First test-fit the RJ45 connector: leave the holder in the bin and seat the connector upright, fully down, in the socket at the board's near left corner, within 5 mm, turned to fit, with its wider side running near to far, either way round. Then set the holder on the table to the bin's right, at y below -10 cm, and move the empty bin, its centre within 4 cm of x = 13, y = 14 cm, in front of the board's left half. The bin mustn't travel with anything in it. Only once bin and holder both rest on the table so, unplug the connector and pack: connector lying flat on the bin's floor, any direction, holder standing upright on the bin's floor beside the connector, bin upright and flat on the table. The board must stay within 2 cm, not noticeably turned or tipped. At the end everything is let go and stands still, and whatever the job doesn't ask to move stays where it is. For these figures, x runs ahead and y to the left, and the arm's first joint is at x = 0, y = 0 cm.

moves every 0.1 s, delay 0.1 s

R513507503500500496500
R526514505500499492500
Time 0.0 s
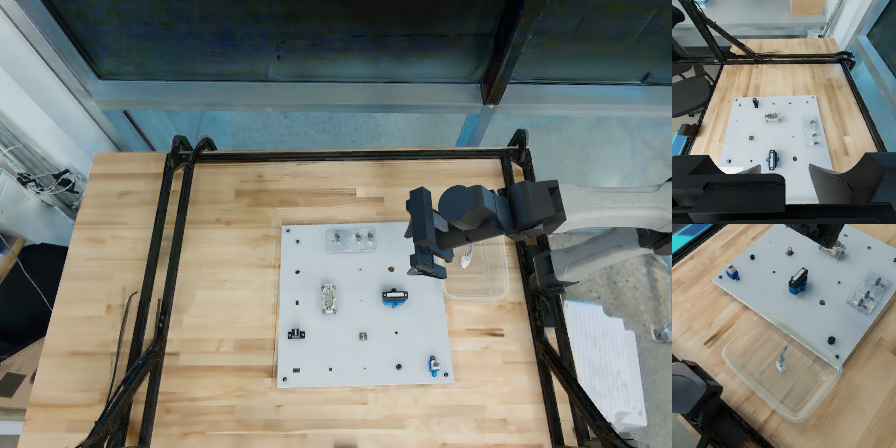C566 R526699322427568499500501600074

R539521510500500488500
R550531513500500484500
R552539511499499481500
R554544510499498479500
R554543509498498479500
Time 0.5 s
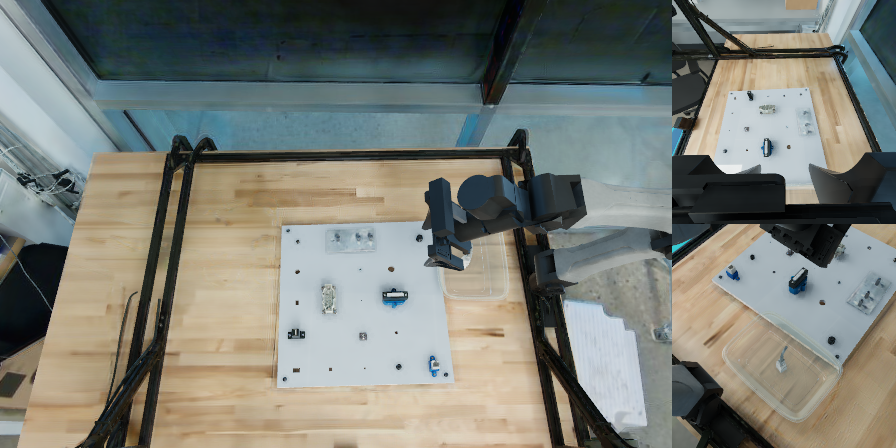C566 R536700326429571502502500600074

R551540508498498480500
R552538508498499480500
R553538508498498480500
R544534505498498482500
R543533504498498485500
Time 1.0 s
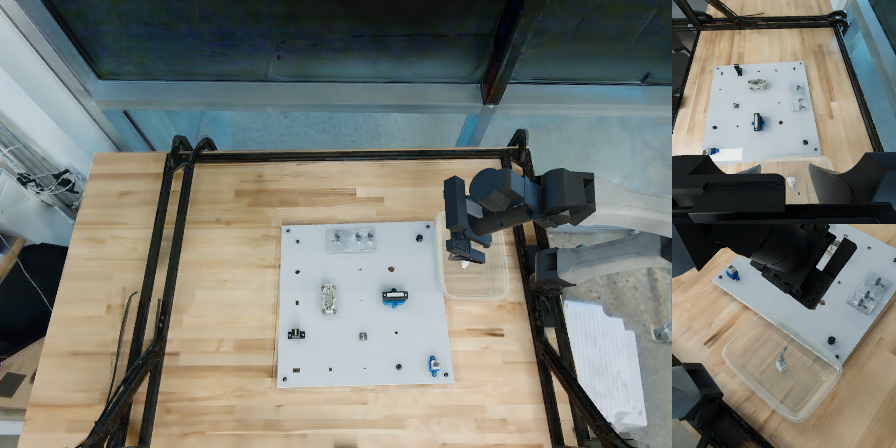C566 R550708332440580504505499600074

R542533502497497488500
R536529501497498489500
R535528499497498489500
R531527497496497489500
R533529498496498489500
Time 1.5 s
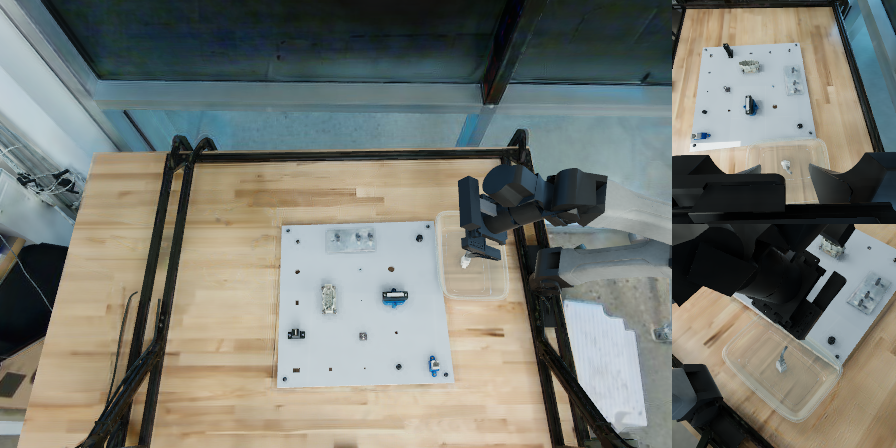C566 R560713335444582505506498600074

R530527497496498489500
R527524496496498490500
R524523496496499491500
R523523496495500491500
R522522495495500491500
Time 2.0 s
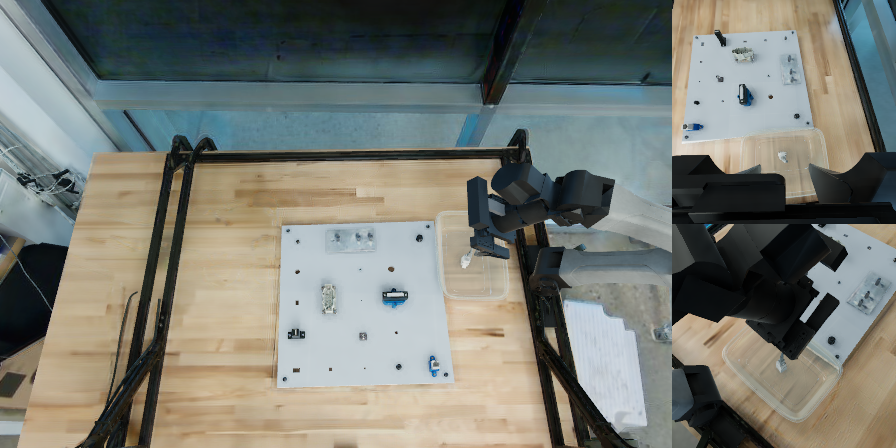C566 R566716337446584506507498600074

R521522495495500491500
R521522495495500491500
R520521494495500491500
R518519493495499491500
R515518492495498492500
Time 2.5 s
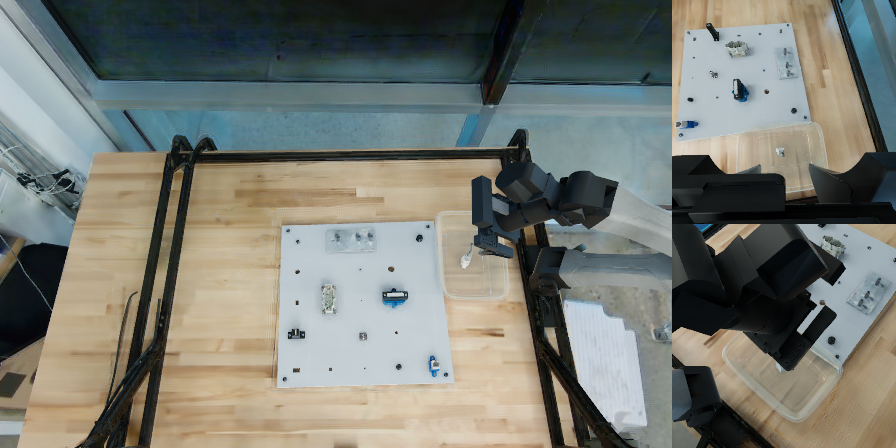C566 R569718339447585507510498599074

R514517492495499492500
R514517492495499492500
R514517492495499492500
R512514493496499493500
R508508496497499496500
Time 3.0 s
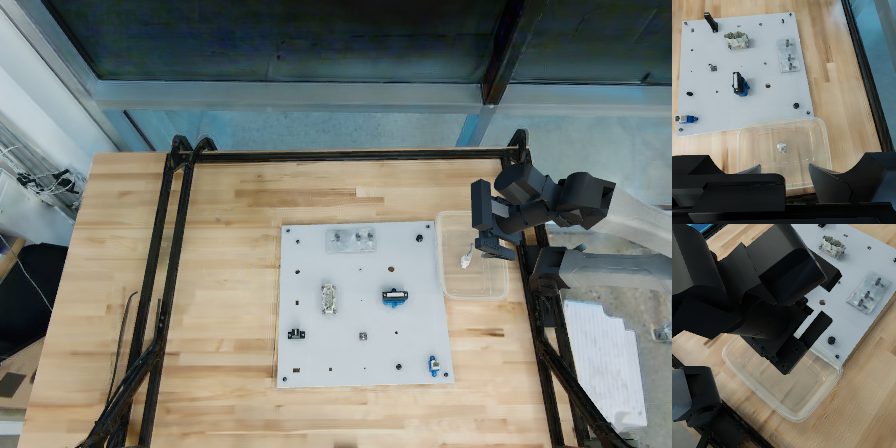C566 R571721337451587505509500600074

R503504498
hold
hold
hold
hold
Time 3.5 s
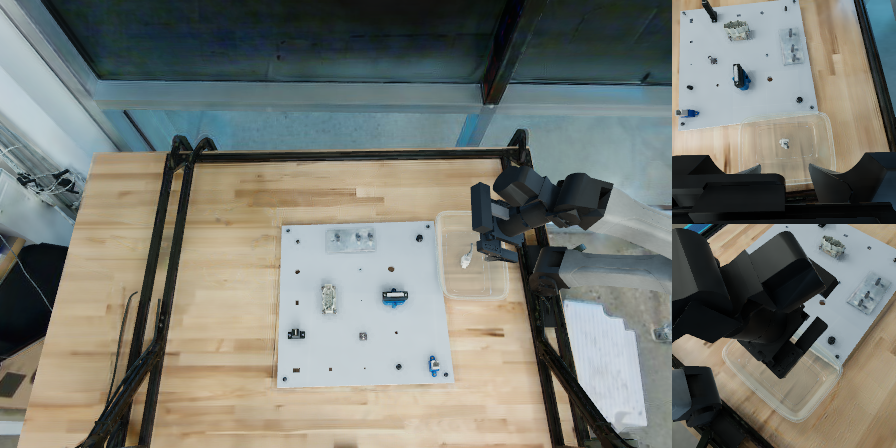C566 R573722336453588503508502600074

hold
R494506503501506504500
R490512506503511509500
R490518506503514512500
R489515508505515513500
R487510509505514512500
R488506508505511510500
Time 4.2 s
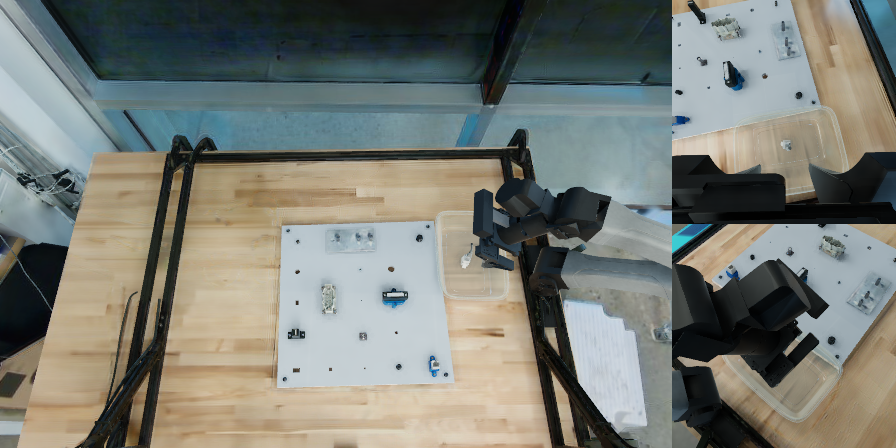C566 R573731335449586506518504598074

R490503507504508508500
R493502507504506506500
R494502506504505505500
R495502505504505504500
R496502504503505504500
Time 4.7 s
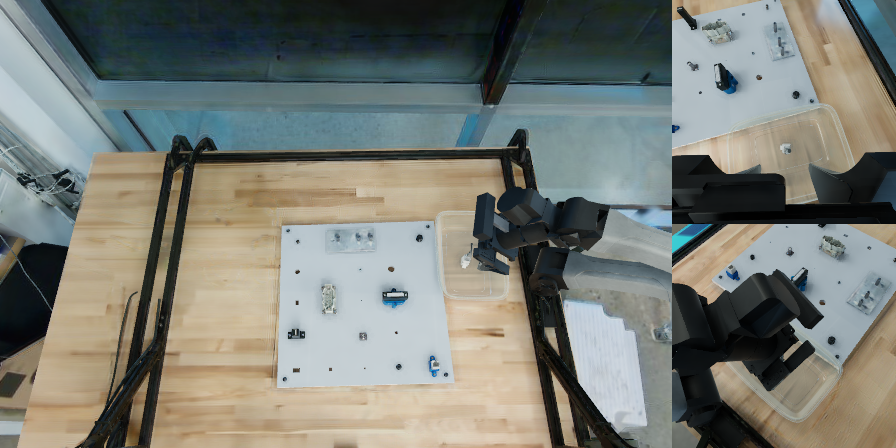C566 R573735335446584510523503597074

R496502504503505504500
R496500505503504504500
R495498506503504504500
R493496506503503504500
R493495507503503504500
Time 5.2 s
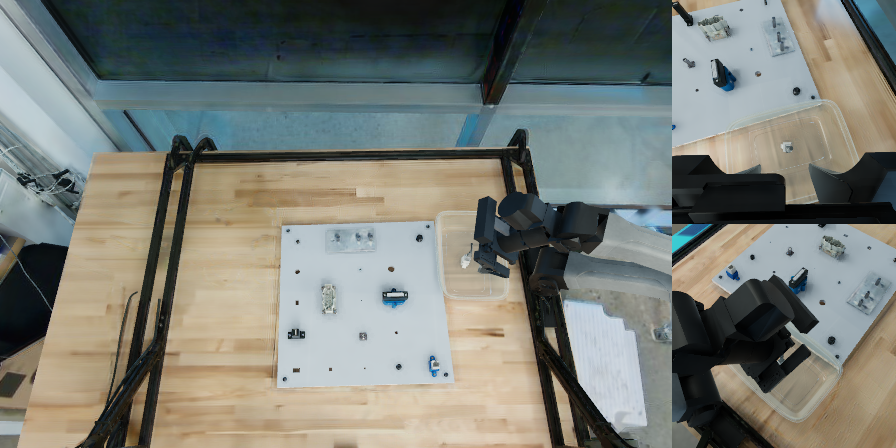C566 R574737334446583511524503597074

R494495506503503504500
R494495506503503504500
R495496505503503503500
R497498504502502502500
R498499502
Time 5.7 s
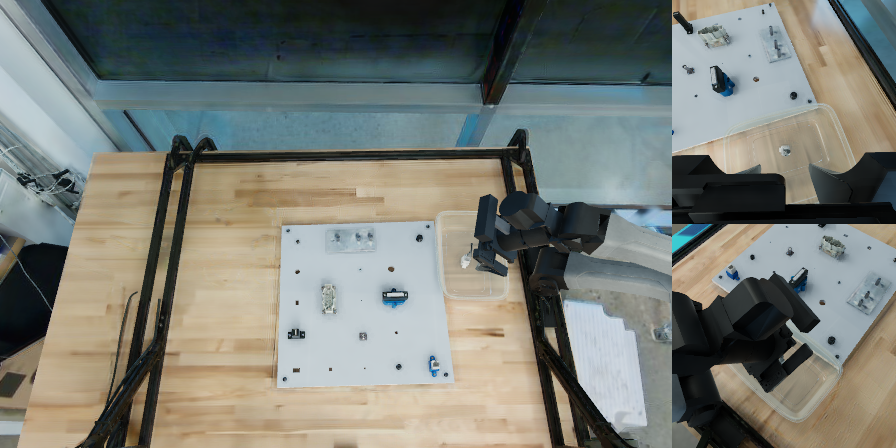C566 R573736336444581513526502597074

hold
hold
hold
hold
R495503502501499501460
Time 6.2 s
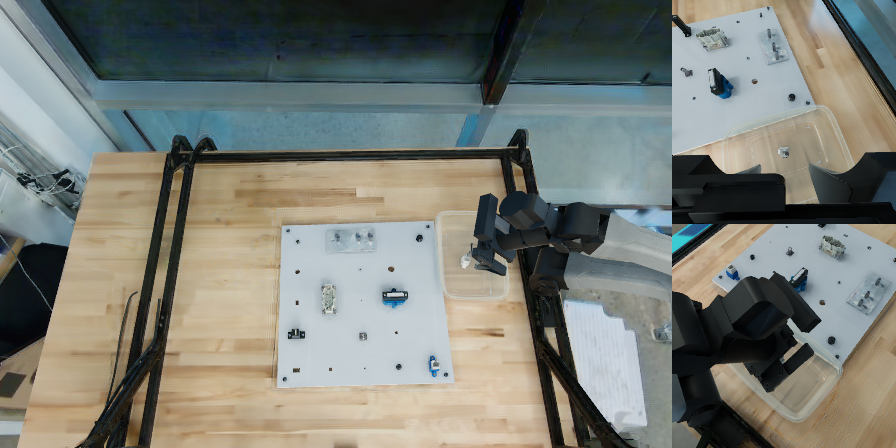C566 R572736336443581515527501596074

R490507504502499502460
R489511504502499502474
R490512504
R492509503501499501509
R494508502
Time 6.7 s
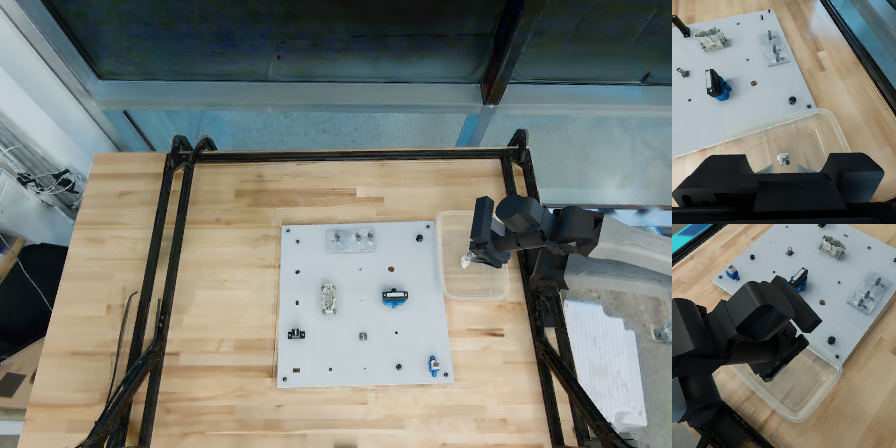C566 R570739337441579516526500597034

R495508502500499499500
R497508501
R499509500
R501510499499499498500
R502509499
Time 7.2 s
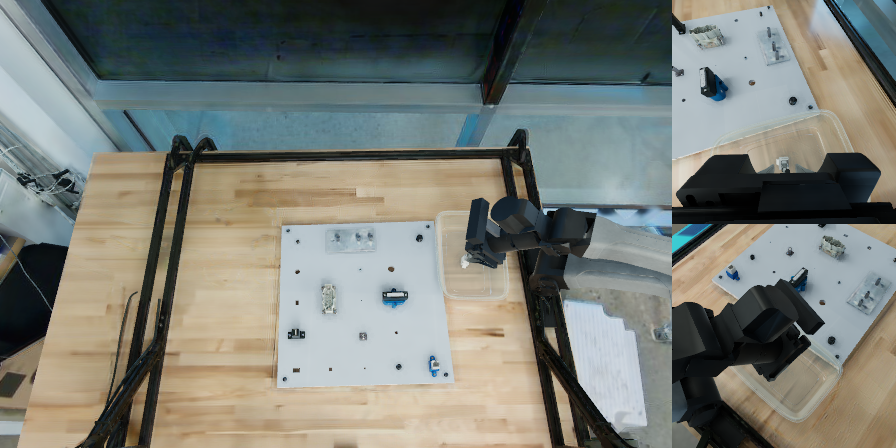C566 R569741337441579516526500597033

R501506499
R501504499
R500502500
R500502499
R500502499499499498467
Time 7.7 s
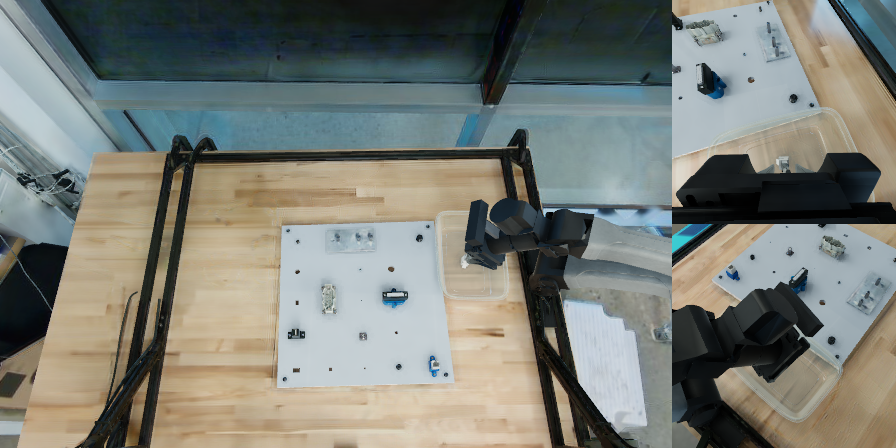C566 R569743337441580515526500597033

R501502499499499498468
R501502499500499498482
R501501500500499499494
R501501500500500499494
R501501500500500499494
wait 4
R502499499
R502498499500500498494
R502496499
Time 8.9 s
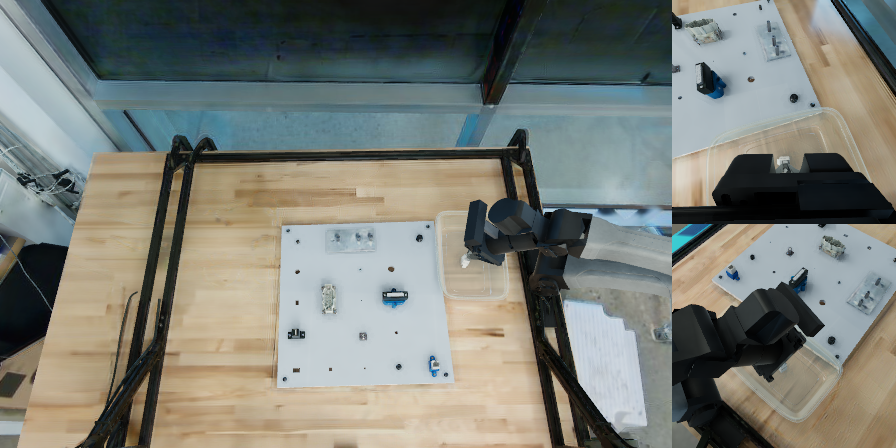C566 R569743337442580515526501597007

R502494499
R501492500
R501490500500500500494
R505480498499501498494
R509470495498503496494
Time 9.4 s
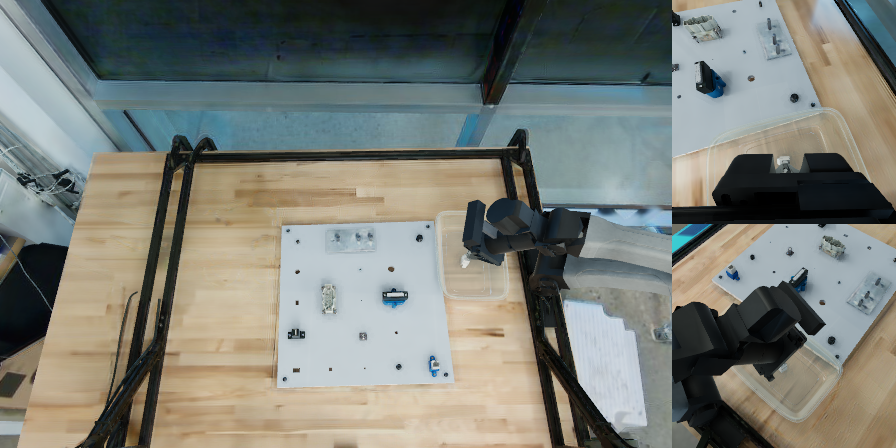C566 R569743337444581514525500597007

R507455495499505497494
R504448495501507498494
R499456485503504498494
R495467476505501497494
R495479475505501497494
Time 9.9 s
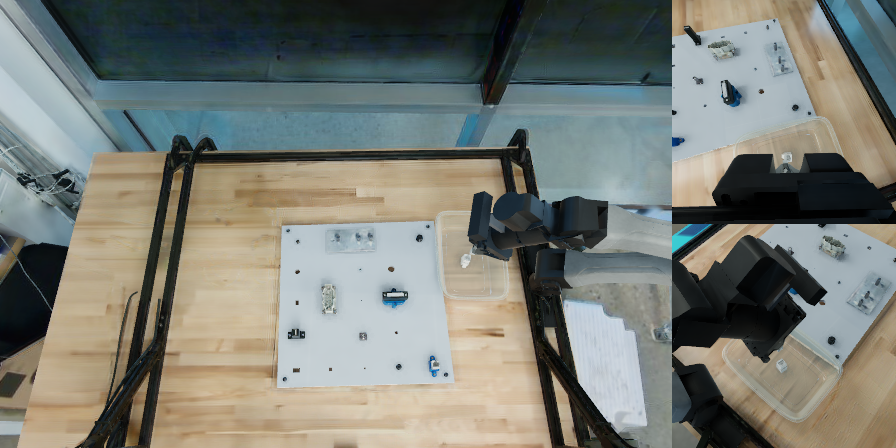C566 R567727333444581515523497597007

R494486476507503497494
R491487475508504499494
R488487472508503500494
R486486471507503501494
R484486471507503501494
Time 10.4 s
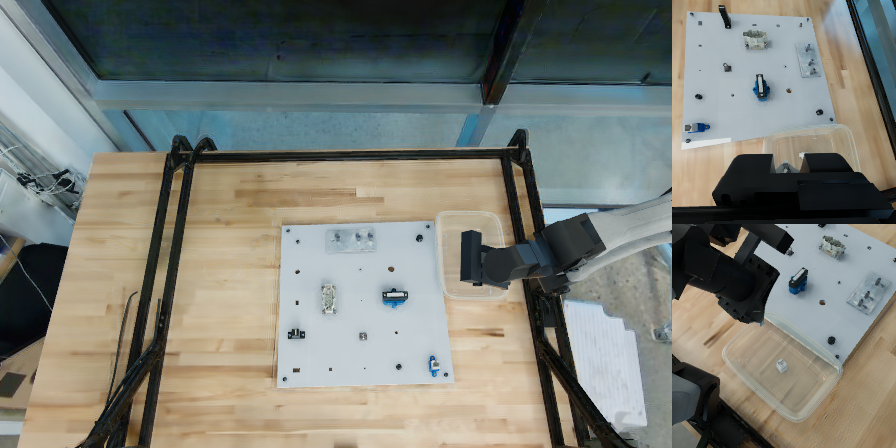C566 R563726318450585517510486599007

R484486470506501502494
R483486468506500501494
R484487466505499500494
R484488466505498500494
R483489466504498500494
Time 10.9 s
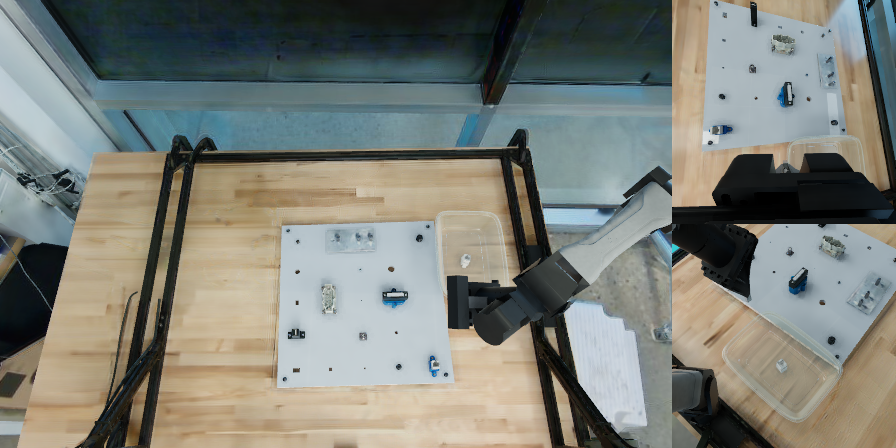C566 R557725303452585522501475597007

R482490466504499500494
R482490468503500500494
R481491467503500500494
R481491467503500500494
R480491467503499500494
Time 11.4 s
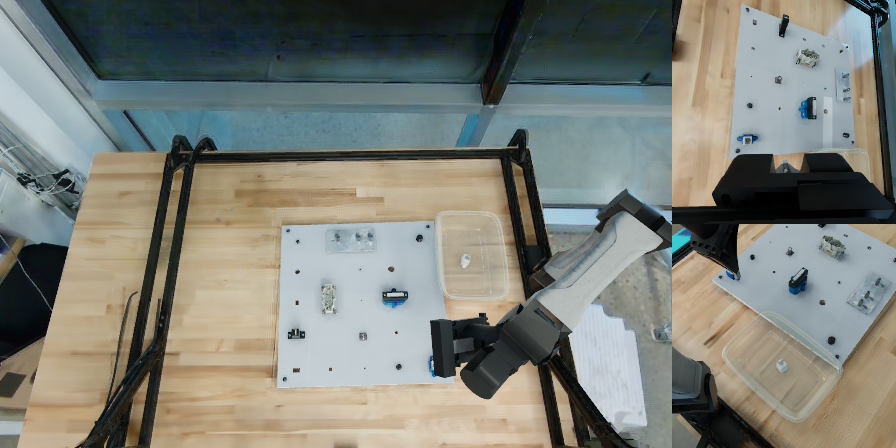C566 R550725289454585525494468595007

R487491478
R490493484
R492495487500501502494
R490497484
R491498483499501503494
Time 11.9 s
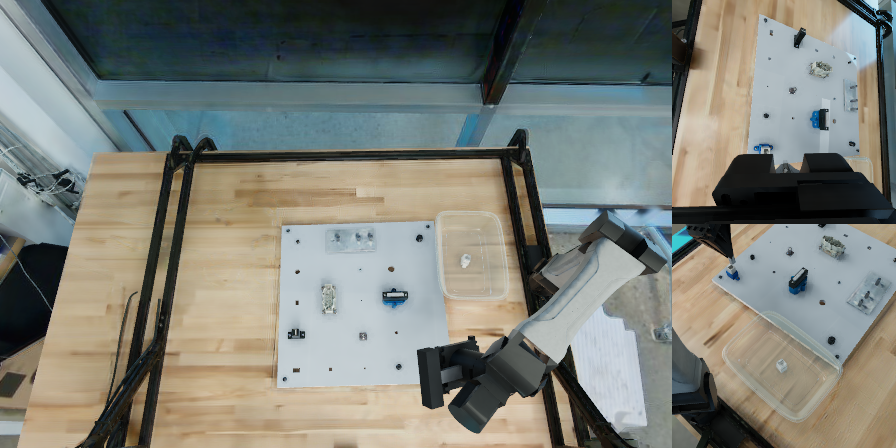C566 R544726280454585527491465593007

R493495487498501503494
R495496491497502503494
R496497493497502503494
R496500493497502503494
R497502493498501503494
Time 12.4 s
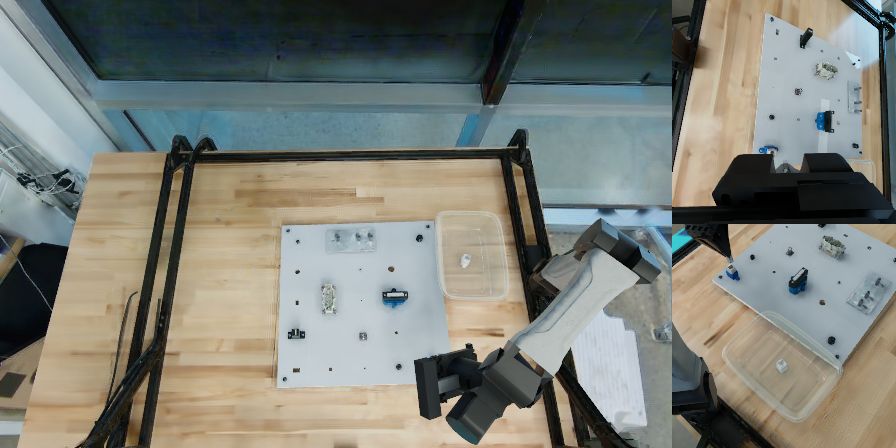C566 R544728277455585528490464593007

R497505493498501503494
R498506494498501502494
R499506496
R499504497499502502494
R499502497498502502494
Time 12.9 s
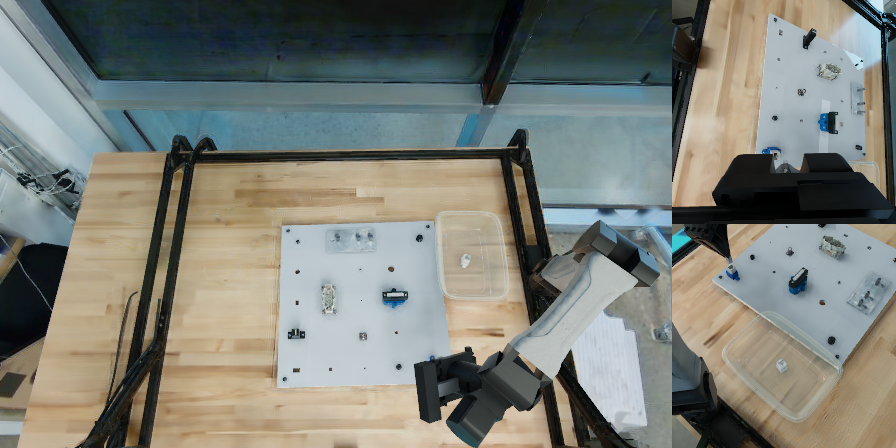C566 R544729276454585527489464593007

R499501498498502502494
R499501498499502502494
hold
R499500499
hold
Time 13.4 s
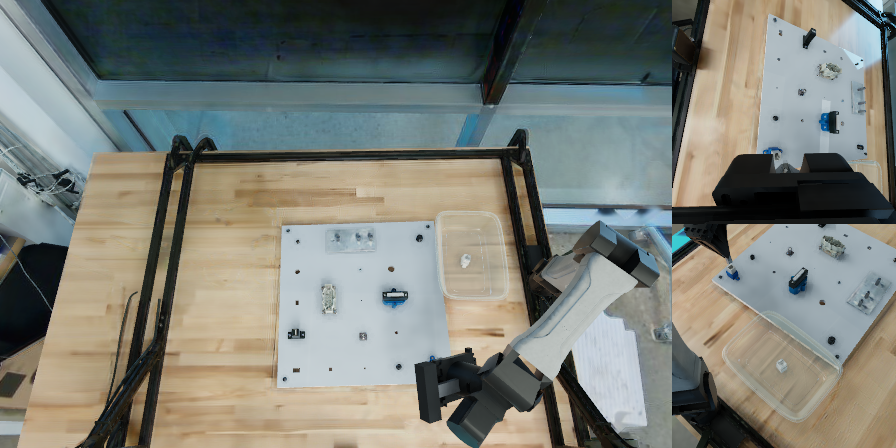C566 R544730275453584527490465593007

hold
hold
hold
R497500497499500499494
R495501494498500499494
R495503494
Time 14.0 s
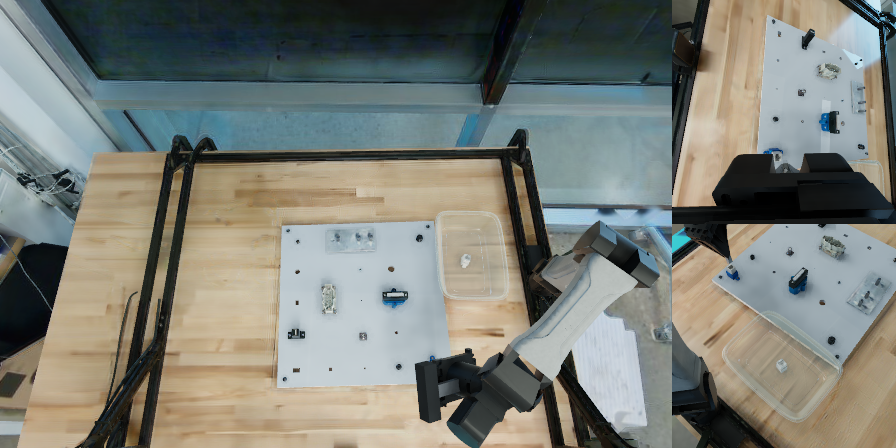C566 R543730275453584527491465593007

R496503494498500499494
R496503495498500498494
R497505496499500497494
R498507496500500497494
R498507495500499497494
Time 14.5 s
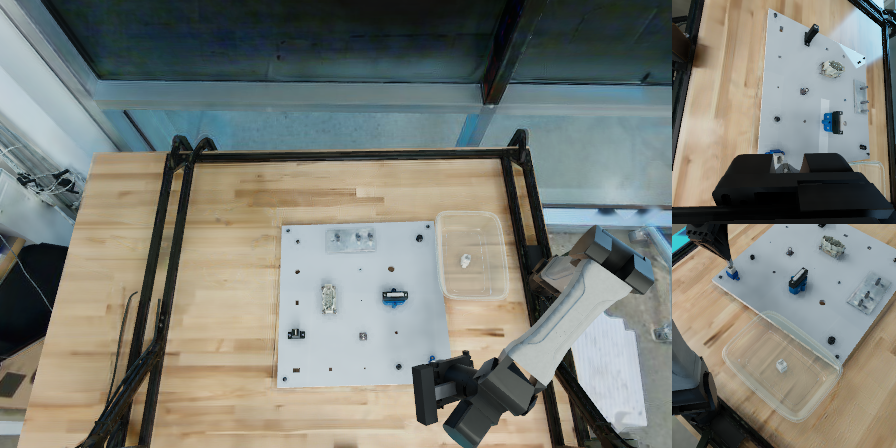C566 R543733275455584529491463593007

R498504495
R497504496499500498494
R498505496499500497494
R498505497
R498504496
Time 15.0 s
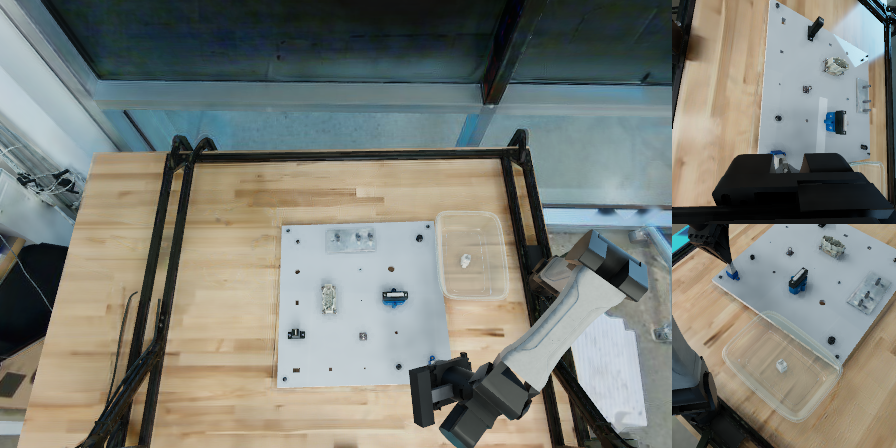C566 R543735275456585531490462592007

R499504496
R499504495
R499504495
R499504496
R499504496
R499504496
R499504496
R499504495
R499503496
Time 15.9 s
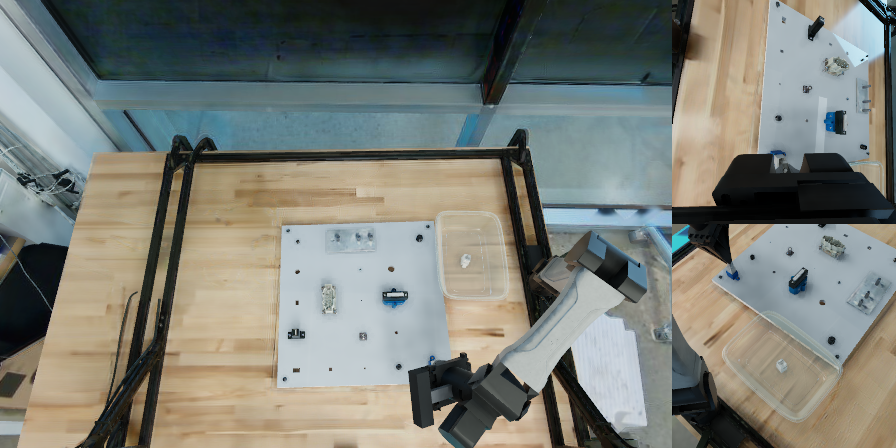C566 R543735275457585531490461592007

R499503496
R499503496
R499503496
R498503496
R498503496
R498503497
R497503493
R497502489
R496502485
R495502483
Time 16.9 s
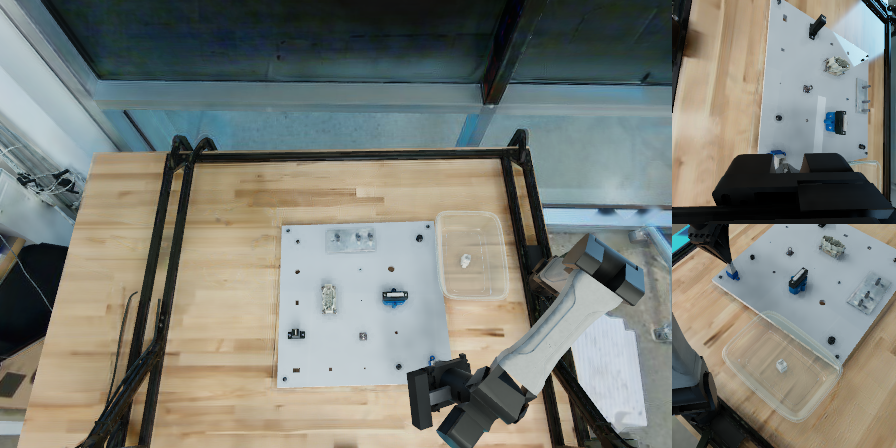C566 R543735275458585533489460591007

R495502484493501504494
R496502486488502508494
R496502486484502511494
R496502486481503514494
R495503486480503514494
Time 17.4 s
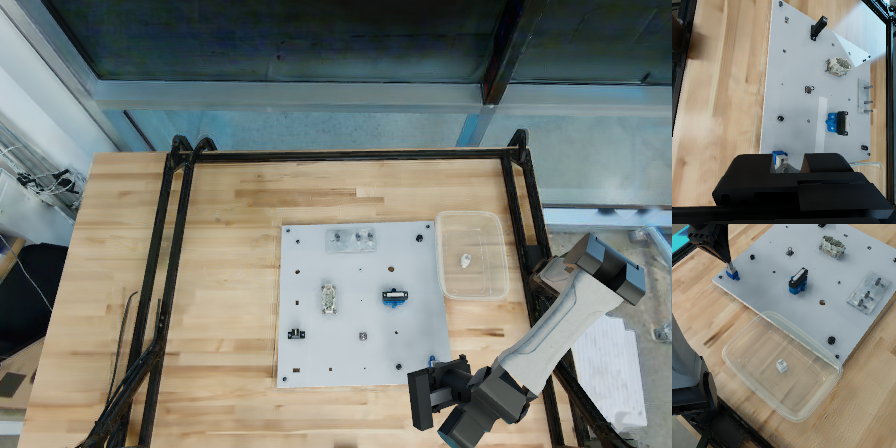C566 R543735274456585530490462592007

R495503486479503513494
R495504487480503512494
R498505489480502510494
R499503490481501510494
R499503491480501510494
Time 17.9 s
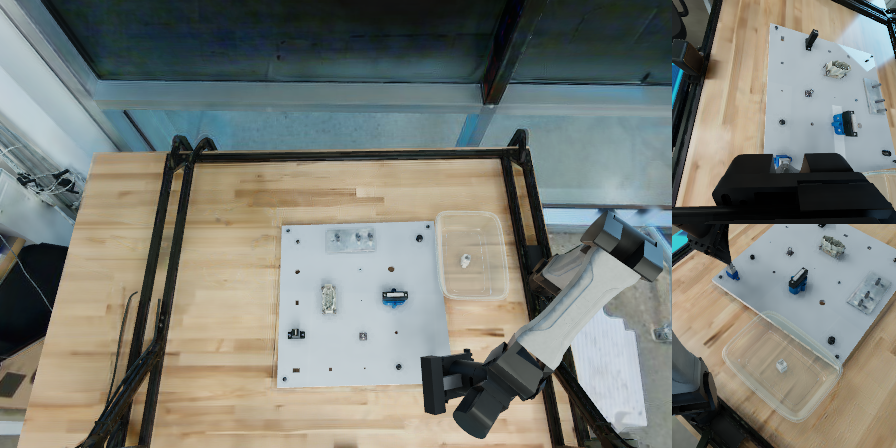C566 R543736274444581517495476597007

R500504492481500509494
R500505493481500508494
R500504495483499507494
R501504496485499505494
R501502496488498503494
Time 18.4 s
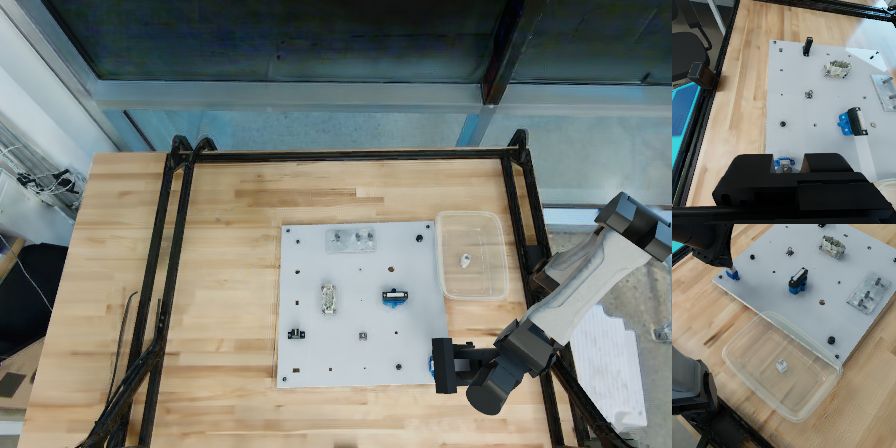C566 R543738275435576506498491600007

R501501496491498502494
R501501496494498501494
R501501496495499500494
R501501496495499500494
R501501496495499500494
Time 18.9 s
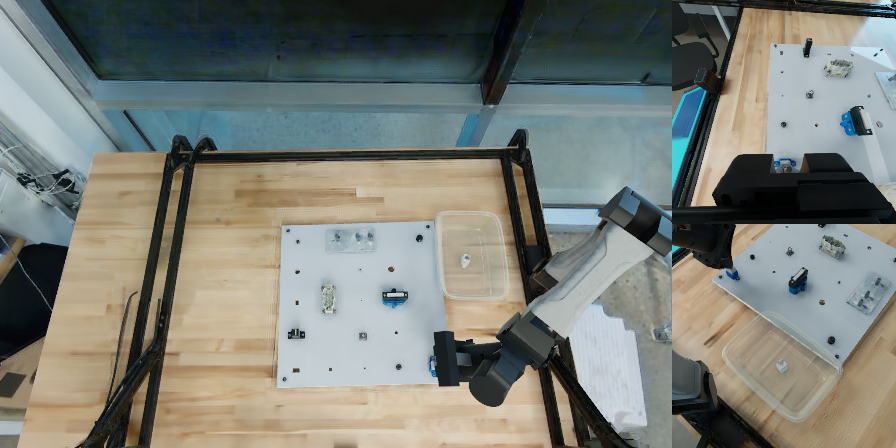C566 R543738275434575502498496600006

R501501496495498500494
R501501496495498500494
R501501496495498500494
R501501496495499500494
R501501496495499500494
R501501496495499500494
R501501496495499500494
R501501496495499500494
R502502498495499500494
R502502500495499500494
R502502500495499500531
R502502500495499500531
R502502499496499500527
R503501499497499500505
R502499502
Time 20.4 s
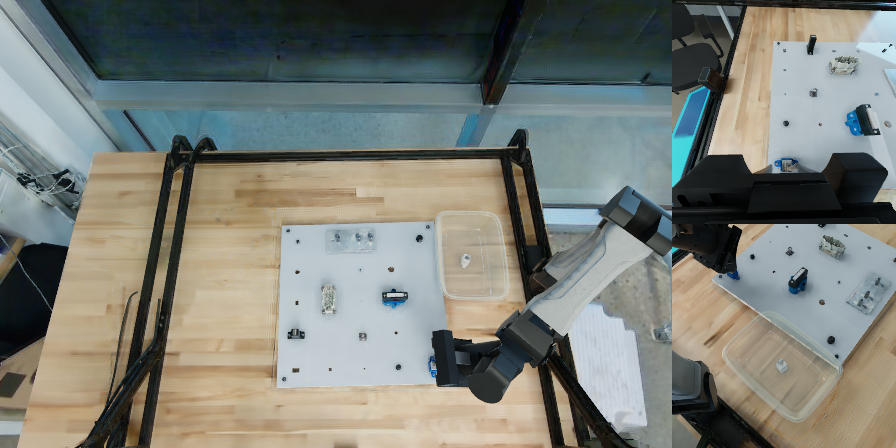C566 R543739274434575498496500600038

R502499504
R503499505
R501496504
R500495503
R499494502
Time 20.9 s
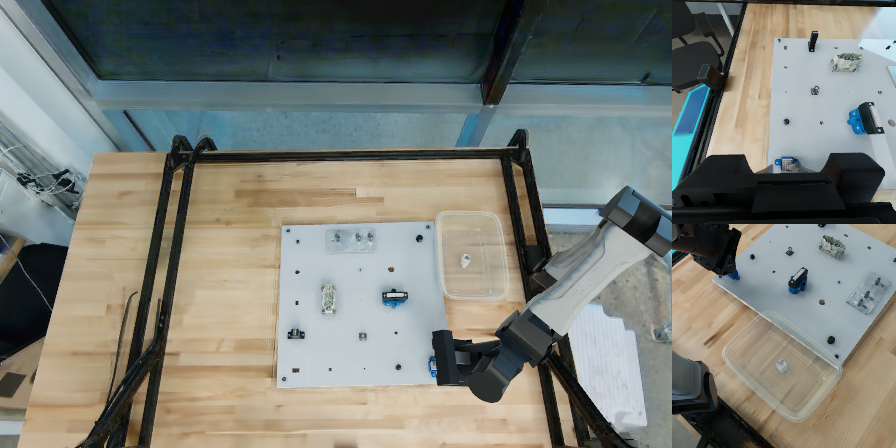C566 R544740274435576497496500600036

R500495502
R511493505502501499500
R523490510504502497500
R531485515504500496508
R534482519505499497508
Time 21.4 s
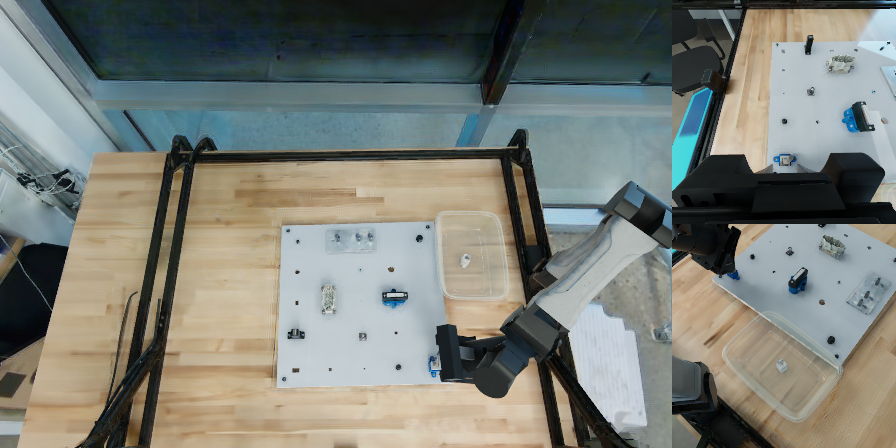C566 R546737275434575497497502600038

R532485529505498497505
R531491539506497495500
R528497541507497494500
R526501543506498491500
R526504544505498489500
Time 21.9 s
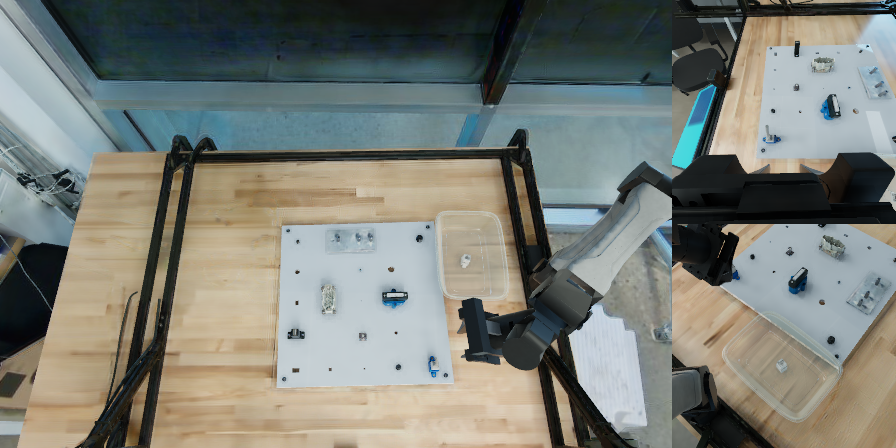C566 R555728285434575495496503600045

R525507542505498488500
R526509542504499486500
R525511541503500485500
R523512538502501485500
R523513538501500485500
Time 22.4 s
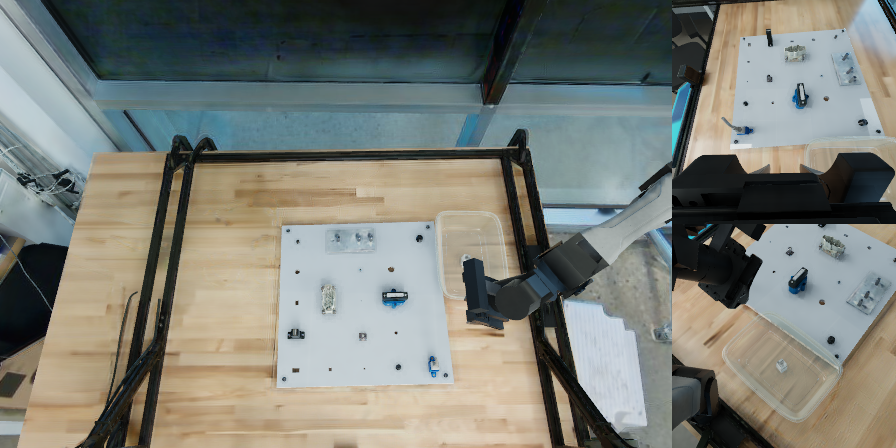C566 R560728302440580499504504600045

R523513537500500485500
R522512534499499486500
R521511533499498486500
R520510533498498486500
R518509532498498487500
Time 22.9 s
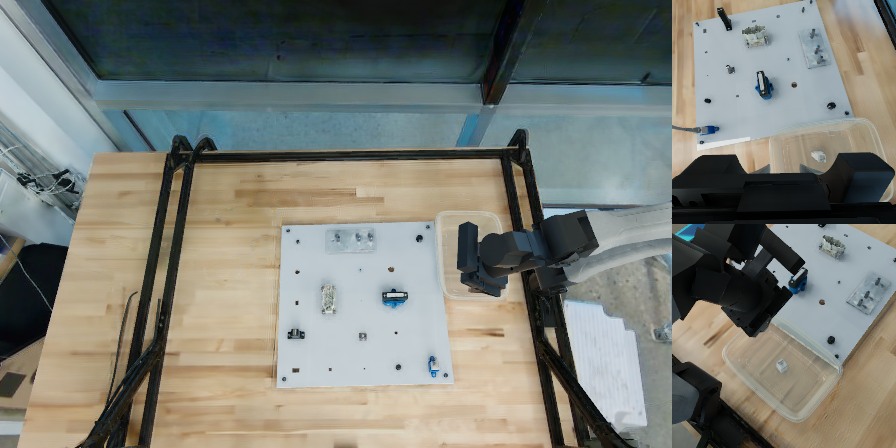C566 R564730320450587504517505598045

R515510531499498488500
R511509527500496489500
R507507524500496491500
R505504520500496493500
R502501515500496495500
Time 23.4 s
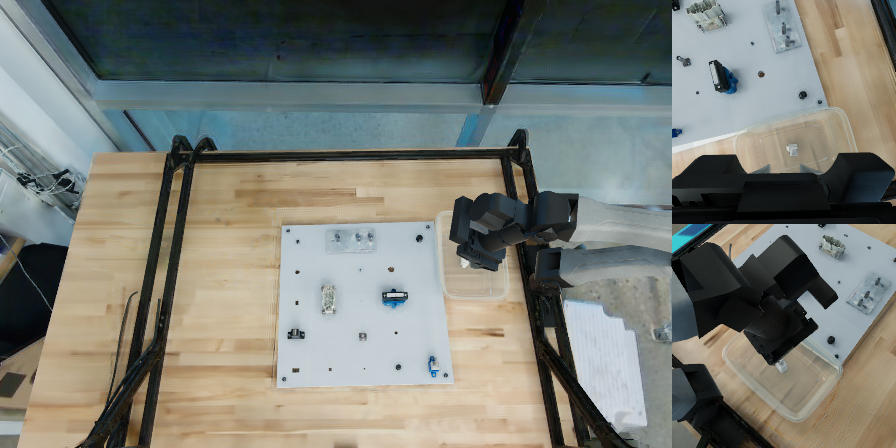C566 R569734333461592507524503597045

R501503508500497496500
R500505504500498497500
R500507502
R500509502499499498500
R501512502499500497500
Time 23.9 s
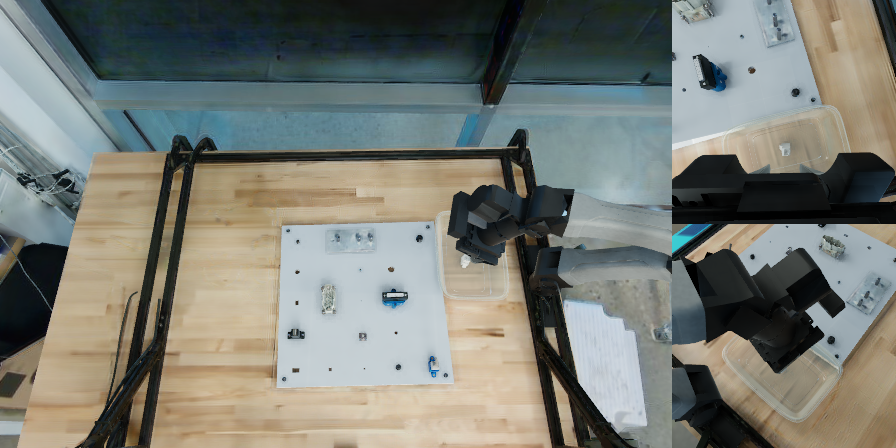C566 R570735336463593507525502597045

R500512502
R500512502499500498500
R499509502
R498506501
R497504501
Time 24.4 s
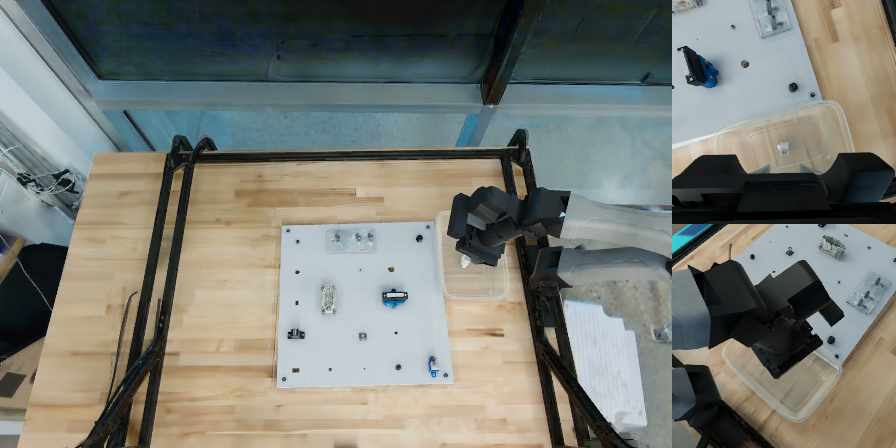C566 R571738337465593507527502596045

R497504501
R498504500
R498504500
R499503500
R499502500
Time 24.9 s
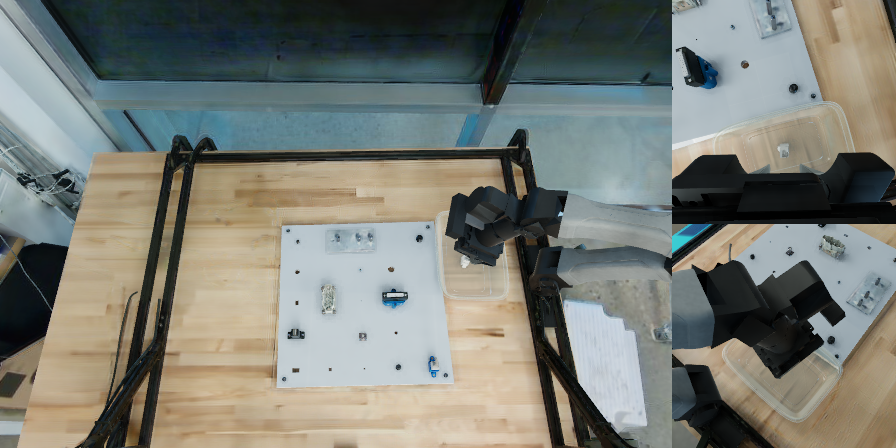C566 R571739337465594507526503596045

hold
hold
hold
hold
R495506501501498502490
R490511503503496504490
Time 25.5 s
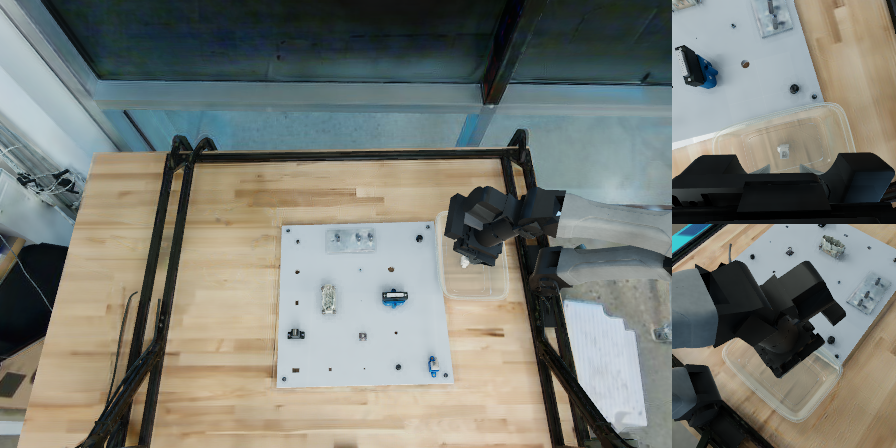C566 R570740337465594507525503597041

R490516503503495504500
R490516502502495504500
R490510502502496504500
R491508501502496503500
R493506501502497503500
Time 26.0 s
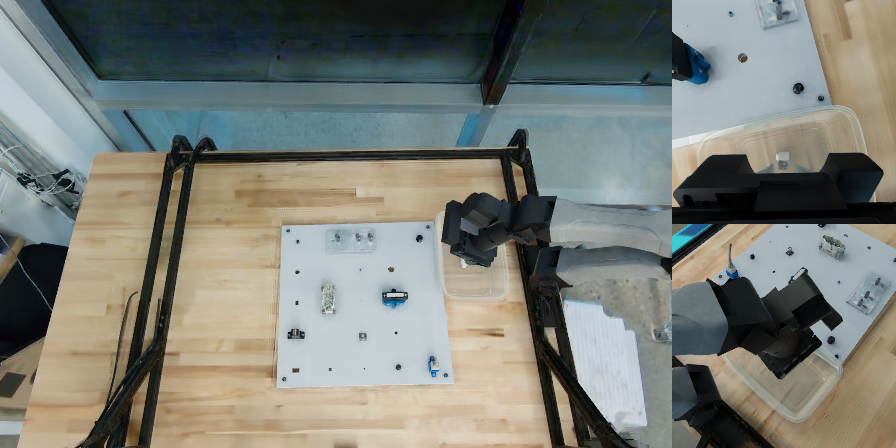C566 R569746338464593506522502598035

R495507500501497502500
R497505499
R498504498500498500500
R499504498
R502506497499499499500
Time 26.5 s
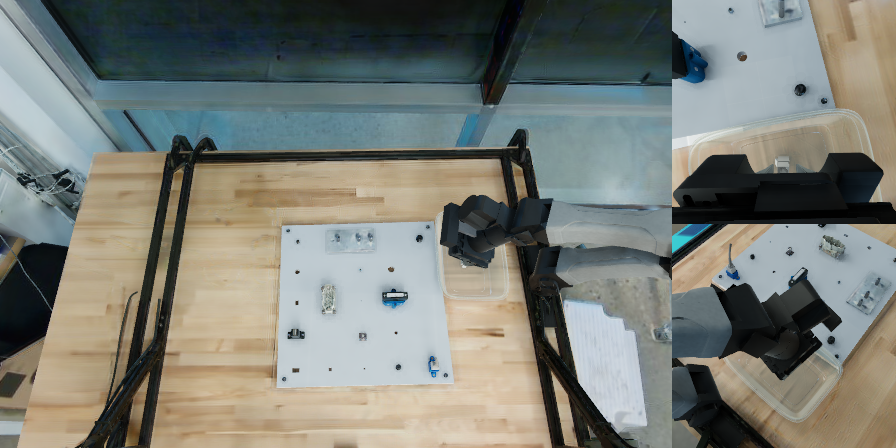C566 R569749338462592506520501598035

R502505497
R501503498
hold
R498500499
R498499499
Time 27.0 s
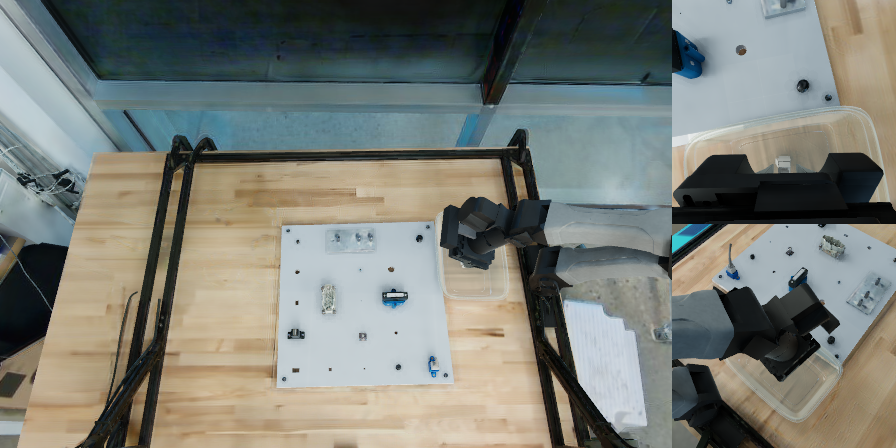C566 R569750337463593505519502598035

R499500499500500500465
R499500499500500500465
R499499499500500500479
R499499499500500500485
R500499499500500500485
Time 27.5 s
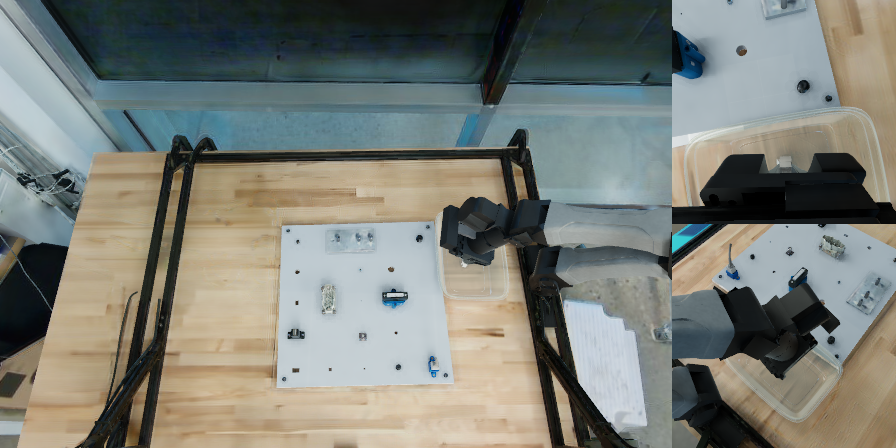C566 R569750337463593505519502598016

R500499500500501500485
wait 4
R505492498500500498490
R510484496499500495490
R510466496499498496490
R506448499500497498490
R498443515501496502490
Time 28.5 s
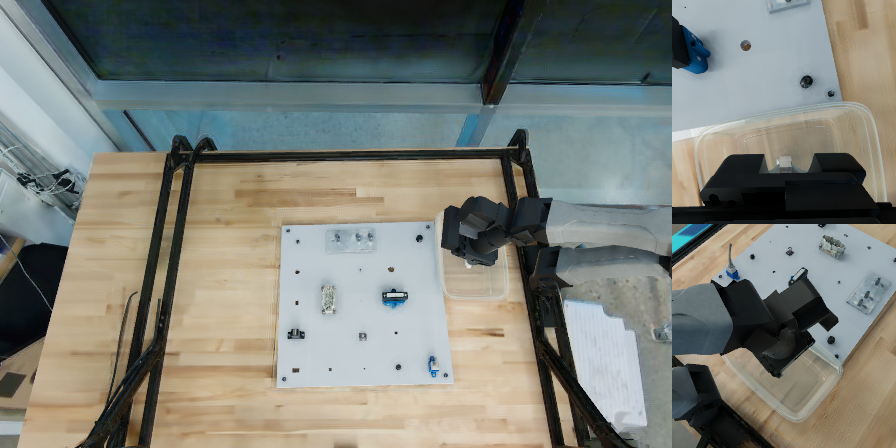C566 R571746336467594503518503598016

R497448528500496502490
R501468537499496500490
R503484539499495499490
R502493537499493499490
R500494527500493501490
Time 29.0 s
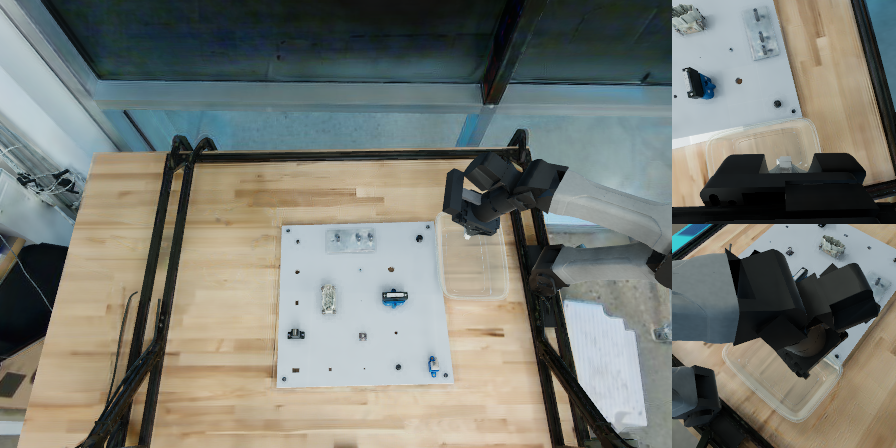C566 R568731349463593505520502598016

R496492531502493502490
R495492537502495503490
R495493546503497502490
R496493536503497502490
R494495537504497503490
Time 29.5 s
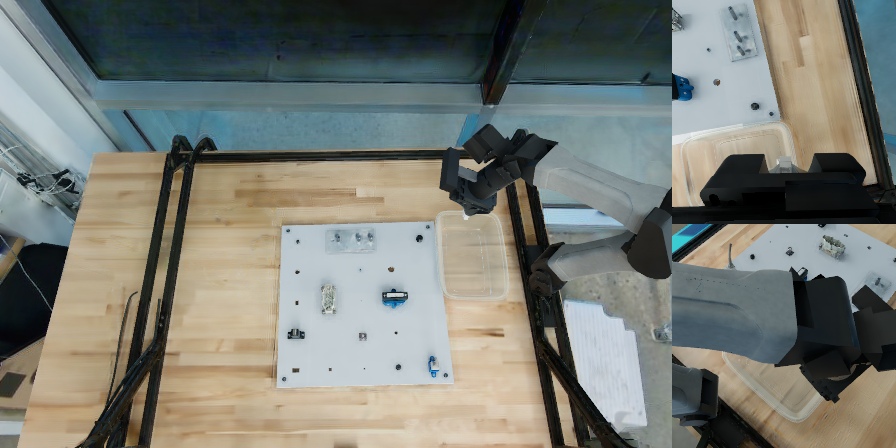C566 R568732362465594504519504598016

R492497541504498504490
R492499550505500504490
R492497541505499505490
R492506533506499505490
R492516529506499505490
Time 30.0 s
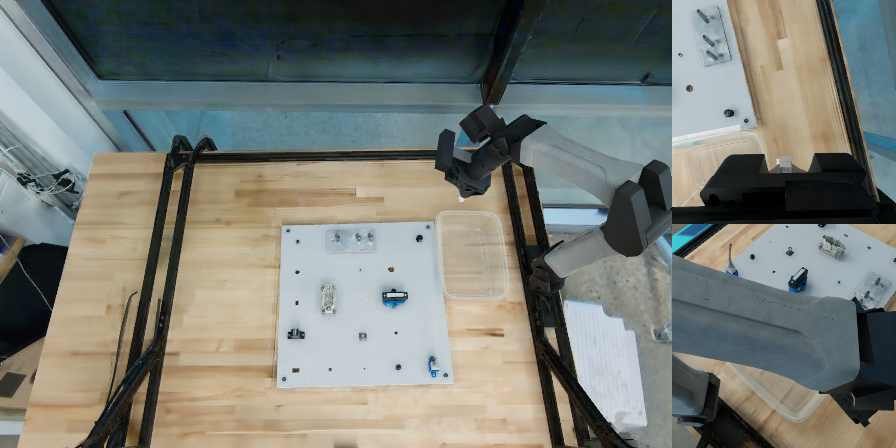C566 R567734374465593505521503598016

R493526523504500504490
R497532516503500503490
R499530508
R499518508502499502490
R498513508502499502490
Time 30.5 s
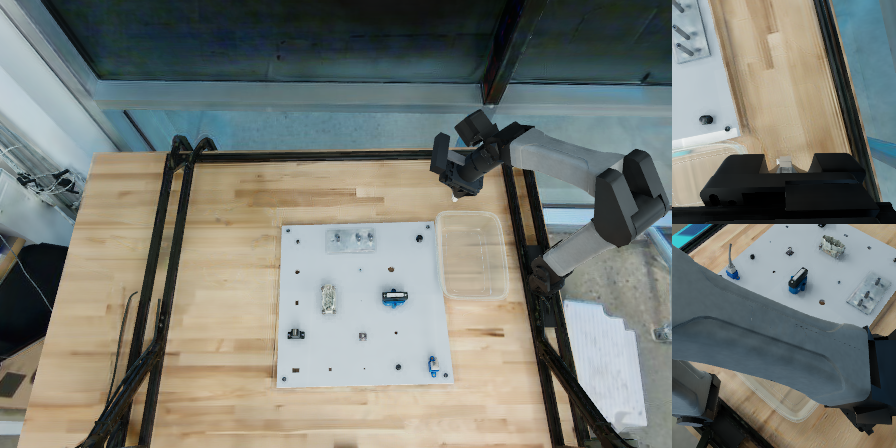C566 R566743378463593506521502598016

R499512507
R502515503
R503515501499499500490
R503511502
R502509502
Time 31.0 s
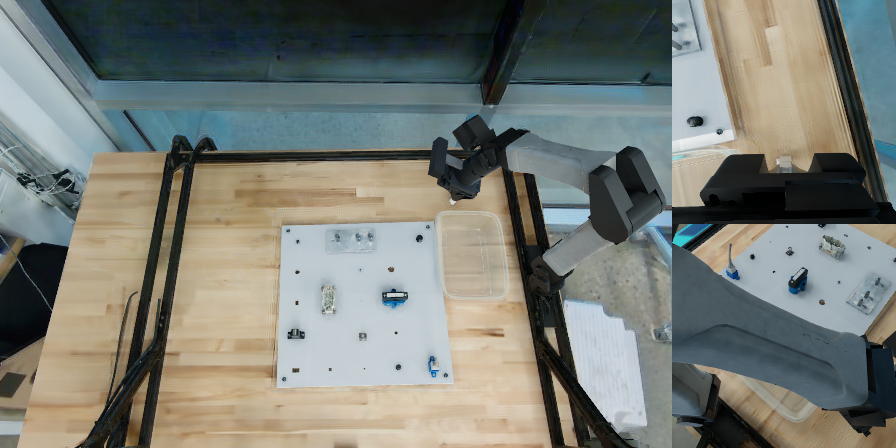C566 R566748379463593507521501598016

R503509501499500500490
R505511498
R505510498
R505508499
R503505501
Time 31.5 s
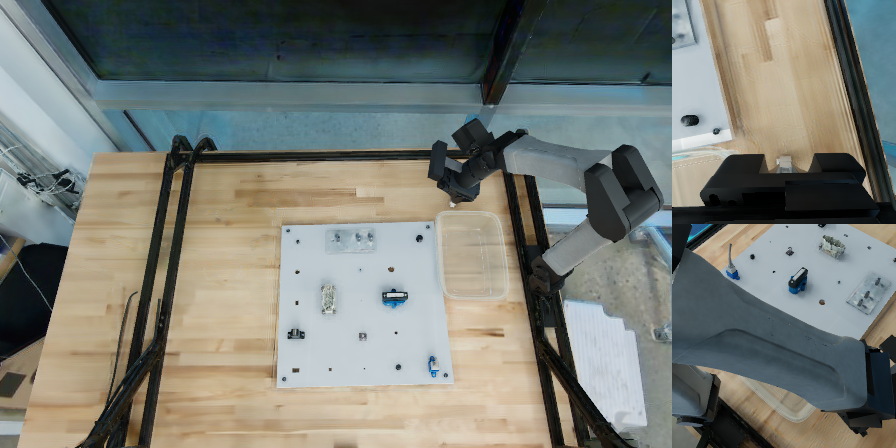C566 R566750378464593506521502598016

R502504503
R502504503
R502504502
R502503501
R502502500
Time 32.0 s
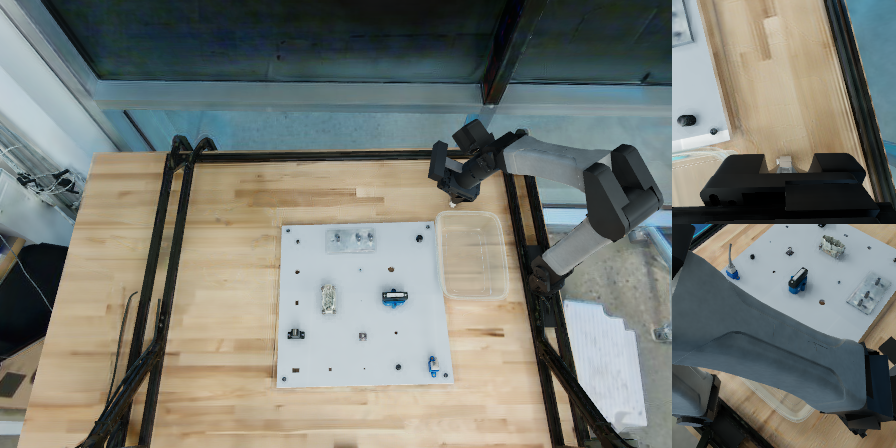C566 R567751378463593506522502598016

hold
hold
hold
hold
R500500500499500499521
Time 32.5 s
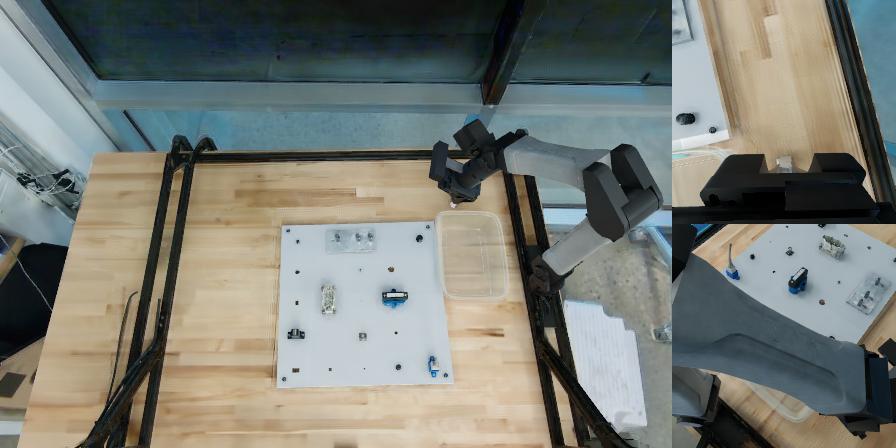C566 R567751378463593506521502598016

R500500500499500499521
R500500500499500499520
hold
R500497501
R500497501
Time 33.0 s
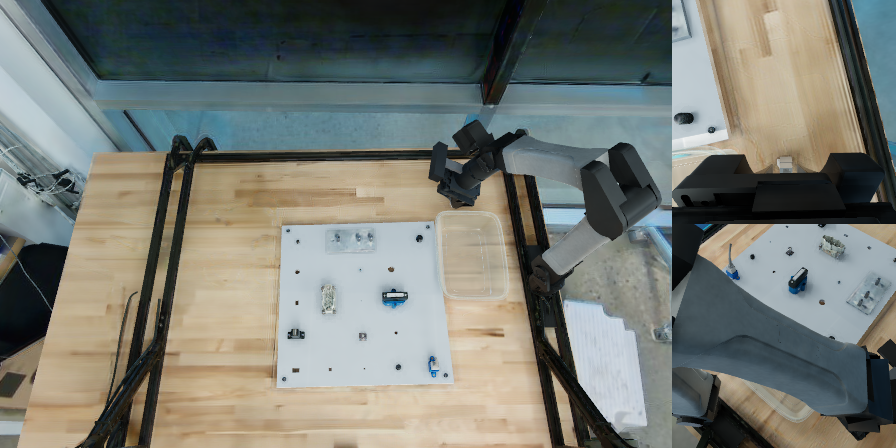C566 R567752378464593505521503598036

R500497501
R500497501
R500497501
R502485497498500499505
R505474492497500498505
R504462490497498499509
R504455487498497501505
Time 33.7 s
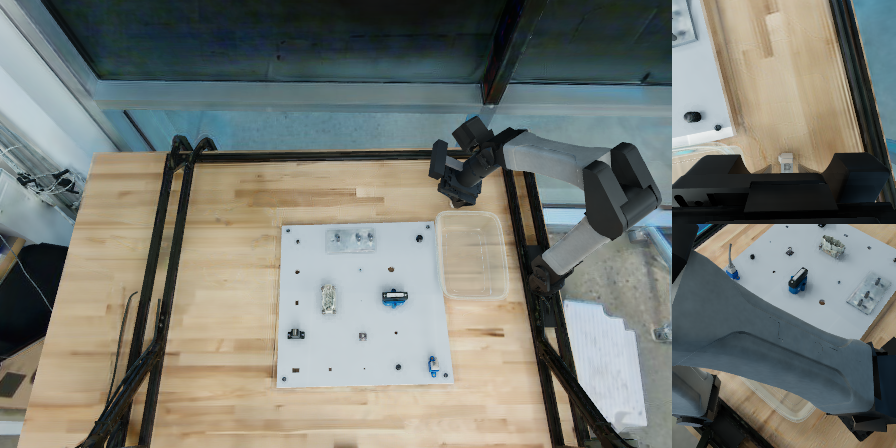C566 R568748377465594503521505598042

R503459484492494502500
R502467481485490502500
R505477478480489501500
R507485475476488499500
R510489470474488497500
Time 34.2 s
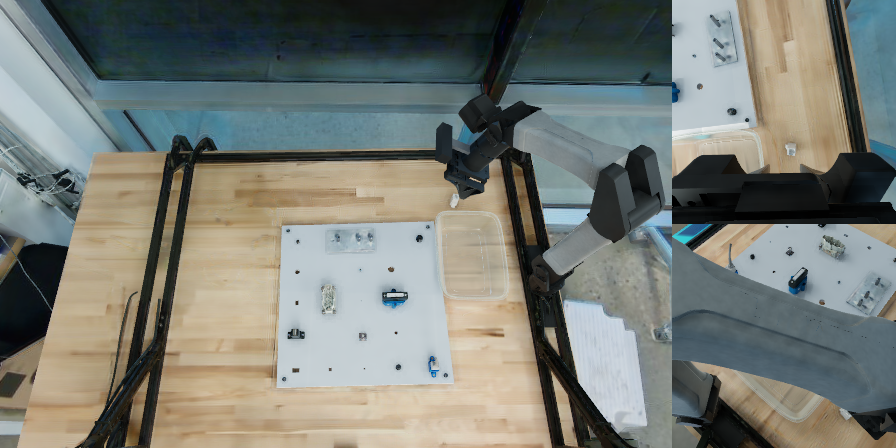C566 R567734376463592491513515598046

R509488469474488498500
R507489474476489499500
R506491480478490499500
R504499485484493499500
R504504488490496499500
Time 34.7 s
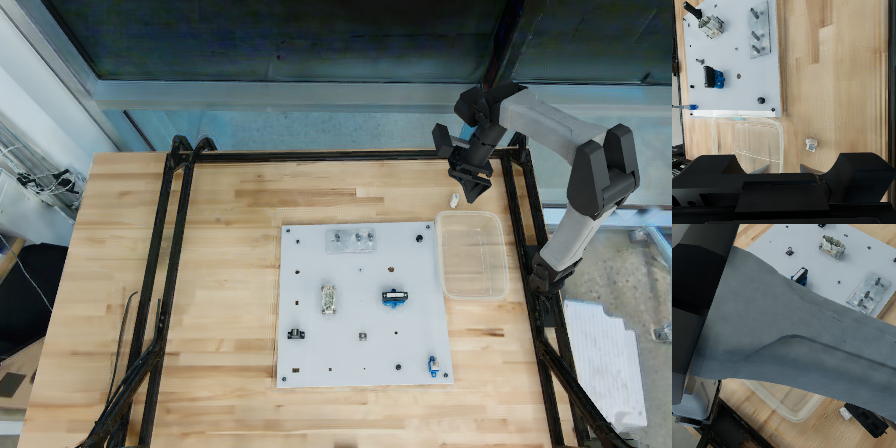C566 R569731370469587461501541591046

R503506490495498500500
R502508493
R502512493
R502515493498501499500
R502514495
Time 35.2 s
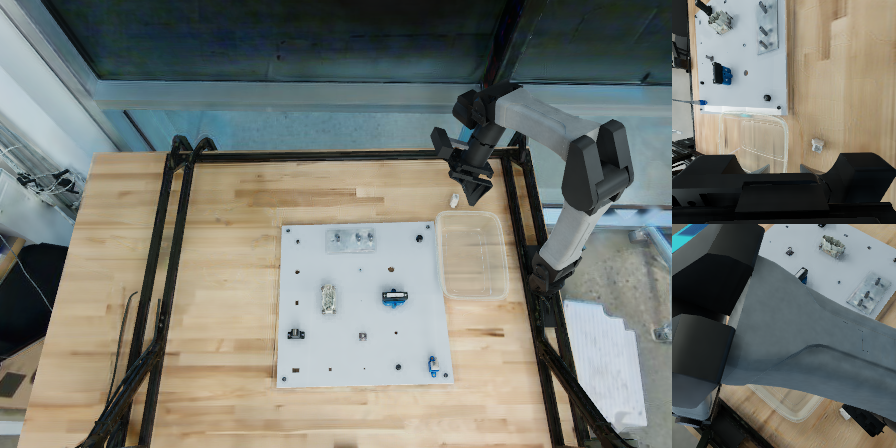C566 R570731368470585456499546589046

R500511498
R499509500
R499508499
R500508499
R500508498
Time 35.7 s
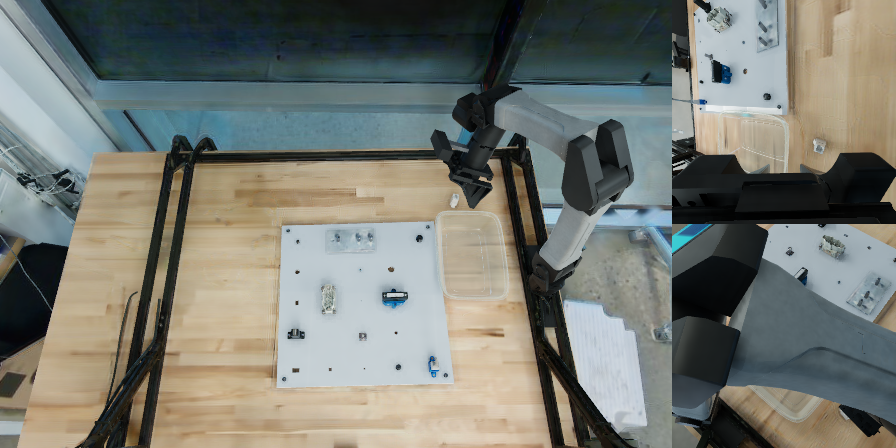C566 R570733368471585456499546589046

R500506499
R499504500
R499502500
hold
hold
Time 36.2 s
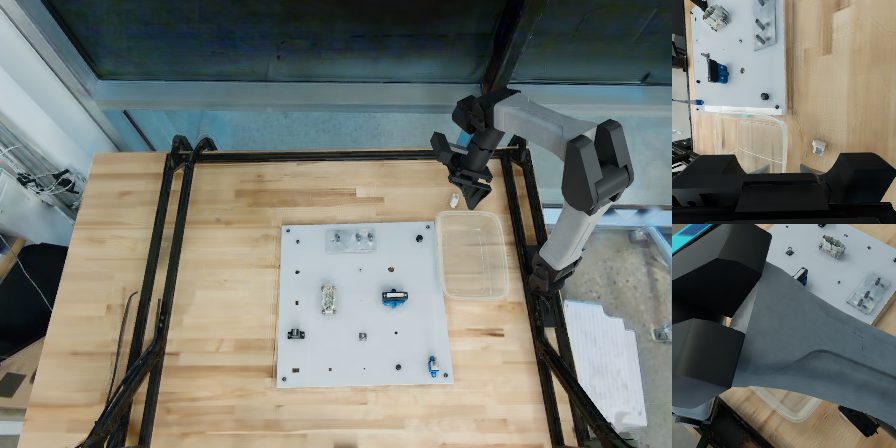C566 R570735368470585456499546589046

hold
hold
R501507499501501500500
R502515498502502500500
R503519494502503499500
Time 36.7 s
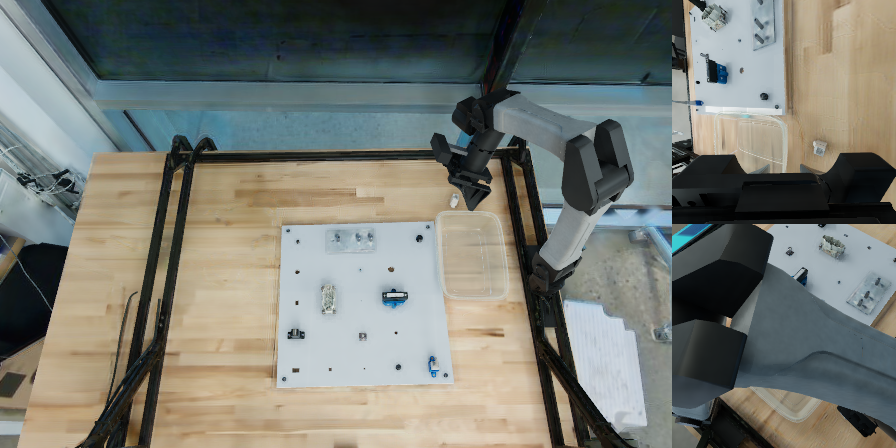C566 R570736367470585456500547589046

R503517495503503499500
R500510499505502500500
R497506501505501501500
R495504502506500502500
R496503501505500502500
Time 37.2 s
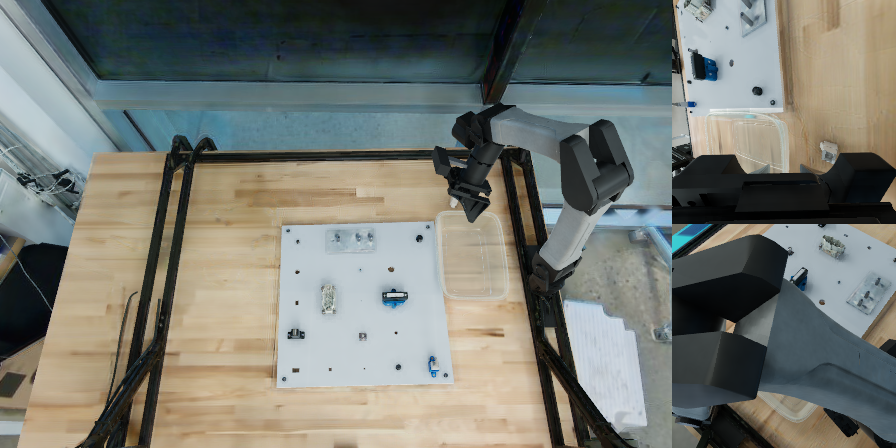C566 R572744363471584455505549587046

R496502499504499502500
R495500497504498501500
R495500496504498501500
R496500495503498501500
R497498498503499501500
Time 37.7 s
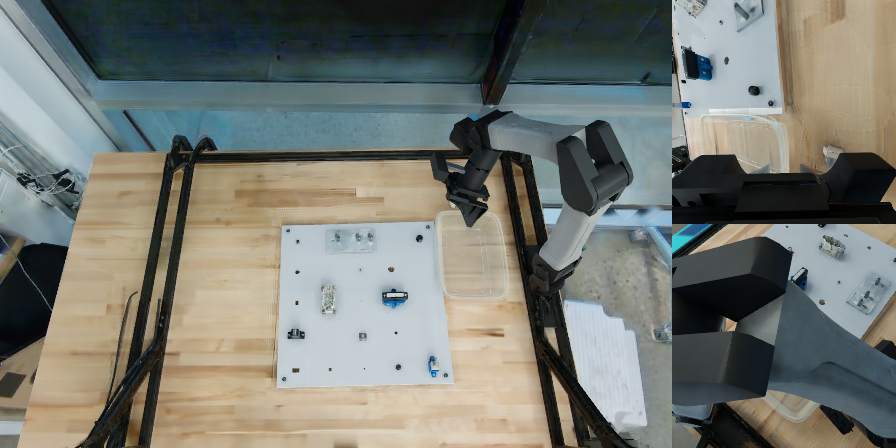C566 R572747361472584454506549587046

R497496501504499502500
R496494502504499502500
R496494501504498502460
R497493501504498502460
R497493501503498502469
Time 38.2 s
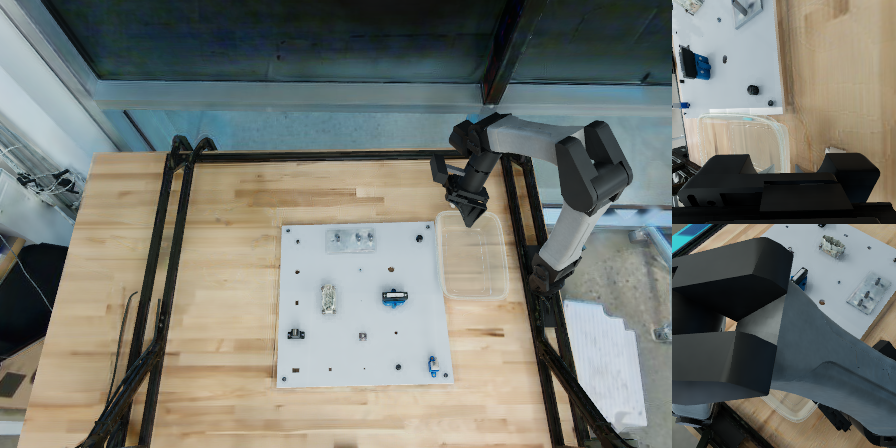C566 R572748361472584455506549587021

R498494501503499502490
R499497501501499501495
R499498500501499500495
R500499500500499500495
hold
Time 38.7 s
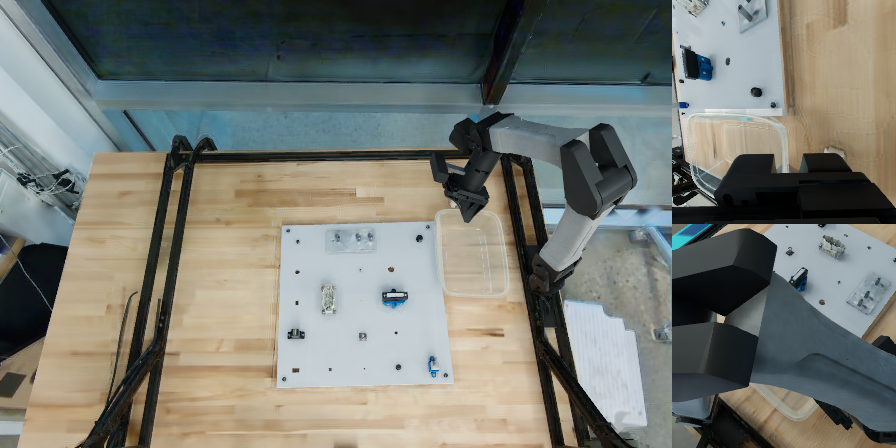C566 R571746361471585457504546589005

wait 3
R502492499499500499495
R503484497
R504482491499501499495
R503482486501502500495
R504488473
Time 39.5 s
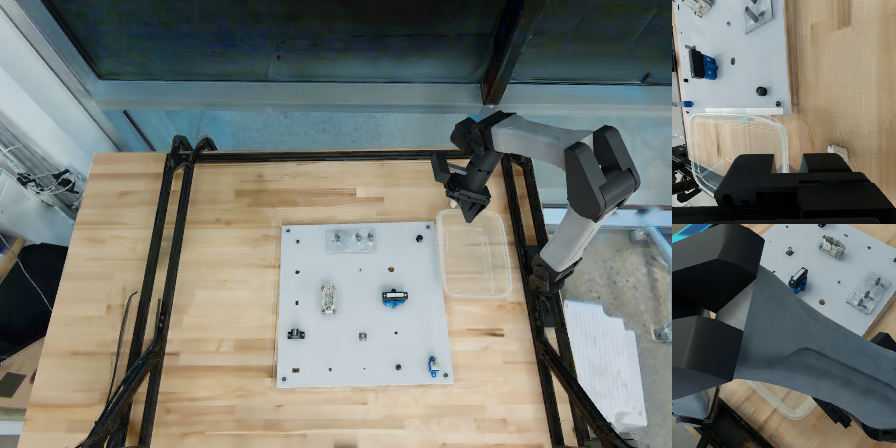C566 R571743360470585457504546589005

R507496459498503499495
R507502463496503498495
R505503465497504499495
R503503465498504499495
R503503468498504500495
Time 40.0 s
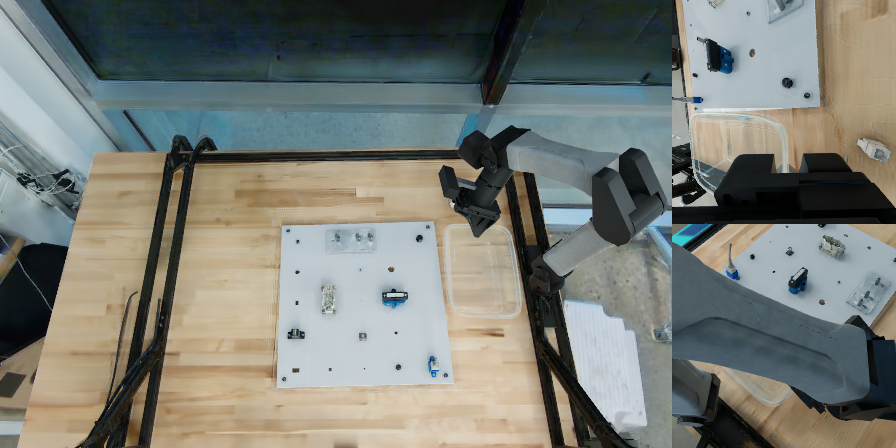C566 R574741348471586459504544590005

R503502465497504499495
R502503463497504499495
R501503467497503499495
R501503465497503500495
R500504463498503500495
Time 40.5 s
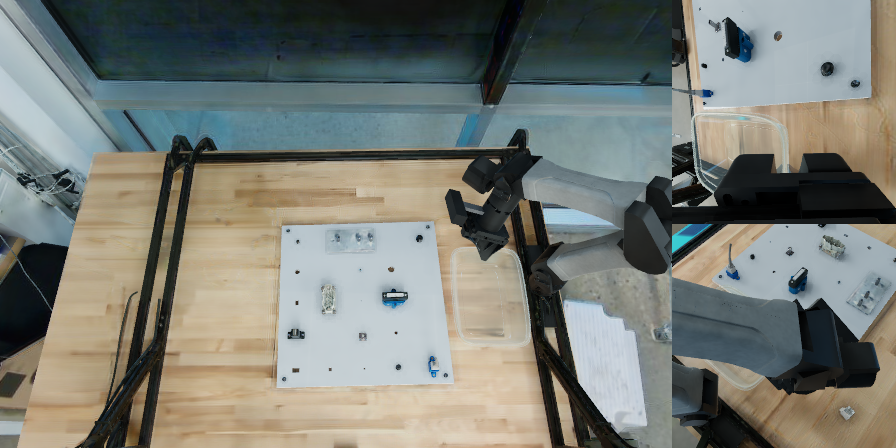C566 R577741334471586458503544590005

R500505468498502499495
R500504466497502499495
R498504469497504499495
R499505469497503499495
R499504472497504499495
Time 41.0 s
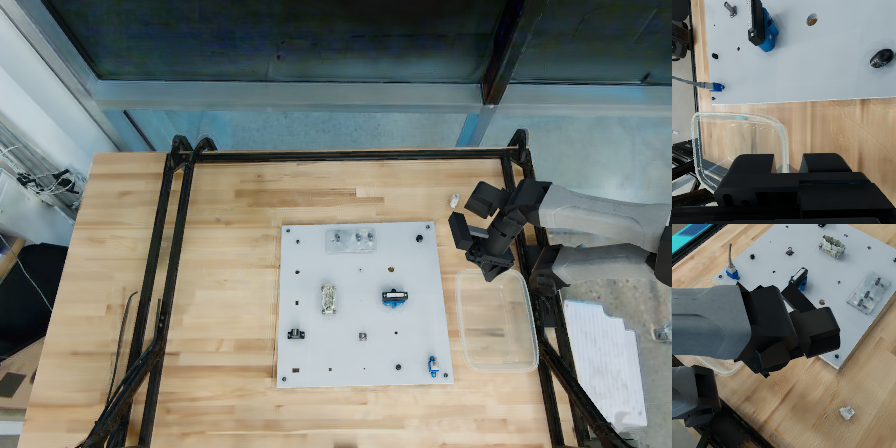C566 R578742321472586458499543590005

R498505477497504498495
R498505480497504498495
R498505484498504498495
R499507490499503499495
R499510494500502500495
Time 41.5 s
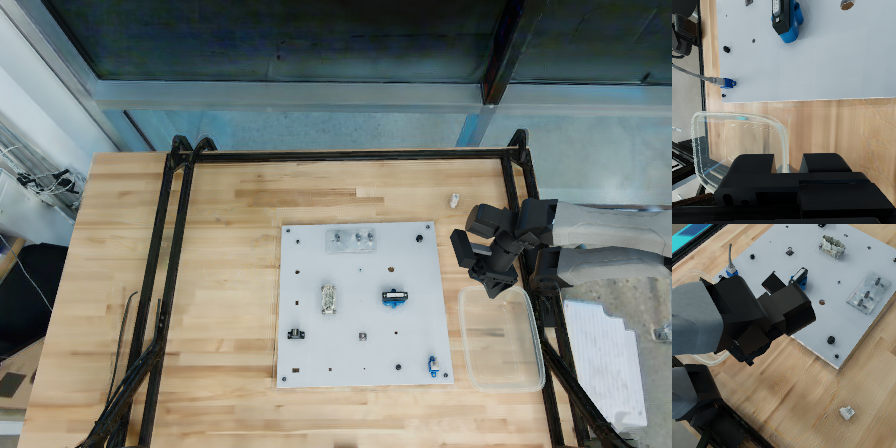C566 R578742312472586456498545589005

R499510498500501500495
R500511499500501499495
R501511499500501498495
R503512499
R503510499499501497495
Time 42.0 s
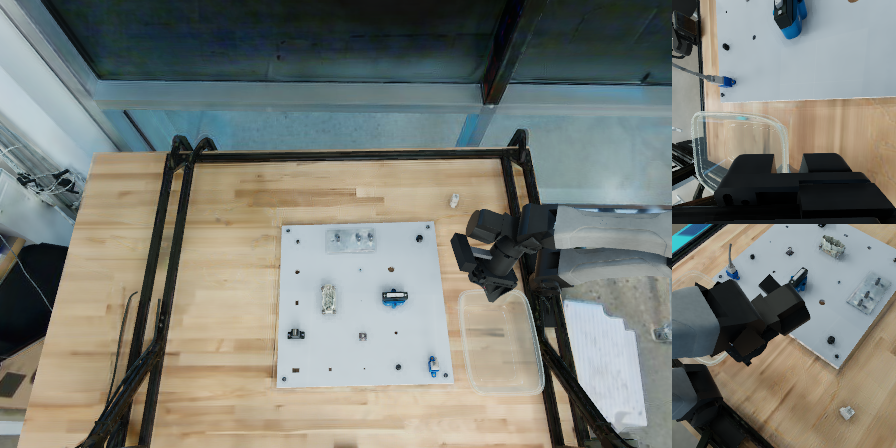C566 R579745311472585456497545589005

R501508500
R500506500
R500506500
R501506500
R501505500
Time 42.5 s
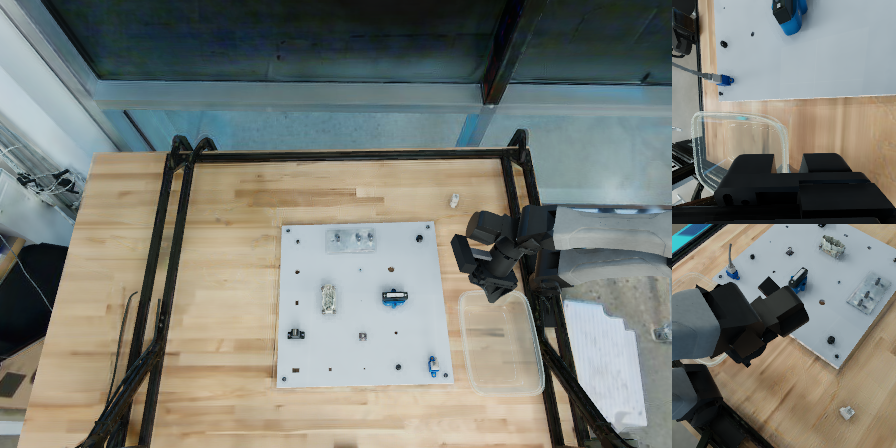C566 R579746311472585456497545589005

R501504500
R500503500
R500501500
hold
hold
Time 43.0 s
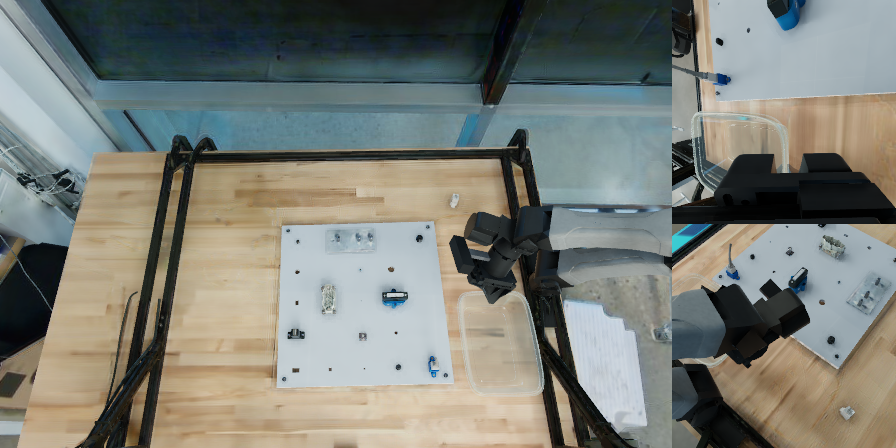C566 R579747310473586455499546589005

hold
R500500500501500500538
R500500500501500500538
R500500500501500500532
R500500501501499500510
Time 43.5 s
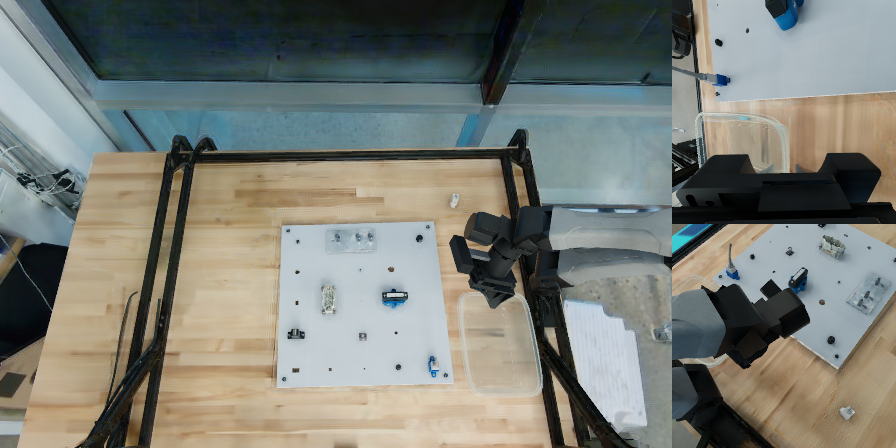C566 R579747310473586455500546589039

hold
hold
hold
hold
hold
hold
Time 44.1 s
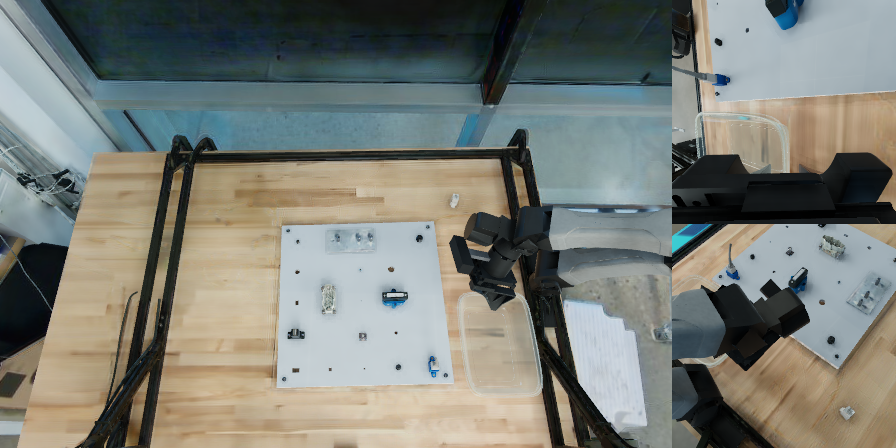C566 R579747310474586456500546589043

hold
R508490504499498499500
R516480507499497497500
R513469510501501498500
R505462511503506500500
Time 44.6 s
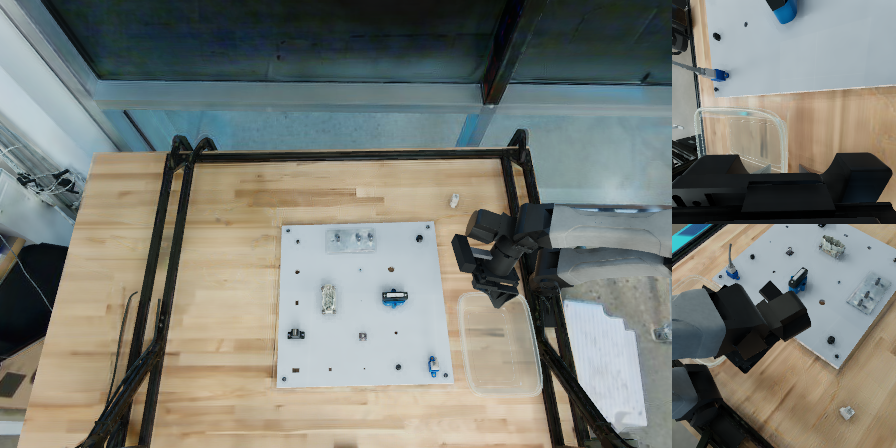C566 R581745312476586456500545589043

R496467506506507504500
R492475500507507506500
R488481496508508507500
R484482495508508508500
R474478490509511512500
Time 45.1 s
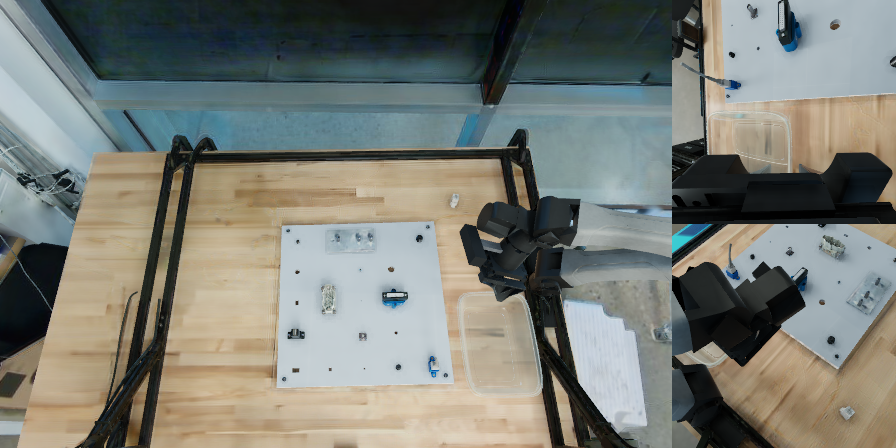C566 R579736313468588464499537593043

R466474484510513516500
R468475485508513515500
R467475485505516518500
R466477486504518520500
R466476479504516524500
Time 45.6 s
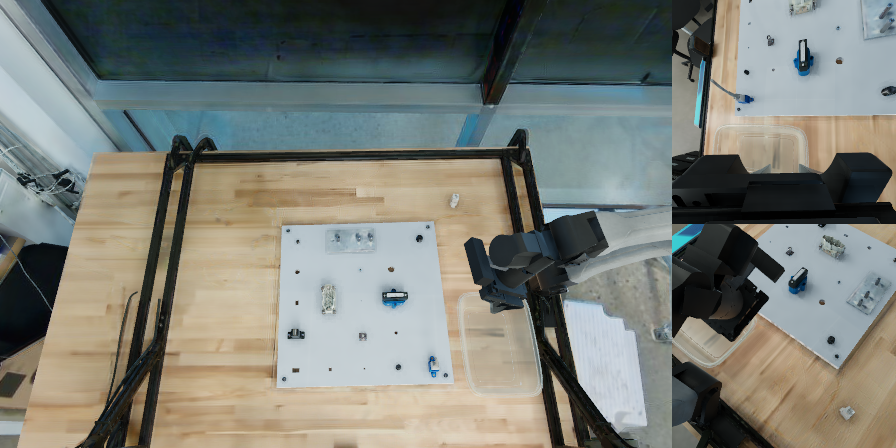C566 R573731305455586476496525597043

R465476476503515526500
R464477476503516526500
R463479477503517526500
R465484479505516526500
R467488481506515525500
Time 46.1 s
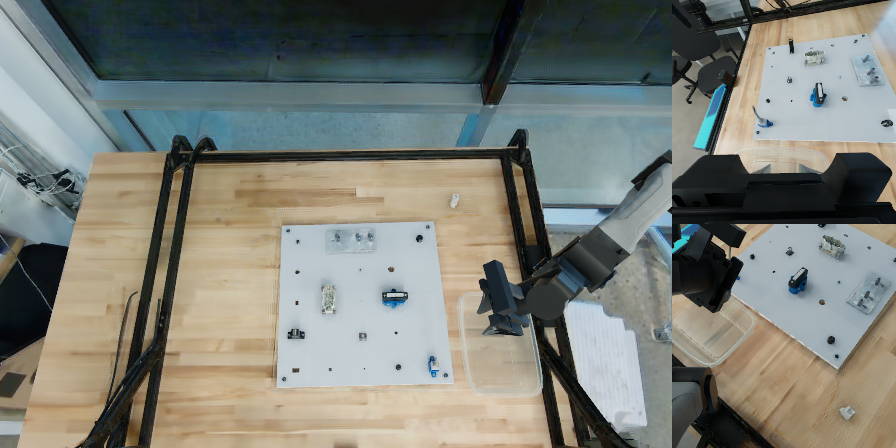C566 R564725292431571484493516599043

R468493481505513525500
R470497480504512524500
R473503480503510523500
R476504480501508522500
R480503483499507519500
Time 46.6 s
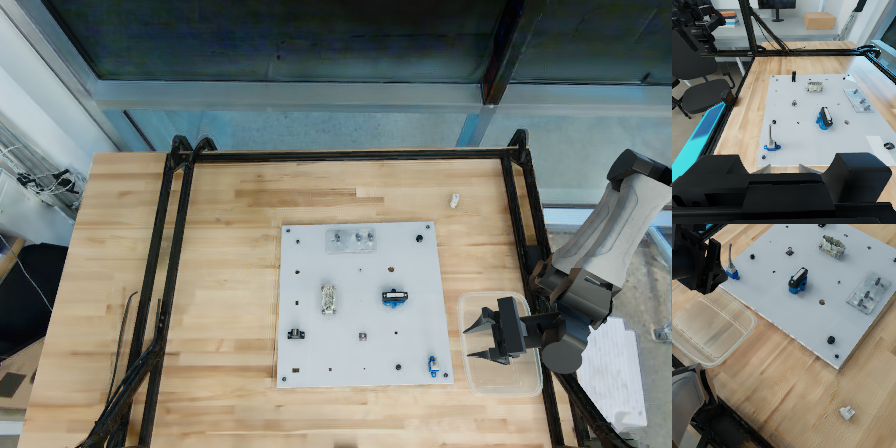C566 R556727283414552496496501600043

R484502486498505515500
R488501488498503511500
R492503490498502508500
R495505492499501506500
R496506494500500504500
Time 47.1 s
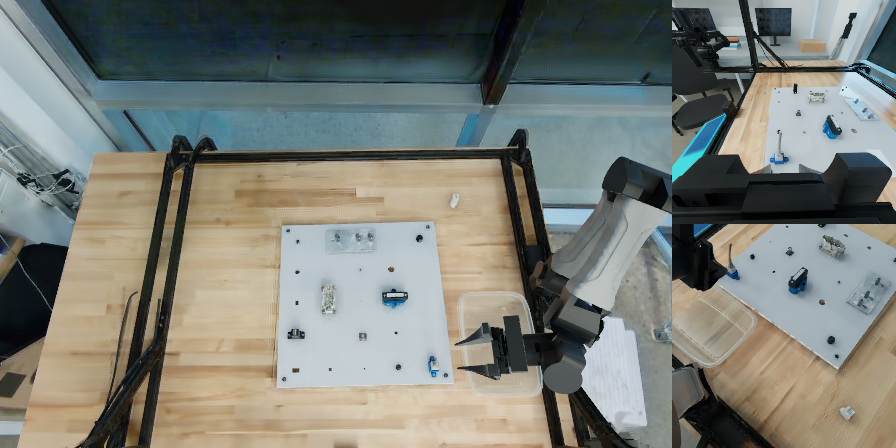C566 R552729277408539500500500600043

R497507495500500503500
R497507495501500503500
R498508495
R499507497
R499504499
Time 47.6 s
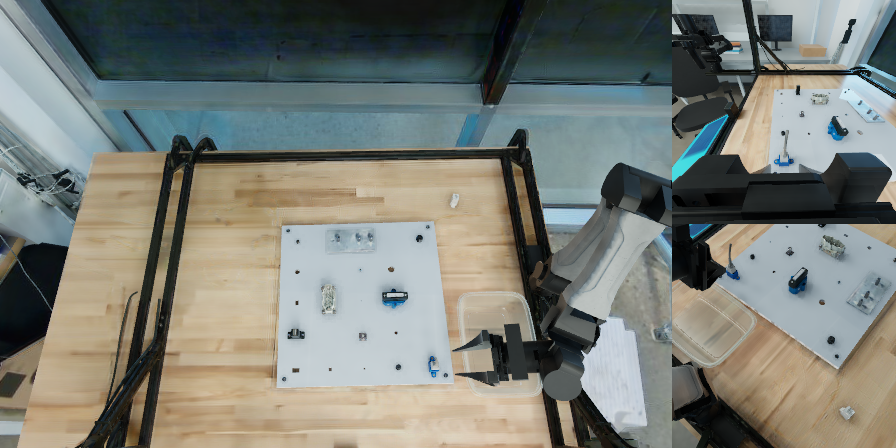C566 R551731275406535499499500600043

R500503501
R500503501
R501504501
R501504502
R501504502
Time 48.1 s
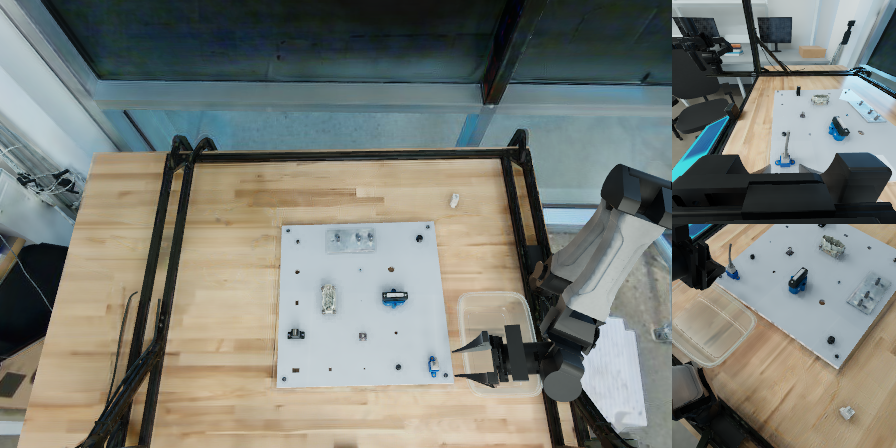C566 R550731275406534499499500600043

R500503502
hold
hold
hold
hold
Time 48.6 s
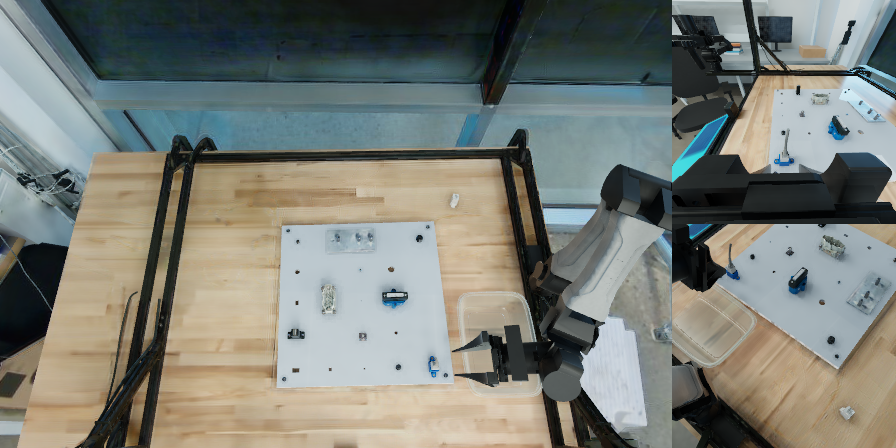C566 R551732275406535499499499600043

R493501496499498501491
R487502493497496501491
R488502492497496501500
R487502493497496501500
R488502492496496500500
R488504494497497500500
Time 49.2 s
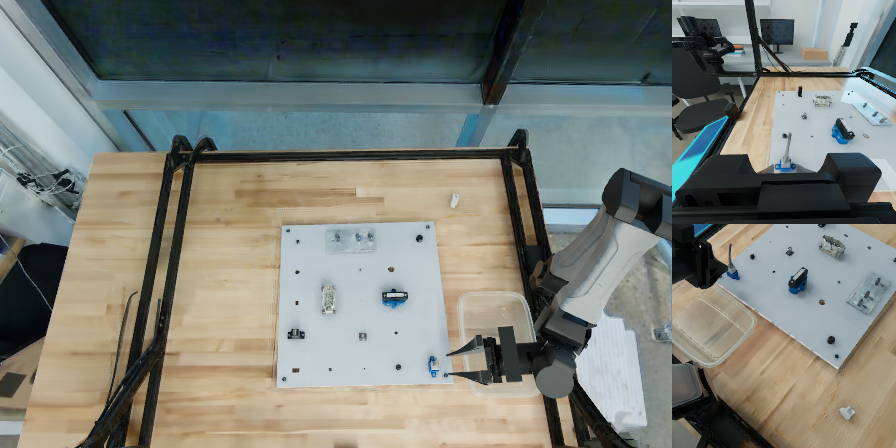C566 R547733274406533498498500600033

R489504496498497499500
R491504497498498499500
R493503497
R493504498499498498500
R493505499500499498500
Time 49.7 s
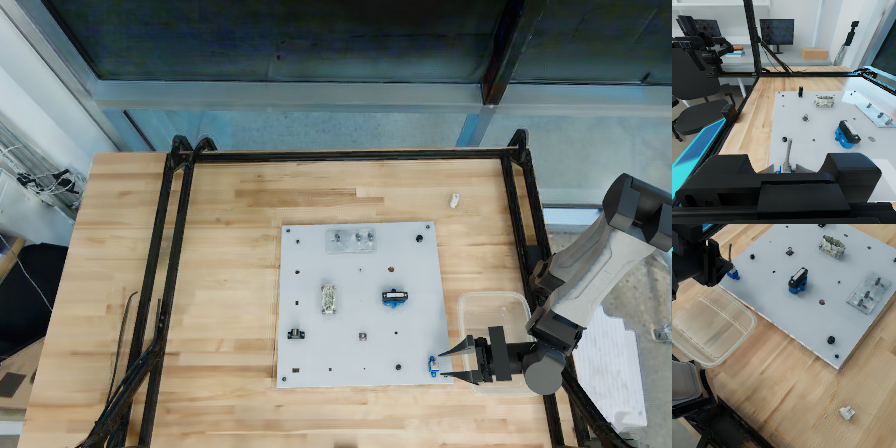C566 R544735274406533498498500600033

R493504500
R495502498
R496500497
R497499496498498499500
R498500496
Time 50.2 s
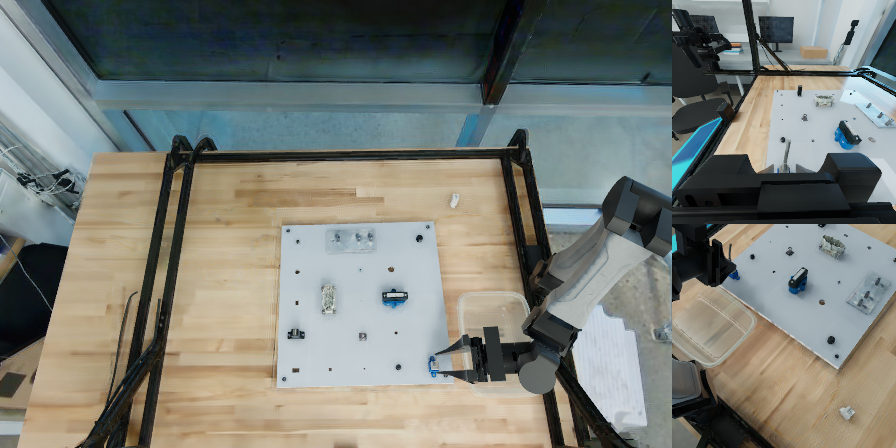C566 R543736275406534499498499600033

R498500496498498499467
R498500497498498499467
R498500497498499499481
R499500498499499499494
R499499498499499500494
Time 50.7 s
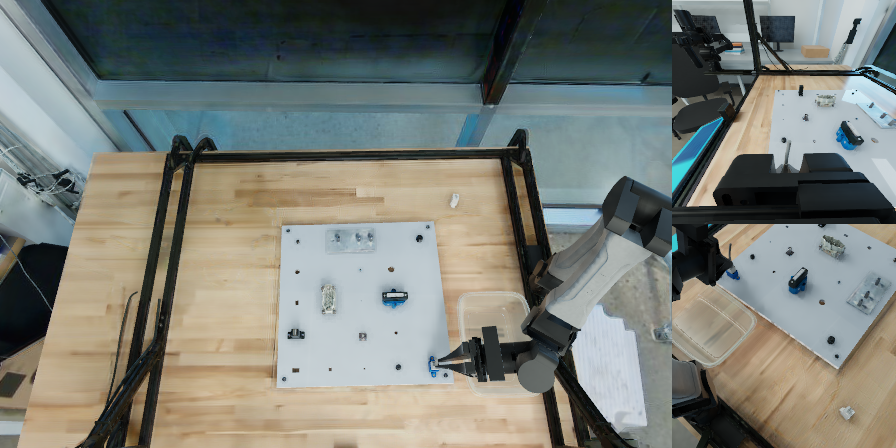C566 R542736275406534498497500600006

R499499498499500500494
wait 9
R501496501501500499494
R502493504503500498494
R503487505503501498494
R504482506
R511474504501499498494
R518471503501497498494
R520479503503494495494
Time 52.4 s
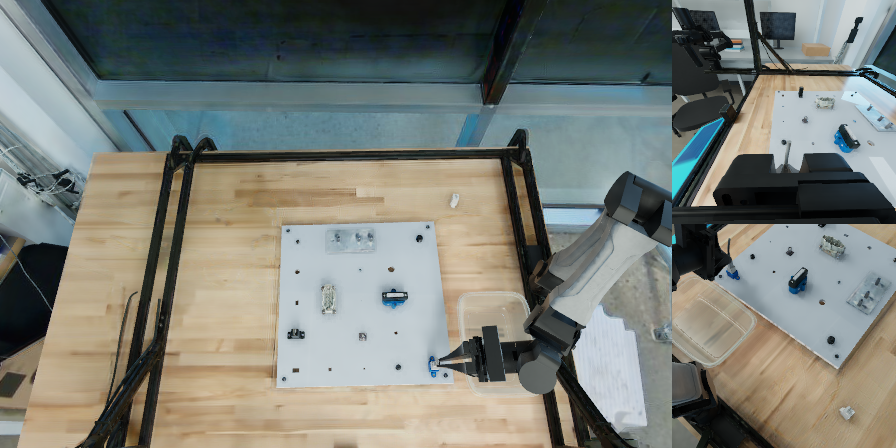C566 R542732275407536498497499600006

R521491504506492492494
R520502505509490489494
R520504505510489488494
R523502507510487486494
R525499509510485485494
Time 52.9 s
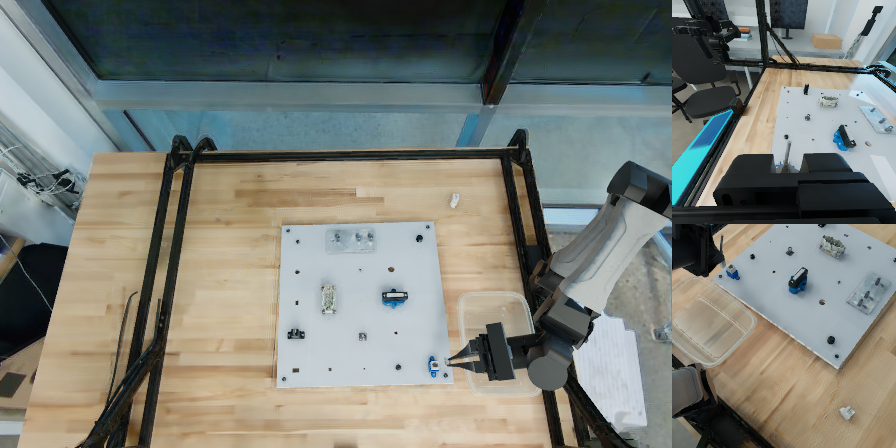C566 R547728274411545491488497599006

R527499513511483483494
R528501515513482482494
R531504515514481481494
R532505515514480481494
R533505516513480481494
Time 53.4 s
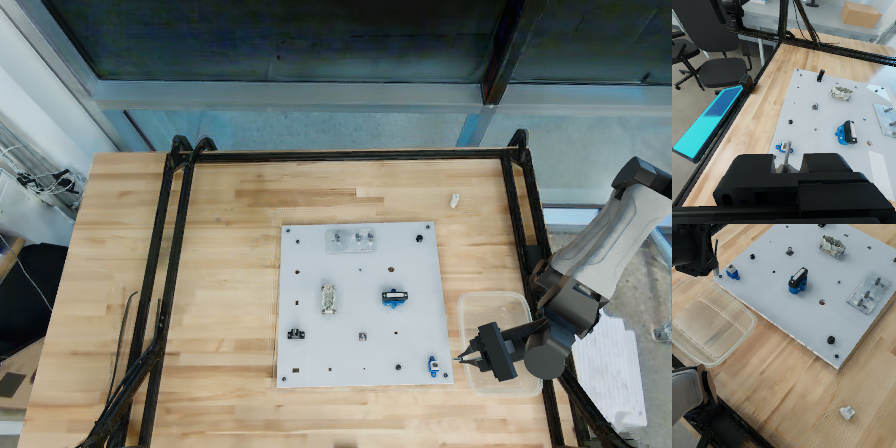C566 R554728276425563481470493595006

R533503516513480481494
R533501516512480482494
R533500515512479482494
R532502516512480482494
R532503517513480482494
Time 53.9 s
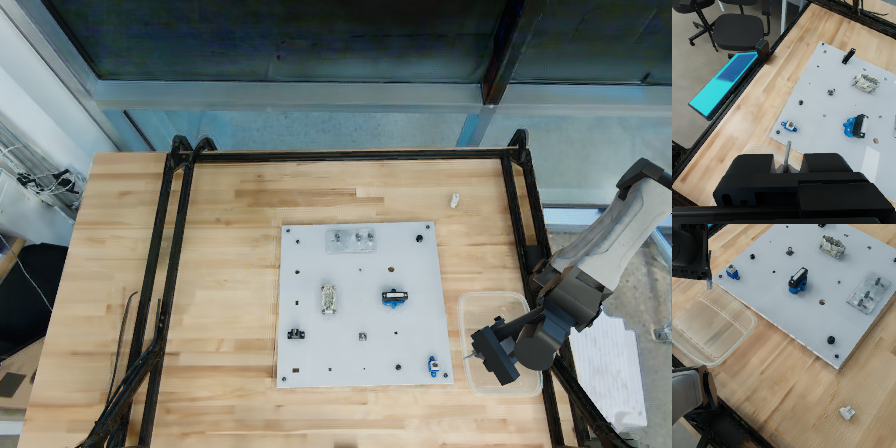C566 R562728280445580475450493586006

R530505517513480481494
R530506516513480481494
R527505516513480482494
R526505515512480483494
R524505515513480484494
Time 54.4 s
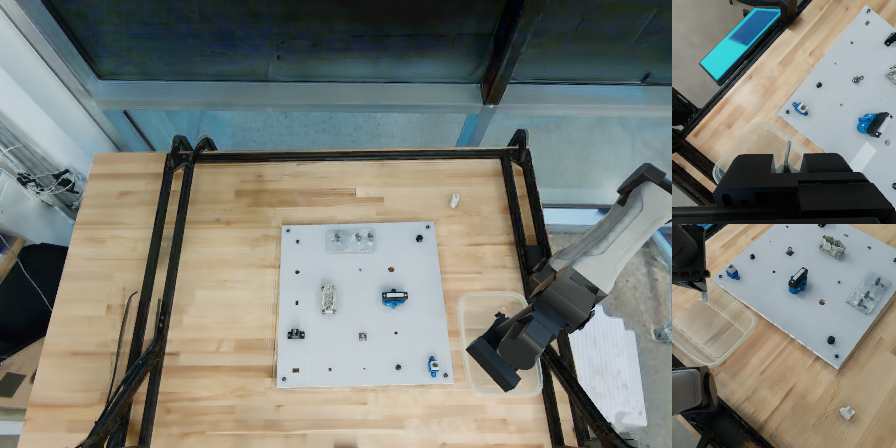C566 R569730283469592476433496574006

R523506516513481486494
R523509516515480489494
R522511516516480492494
R521514514517479493494
R520517512517478493494
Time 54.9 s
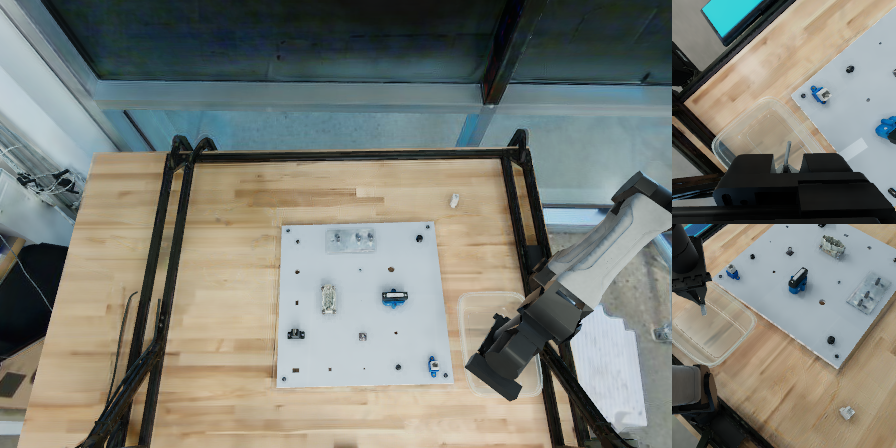C566 R574733286488598485420499560006

R518521513518478493494
R518522515518478493494
R516523515517480494494
R515523516516482496494
R510521515513487498494
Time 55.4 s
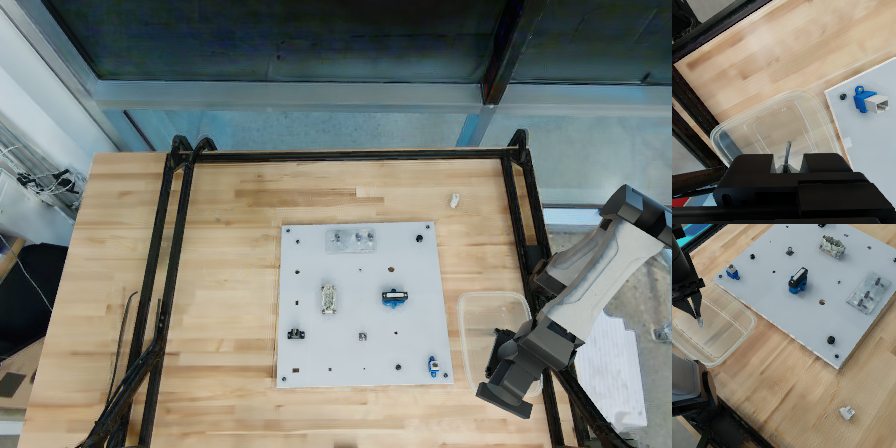C566 R580741285501600499409501541006

R506519512508491501494
R501513510505494503494
R500512508504494504494
R500512508504494504494
R500513508504494503494
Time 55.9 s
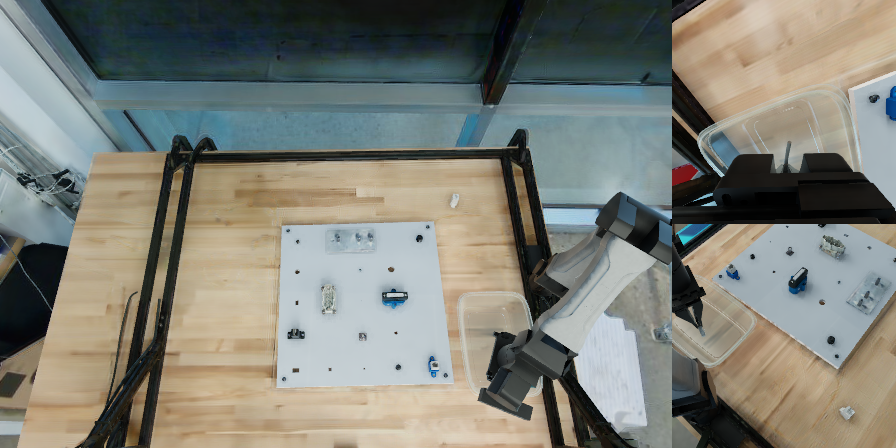C566 R582747287503600504407502536006

R502512511505494502494
R502511511506494502494
R504511513506495502494
R504510513506495502494
R503507512505495502494
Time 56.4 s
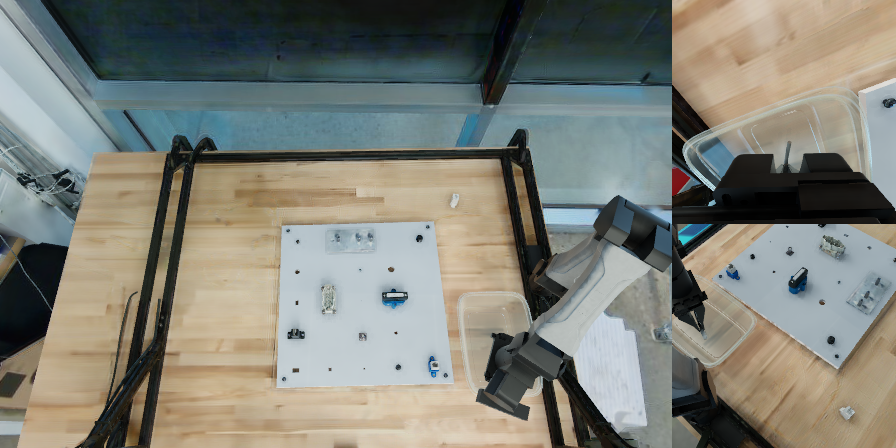C566 R582750287504600505407502536006

R502505510505495503494
R501503510505495503494
R502503510505495503494
R502503511505495502494
R502503511505495502494
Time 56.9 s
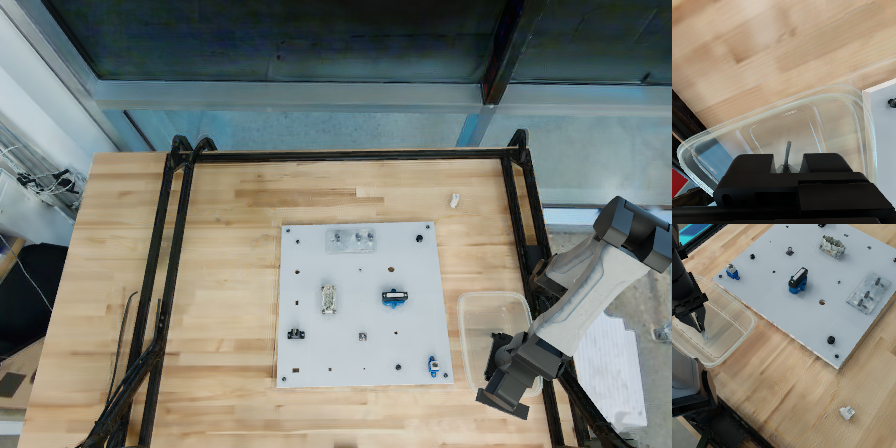C566 R582751287504600505407502536006

R502502509504495502494
R501501507503496502494
R501501506502498501494
R501500504
hold
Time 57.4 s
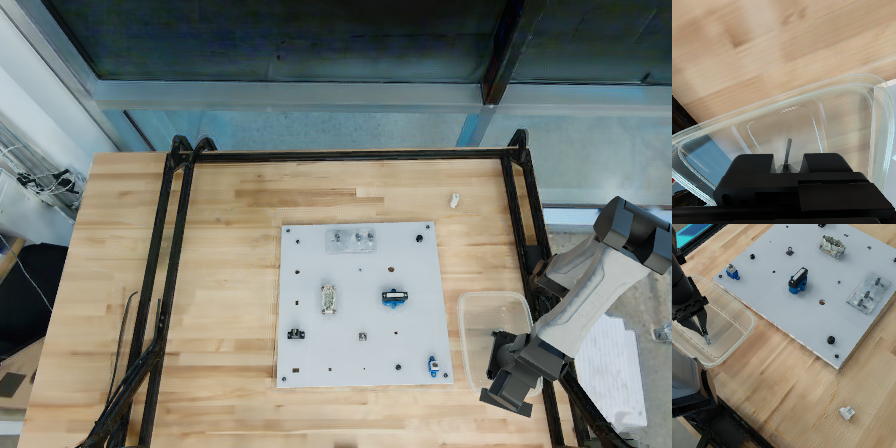C566 R583752290502600510405498531006

hold
hold
hold
R500498499
R500498498
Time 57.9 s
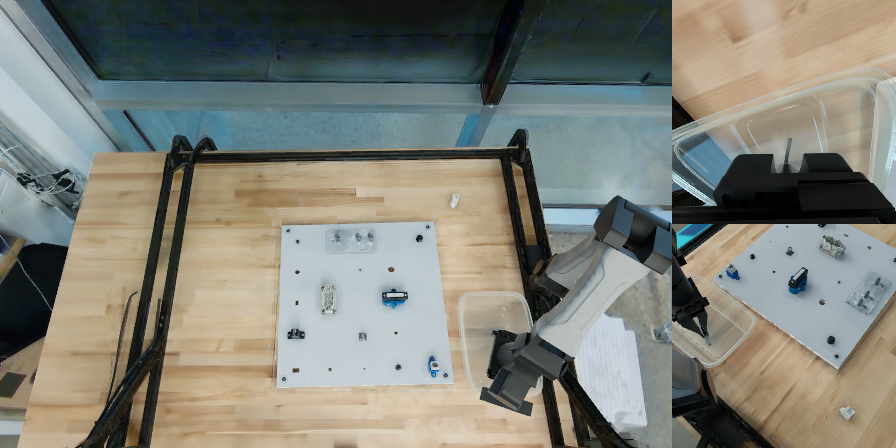C566 R583752290501599510405498531006

R500498498
R500498498
R500499498
R500499498
hold
R500499499500500499519
R500499498500500500519
R499499498500500500517
R499499498
R499499498
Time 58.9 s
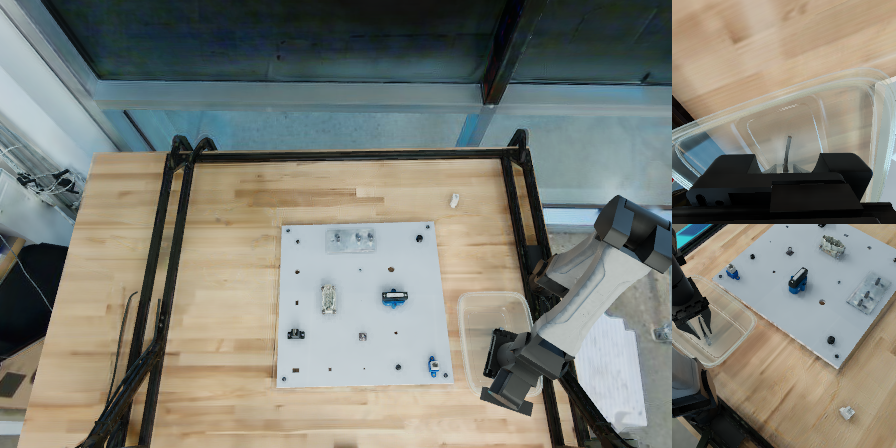C566 R583752290501600510405498531025

R499499498
R499499498
R499499498
hold
R503486504502500498500
R507473510504500497500
R506460510504500497500
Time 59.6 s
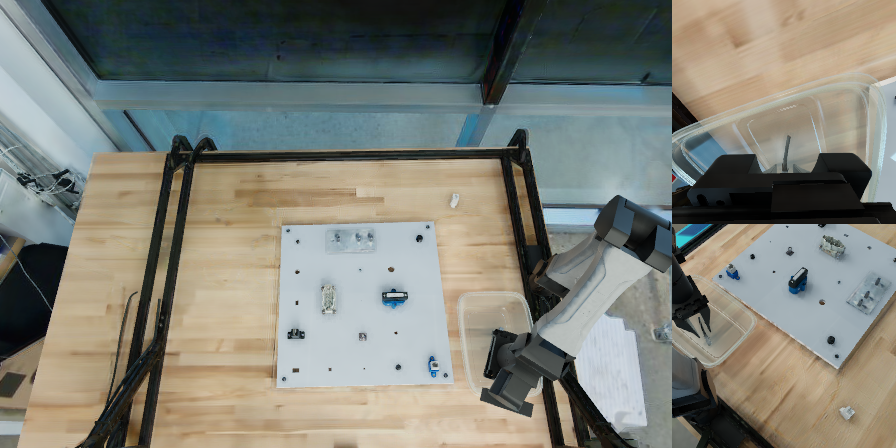C566 R583750290501599510405498531025

R505453510503500498500
R502457514500503500520
R499464519499506501520
R497476529497511502510
R493484534495515503500
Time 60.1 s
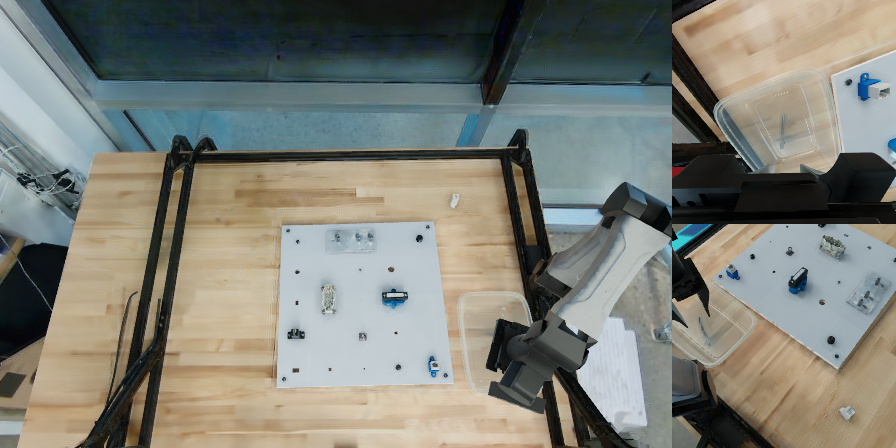C566 R582734292500600507406497535046

R492490539493516504500
R494496542493515504500
R498501545494514502500
R499503543494513501500
R498503541493513502500
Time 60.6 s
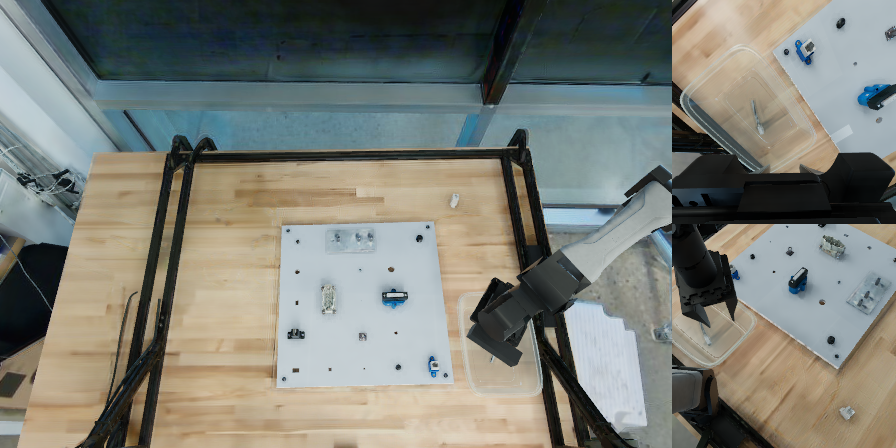C566 R576728307490600498420494559045

R498503539493513502500
R498504538492513503500
R497506537491512503500
R497507537491512504500
R495508536492513505500
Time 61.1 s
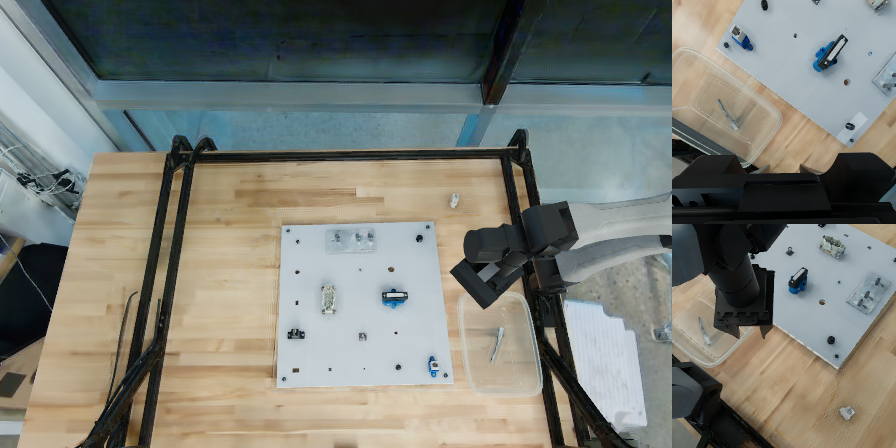C566 R573726324482598492440496580045

R493508537494513506500
R490508538495514506500
R490508528497509505500
R488508530498509505500
R487507535499512506500
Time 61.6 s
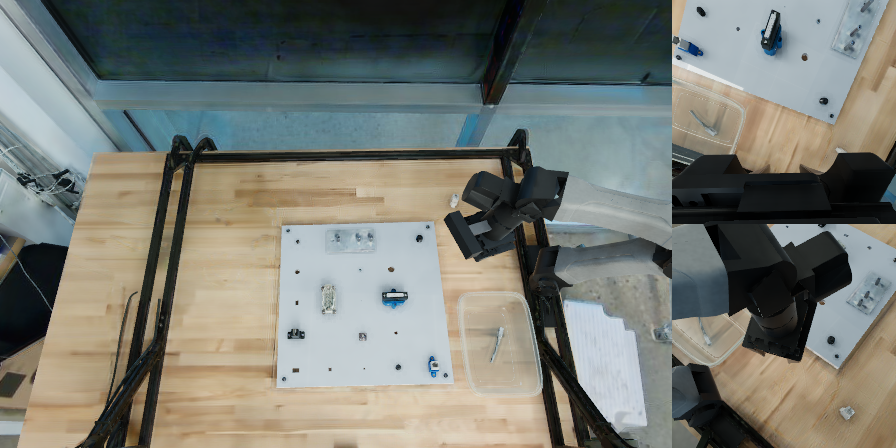C566 R573728339476597491462499592045

R488506533499511505500
R486505538501513506500
R485504541501514507500
R487503536501512507500
R488505539501514507500
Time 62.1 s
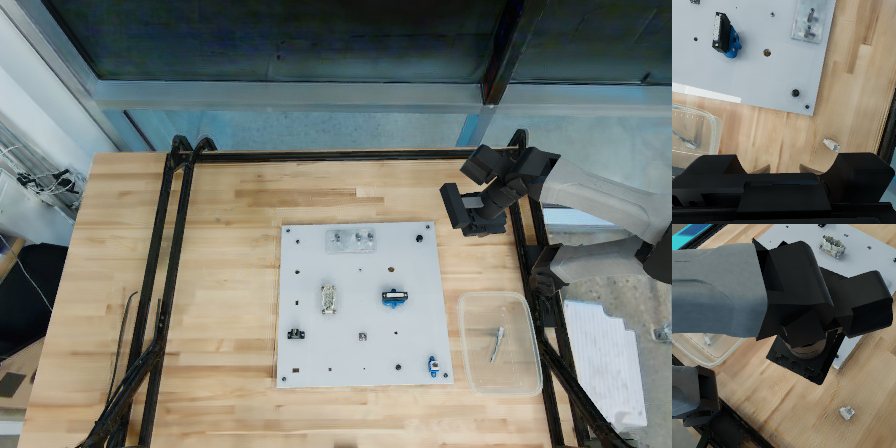C566 R572730351473596494482501598045

R488506541501515507500
R490506537501513506500
R489506540501515506500
R489506542501517506500
R490505537501515505500
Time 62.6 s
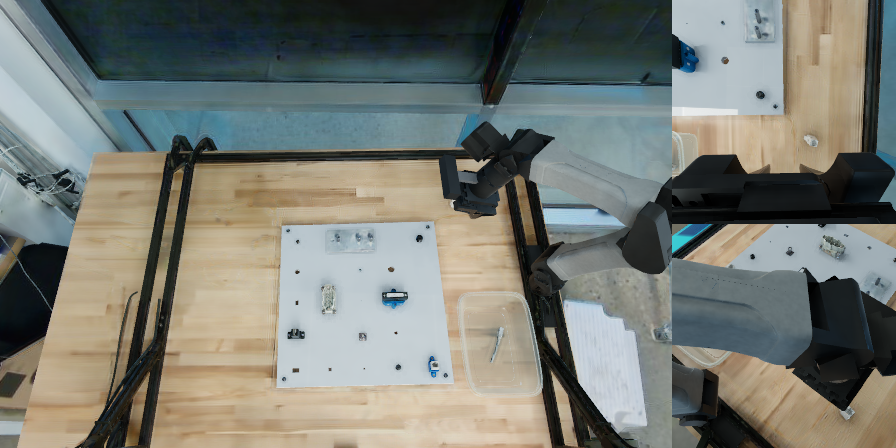C566 R570732364469595499500501600045

R491507536502514506500
R491507532502513505500
R492508532502513505500
R492507528502511505500
R495509519501507504500
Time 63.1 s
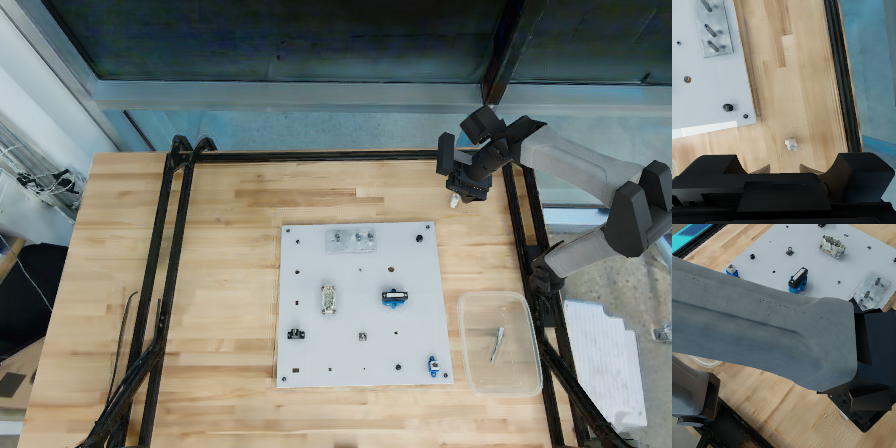C566 R568734375466594505516501599045

R497511512500504502500
R498512508
R499514506
R500515504
R502518502498501500500
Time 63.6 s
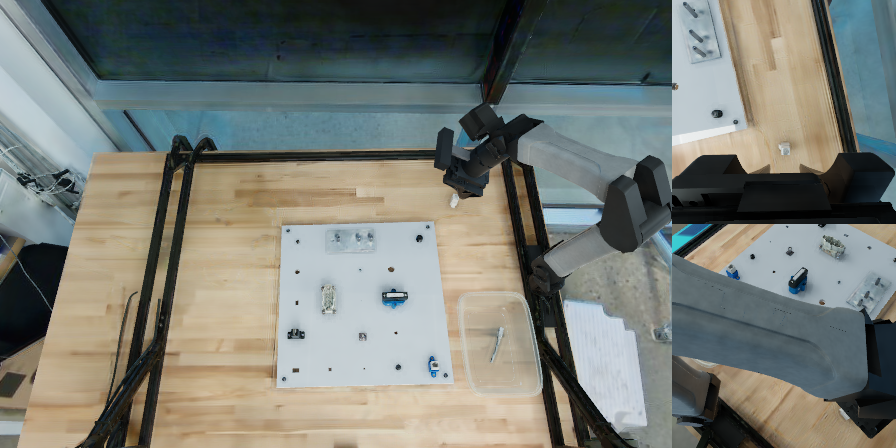C566 R568736378465593508519499598045

R504521500497501499500
R505520498496501499500
R505518498497501499500
R504515498
R503514499
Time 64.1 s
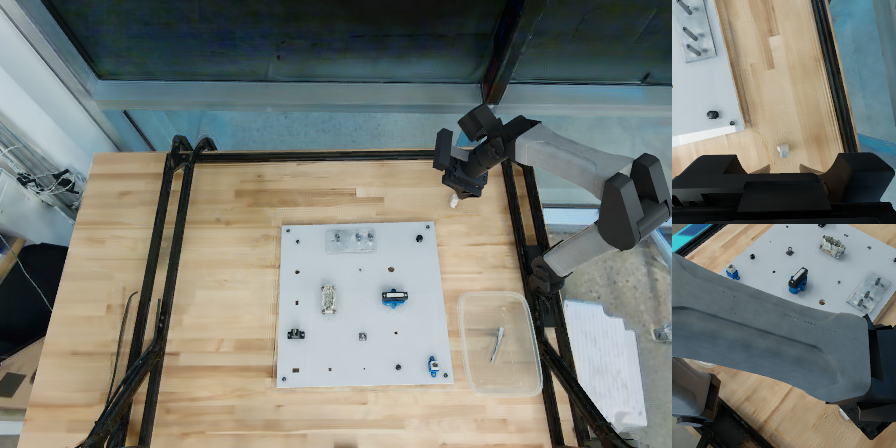C566 R568738378465593507520500598045

R504514498
R504513498
R503511498
R501506500
R499502501
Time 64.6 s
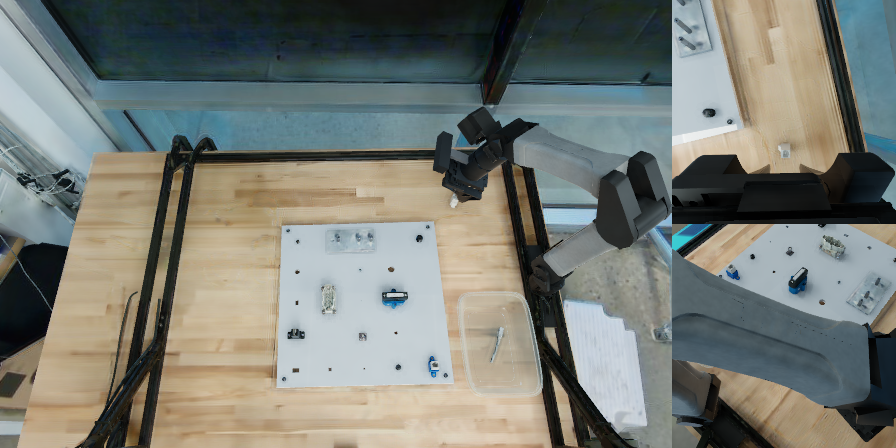C566 R569741378466594506520502598045

hold
hold
hold
hold
R497507503501499501491
R494512505502498501491
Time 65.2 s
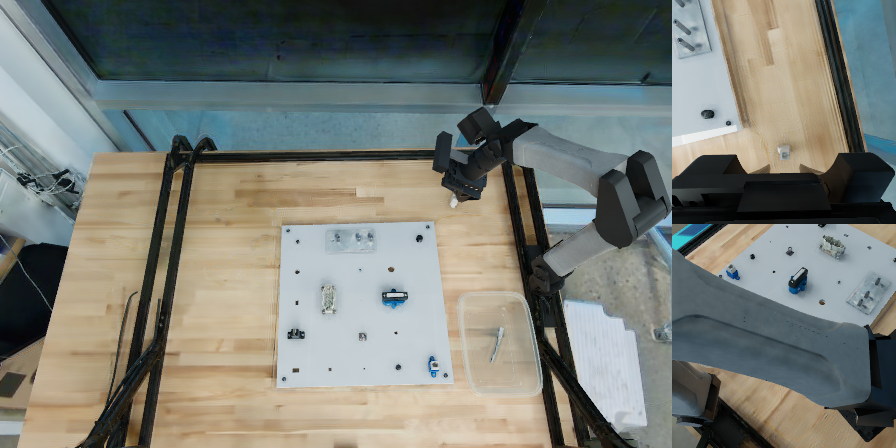C566 R568741378465594506520501598041

R493513506
R493512505
R493510504
R494510502501498501500
R495509501
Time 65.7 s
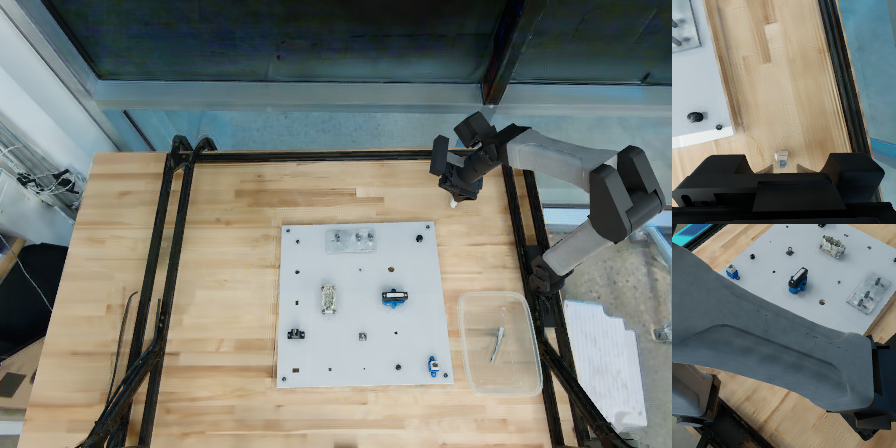C566 R567746379465593506520501598036

R496508500
R497507498500498500500
R498507496
R498506496499498499500
R498504497
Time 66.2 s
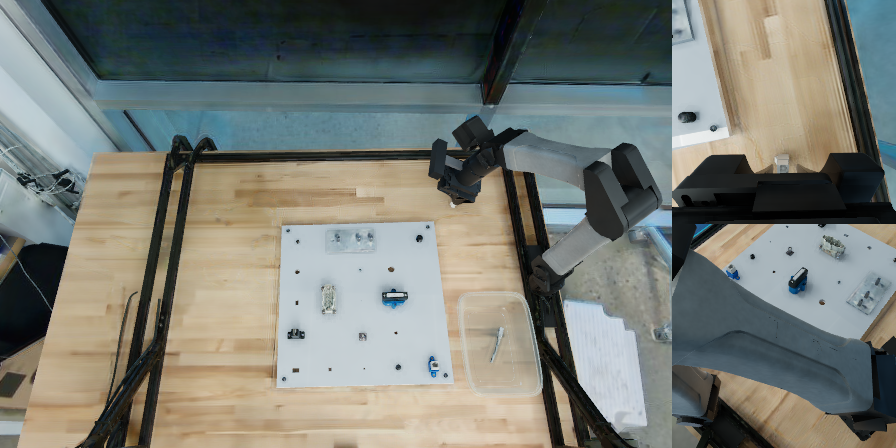C566 R567750379465593506519501598036

R497501499
R497500500
R497499500
R497499500500499500464
R497499500500499500464
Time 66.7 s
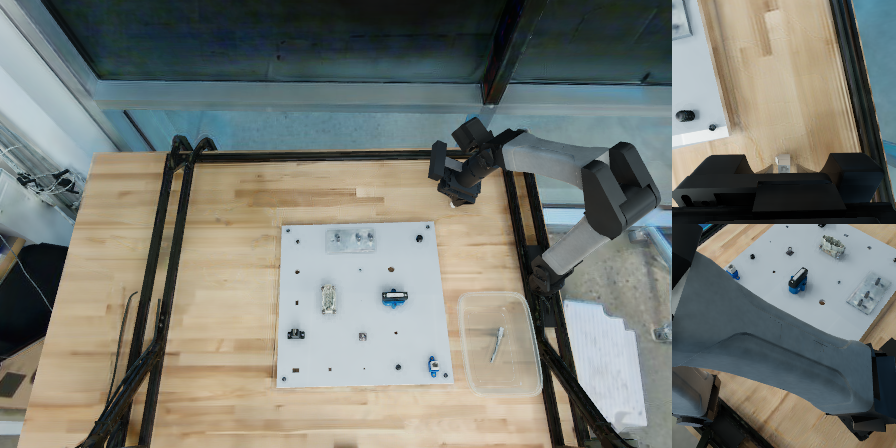C566 R568750379466594505519502598029

R497499500501499500479
R497499501501499500485
R498499501501499500486
R499499501501500500485
hold
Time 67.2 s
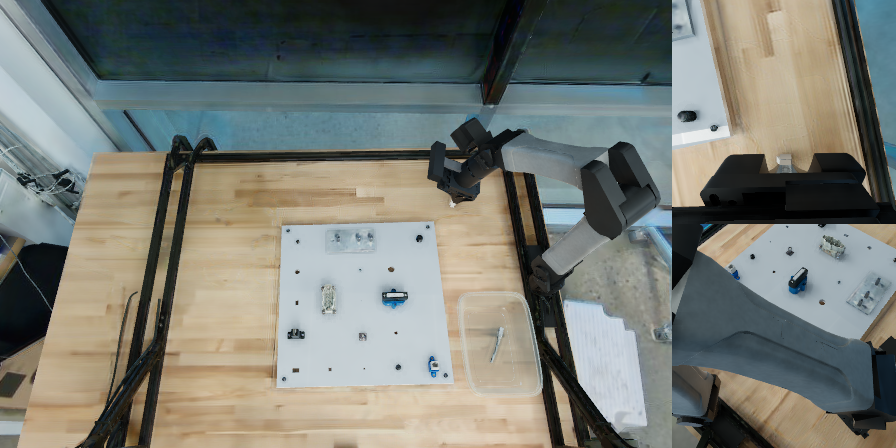C566 R567750378465594504518502598015

hold
R500499502
R500499502
R500499502
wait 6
R504491496498500498490
R507483492496500497490
R507466492496501497490
R507452492496502498490
R507445482498503498490
R507443471499504499490
R509460455498504499490
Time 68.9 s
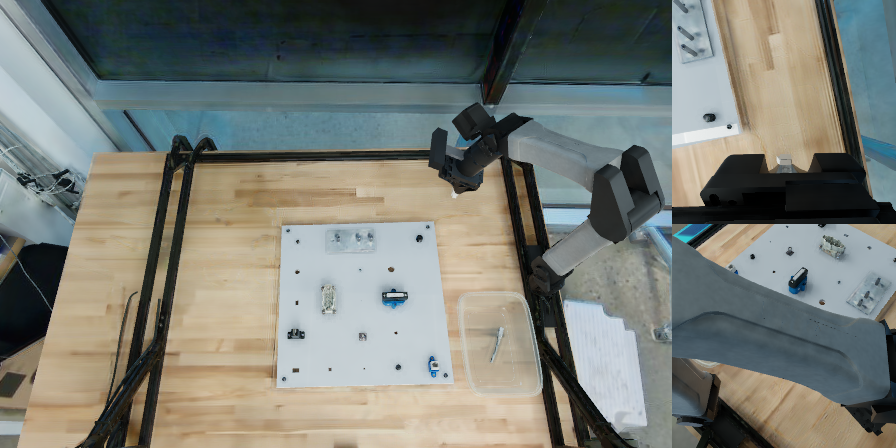C566 R566737379466594505519502598015

R510477445497504498490
R511491449497504497490
R515501447496505496490
R518504448495505495490
R518503449496505495490
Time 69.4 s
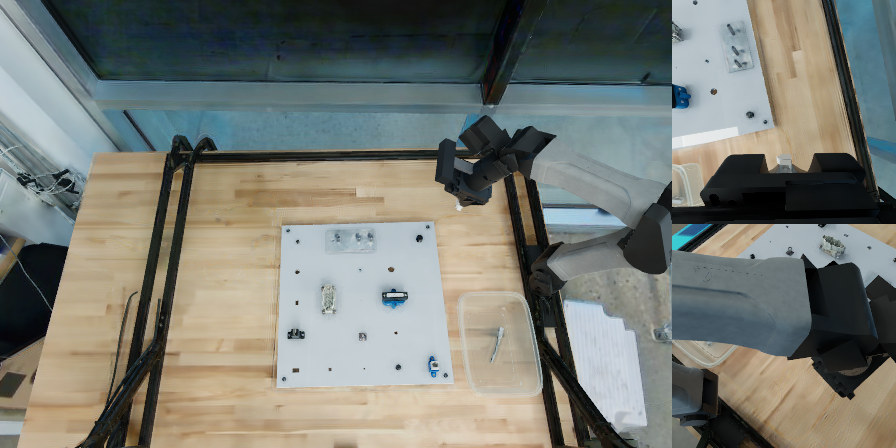C566 R565728363463593507518500598015

R517502448497505496490
R516503448497506496490
R517504450497506496490
R517505452497505495490
R517506453498503496490
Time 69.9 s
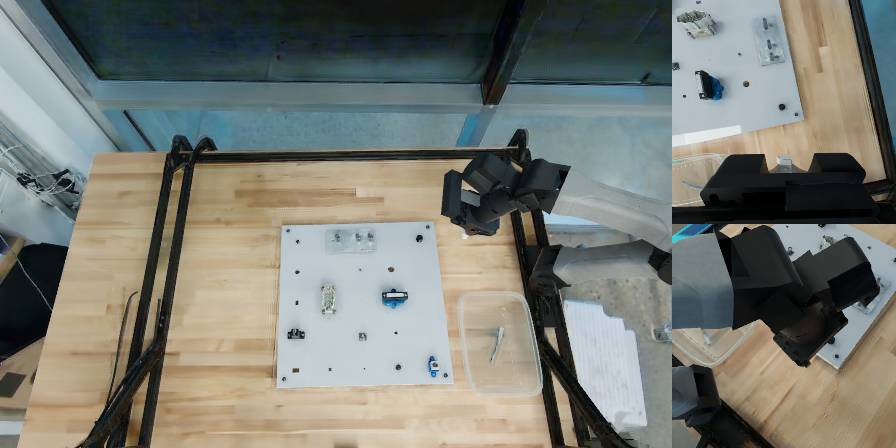C566 R566727344463593507517499599015

R518506455498502495490
R518507455498500496490
R517507457499500496490
R516508459499499496490
R515508460499499497490
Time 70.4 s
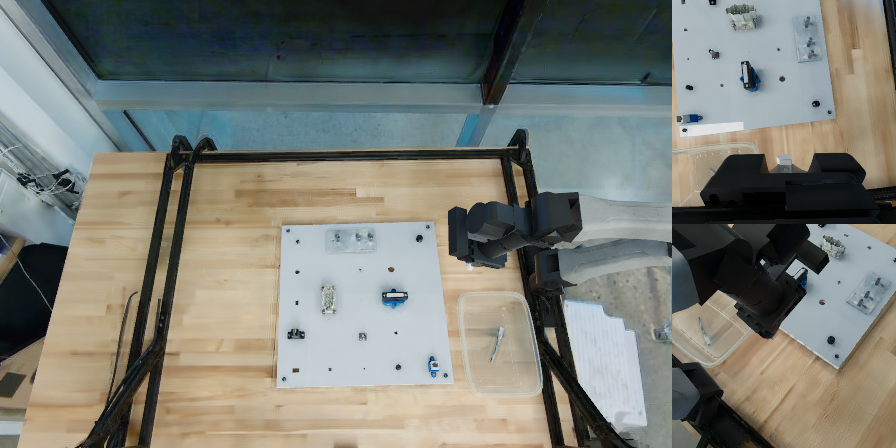C566 R566726325461592503507499600015

R514508461499499497490
R513508460500498498490
R511509461499498498490
R508510462499498498490
R505511462498499499490
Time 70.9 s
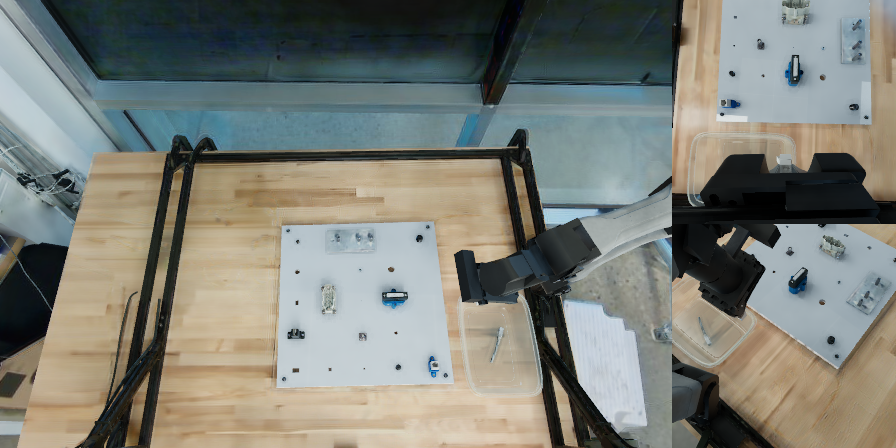C566 R568727307462592497493500600015

R501508473
R499516479498500502490
R498525483499499502490
R500525489
R502529494
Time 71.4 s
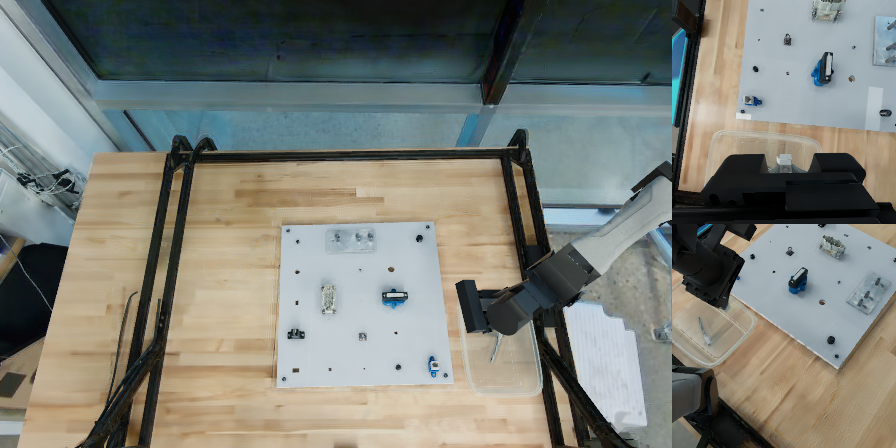C566 R569732296462592493487501599015

R500527499499501500490
R500529500
R502522501
R502519501
R503516501500500500490
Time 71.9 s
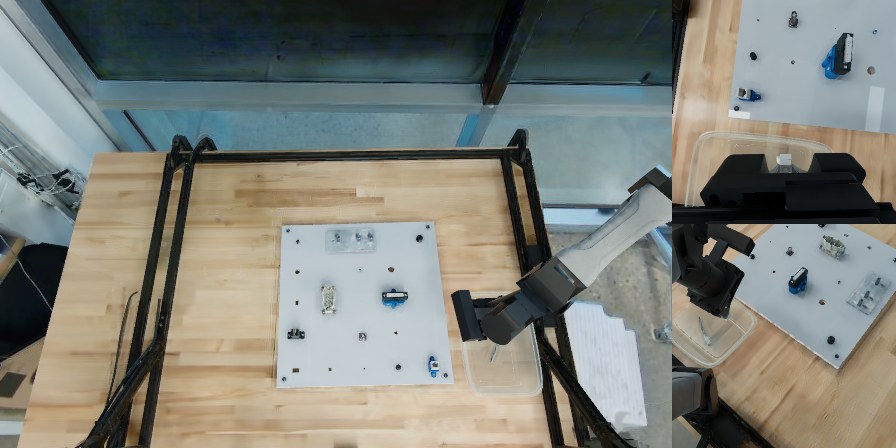C566 R569741295462592493486501599015

R505518502
R506517504501500498490
R507516505502500497490
R508515505502500497490
R509514506502501496490
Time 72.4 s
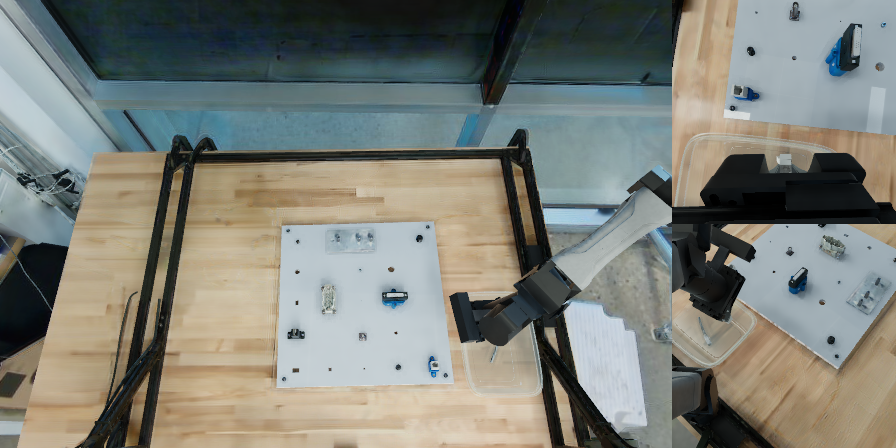C566 R569745295462592493486501599015

R509514507502501496490
R508512506502500497490
R508510505
R507508504
R506507504
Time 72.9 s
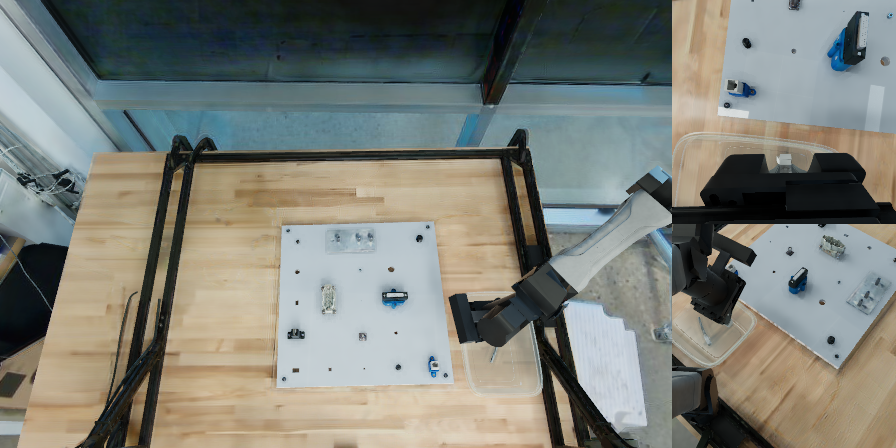C566 R570747295463593494486500599015

R506507504
R507507505
R506506504
R504503503
hold
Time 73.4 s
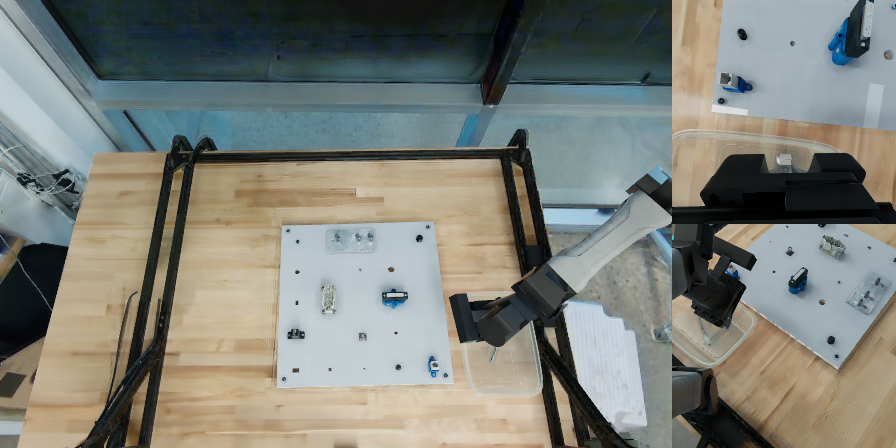C566 R571749296465593495486500599015

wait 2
R501500500500501500521
R501500500500501500521
R501500500500501500520
R501500500
R500499500
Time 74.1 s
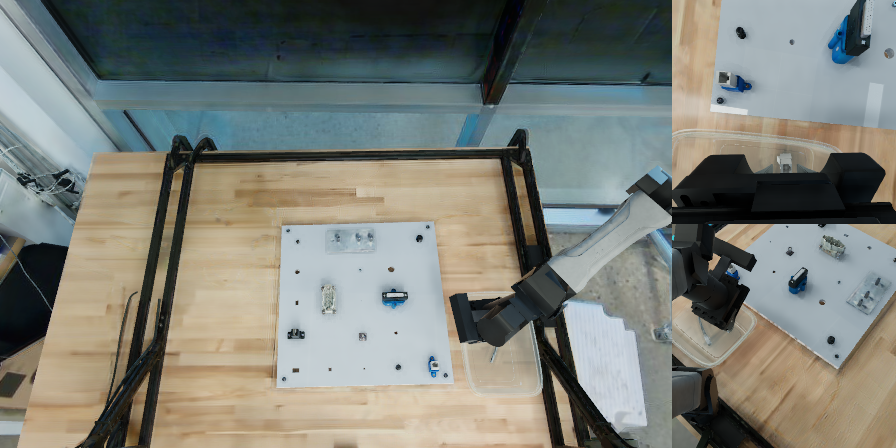C566 R572749296465594496486500599036

hold
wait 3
R505488504501500498500
R509477507503500496500
R509462505502501496500
R504451501
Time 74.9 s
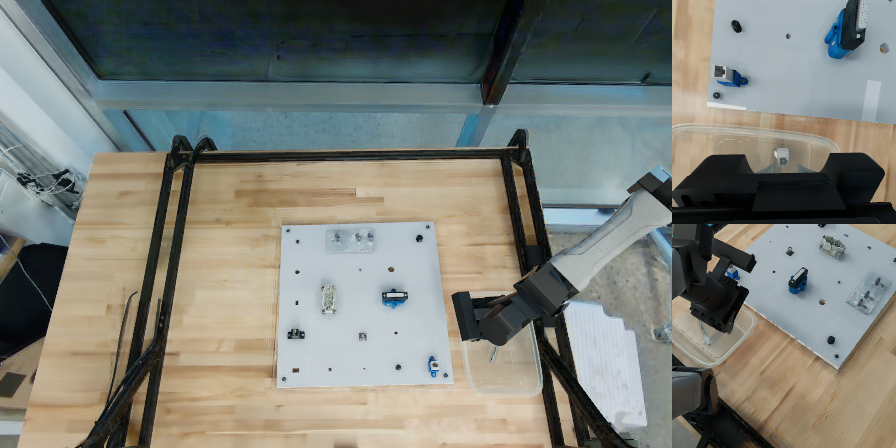C566 R574746298467594498487498599036

R507446496500502500538
R515445495501503499538
R518451492501501499525
R515456490499499500500
R511472495
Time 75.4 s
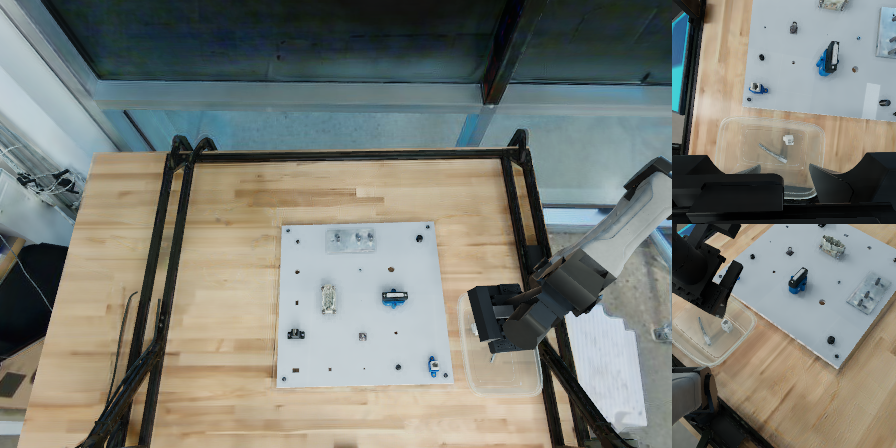C566 R575727293465594495486500599075

R507484500
R504492504
R501493502
R499493500
R498493499
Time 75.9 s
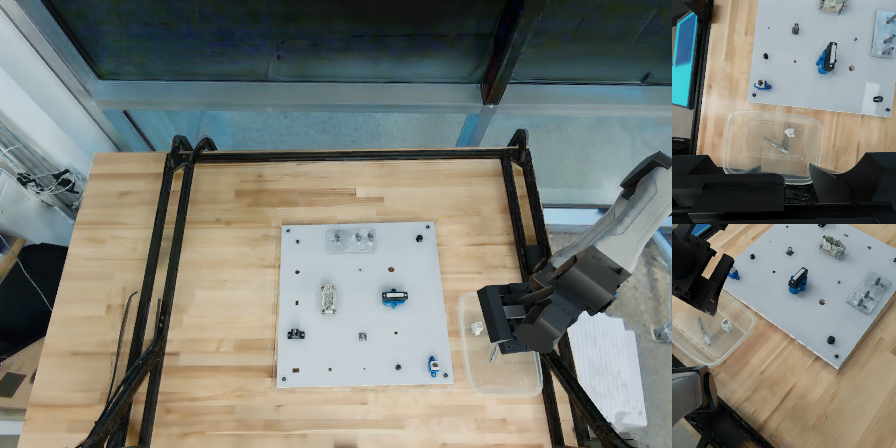C566 R578723293466594496486499599074

R498495499
R499498500
hold
hold
hold
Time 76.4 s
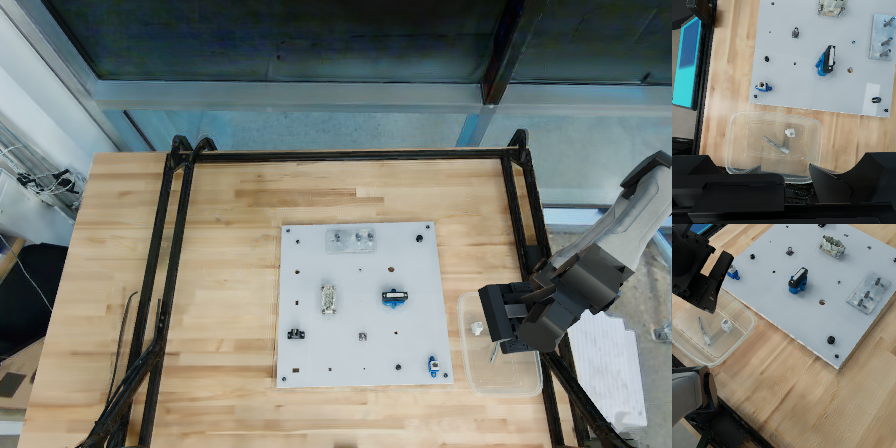C566 R578721293466594495486500599074

hold
hold
hold
hold
hold
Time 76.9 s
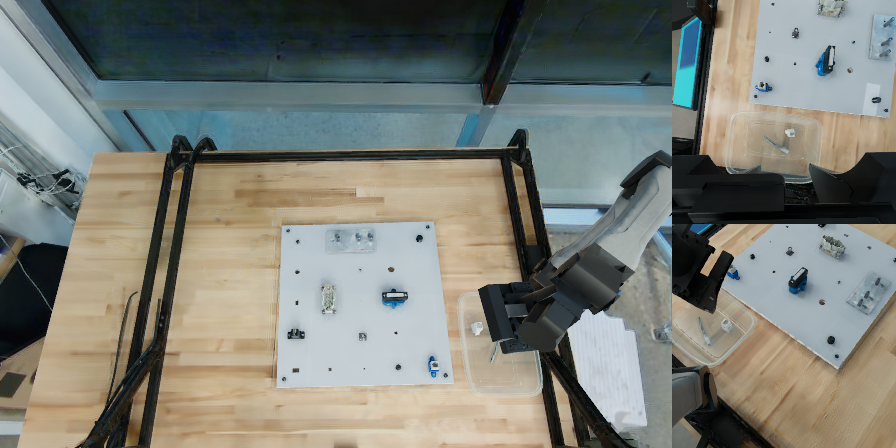C566 R578721293465594495486500599074

hold
hold
hold
hold
hold
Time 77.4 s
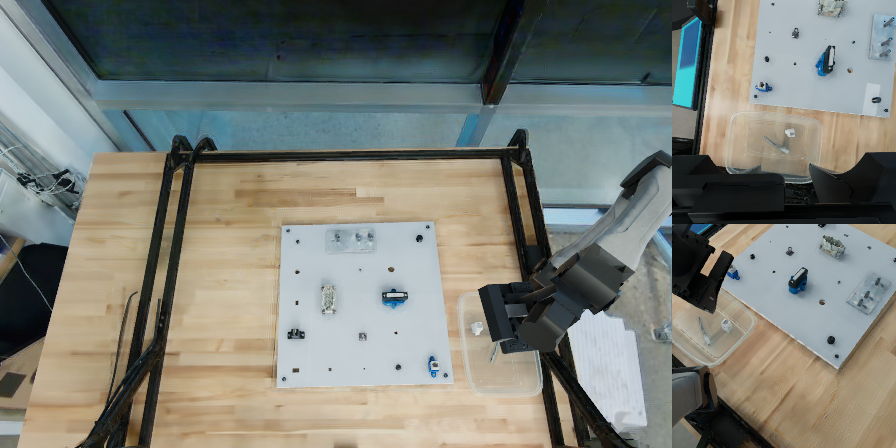C566 R578721293465594495486500599074

done
